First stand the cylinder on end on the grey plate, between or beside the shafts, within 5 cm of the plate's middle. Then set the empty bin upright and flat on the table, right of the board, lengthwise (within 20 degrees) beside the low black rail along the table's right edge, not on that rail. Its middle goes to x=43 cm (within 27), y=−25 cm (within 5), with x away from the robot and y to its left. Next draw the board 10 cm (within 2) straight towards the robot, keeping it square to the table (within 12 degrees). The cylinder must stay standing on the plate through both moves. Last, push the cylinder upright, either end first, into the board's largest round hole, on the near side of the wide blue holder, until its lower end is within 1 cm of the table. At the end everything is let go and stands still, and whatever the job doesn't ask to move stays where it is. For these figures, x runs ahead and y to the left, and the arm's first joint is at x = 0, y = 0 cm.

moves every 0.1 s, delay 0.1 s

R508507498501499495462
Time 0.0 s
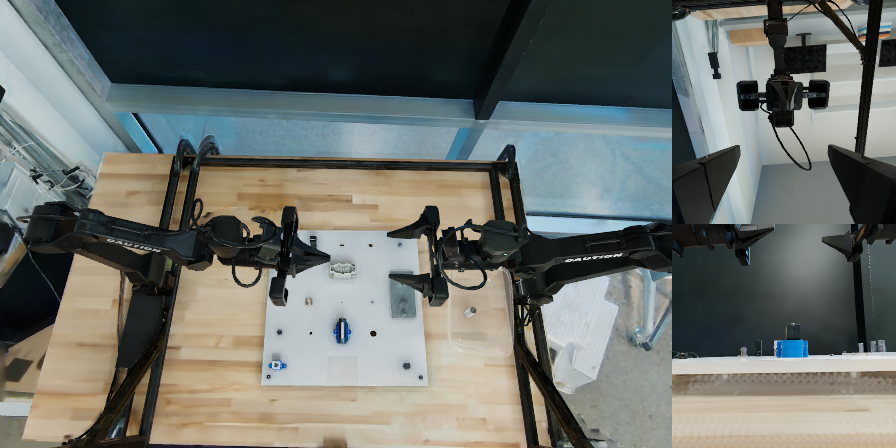C567 R523685314400503501499493400074

R516514496502498490462
R528526493503496482474
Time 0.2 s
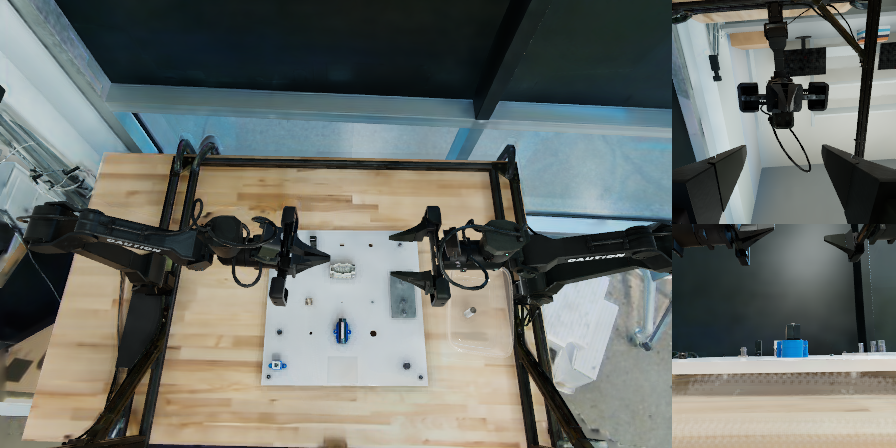C567 R527688313401512499500495400046

R536533491504495477493
R541534490505494475500
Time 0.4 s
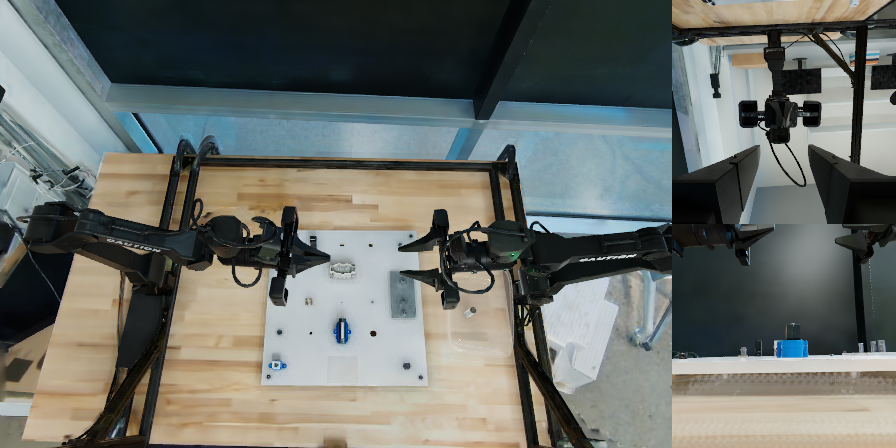C567 R533694311403525497503496400043

R542534490505493475500
R541535490505494474500
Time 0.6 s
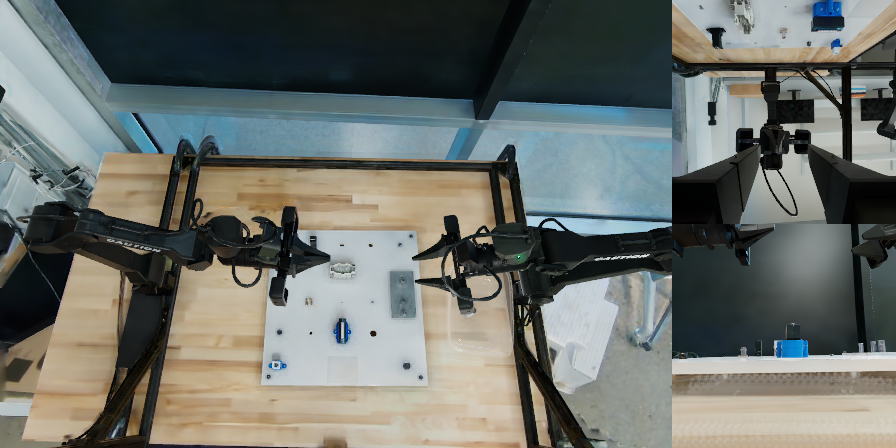C567 R541701309409542494507499400043

R541535489505494474500
R542535490505494475500
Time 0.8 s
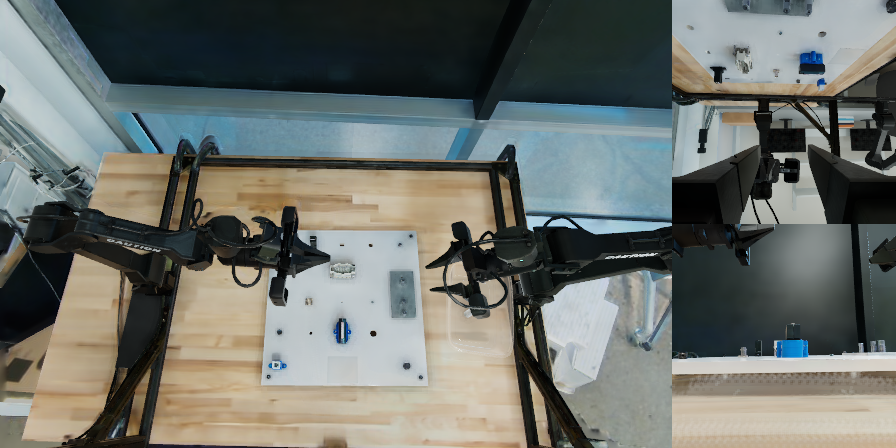C567 R550708306419558491511501401043

R542535491505494475500
R542534491504494474500
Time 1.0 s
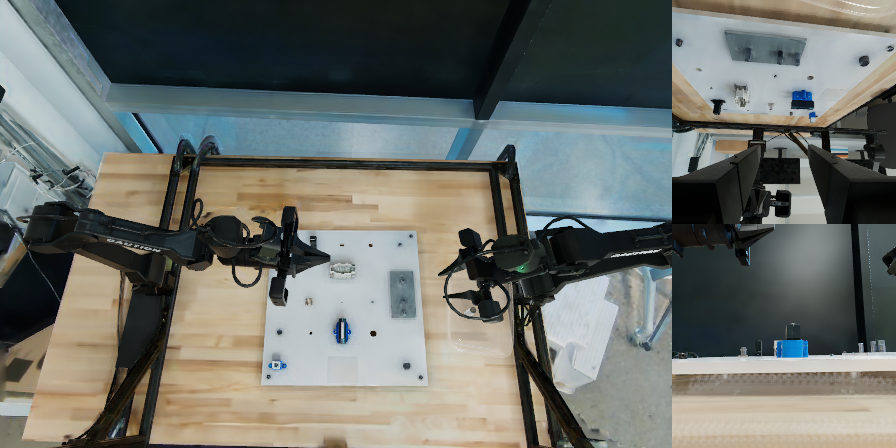C567 R558715304431571490516501401043

R542533490504494475500
R540535491505495474500
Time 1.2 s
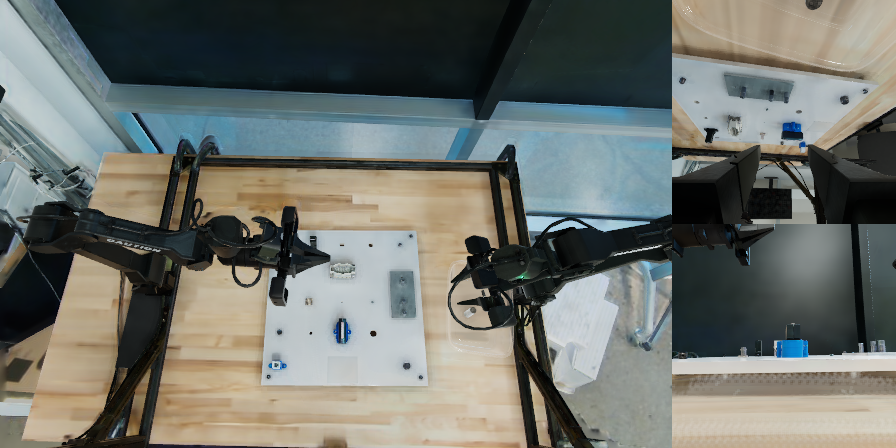C567 R569723302448585489522500402043

R537535492505494474500
R531534495503496483500
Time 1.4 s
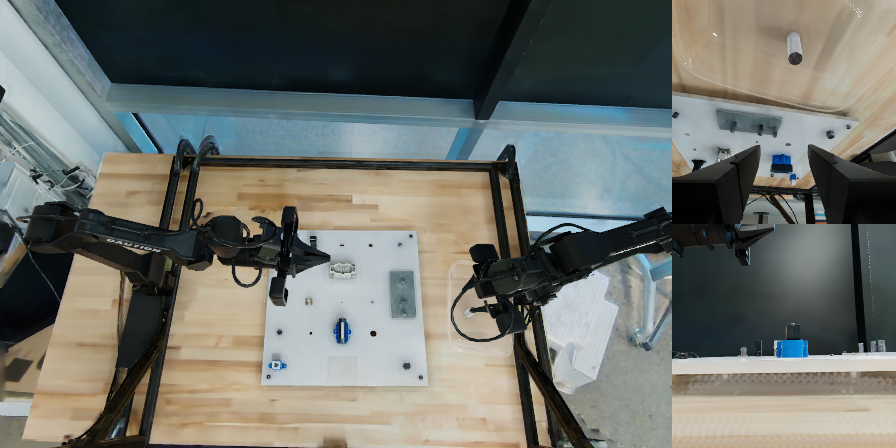C567 R574728301460591490523500403043

R525534496502498491500
R516528497501499497500
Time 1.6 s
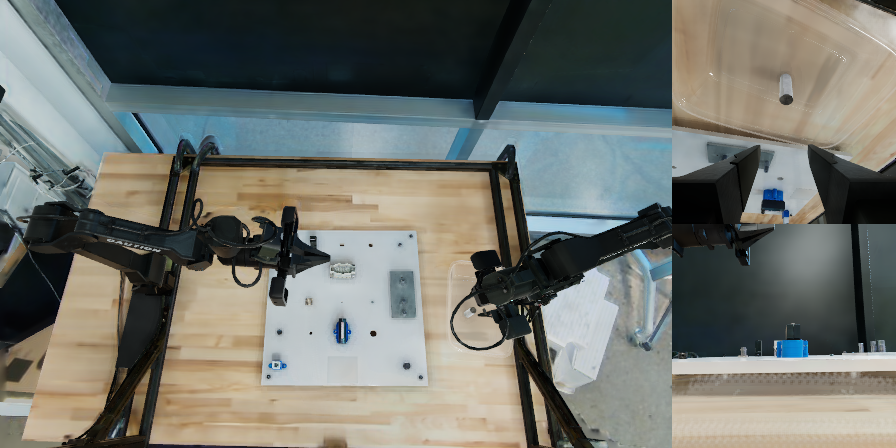C567 R580736300469595491526499404043

R509519499
R503509500
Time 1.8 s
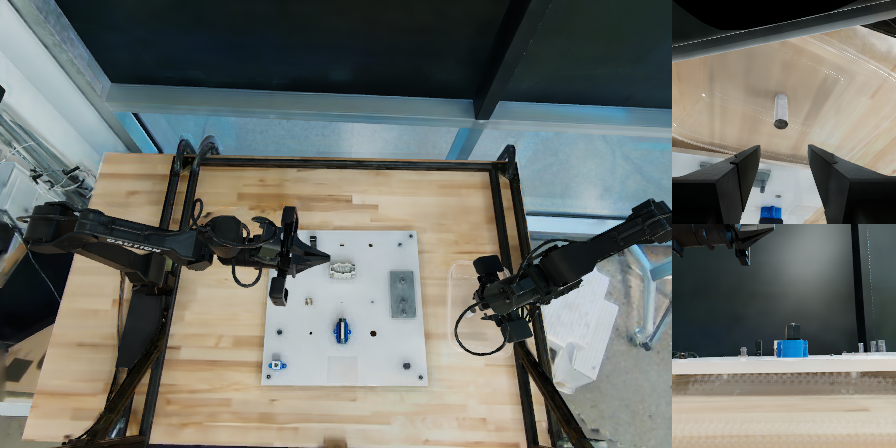C567 R582740300469595491526499403043

R501503500
hold
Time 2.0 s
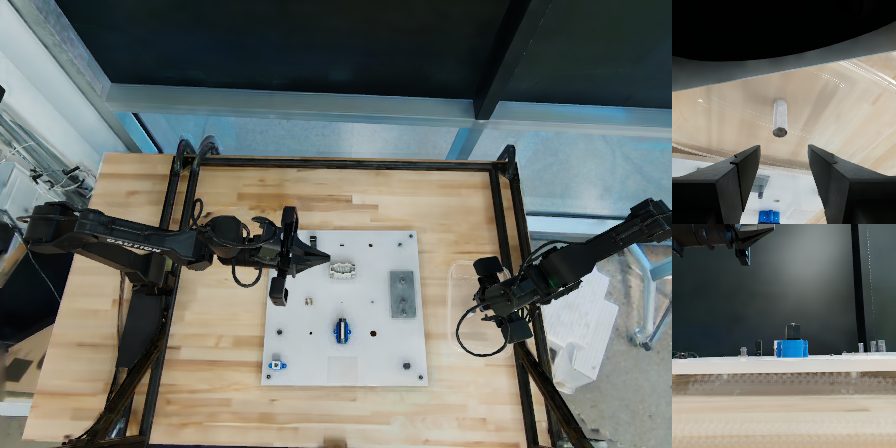C567 R582740299469595491526499404043

hold
hold
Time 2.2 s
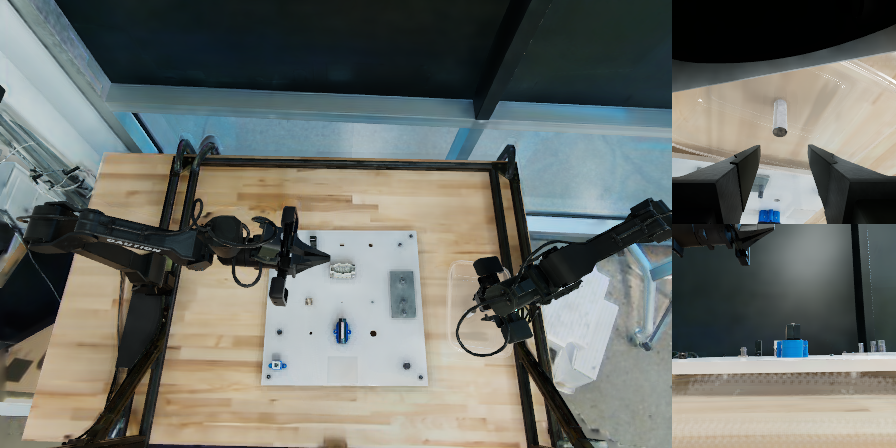C567 R582740300469595491526499404043

hold
R498507500500501499488
R498515501501501499488
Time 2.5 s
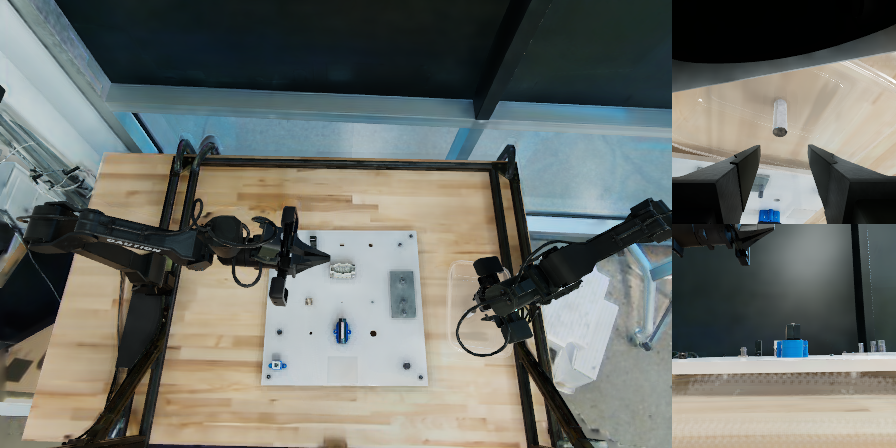C567 R582741300469595491526499403039

R498520501501501498492
R498521500
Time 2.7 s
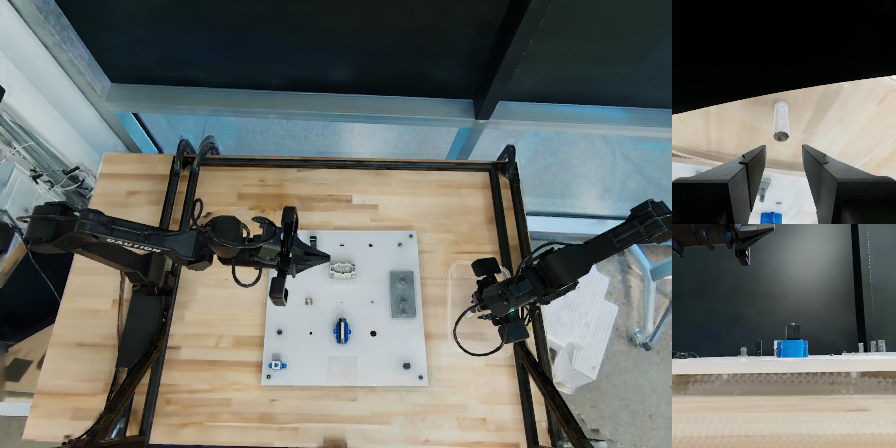C567 R581745300469595491525500403032

R497518501501500499500
R498514500
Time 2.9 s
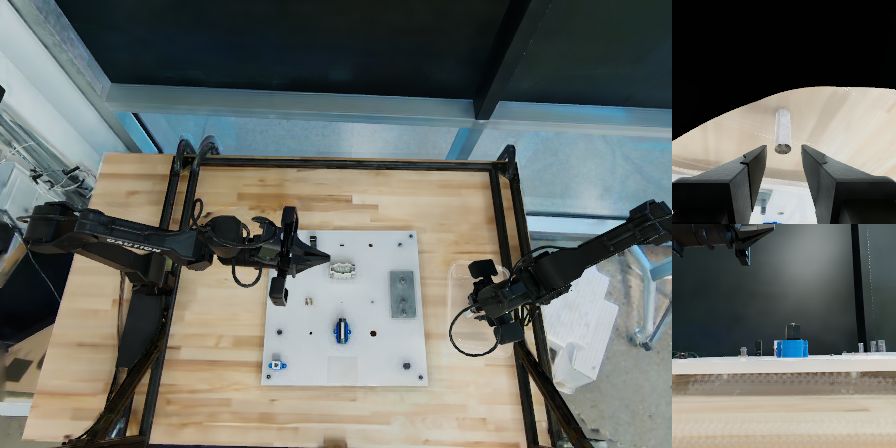C567 R581749300469595492525500403031

R499507500501500499469
R500502500500500499469
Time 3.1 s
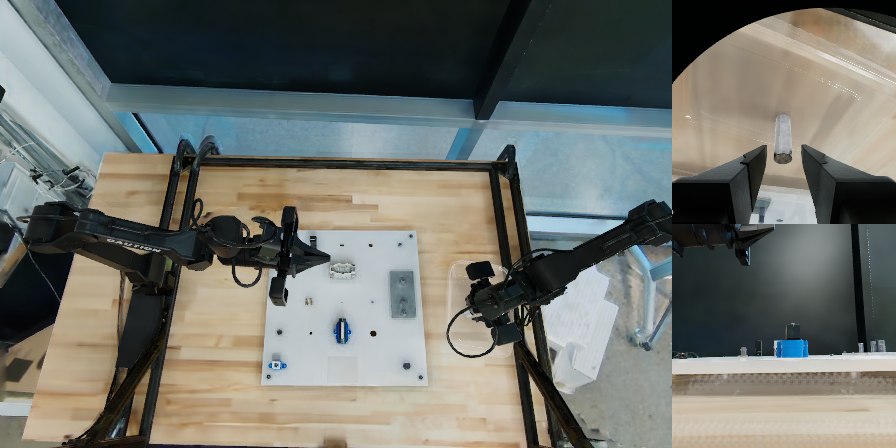C567 R580750300470595493525500403017

R500500500500500500482
R499499500500500500486
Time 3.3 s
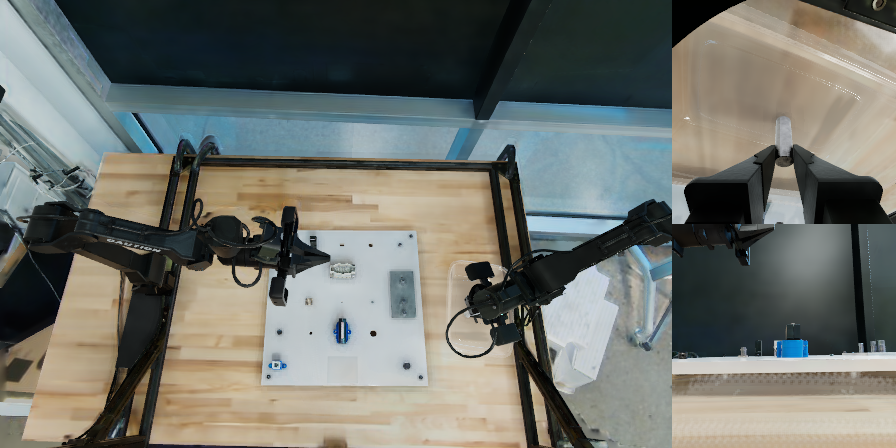C567 R580750300470595493524500403016

R500500499500500500485
R500500500500500500486
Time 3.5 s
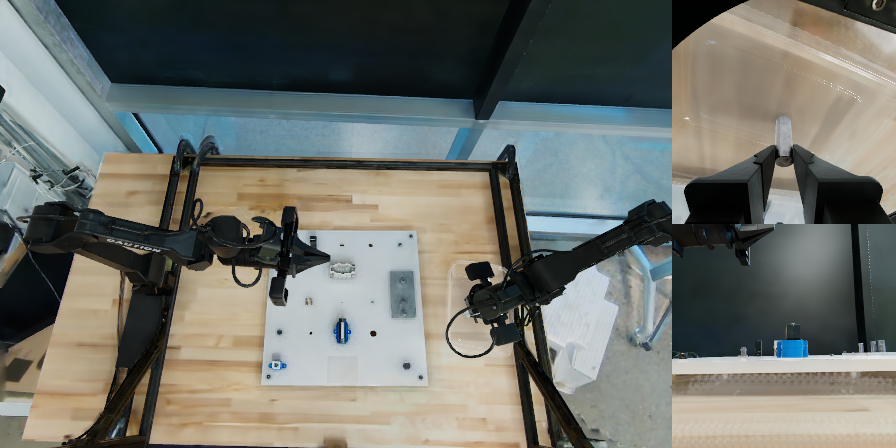C567 R580750300470595493524500403016

hold
hold
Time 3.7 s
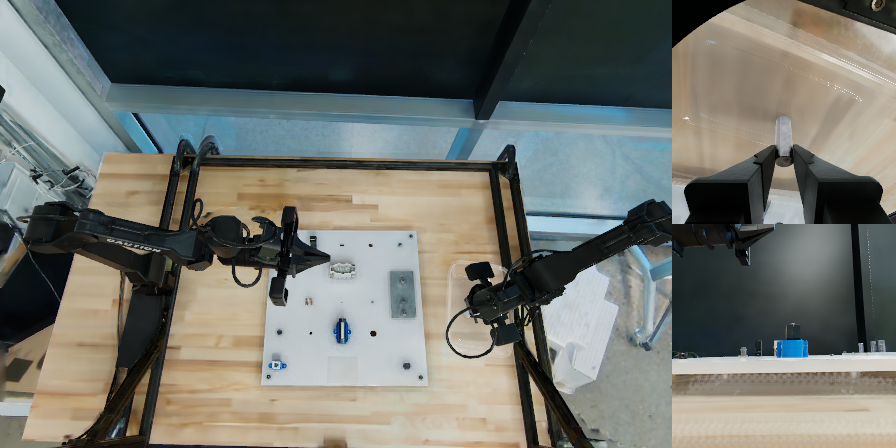C567 R580750300470595493524500403016

hold
hold
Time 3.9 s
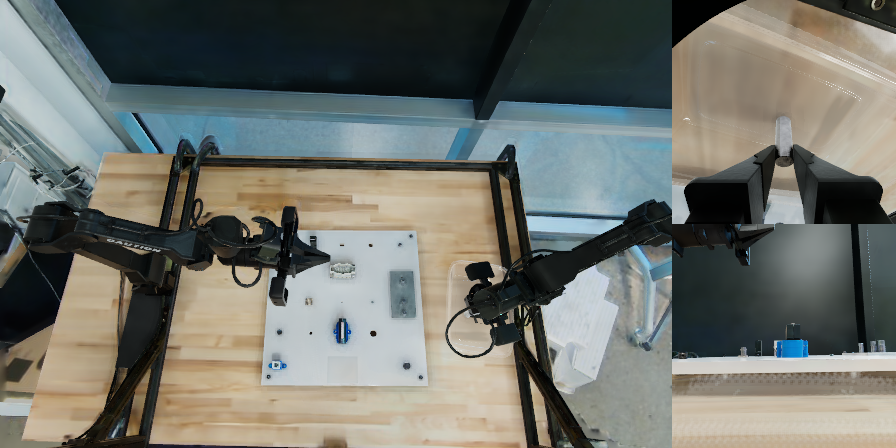C567 R580750300470595493524500403016

R499489500
R499478500
R496460500
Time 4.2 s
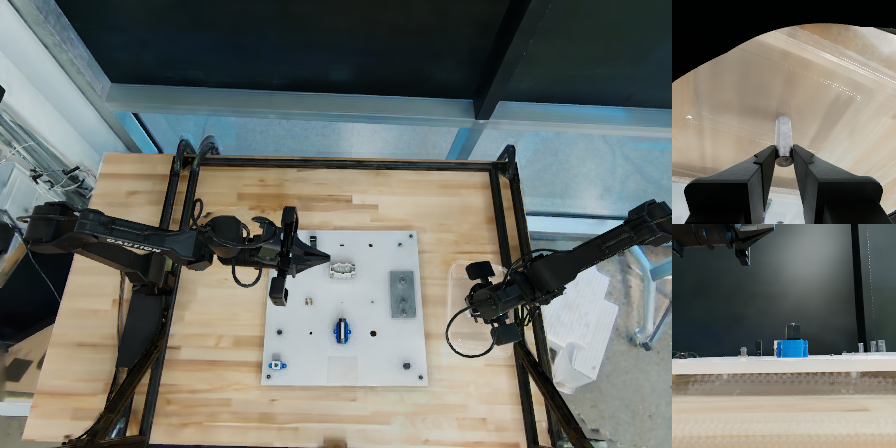C567 R581747300472596493524500403016

R493449501
R471458507
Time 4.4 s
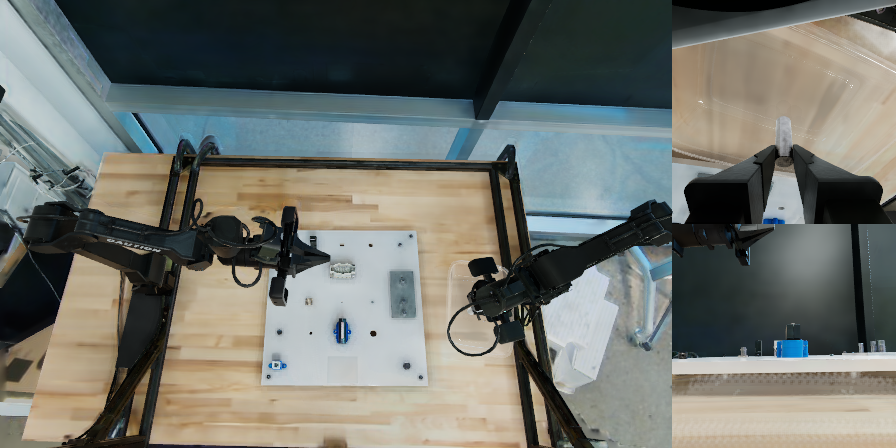C567 R578735301471595493524501403016

R452474512
R441490516
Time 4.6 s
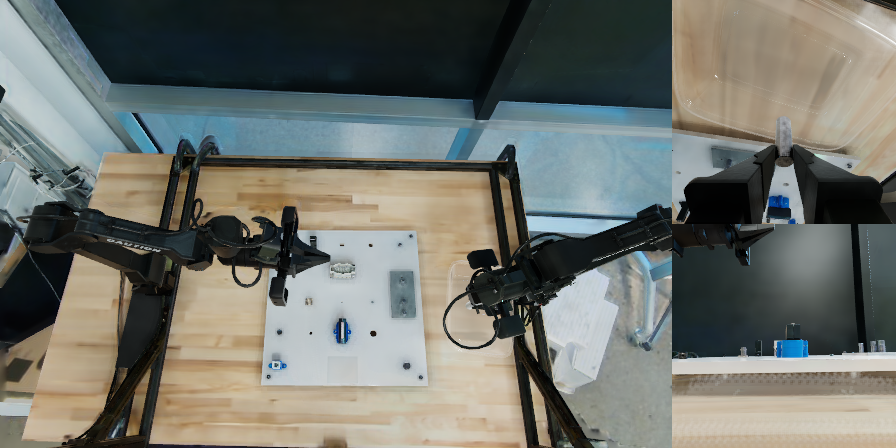C567 R570731303472596494524501403016

R439498516
R441502516
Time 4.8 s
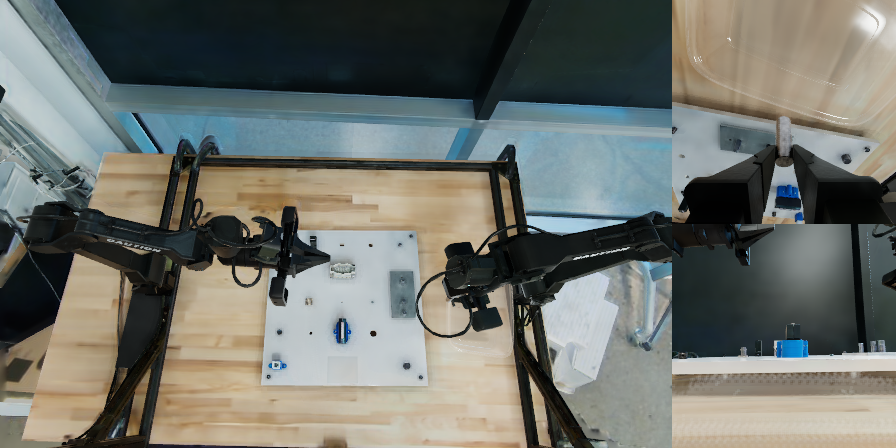C567 R555731307472596493524500403016

R445502515
R459509512
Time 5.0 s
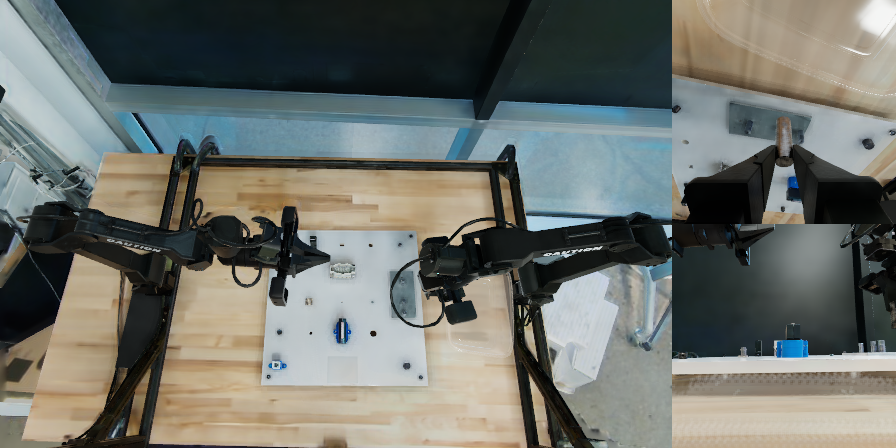C567 R547732310472596493524500403016

R470517508500500501490
R486522503
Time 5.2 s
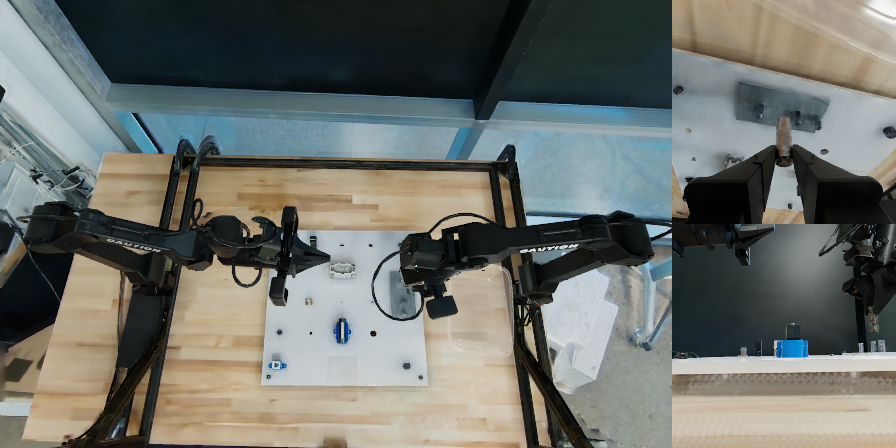C567 R541735312472596493524500403016

R495523501
R500518500
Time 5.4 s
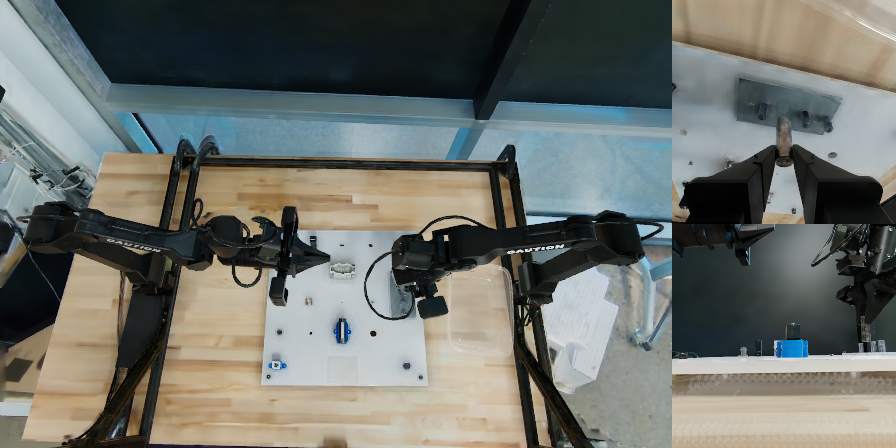C567 R540740312472596493524500403016

R500513499
R500506499
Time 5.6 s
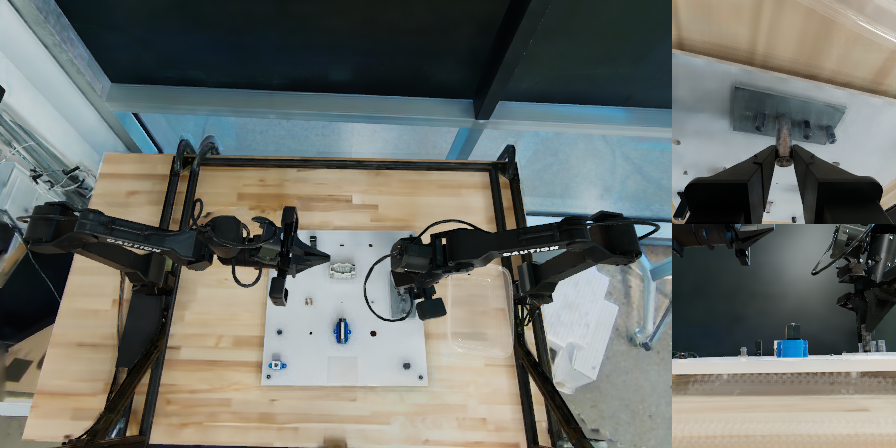C567 R540742312472596493524500403016

hold
hold
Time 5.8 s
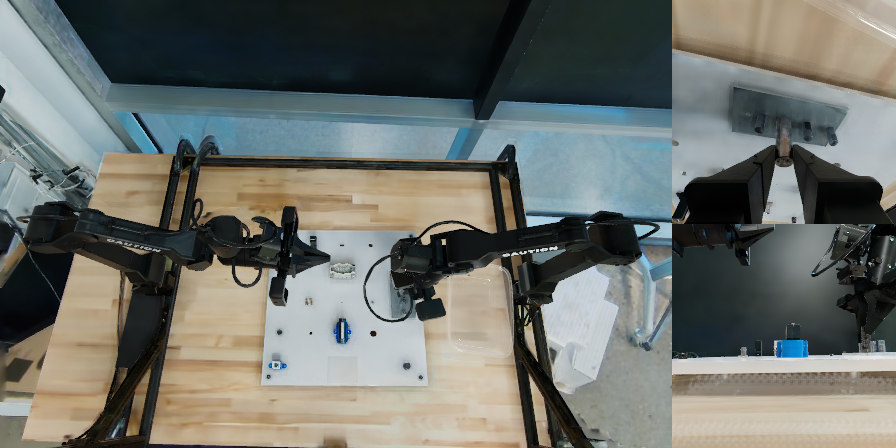C567 R539742312471595493524500403016

hold
R501501500500500499514
R501501500500500499511
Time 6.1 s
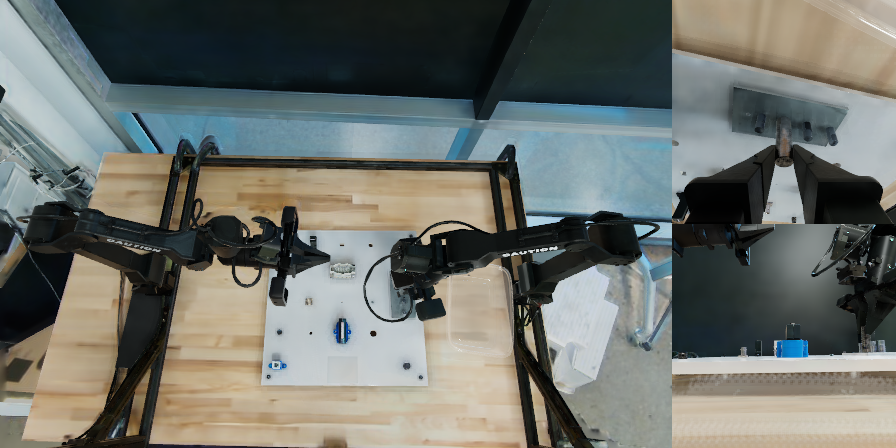C567 R539742312471595493524500403017

R500501500500500500508
hold
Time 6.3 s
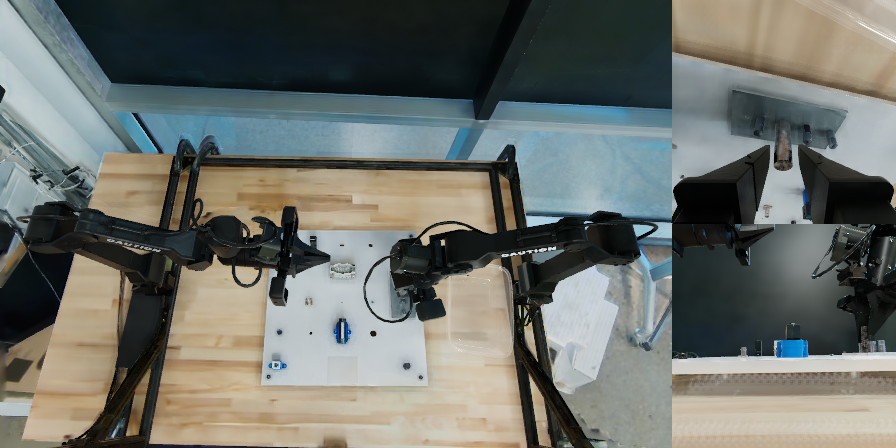C567 R540743312472596493524500403026

R502488501500500501509
R504477502500500500509
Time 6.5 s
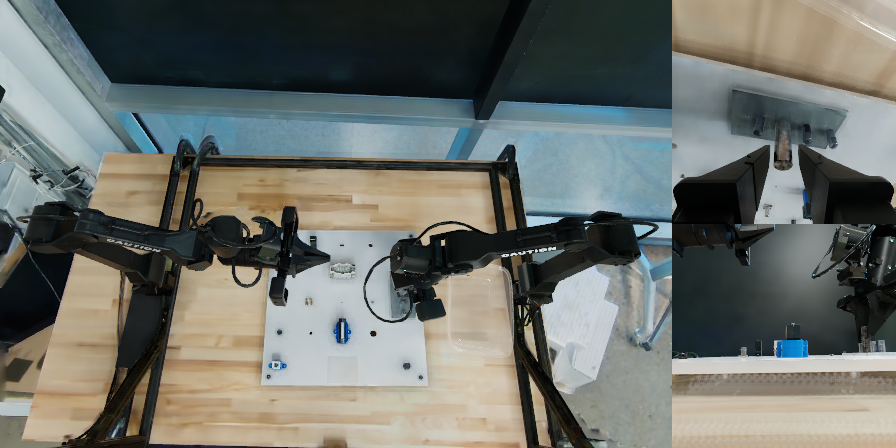C567 R540742312471596493524500403028

R518473507497503499506
R533474512494506498500
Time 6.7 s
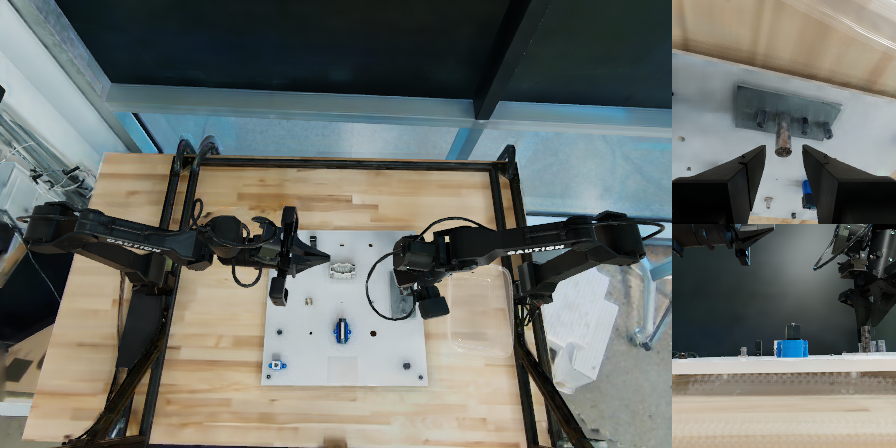C567 R542736313472596493523499403034

R548487518490510496507
R556499521488512495507
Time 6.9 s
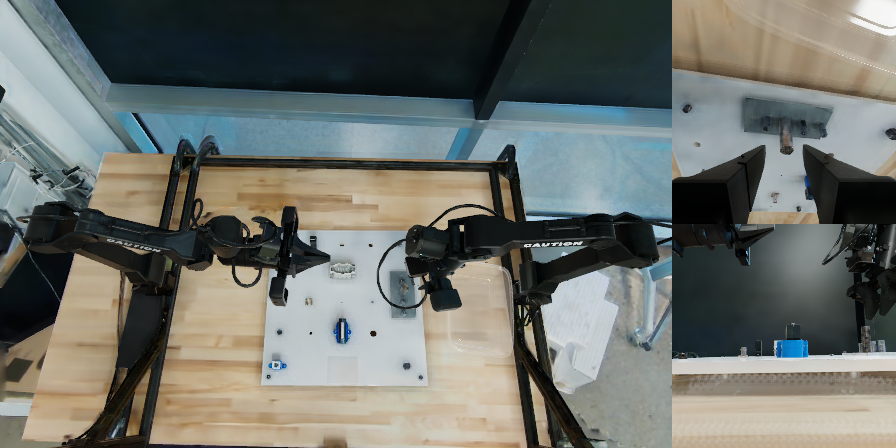C567 R552732316473596488516492402036

R559504522487513495500
R559504522487513495500
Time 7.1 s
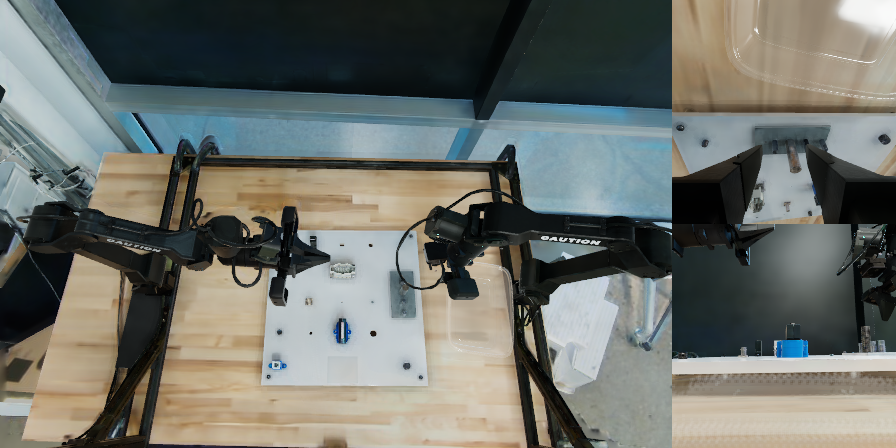C567 R566733322475595480503481402040

R557504521487512495500
R556503520488512495500
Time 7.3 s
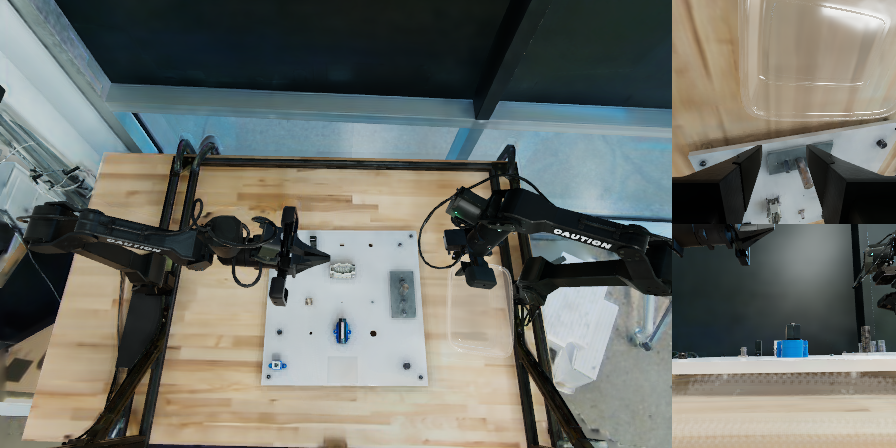C567 R575733325476594476496474404040

R546509516491509496500
R536515510494506498500
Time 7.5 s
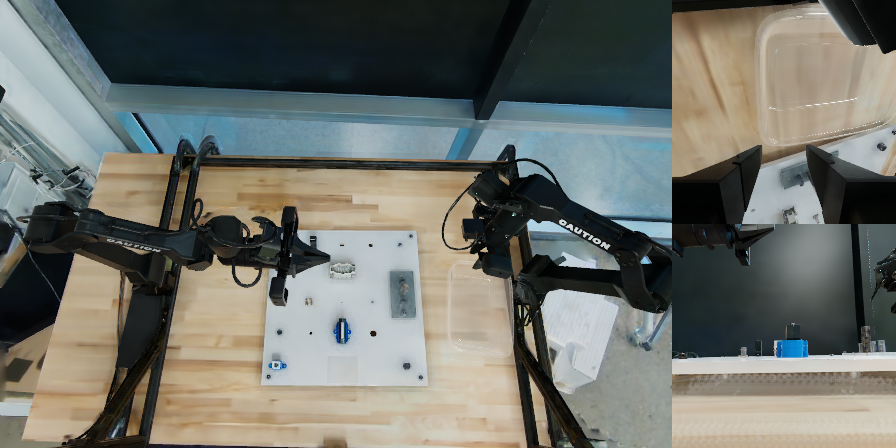C567 R585734328477593471489468406040

R522517505497503499500
R514514501
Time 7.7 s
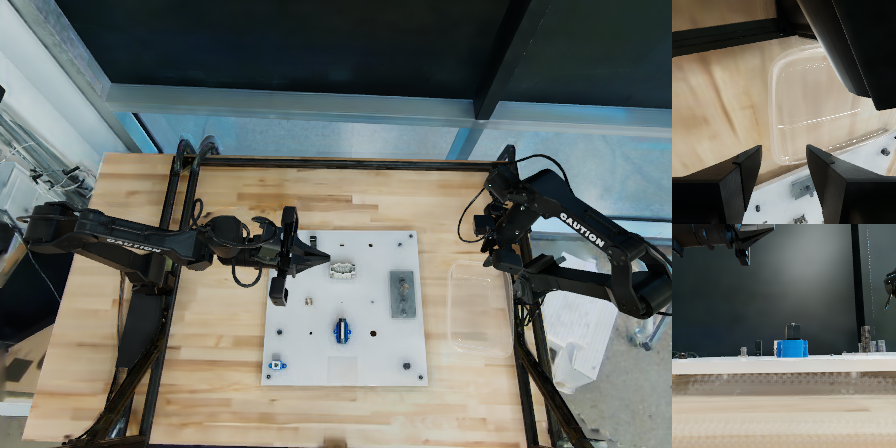C567 R590738330476592469486466407040

R506508500
R502503500
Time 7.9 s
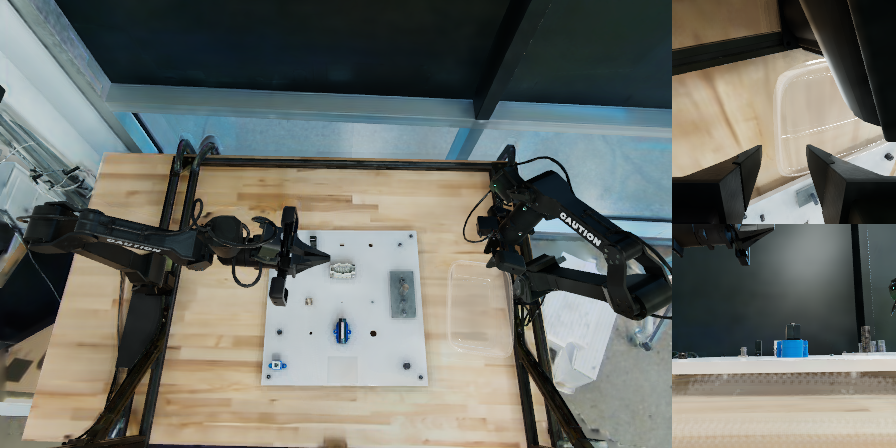C567 R592740330476592469486465407040

hold
hold
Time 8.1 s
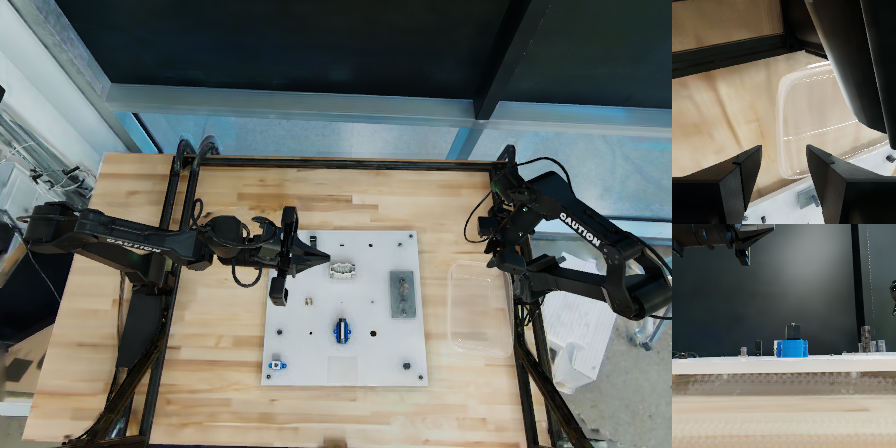C567 R592740330476592469486465407040

hold
R498507498500499500490
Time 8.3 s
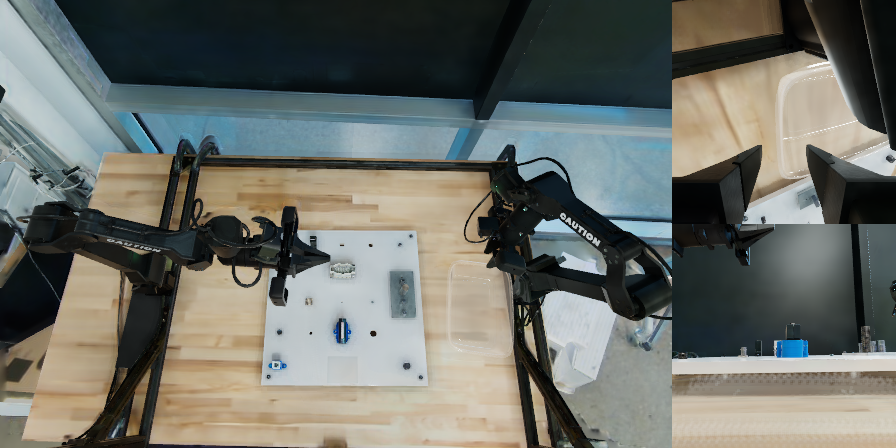C567 R592740330476592469486465407040

R495515497501499500490
R494521495501499500493
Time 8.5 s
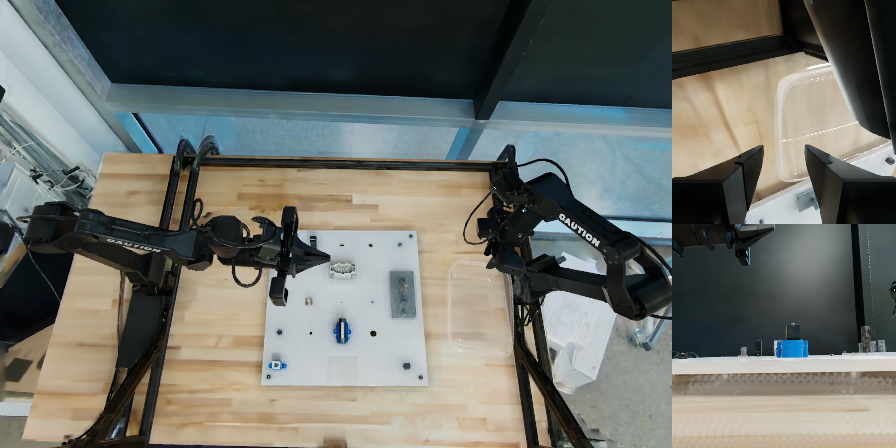C567 R591743329477592469487466407032

R493523494
R495519494
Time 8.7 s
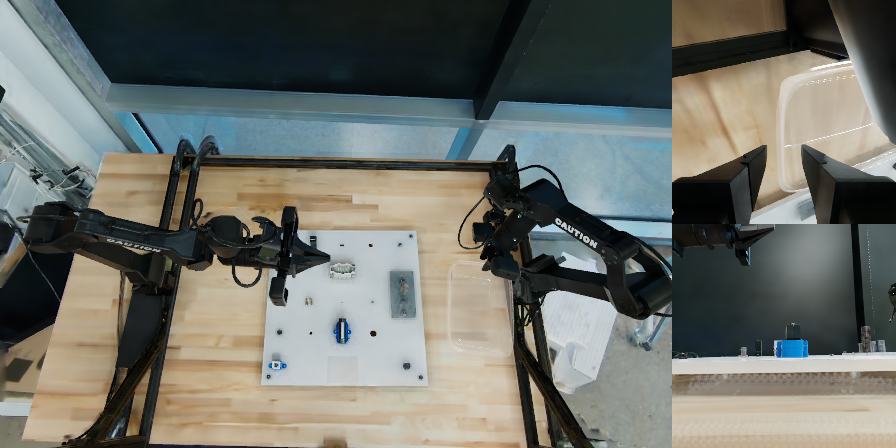C567 R590747328477592470488466407031

R496514496
R498507498500500500470
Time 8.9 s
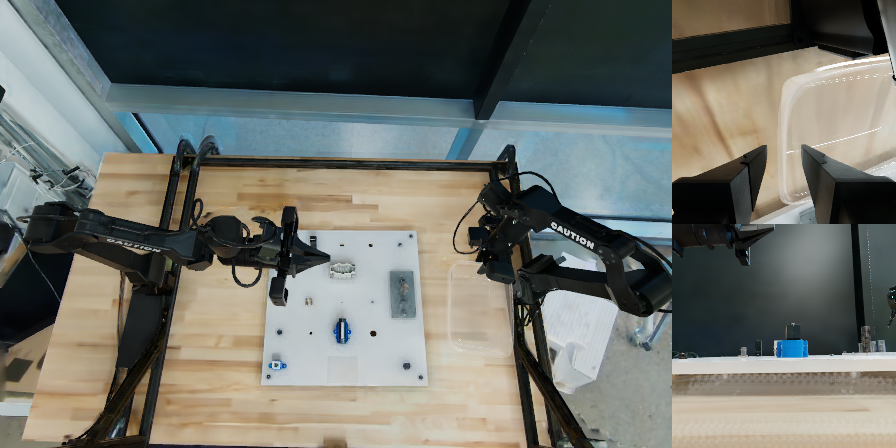C567 R589750327477593470487467407031

R499502499500499500470
R499500500500500500482
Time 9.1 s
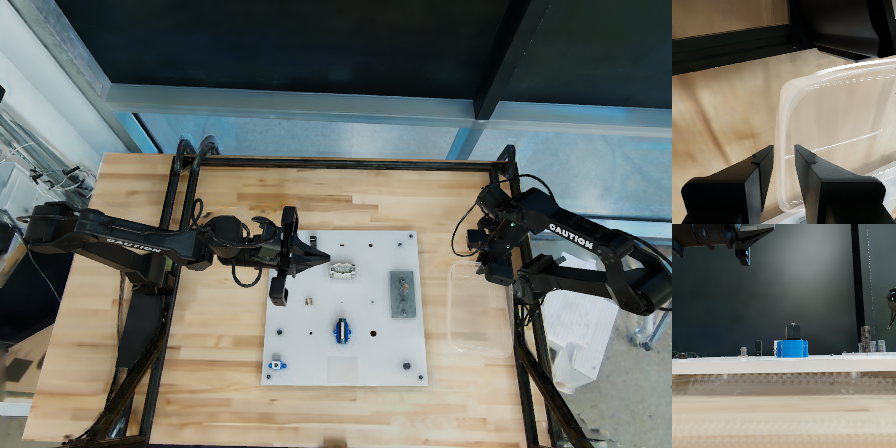C567 R589751327477592470488466407006

hold
hold
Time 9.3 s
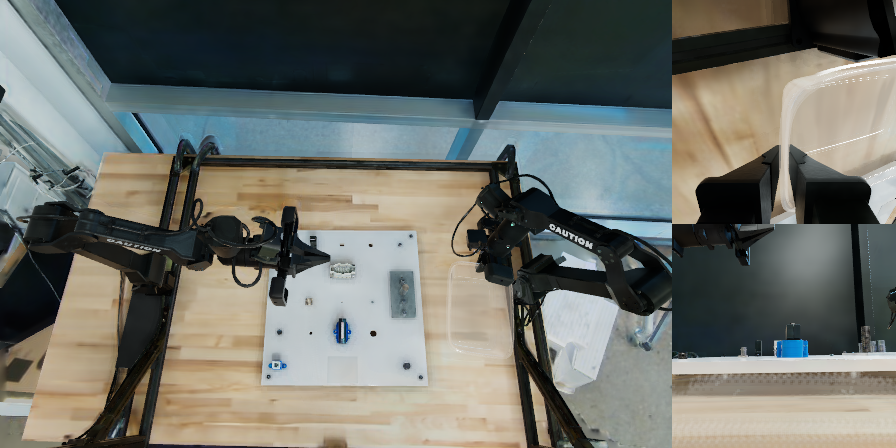C567 R588751327477592470488466407006

hold
R490493501
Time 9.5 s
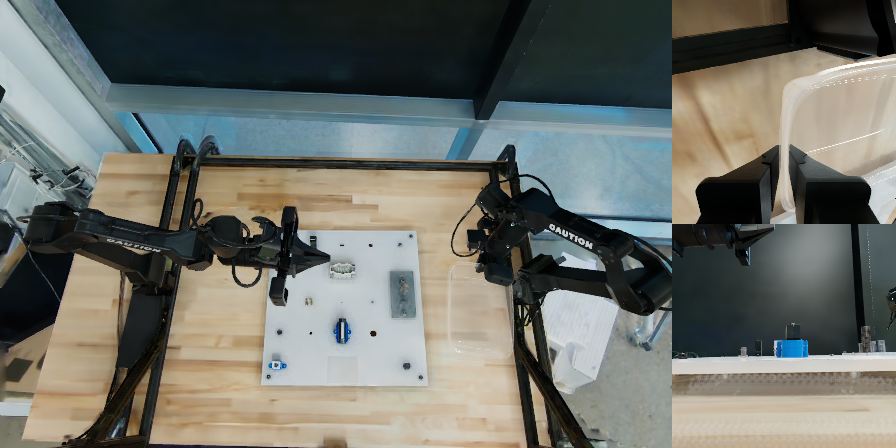C567 R588751326477592470488466407006

R481487500
R469474503
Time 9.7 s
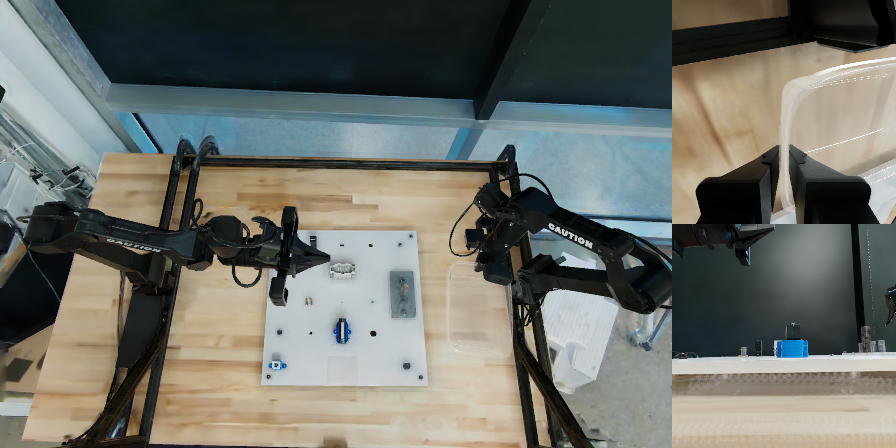C567 R585748327477593470488467406006

R462463506
R474452515497502501496
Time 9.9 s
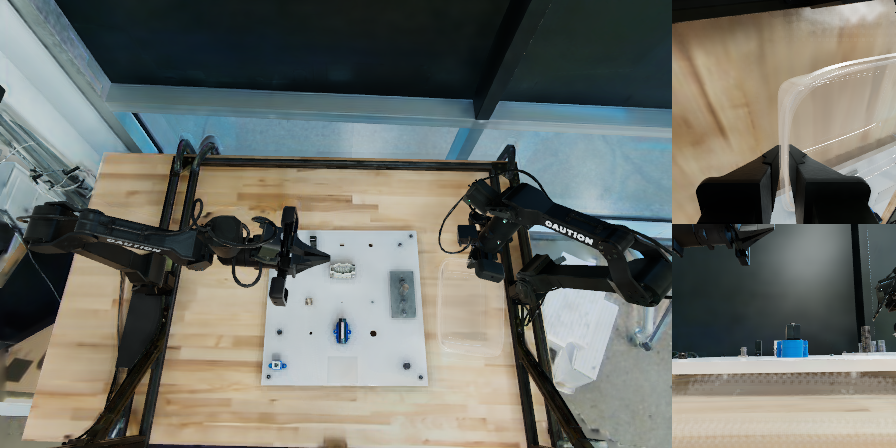C567 R577742328477593470488467406005

R489446522494504501496
R498455527495506501496
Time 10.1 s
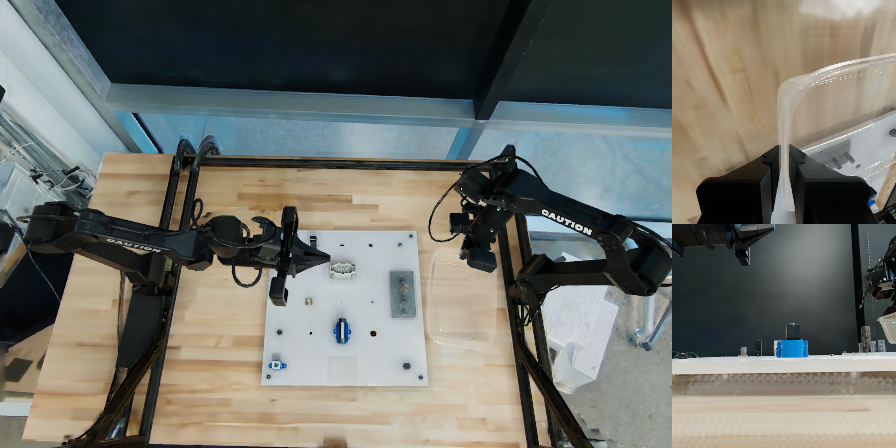C567 R575731333476591467486463408005

R499466527497507501496
R498479529498516501496
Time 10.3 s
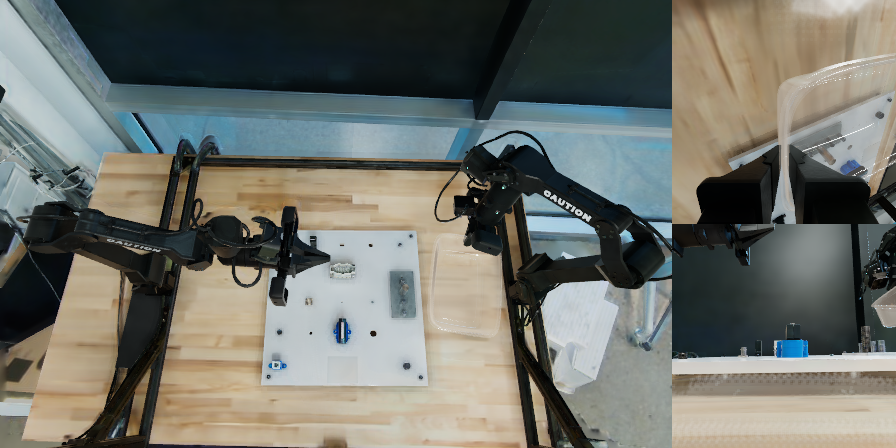C567 R575724339473590467481461410005

R498485529499523500496
R498492531499528500496
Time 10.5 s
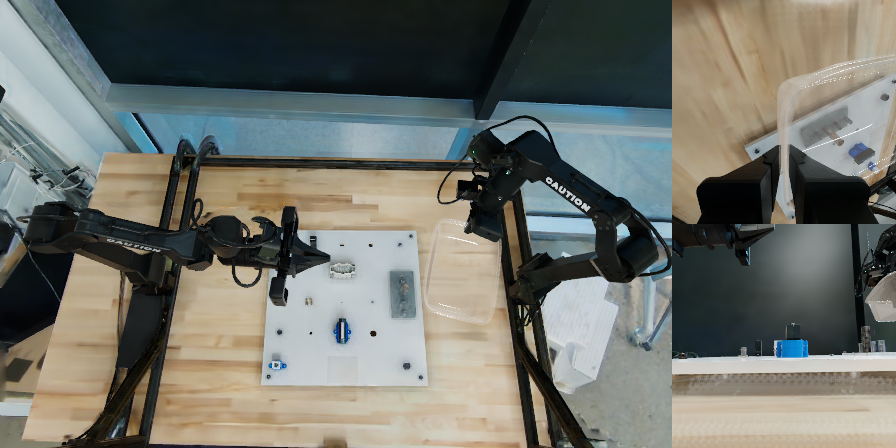C567 R575721344469590470468460414005

R497494534500527501496
R497497533500527501496
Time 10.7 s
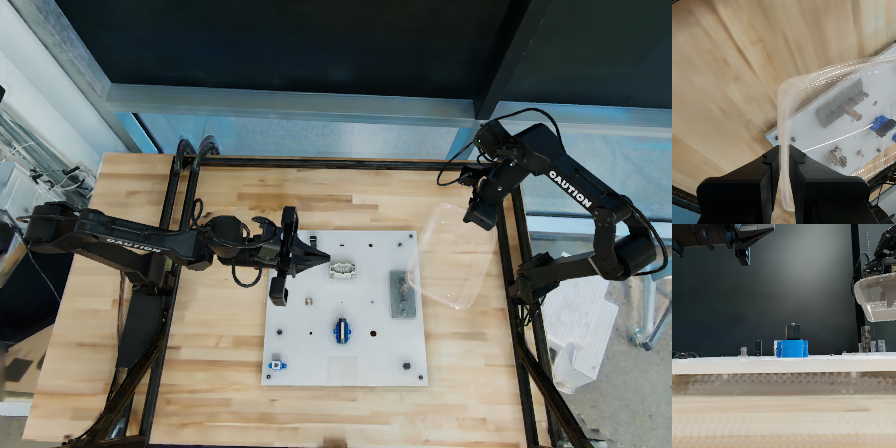C567 R574720351463590477452460422005

R496499532500527500496
R495502530500527500496
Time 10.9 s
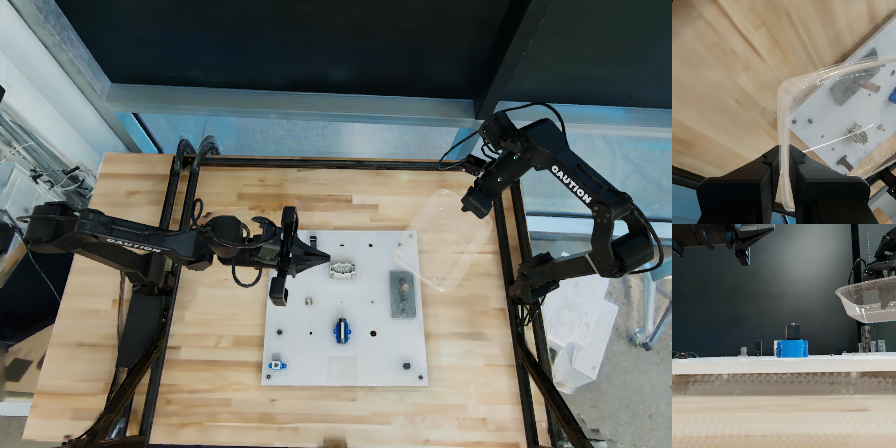C567 R573720357460590484438460432005

R496504529501527500496
R496508526500527501496
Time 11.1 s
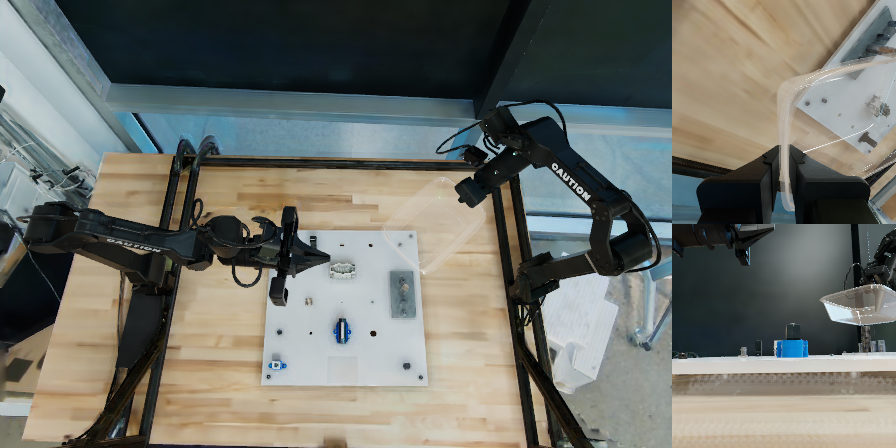C567 R573721363458590492427461444005

R495511524500527501496
R494512522500527501496
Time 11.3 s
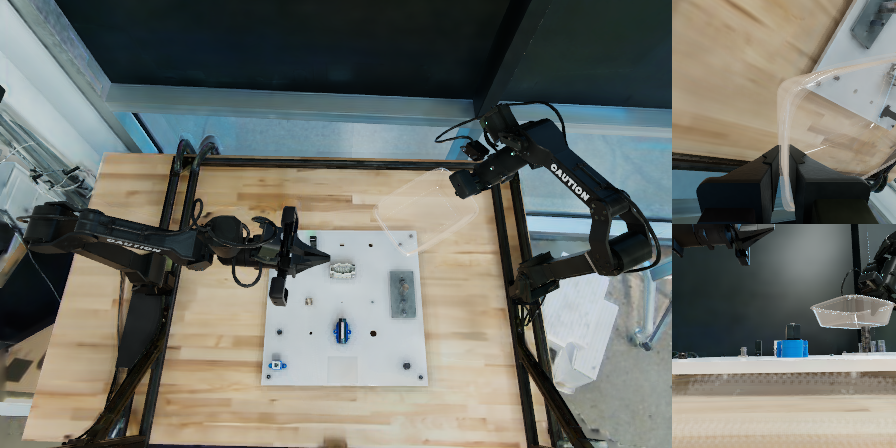C567 R572723368456590500418460459005

R494514521500527500496
R494516519500527500496
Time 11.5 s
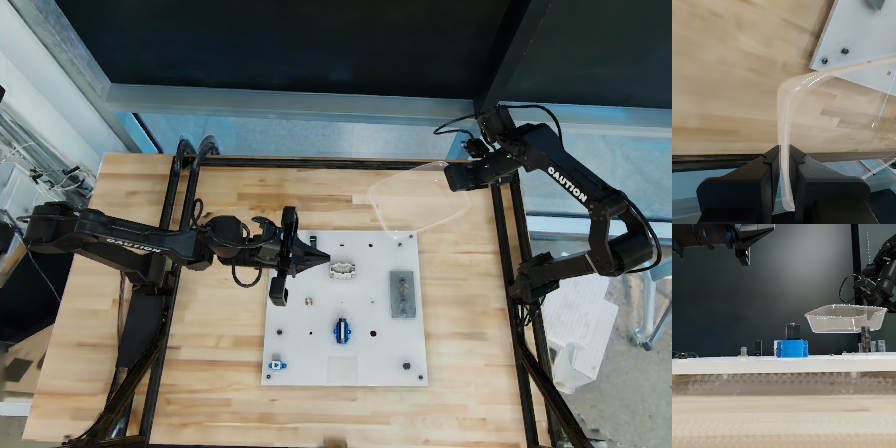C567 R571726373457590508412460475005

R495517517500527501496
R496524514500520499496
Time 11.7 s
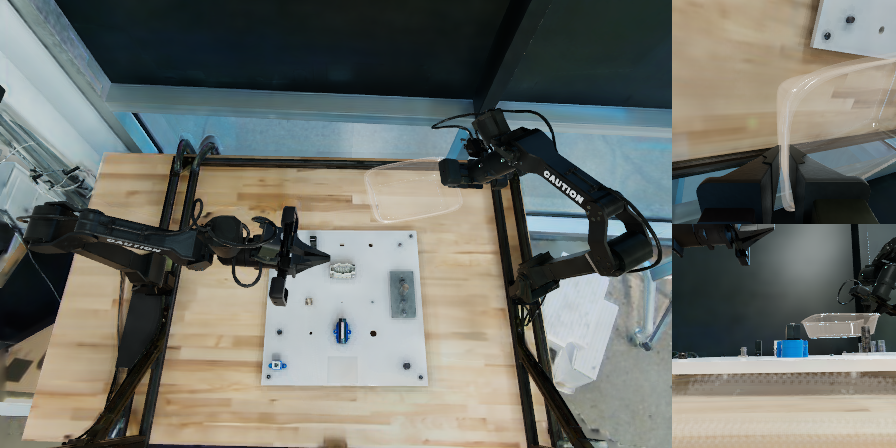C567 R570729376460590516409461491005

R496529512500514498496
R499536506500506496496
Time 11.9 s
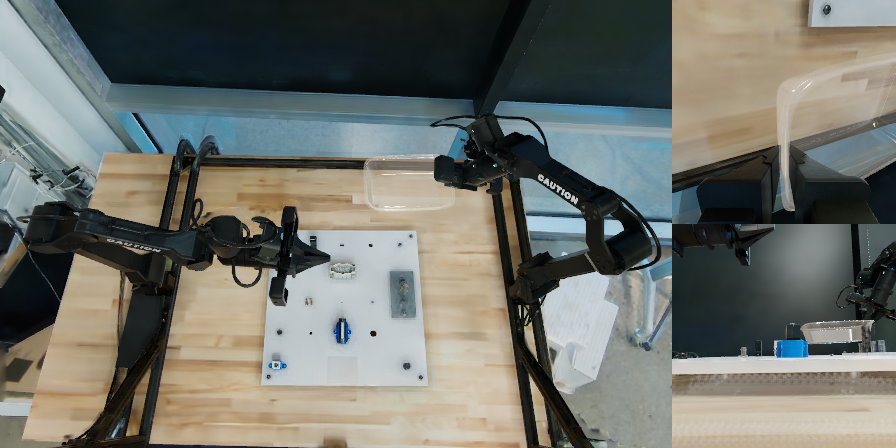C567 R569735378463591520407462501005

R500538502500502495496
R501531500499500496496
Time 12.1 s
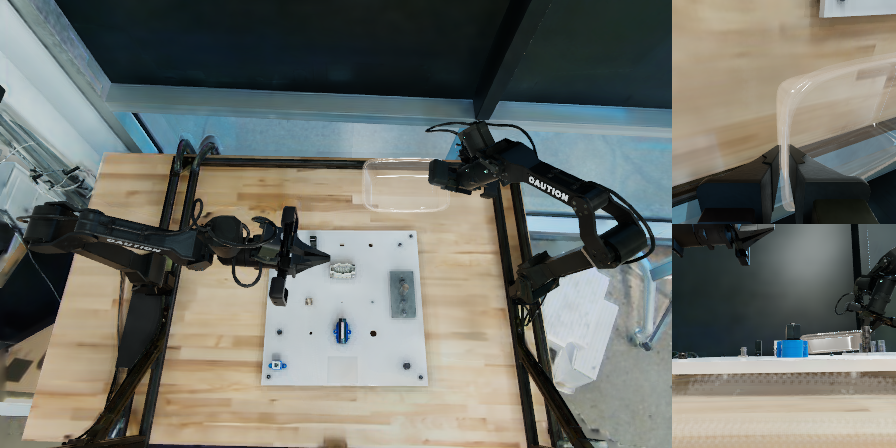C567 R569742379466592521406465503005

R500522500
R500516500
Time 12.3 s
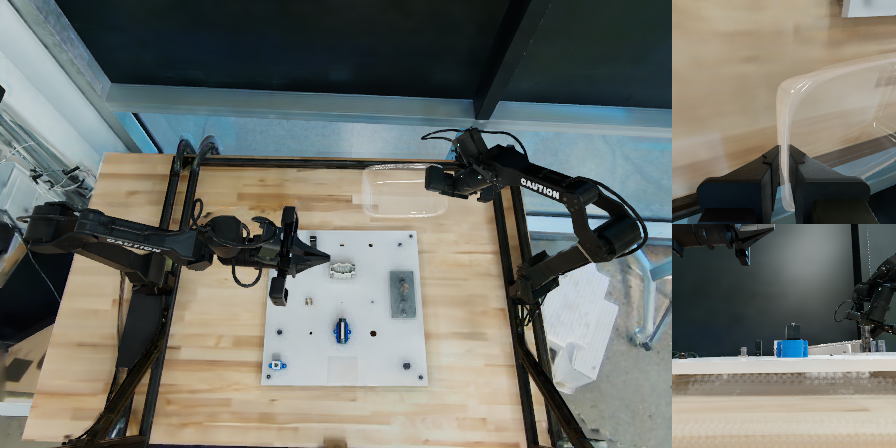C567 R569747379467592521406466502005

R500515499
R501509499
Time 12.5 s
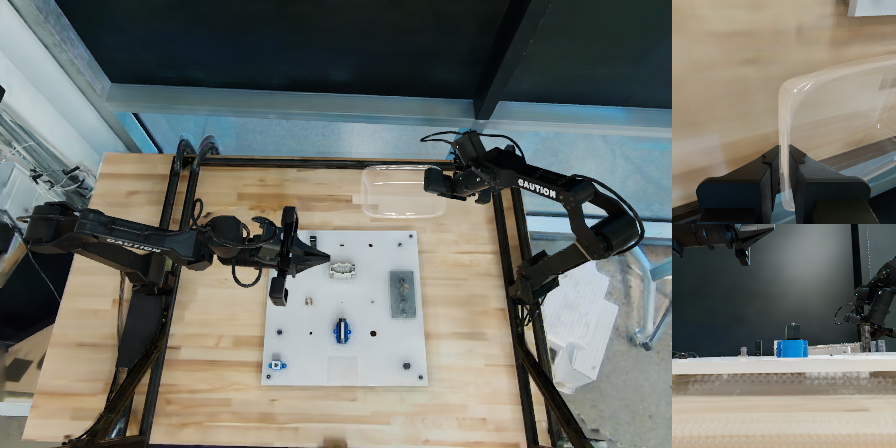C567 R569750379467592521406466502005

R501504499
hold
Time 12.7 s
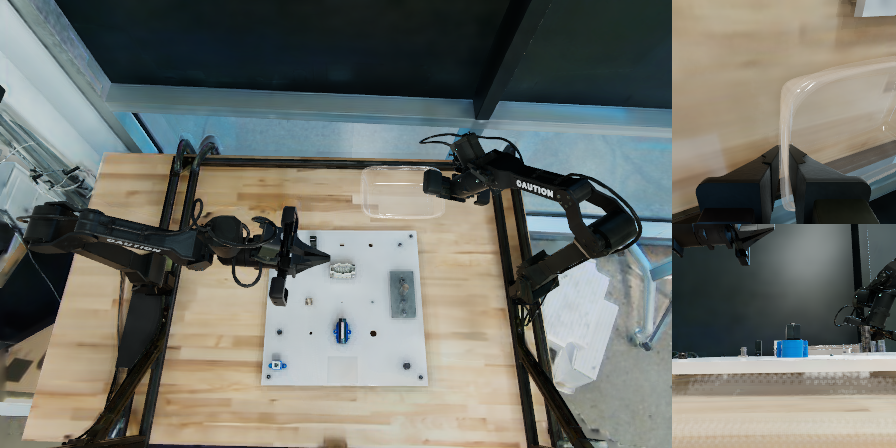C567 R569750379467592521406466502006

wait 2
R501501499500500499518
R501501500500500499518
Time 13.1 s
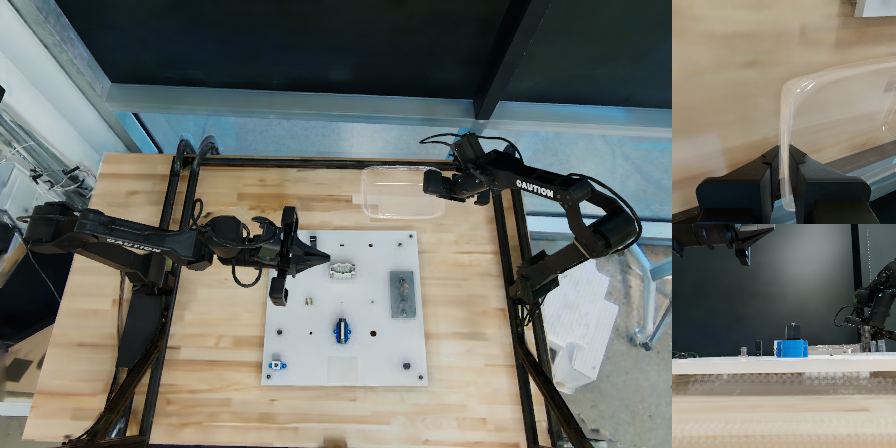C567 R569750379467592521406466502008

R501501500500501500514
hold
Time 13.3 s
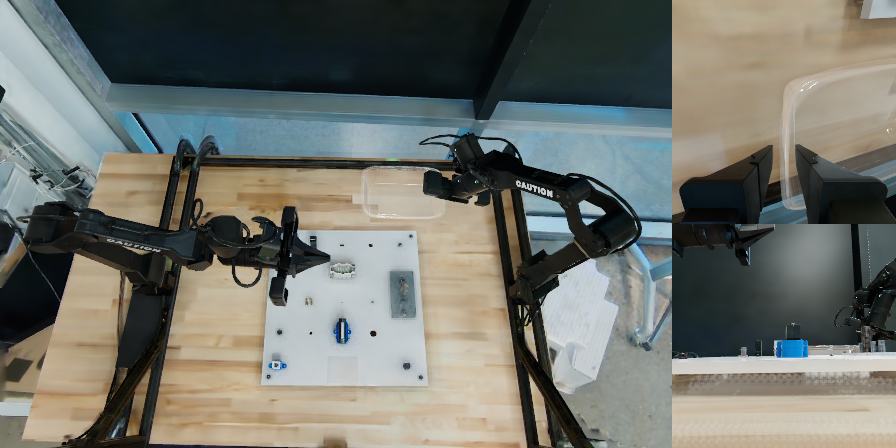C567 R569751379468593521406467503022

R502489498500500500513
R504476497500499500513
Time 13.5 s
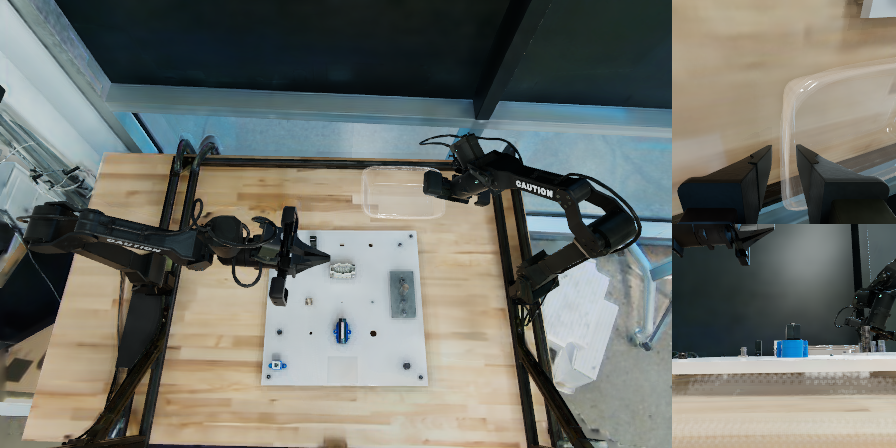C567 R569750379468592521406467502026

R504467491501497501508
R504464486502495501500
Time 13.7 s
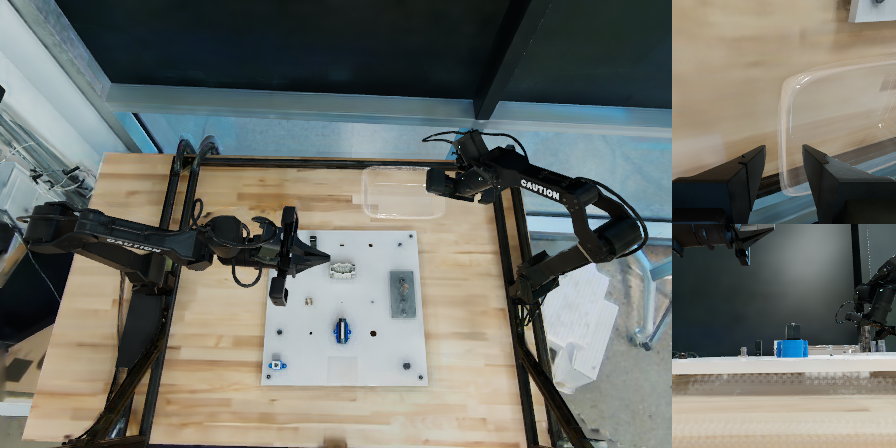C567 R571743377468592520406467501034

R495472474505486500486
R487482465507478500486
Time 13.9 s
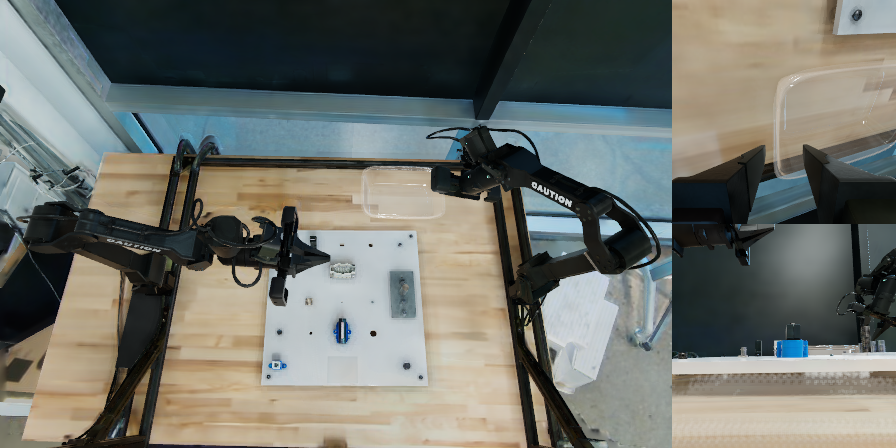C567 R570737373466592520406466494030

R483488460508475500491
R484489459509475499500
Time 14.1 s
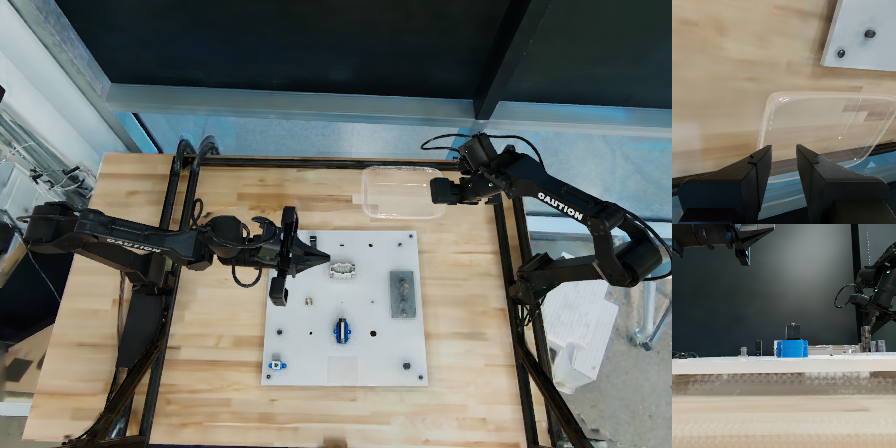C567 R567734365462591519409467474021

R484490459509475499500
R484490459509474499500
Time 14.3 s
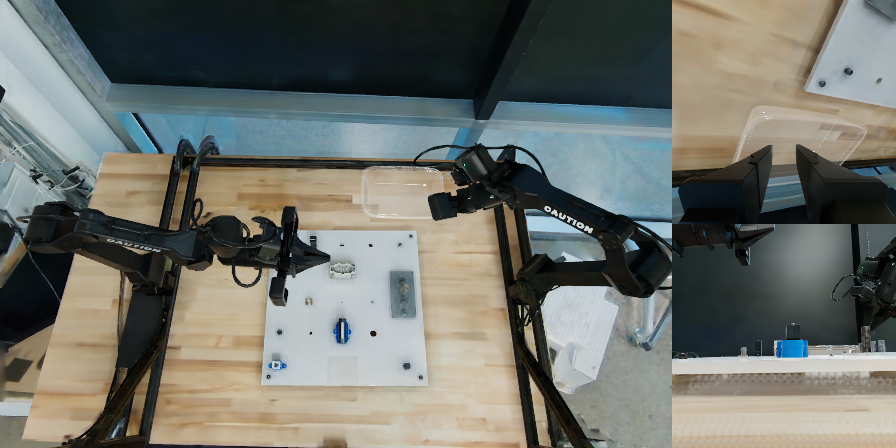C567 R563732357460590518415470457021

R484490459509475499500
R484490458509475499500
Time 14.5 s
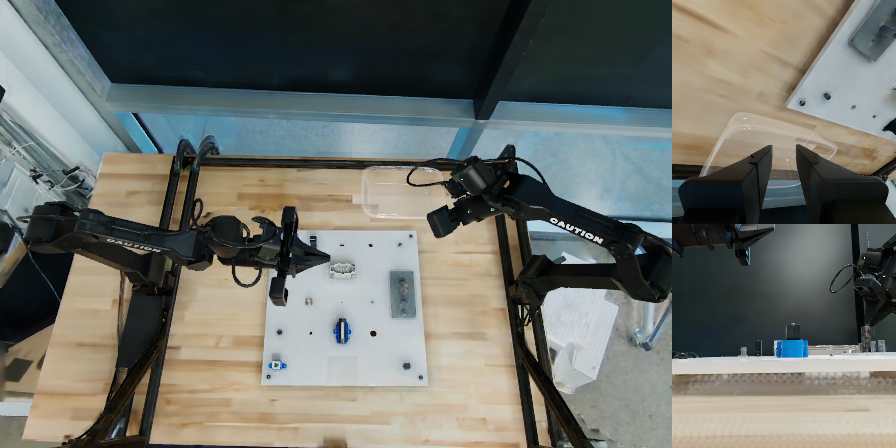C567 R560730348457589515424474440021

R484491460509475500500
R485492461509475500500
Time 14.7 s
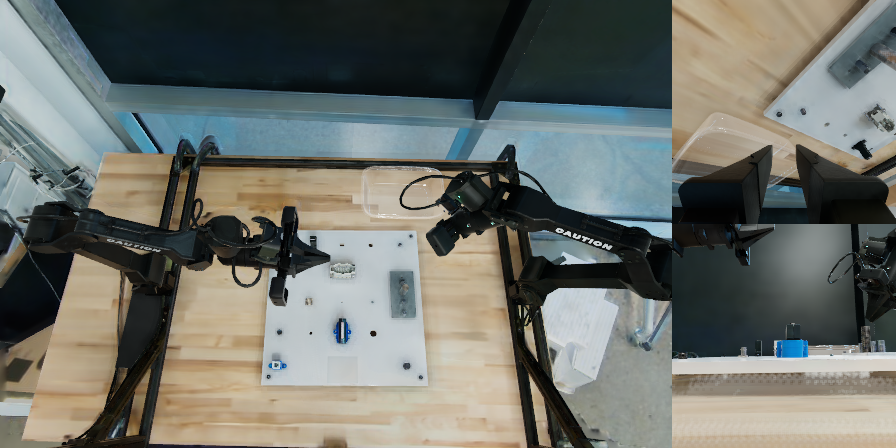C567 R556728340455589513436478426021

R486495459508476499500
R486497458508477499500
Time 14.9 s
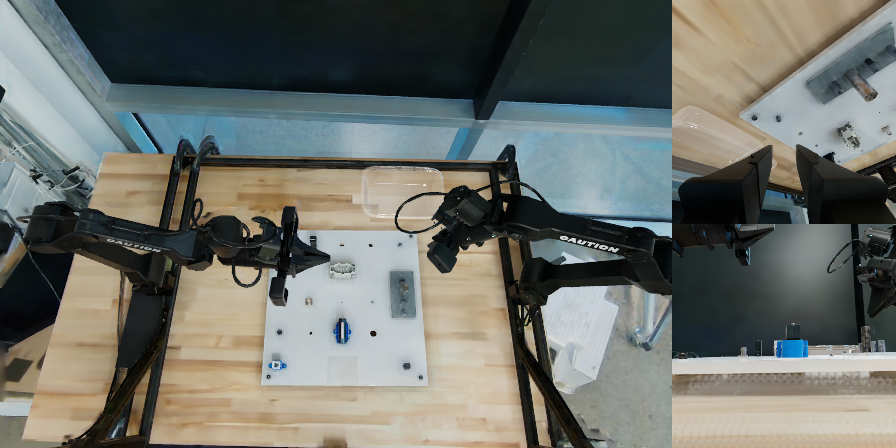C567 R553727332454588510450483415021

R485500452508477500500
R484503445509476500500
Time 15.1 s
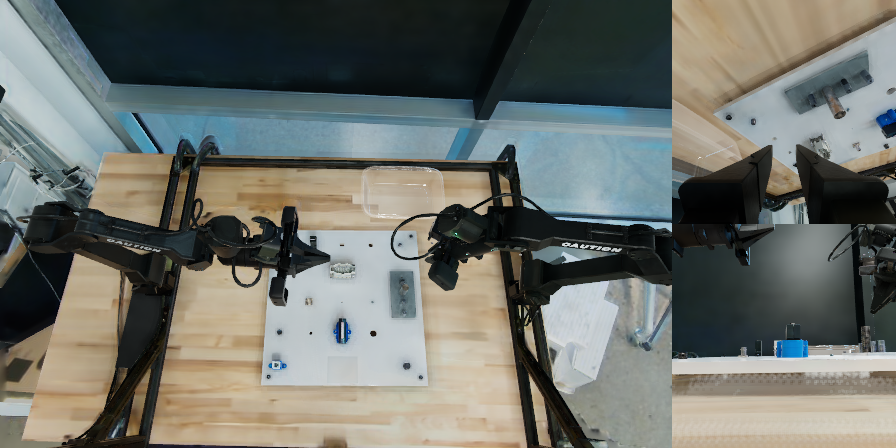C567 R551727323453588507464488407021

R485508443509475500500
R486511445509475500500
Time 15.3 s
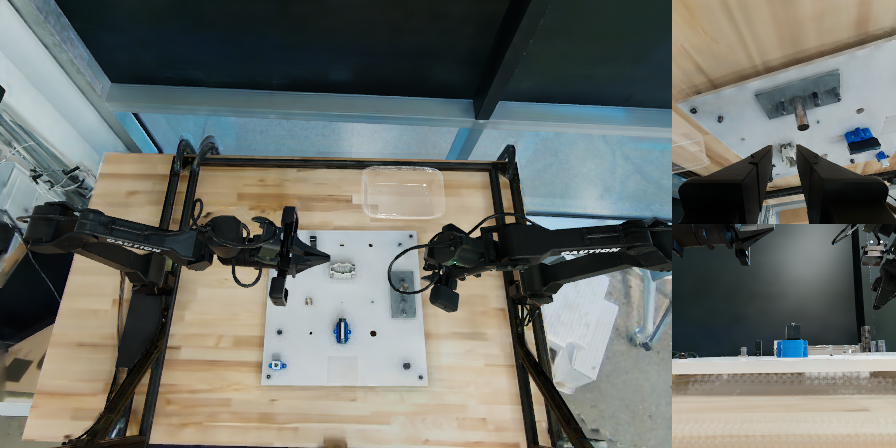C567 R547729311452588504481495402021

R488519459506482500500
R488527472504489500500
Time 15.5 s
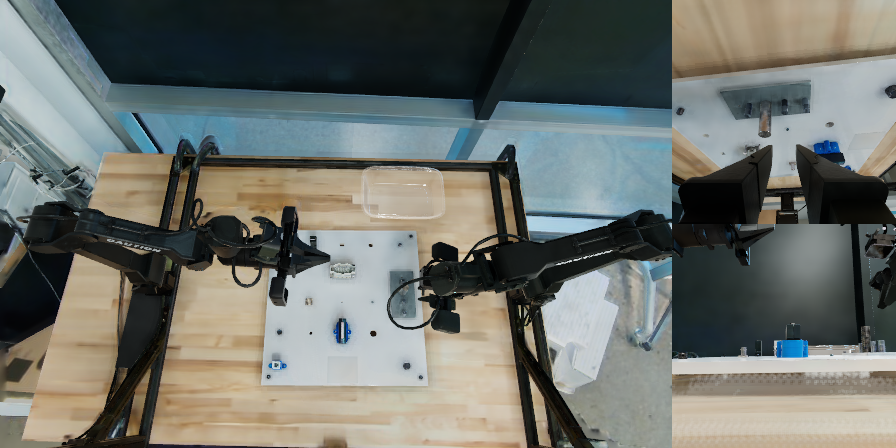C567 R545732302452588501497500400021

R492525487502496500500
R495520494
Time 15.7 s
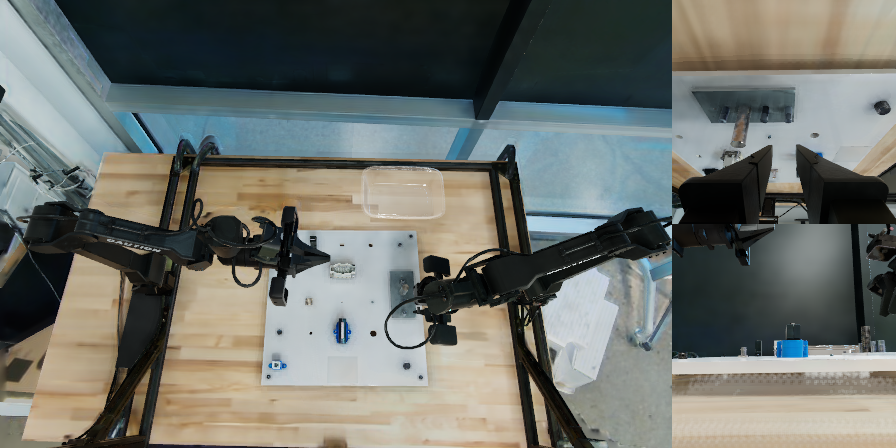C567 R543738298452588501501501400021

R498510499
R499504501
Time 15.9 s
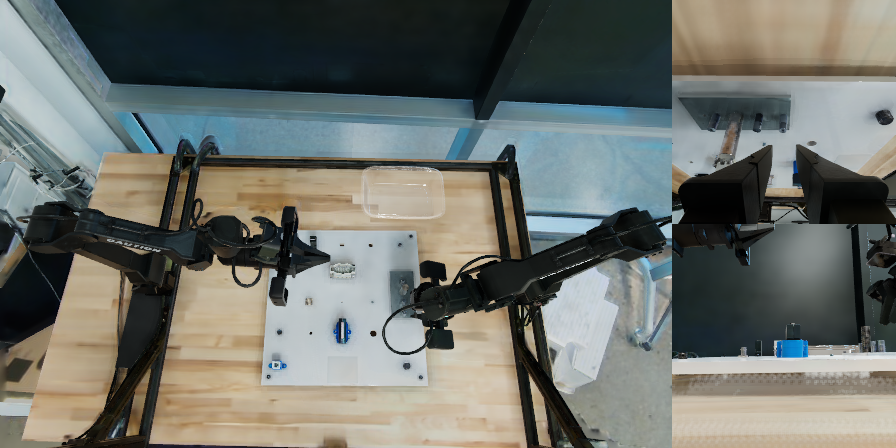C567 R542740298452588501500501400021

hold
hold
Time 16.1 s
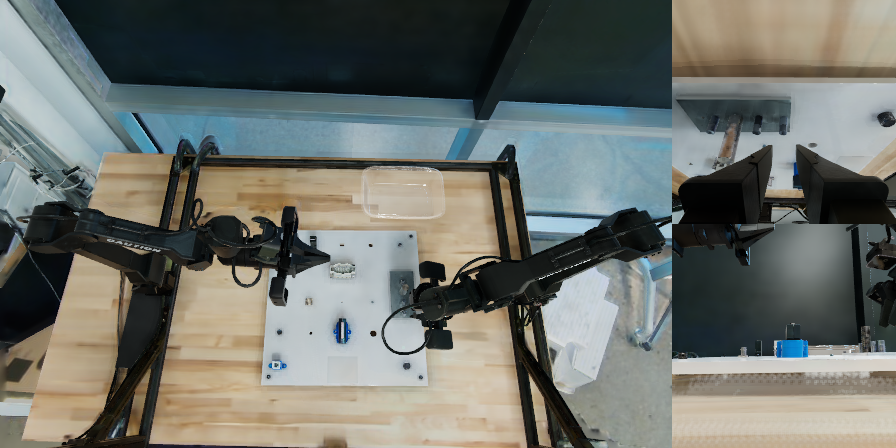C567 R542740299452588501500501400021

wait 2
R497507500
R495513499
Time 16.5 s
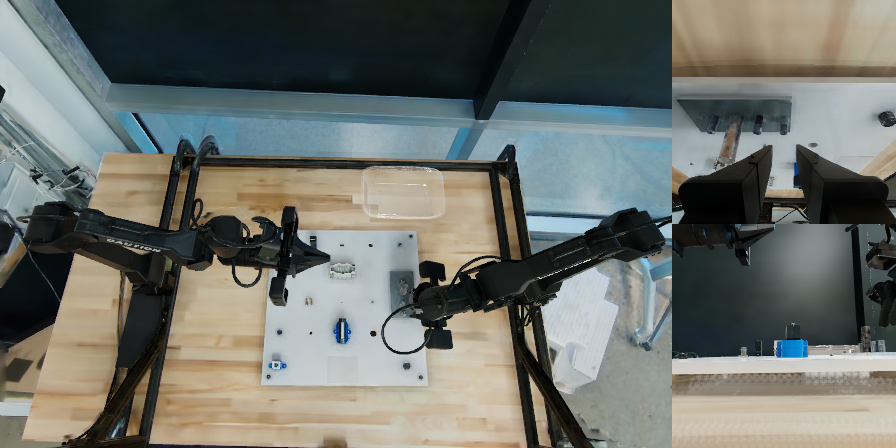C567 R542741298452588501500501400021

R494518500
R495519500
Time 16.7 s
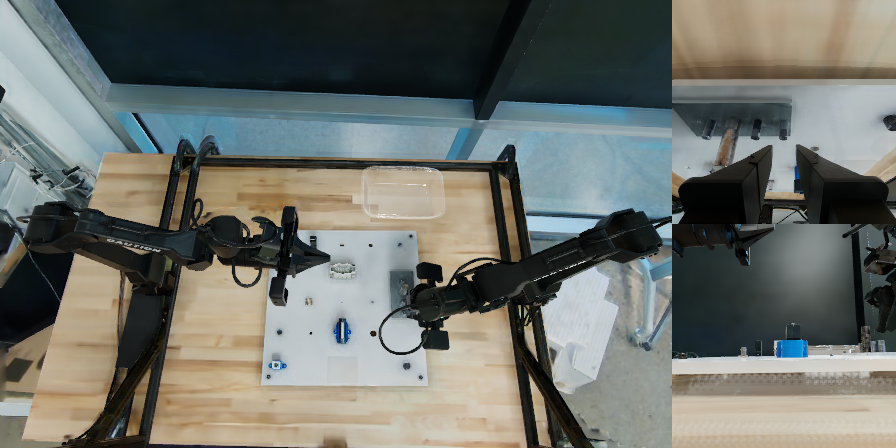C567 R541744298452588501500501400021

R495515500
R496512500
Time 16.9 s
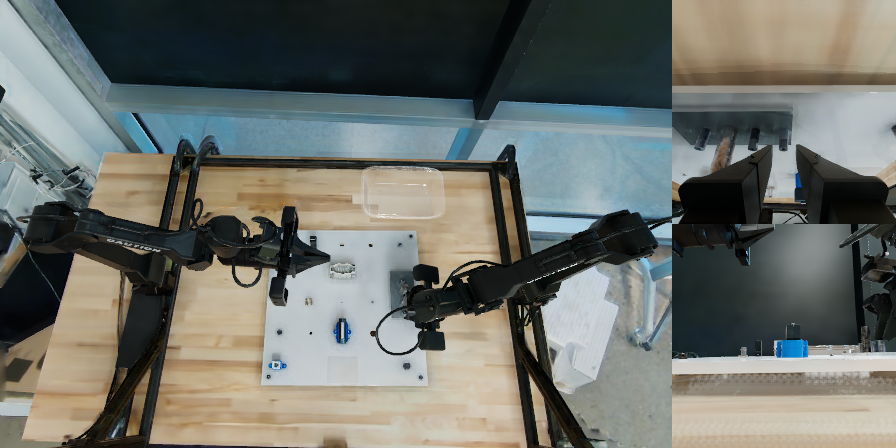C567 R539748299452588501500501400021

R499507500500500500480
R500503500500499500480
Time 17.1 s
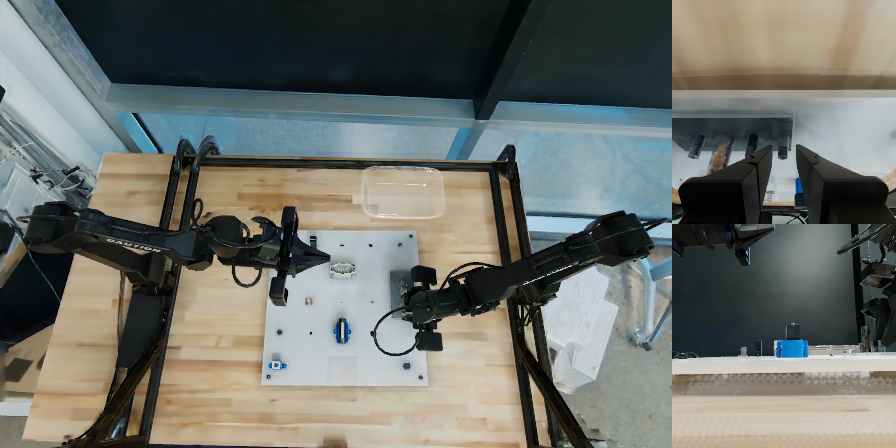C567 R539749299451587501500501400010

R501501500500499500490
R501501500500500500492
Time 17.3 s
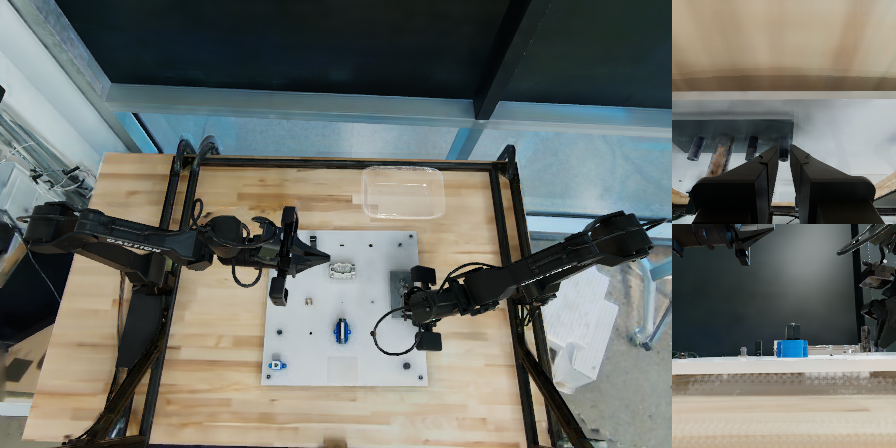C567 R539749299451587501500501400010

R501501500500500499492
R500501500500500499492
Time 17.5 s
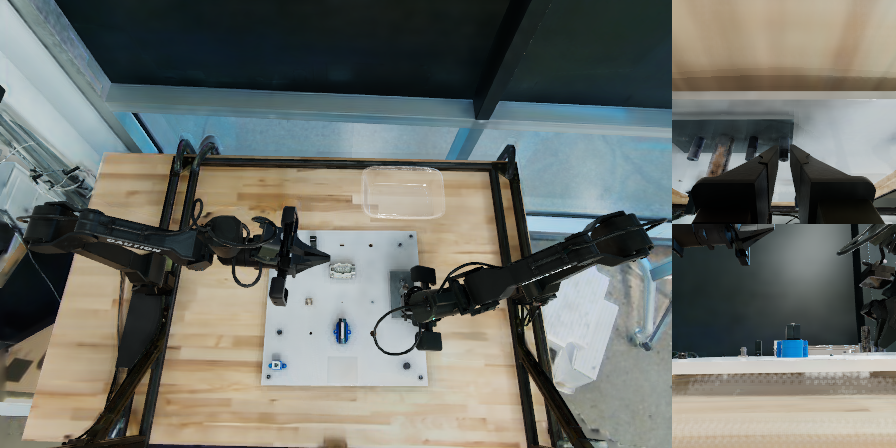C567 R539749299451587501500501400010

hold
hold
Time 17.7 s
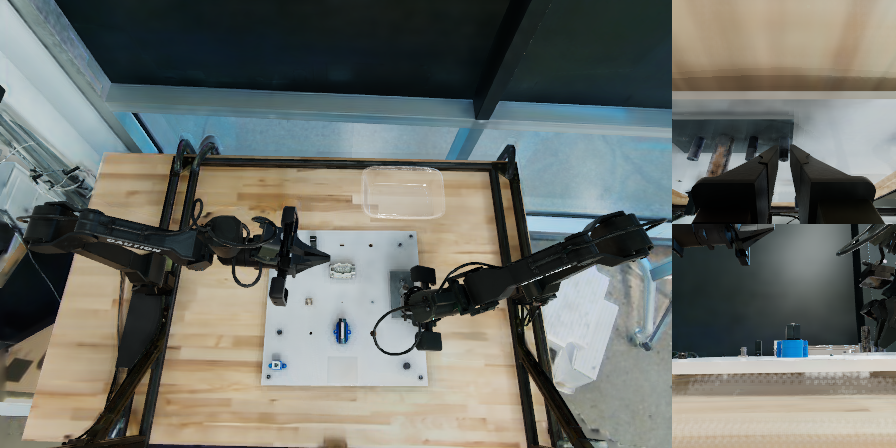C567 R539749299452588501500501400010

hold
R504500500
R509501501
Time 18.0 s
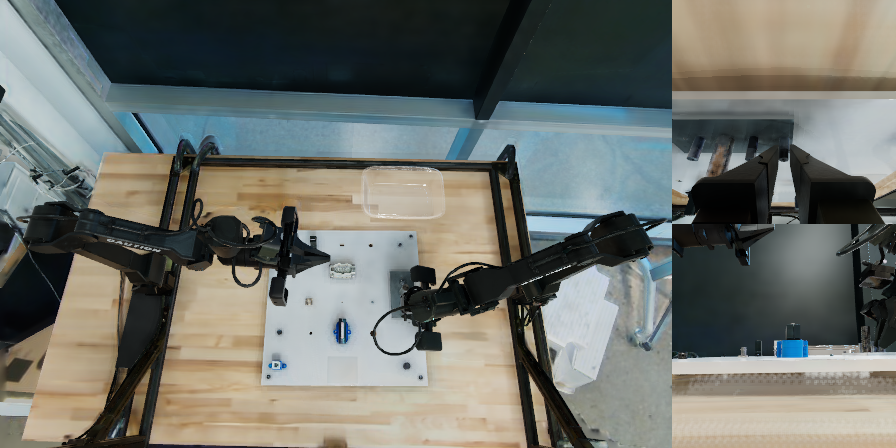C567 R540749299451587501500501400010

R515500500
R519500500
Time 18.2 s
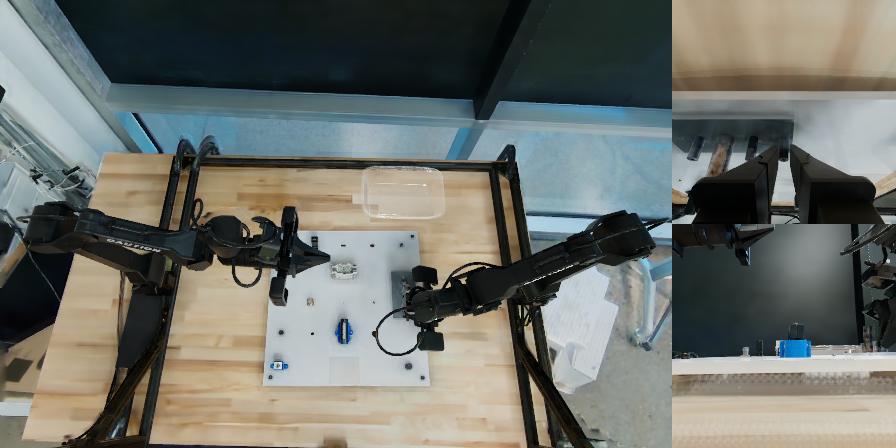C567 R542749298451587501501501400010

R523501501
R525501501
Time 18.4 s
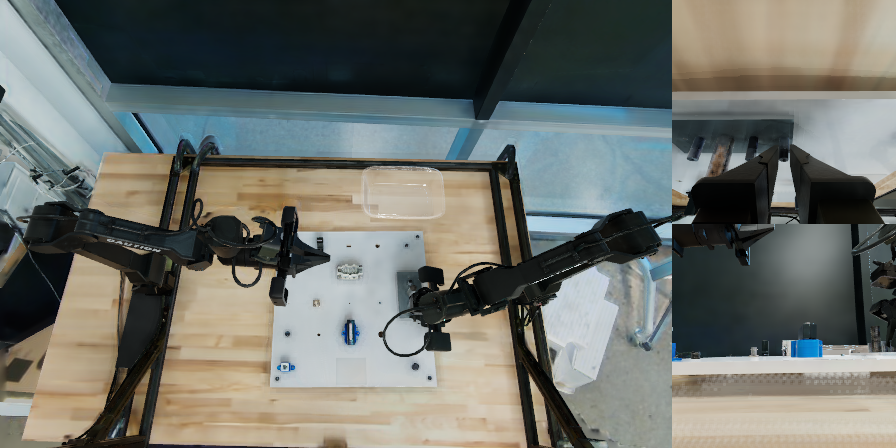C567 R547749298451587500501501400010

R526501501
R526501501
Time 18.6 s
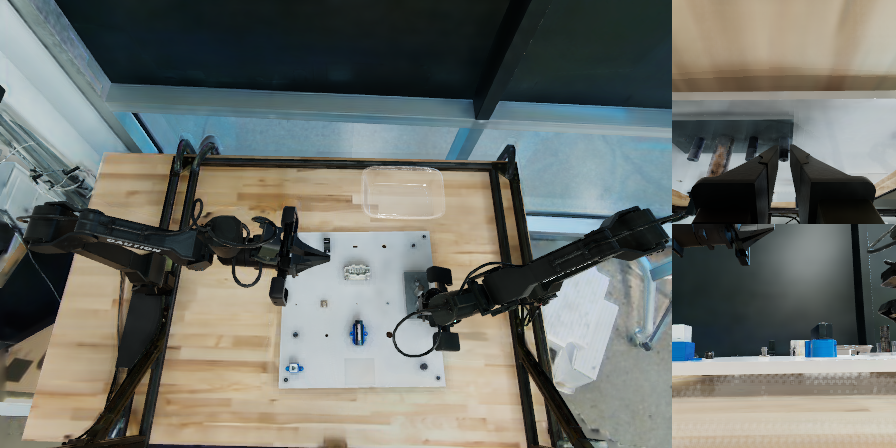C567 R551749298451587500501501400010

R525500501
R524501501
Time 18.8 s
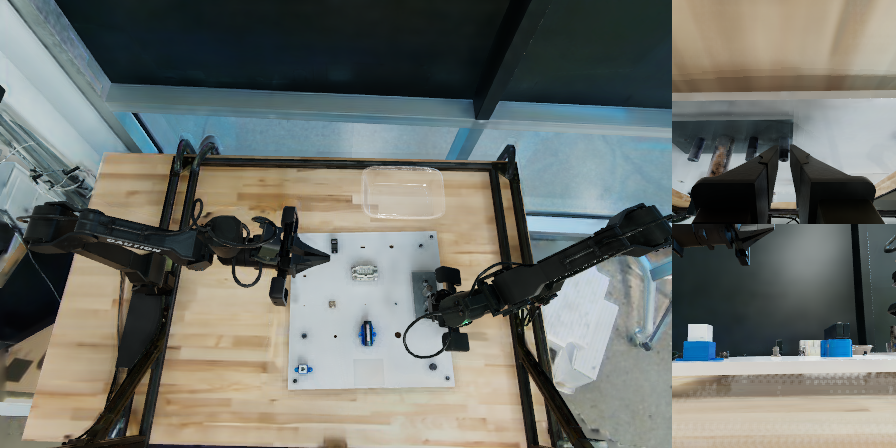C567 R556749298452588501501501400010

R520500501
R517500501
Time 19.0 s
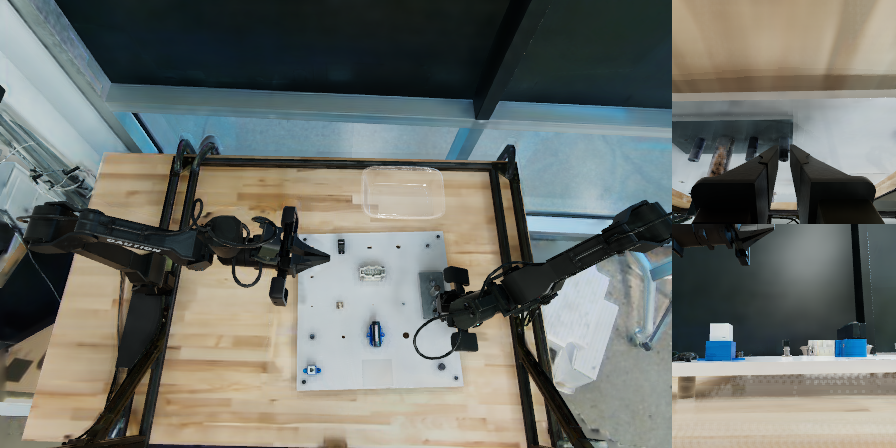C567 R560749298452587501501501400010

R514500501
R511501501
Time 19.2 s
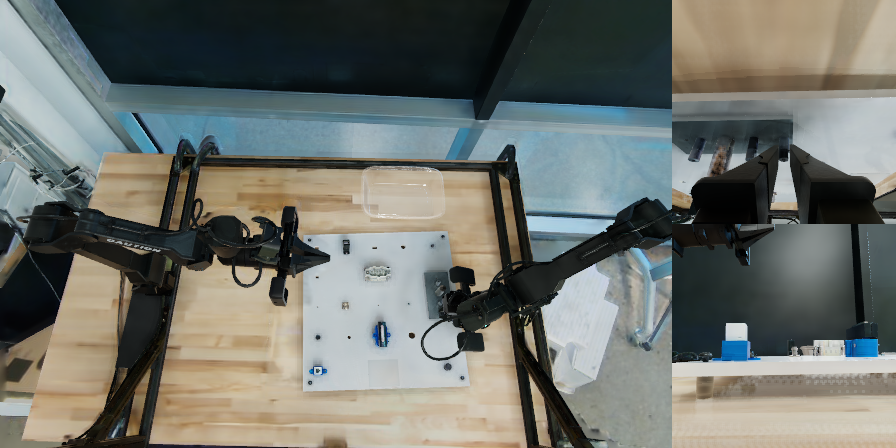C567 R563749298452587501501501400010

R505500501
R502500501
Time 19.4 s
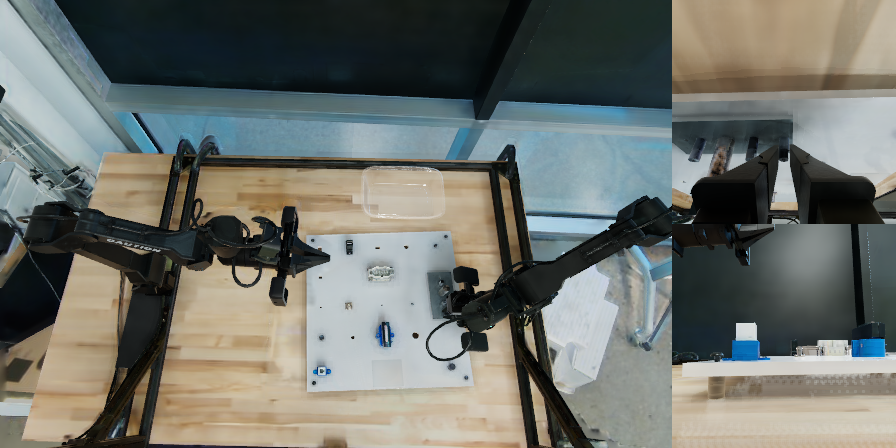C567 R564749298451587501501501400010

hold
hold
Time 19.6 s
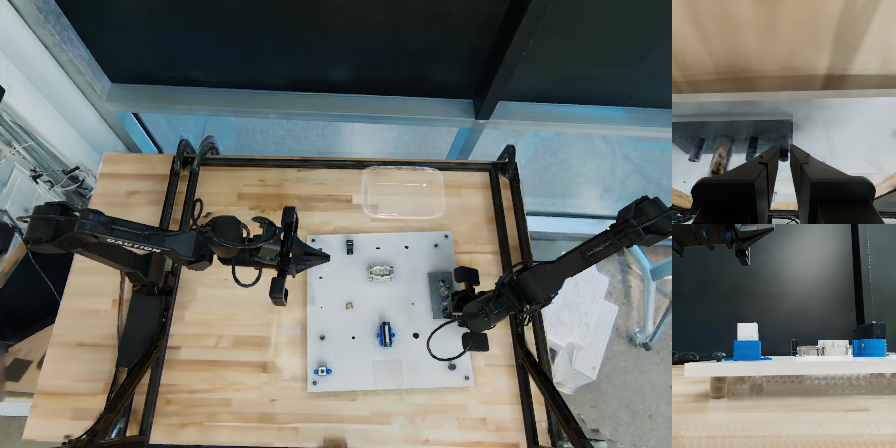C567 R564749298451587501501501400010

R501500500500500500514
R501500501500500500512
R500500501500500500509
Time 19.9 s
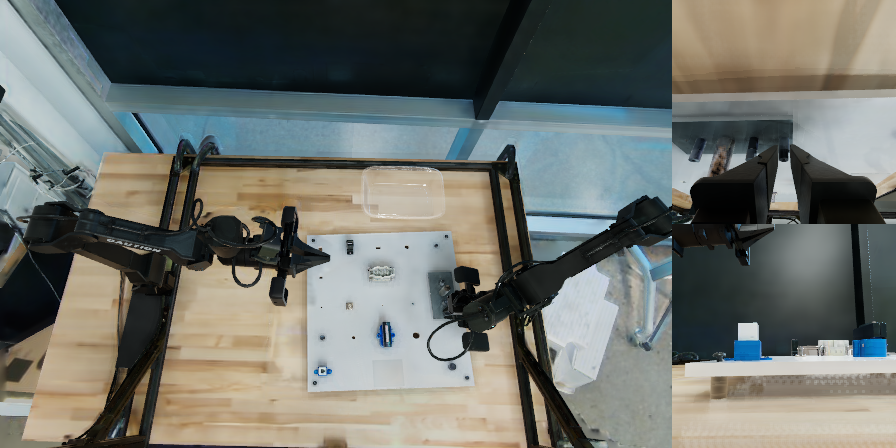C567 R565749298452588501501501400020

hold
R503488499
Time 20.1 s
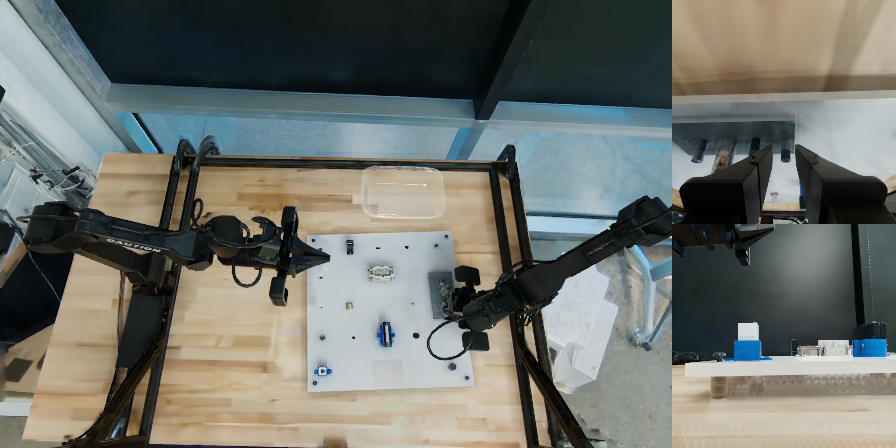C567 R565749299452588501500501400020

R507478499
R509465505
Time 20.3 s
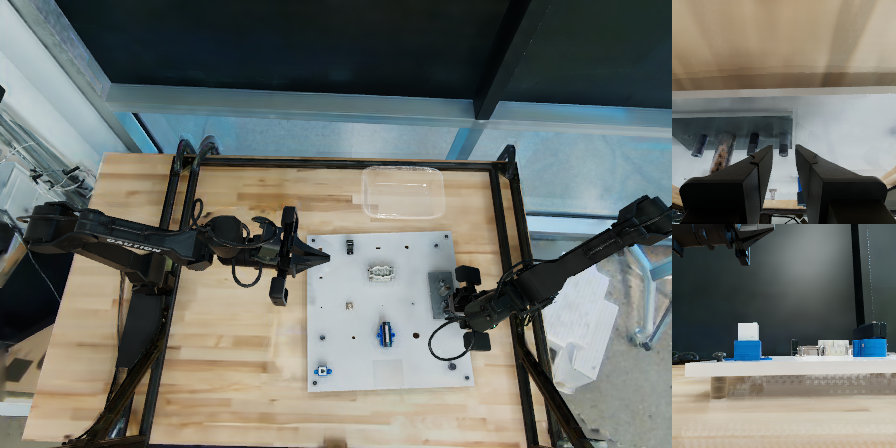C567 R566745298452588501501501400020

R510459511500498500500
R504471524500494500516
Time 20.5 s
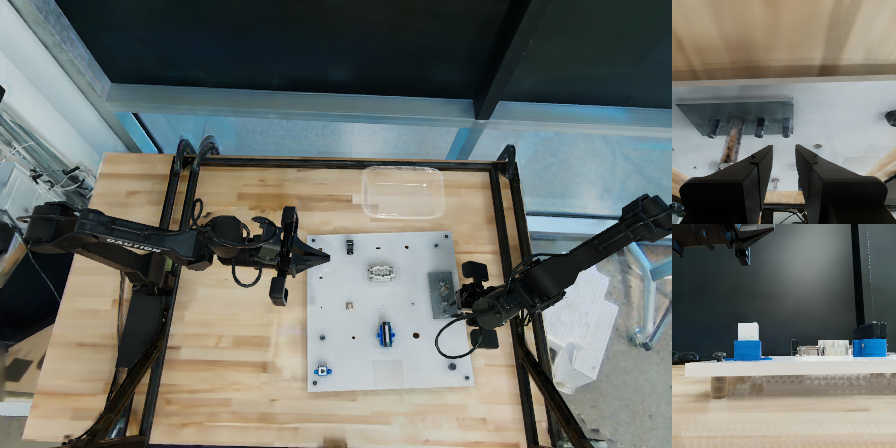C567 R568737300452588501501501400020

R499486534500490500516
R496496529500491500510
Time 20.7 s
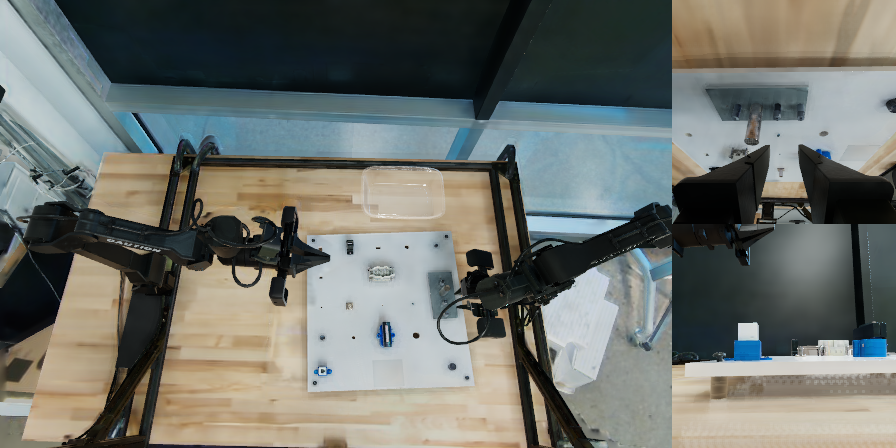C567 R568734307452588498507501400034

R496497520500493501500
R498498510
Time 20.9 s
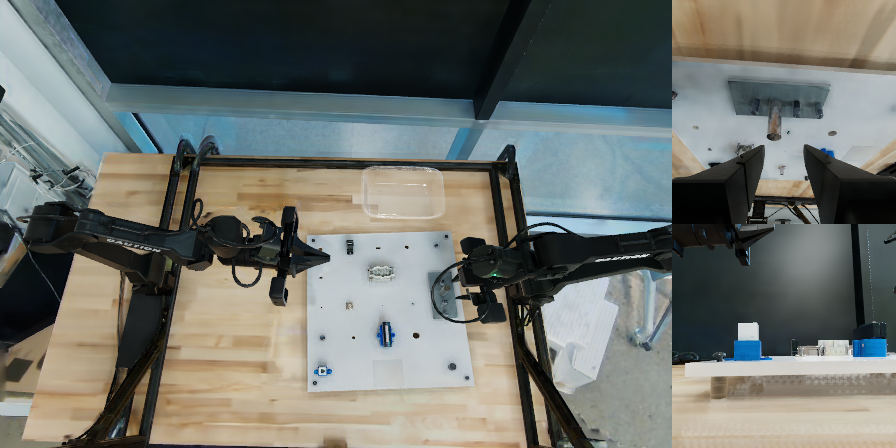C567 R567733311452587495512501401035

R499499504
hold
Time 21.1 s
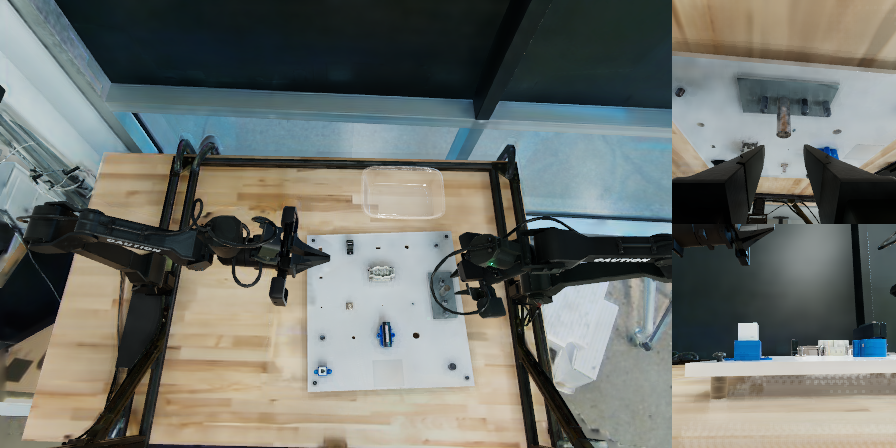C567 R567733312451587494514501401035

hold
hold
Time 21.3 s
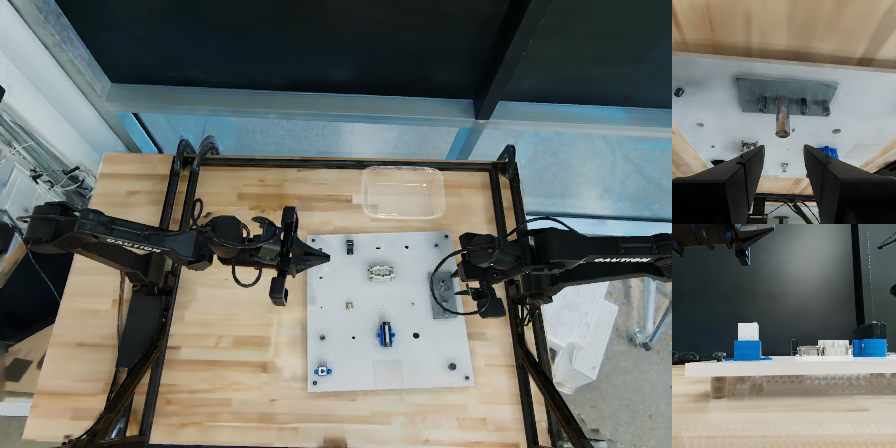C567 R567733312451587494513500401035

hold
R498507500500500500495
R495513499500500500495
R494518499
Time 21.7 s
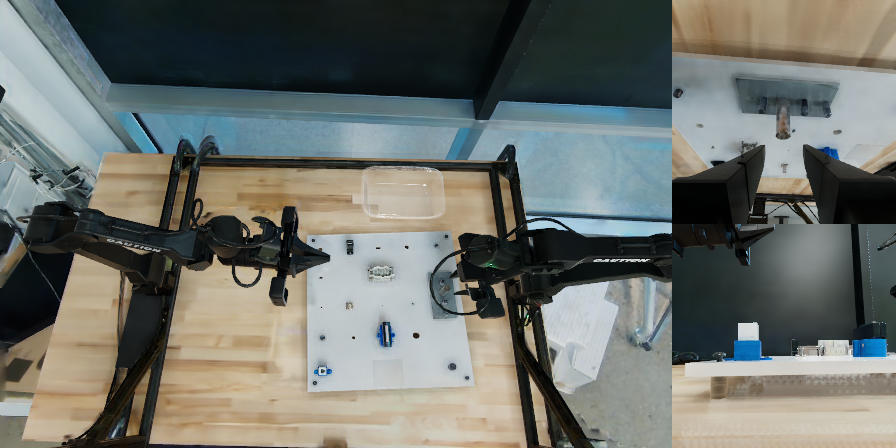C567 R566735312451587494513501401032

R493519499
R494517500
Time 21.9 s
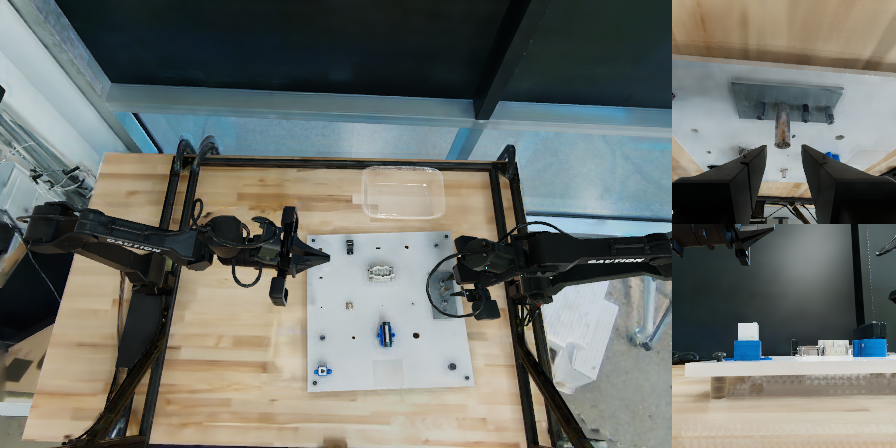C567 R565739311452587494513501401031

R496513500
R498506500500500500469
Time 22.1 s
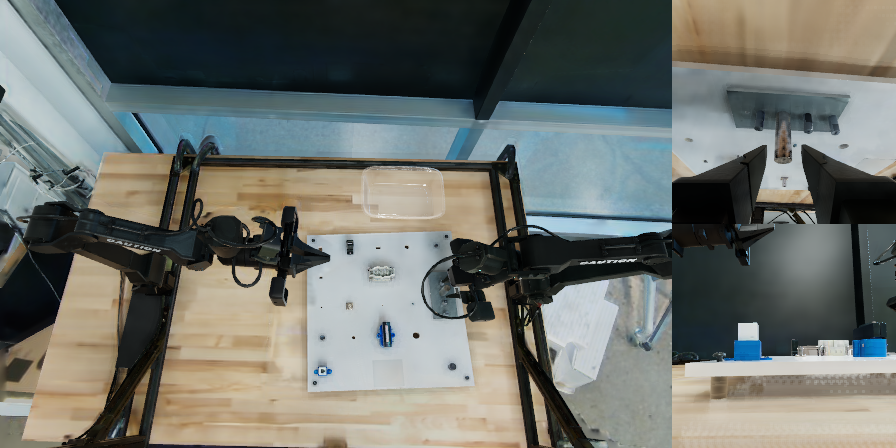C567 R564742312452587494513500401031

R499502500500500500469
R500500500500500500482
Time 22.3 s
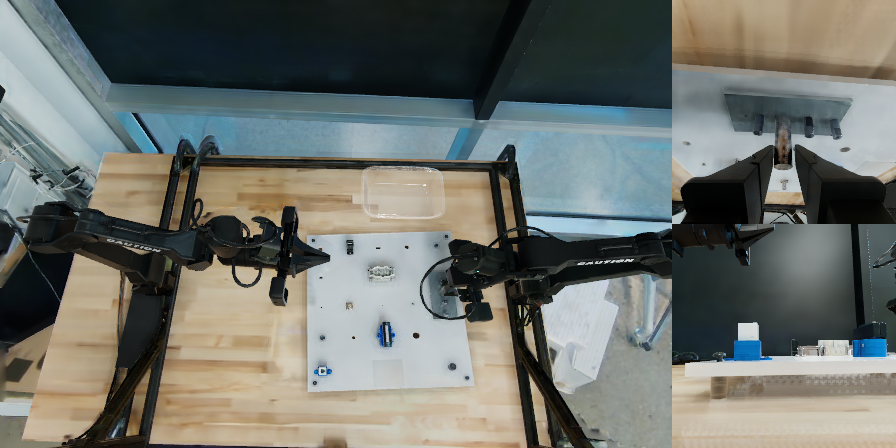C567 R564743312452588494513501401016

R501501500500501500486
R500500500500501500486
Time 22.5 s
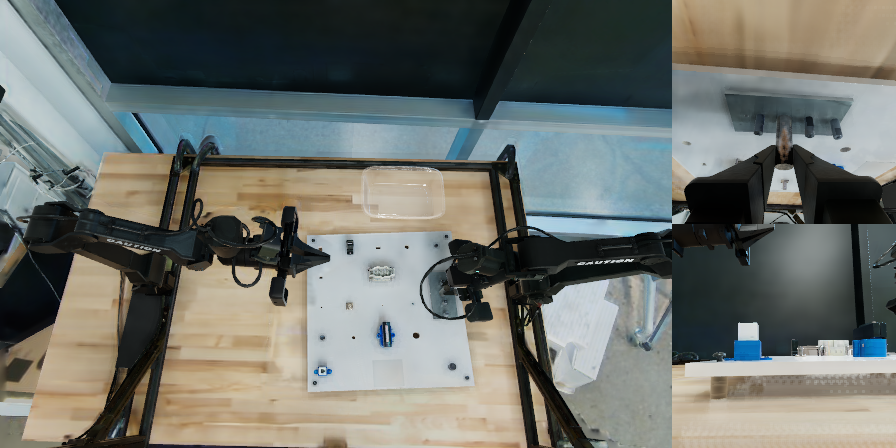C567 R564743312452588494513501401016

R500501500500500500486
R500500500
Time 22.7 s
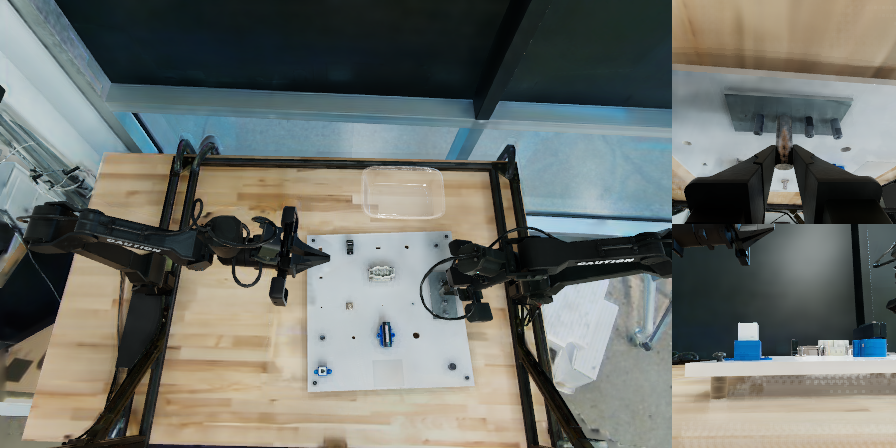C567 R564743312452587494513500401016

hold
hold
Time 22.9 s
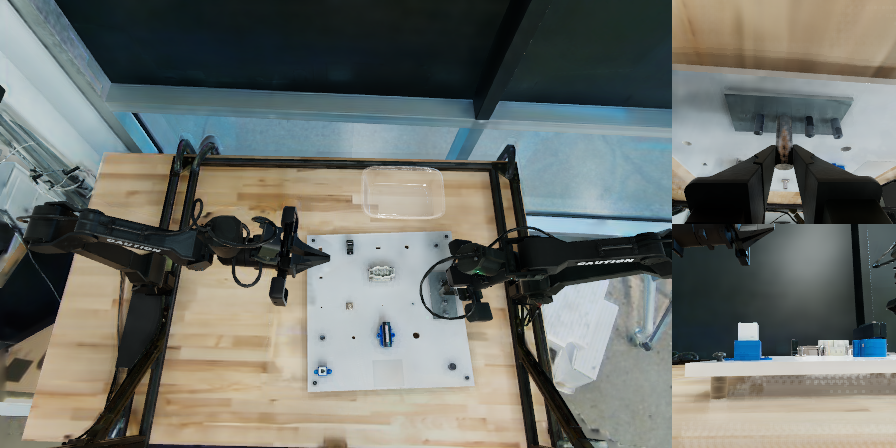C567 R564743312452587494513500401016

hold
R499490500
R497480500
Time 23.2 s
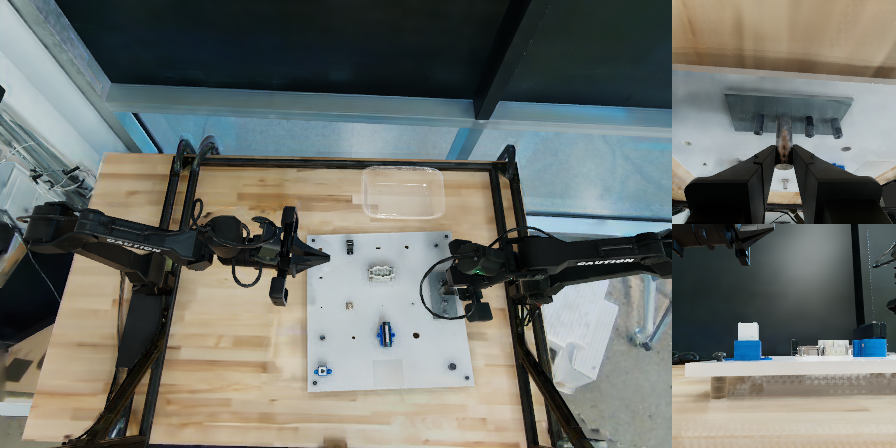C567 R564741312452588494513500401016

R489477488501500497490
R482478476502500495490
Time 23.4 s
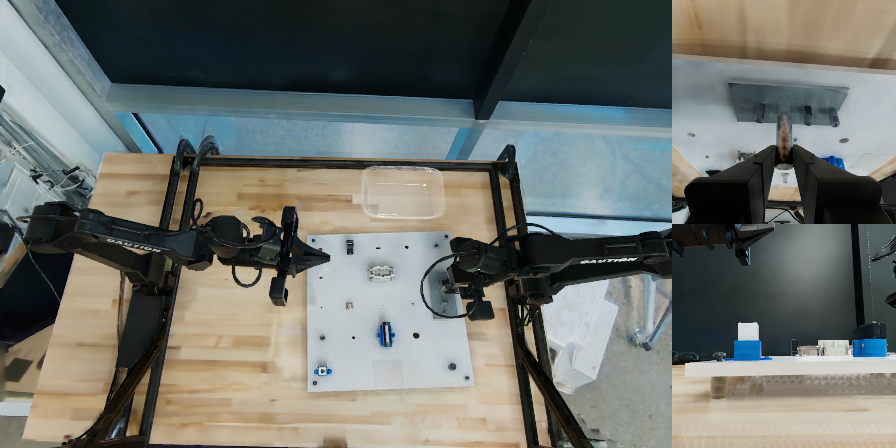C567 R562737310453588494514501401016

R475489463503501492490
R471500457504501490490
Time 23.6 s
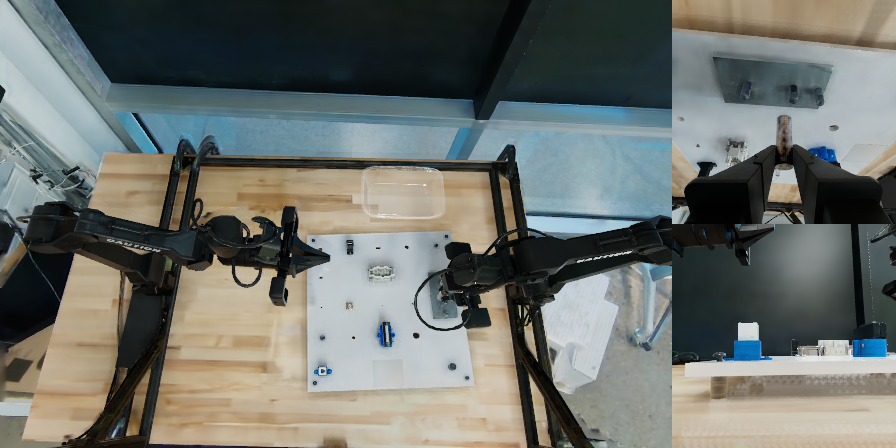C567 R558734304458591497513502401016

R473506458504500490490
R475506463504500492490
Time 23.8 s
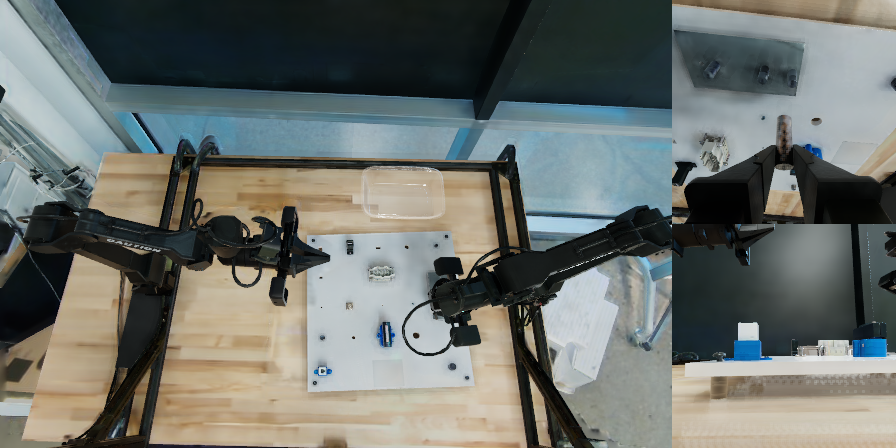C567 R552735294465594499513504401016

R482511474503500495490
R487516482502500497490
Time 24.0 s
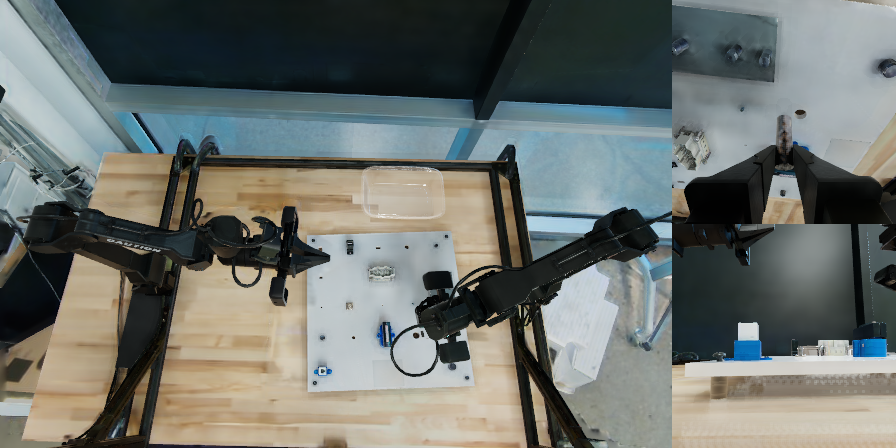C567 R548738289470595501514506401016

R492517490
R495514494
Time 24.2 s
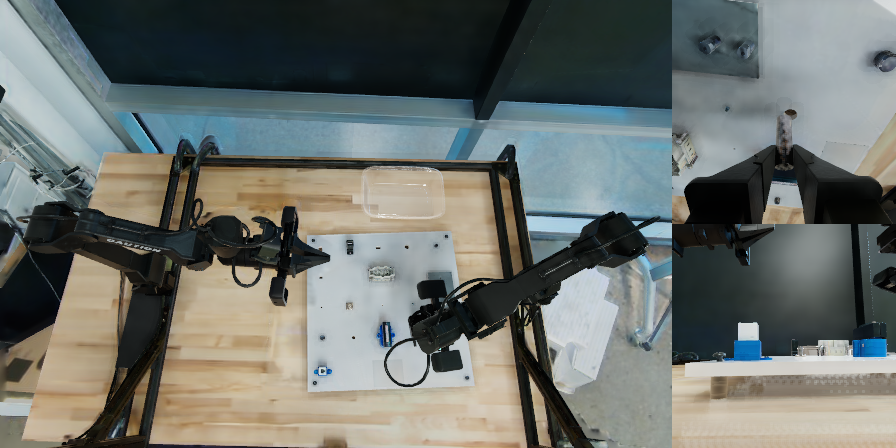C567 R546741287471596502514506401016

R499508498
R500503500
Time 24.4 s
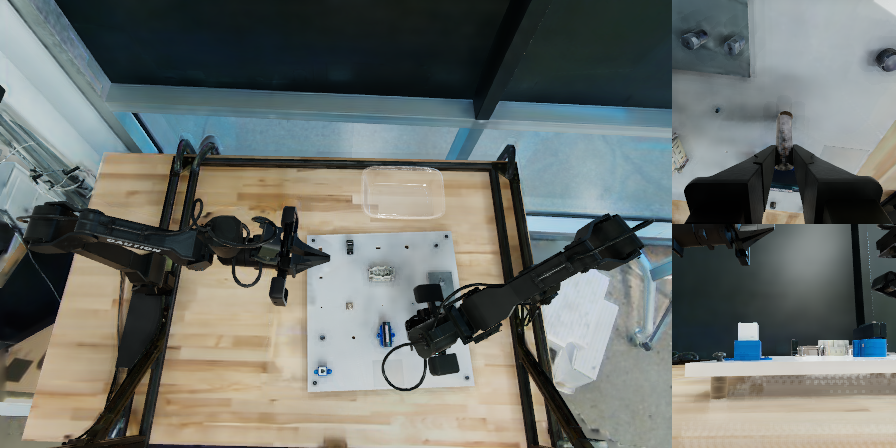C567 R546743286471596502514506401016

hold
hold
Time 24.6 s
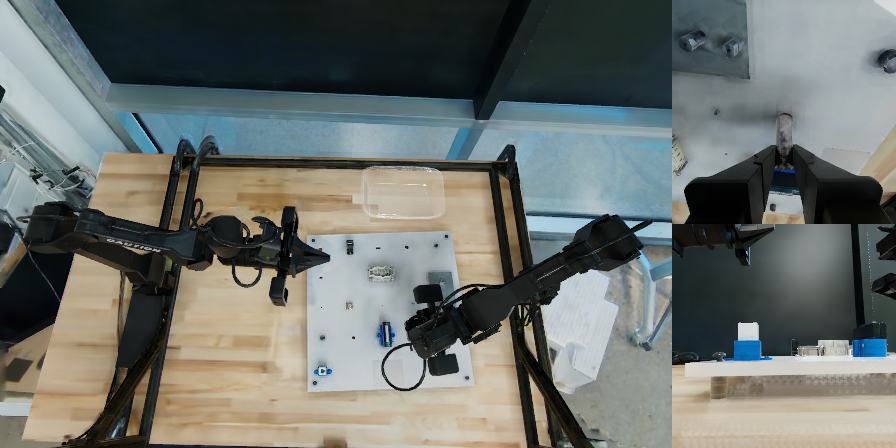C567 R546743286471596502514507401016

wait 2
R499502499
R500505500
R500506501
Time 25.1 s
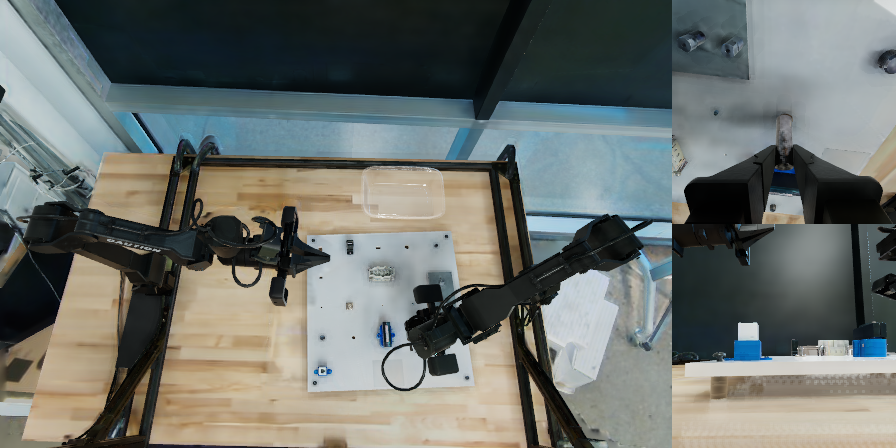C567 R546744286471596502514506401016

R500504501
R499502499
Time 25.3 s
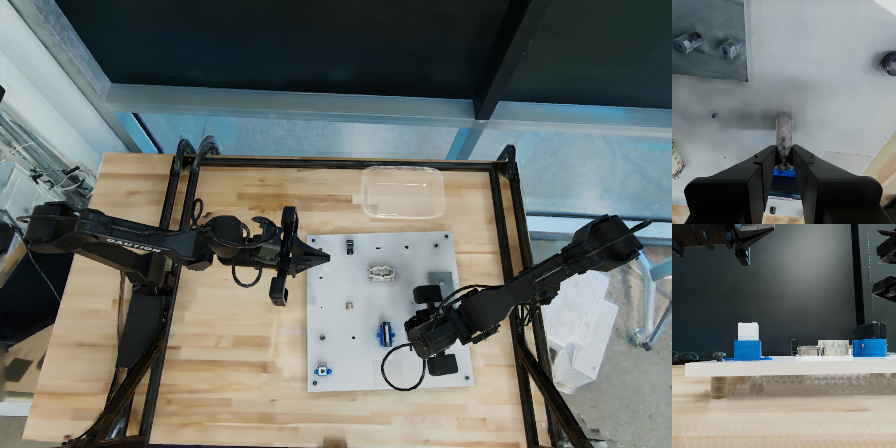C567 R545745286470596502514506401016

R499502500
R498503499
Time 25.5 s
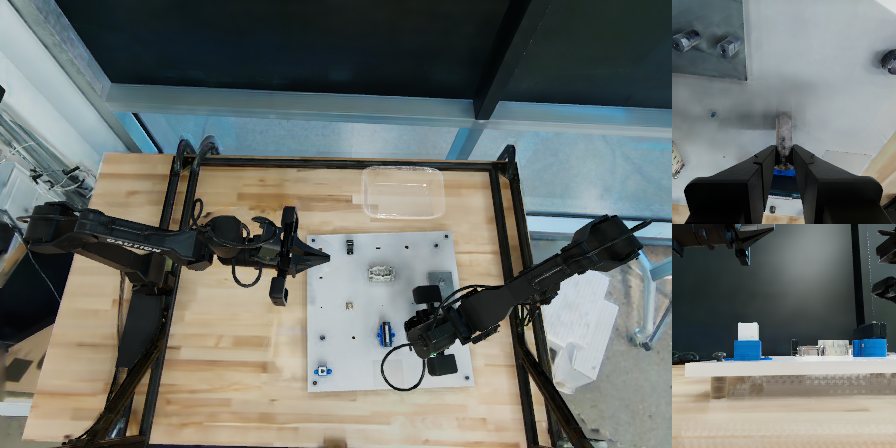C567 R545745286470595502514506401016

R498503499
R497502499
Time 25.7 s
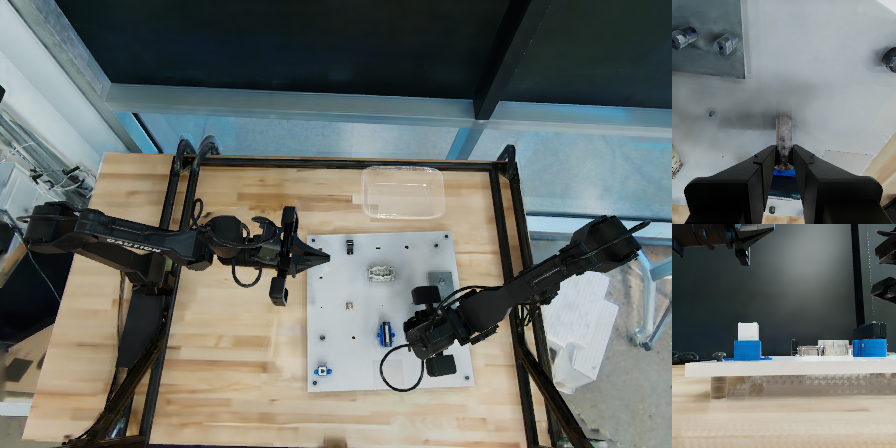C567 R545746286471596502514507401016

R497500499
R499500499497500505490
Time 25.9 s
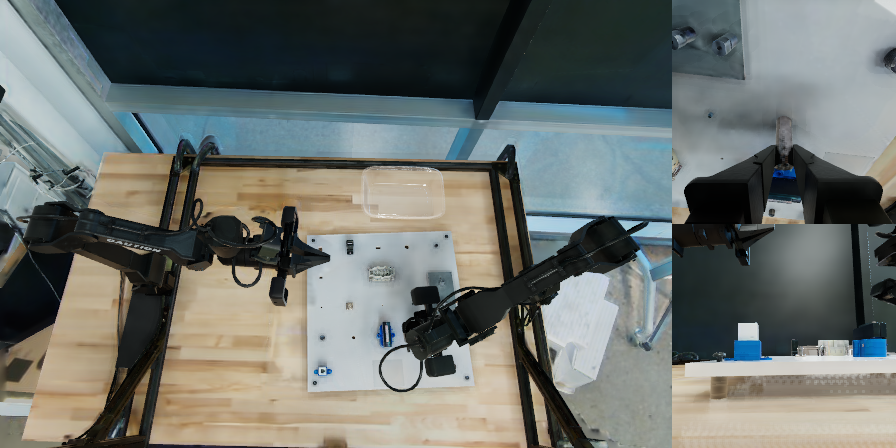C567 R545746286472596503514507401016

R501499500495500511490
R503501501495500513490
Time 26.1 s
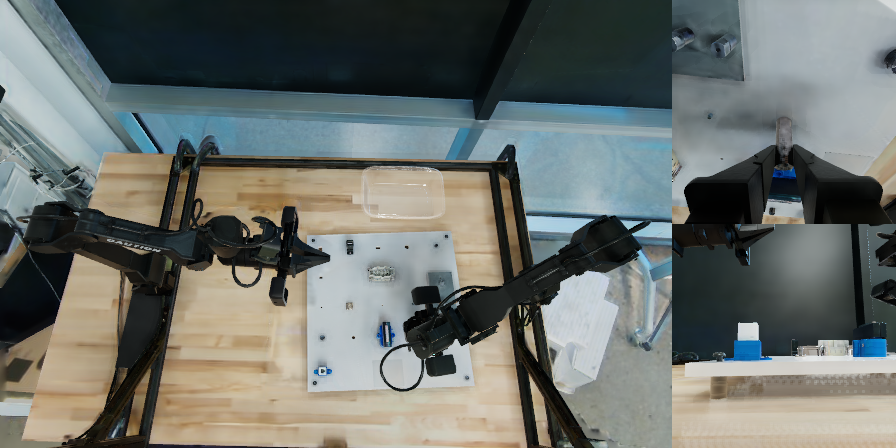C567 R545746286466594500513505401016

R503501502495500513490
R502500501496500509490
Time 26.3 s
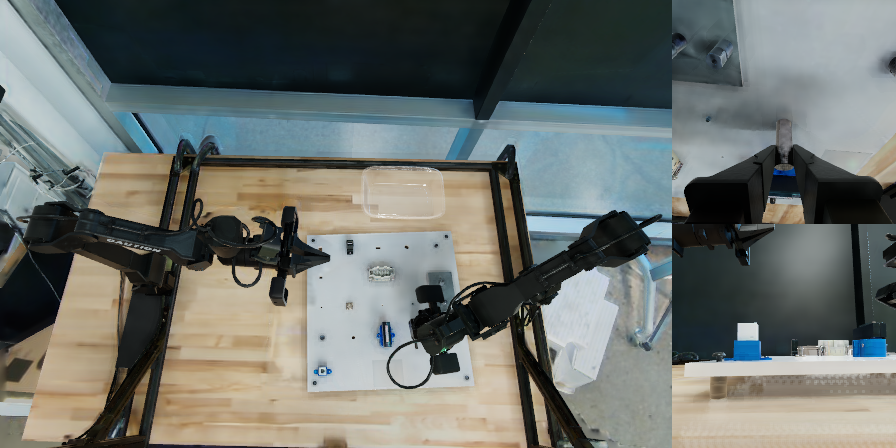C567 R546746286457590497514503401016

R501502500498500505490
R500504500
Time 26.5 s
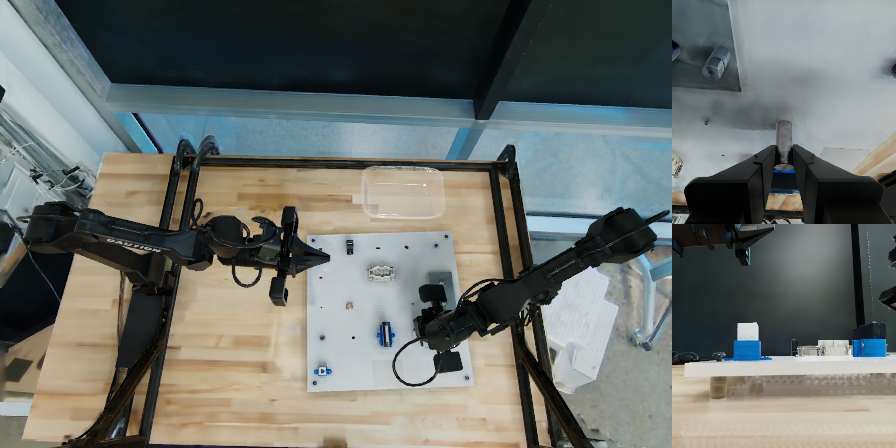C567 R546747286454588495513502401016

R501505501499500502490
R500505500
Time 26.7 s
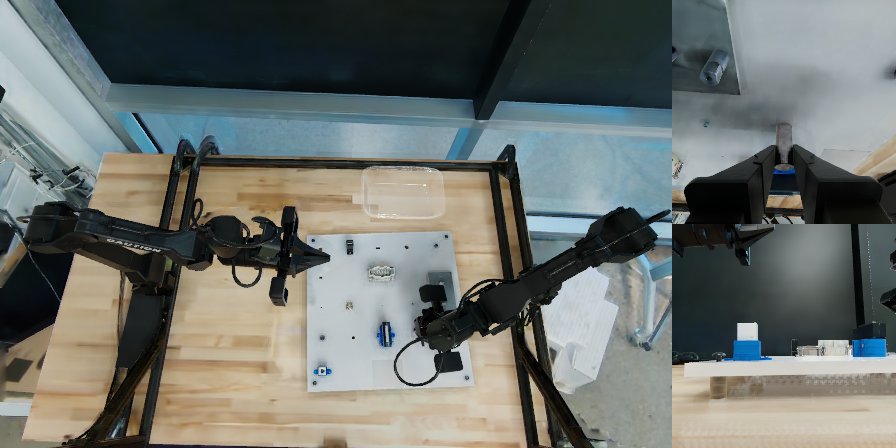C567 R546748286452588495513501401016

R500505500
R500505500
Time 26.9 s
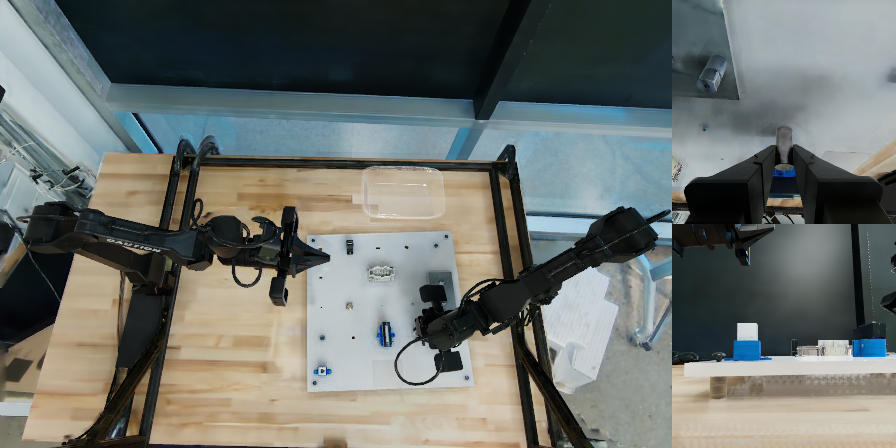C567 R546749286452587494513501401016

R500504500
R500504500
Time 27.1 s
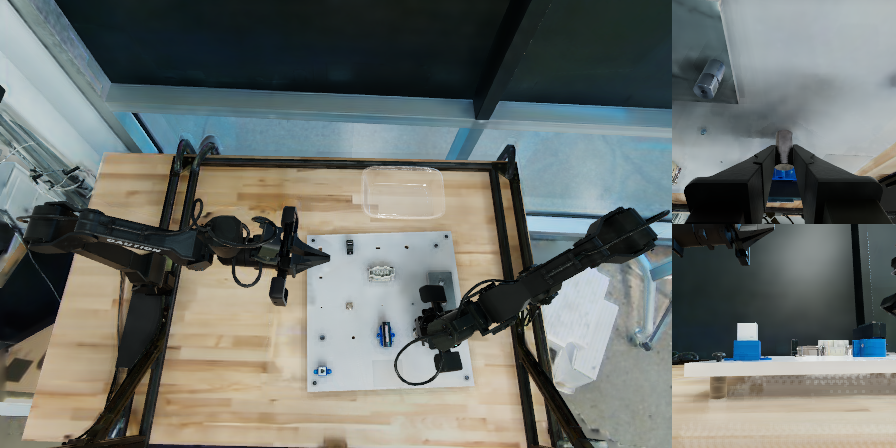C567 R546750286452587494513501401016

R500505500
R500505499
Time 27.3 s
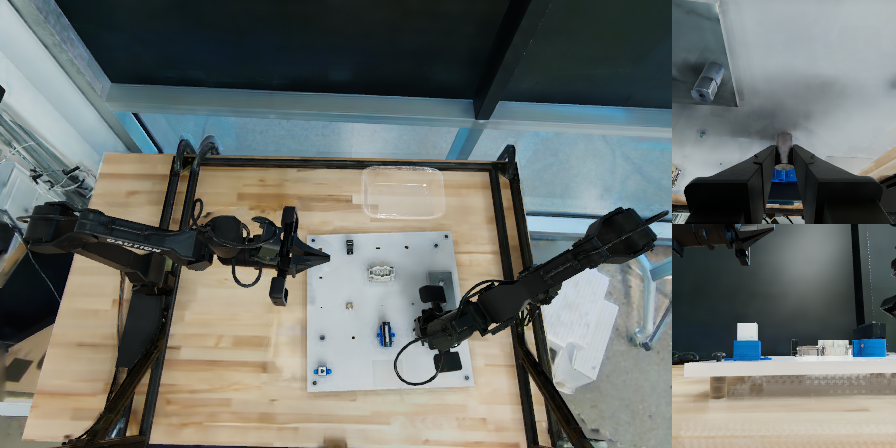C567 R546750286452587494513501401016

R500503500
hold
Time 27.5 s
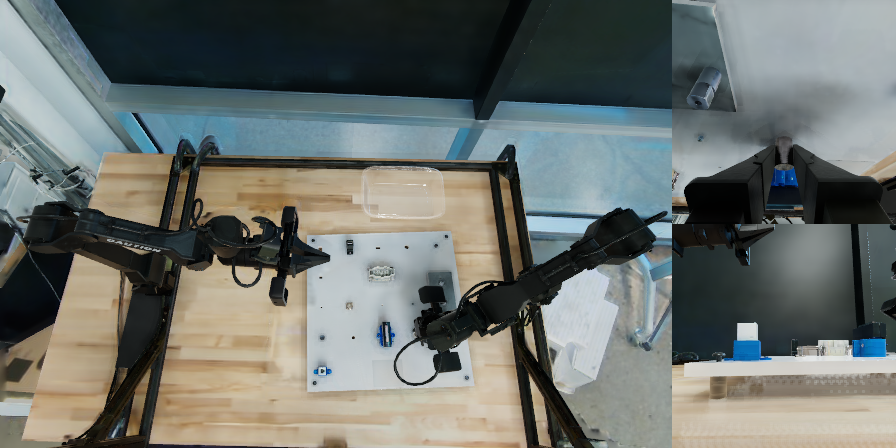C567 R546751286452587494513501401016

hold
hold
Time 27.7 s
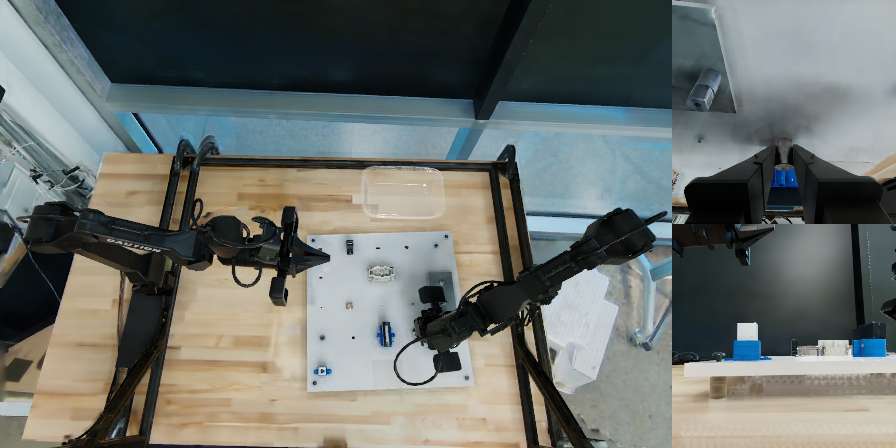C567 R546751286452587494513501401016

hold
R500500500500500500514
R500500500500500500511
R500499499500500500509
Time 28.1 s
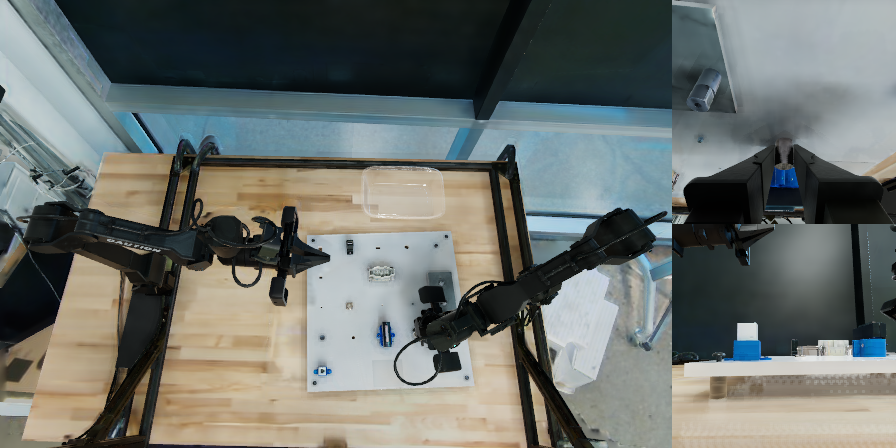C567 R546751286452587494513501401025

hold
R503491501500500500509
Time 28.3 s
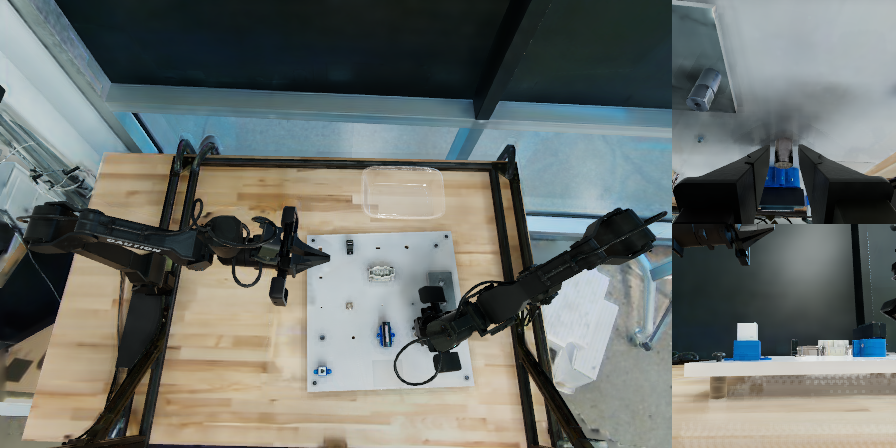C567 R546751286452587494513501401025

R506481501500500500509
R514469502500500500532
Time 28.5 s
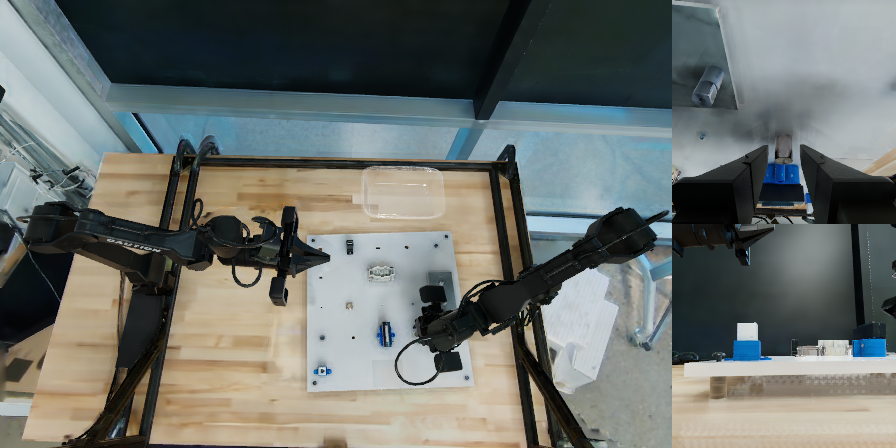C567 R547748287452587494513501401033

R520462502500500500527
R520464503500500500516
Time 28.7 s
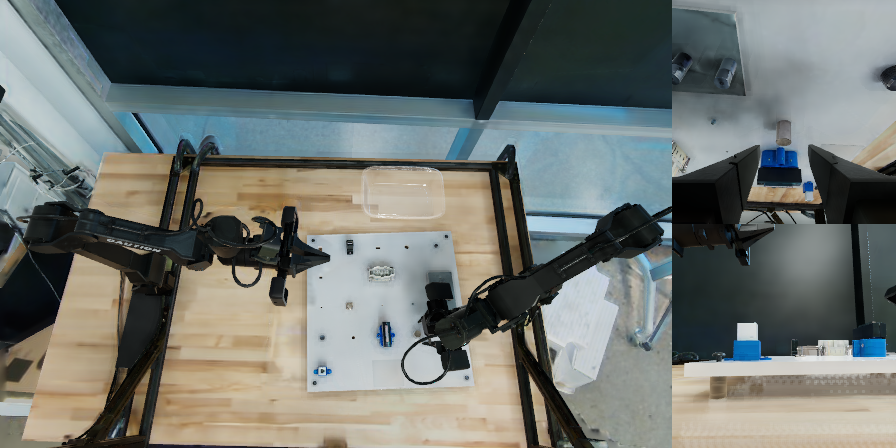C567 R552739287452587494514501401059

R518469504
R514478502
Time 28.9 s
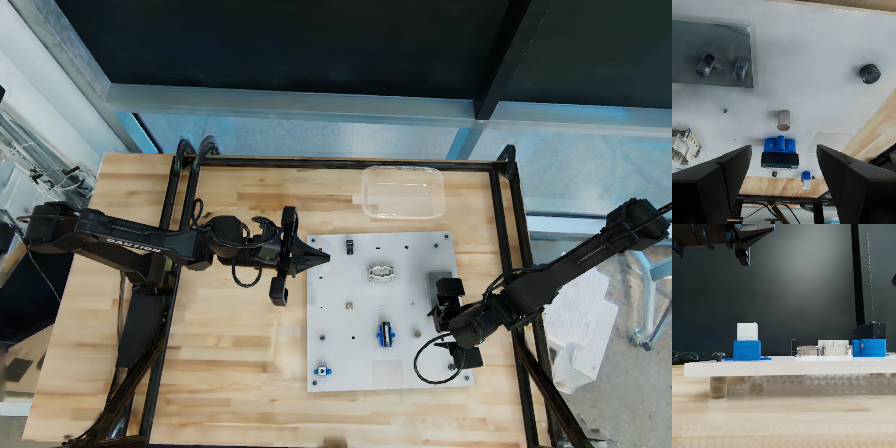C567 R555733288452587494514501401059

R510484502
R505492500
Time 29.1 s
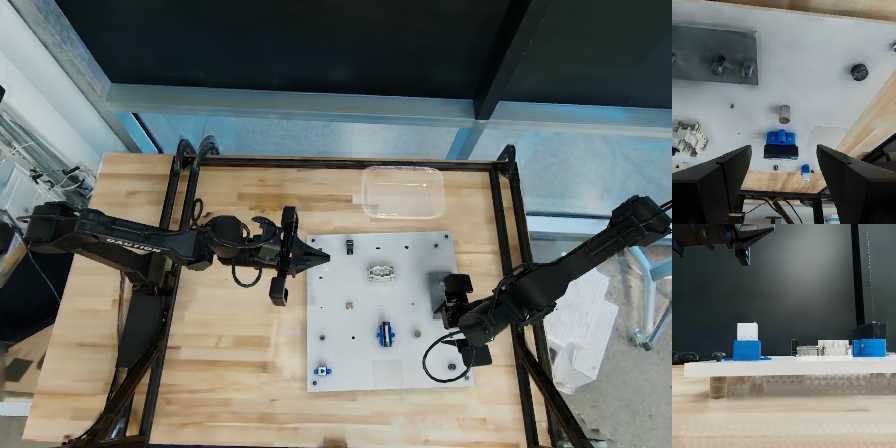C567 R557731288452587494514501401059

R501497500
hold
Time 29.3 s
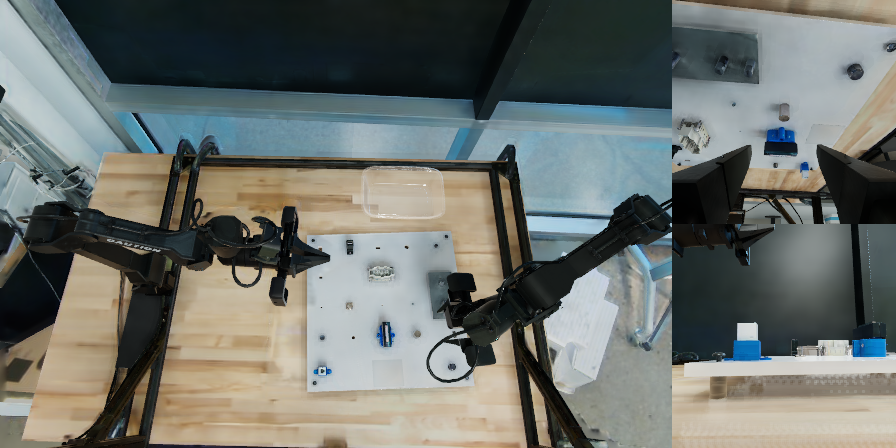C567 R557730288452587494514501401059

hold
hold
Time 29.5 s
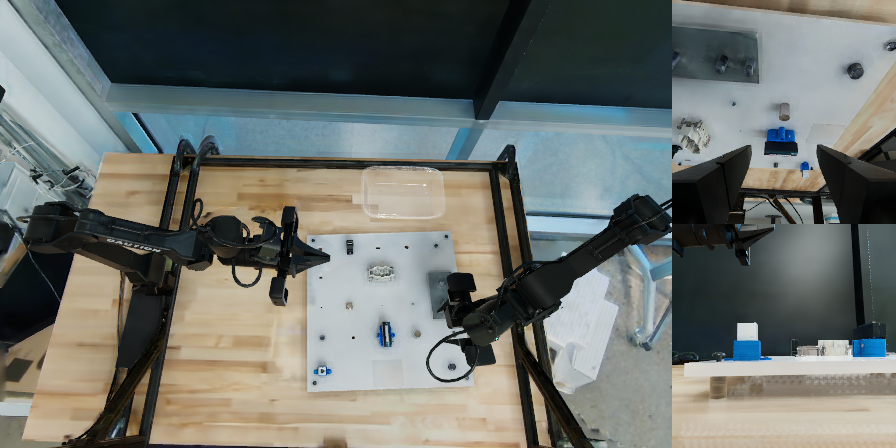C567 R557730288452587494513501401059

hold
hold
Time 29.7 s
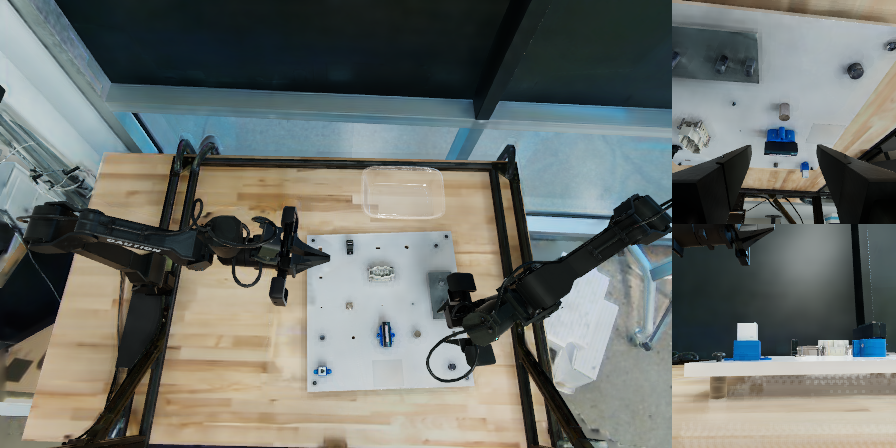C567 R557730288452587494513501401059

hold
hold
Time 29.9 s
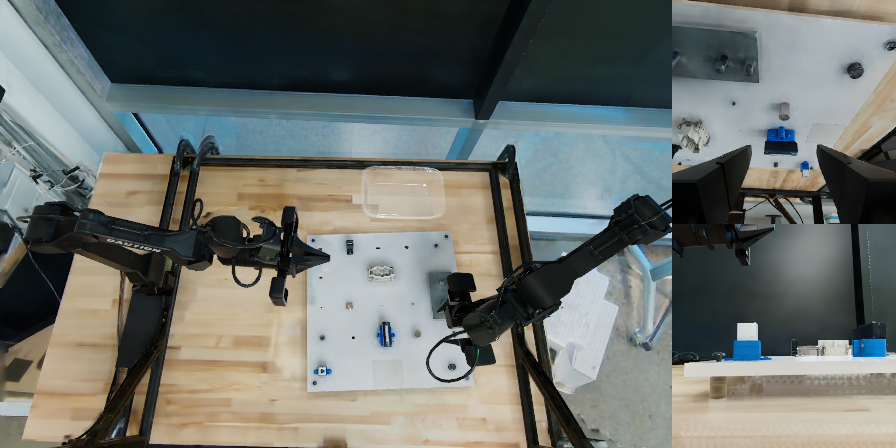C567 R557730288451587494513501401059

hold
hold
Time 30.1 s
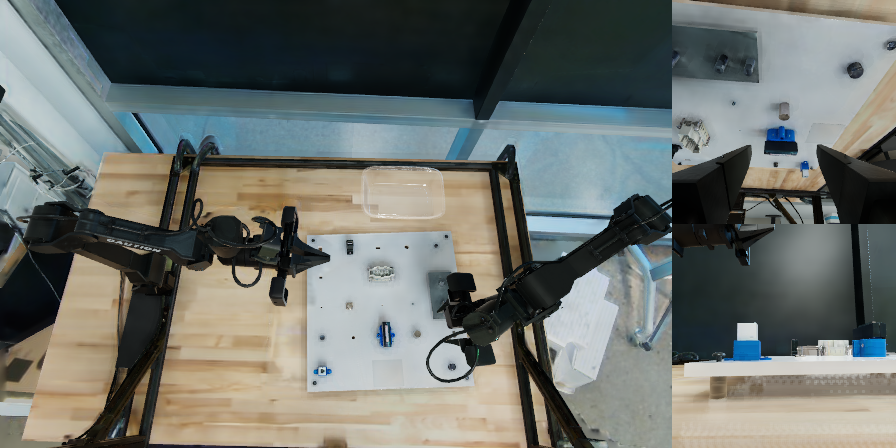C567 R557730288451587494513501401059

hold
hold
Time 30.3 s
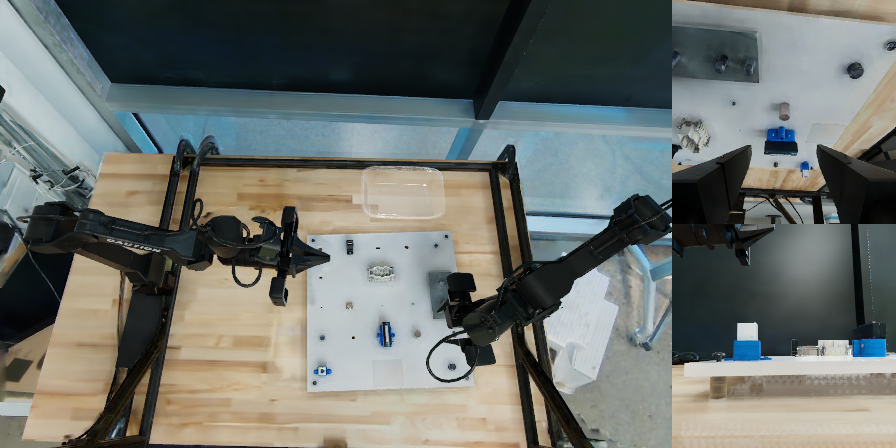C567 R557730288452587494513501401059

hold
hold
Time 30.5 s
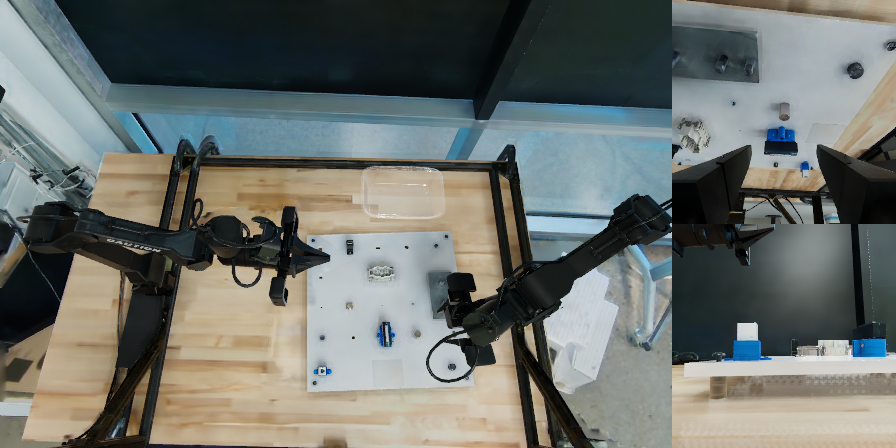C567 R557730288452587494513501401059

done
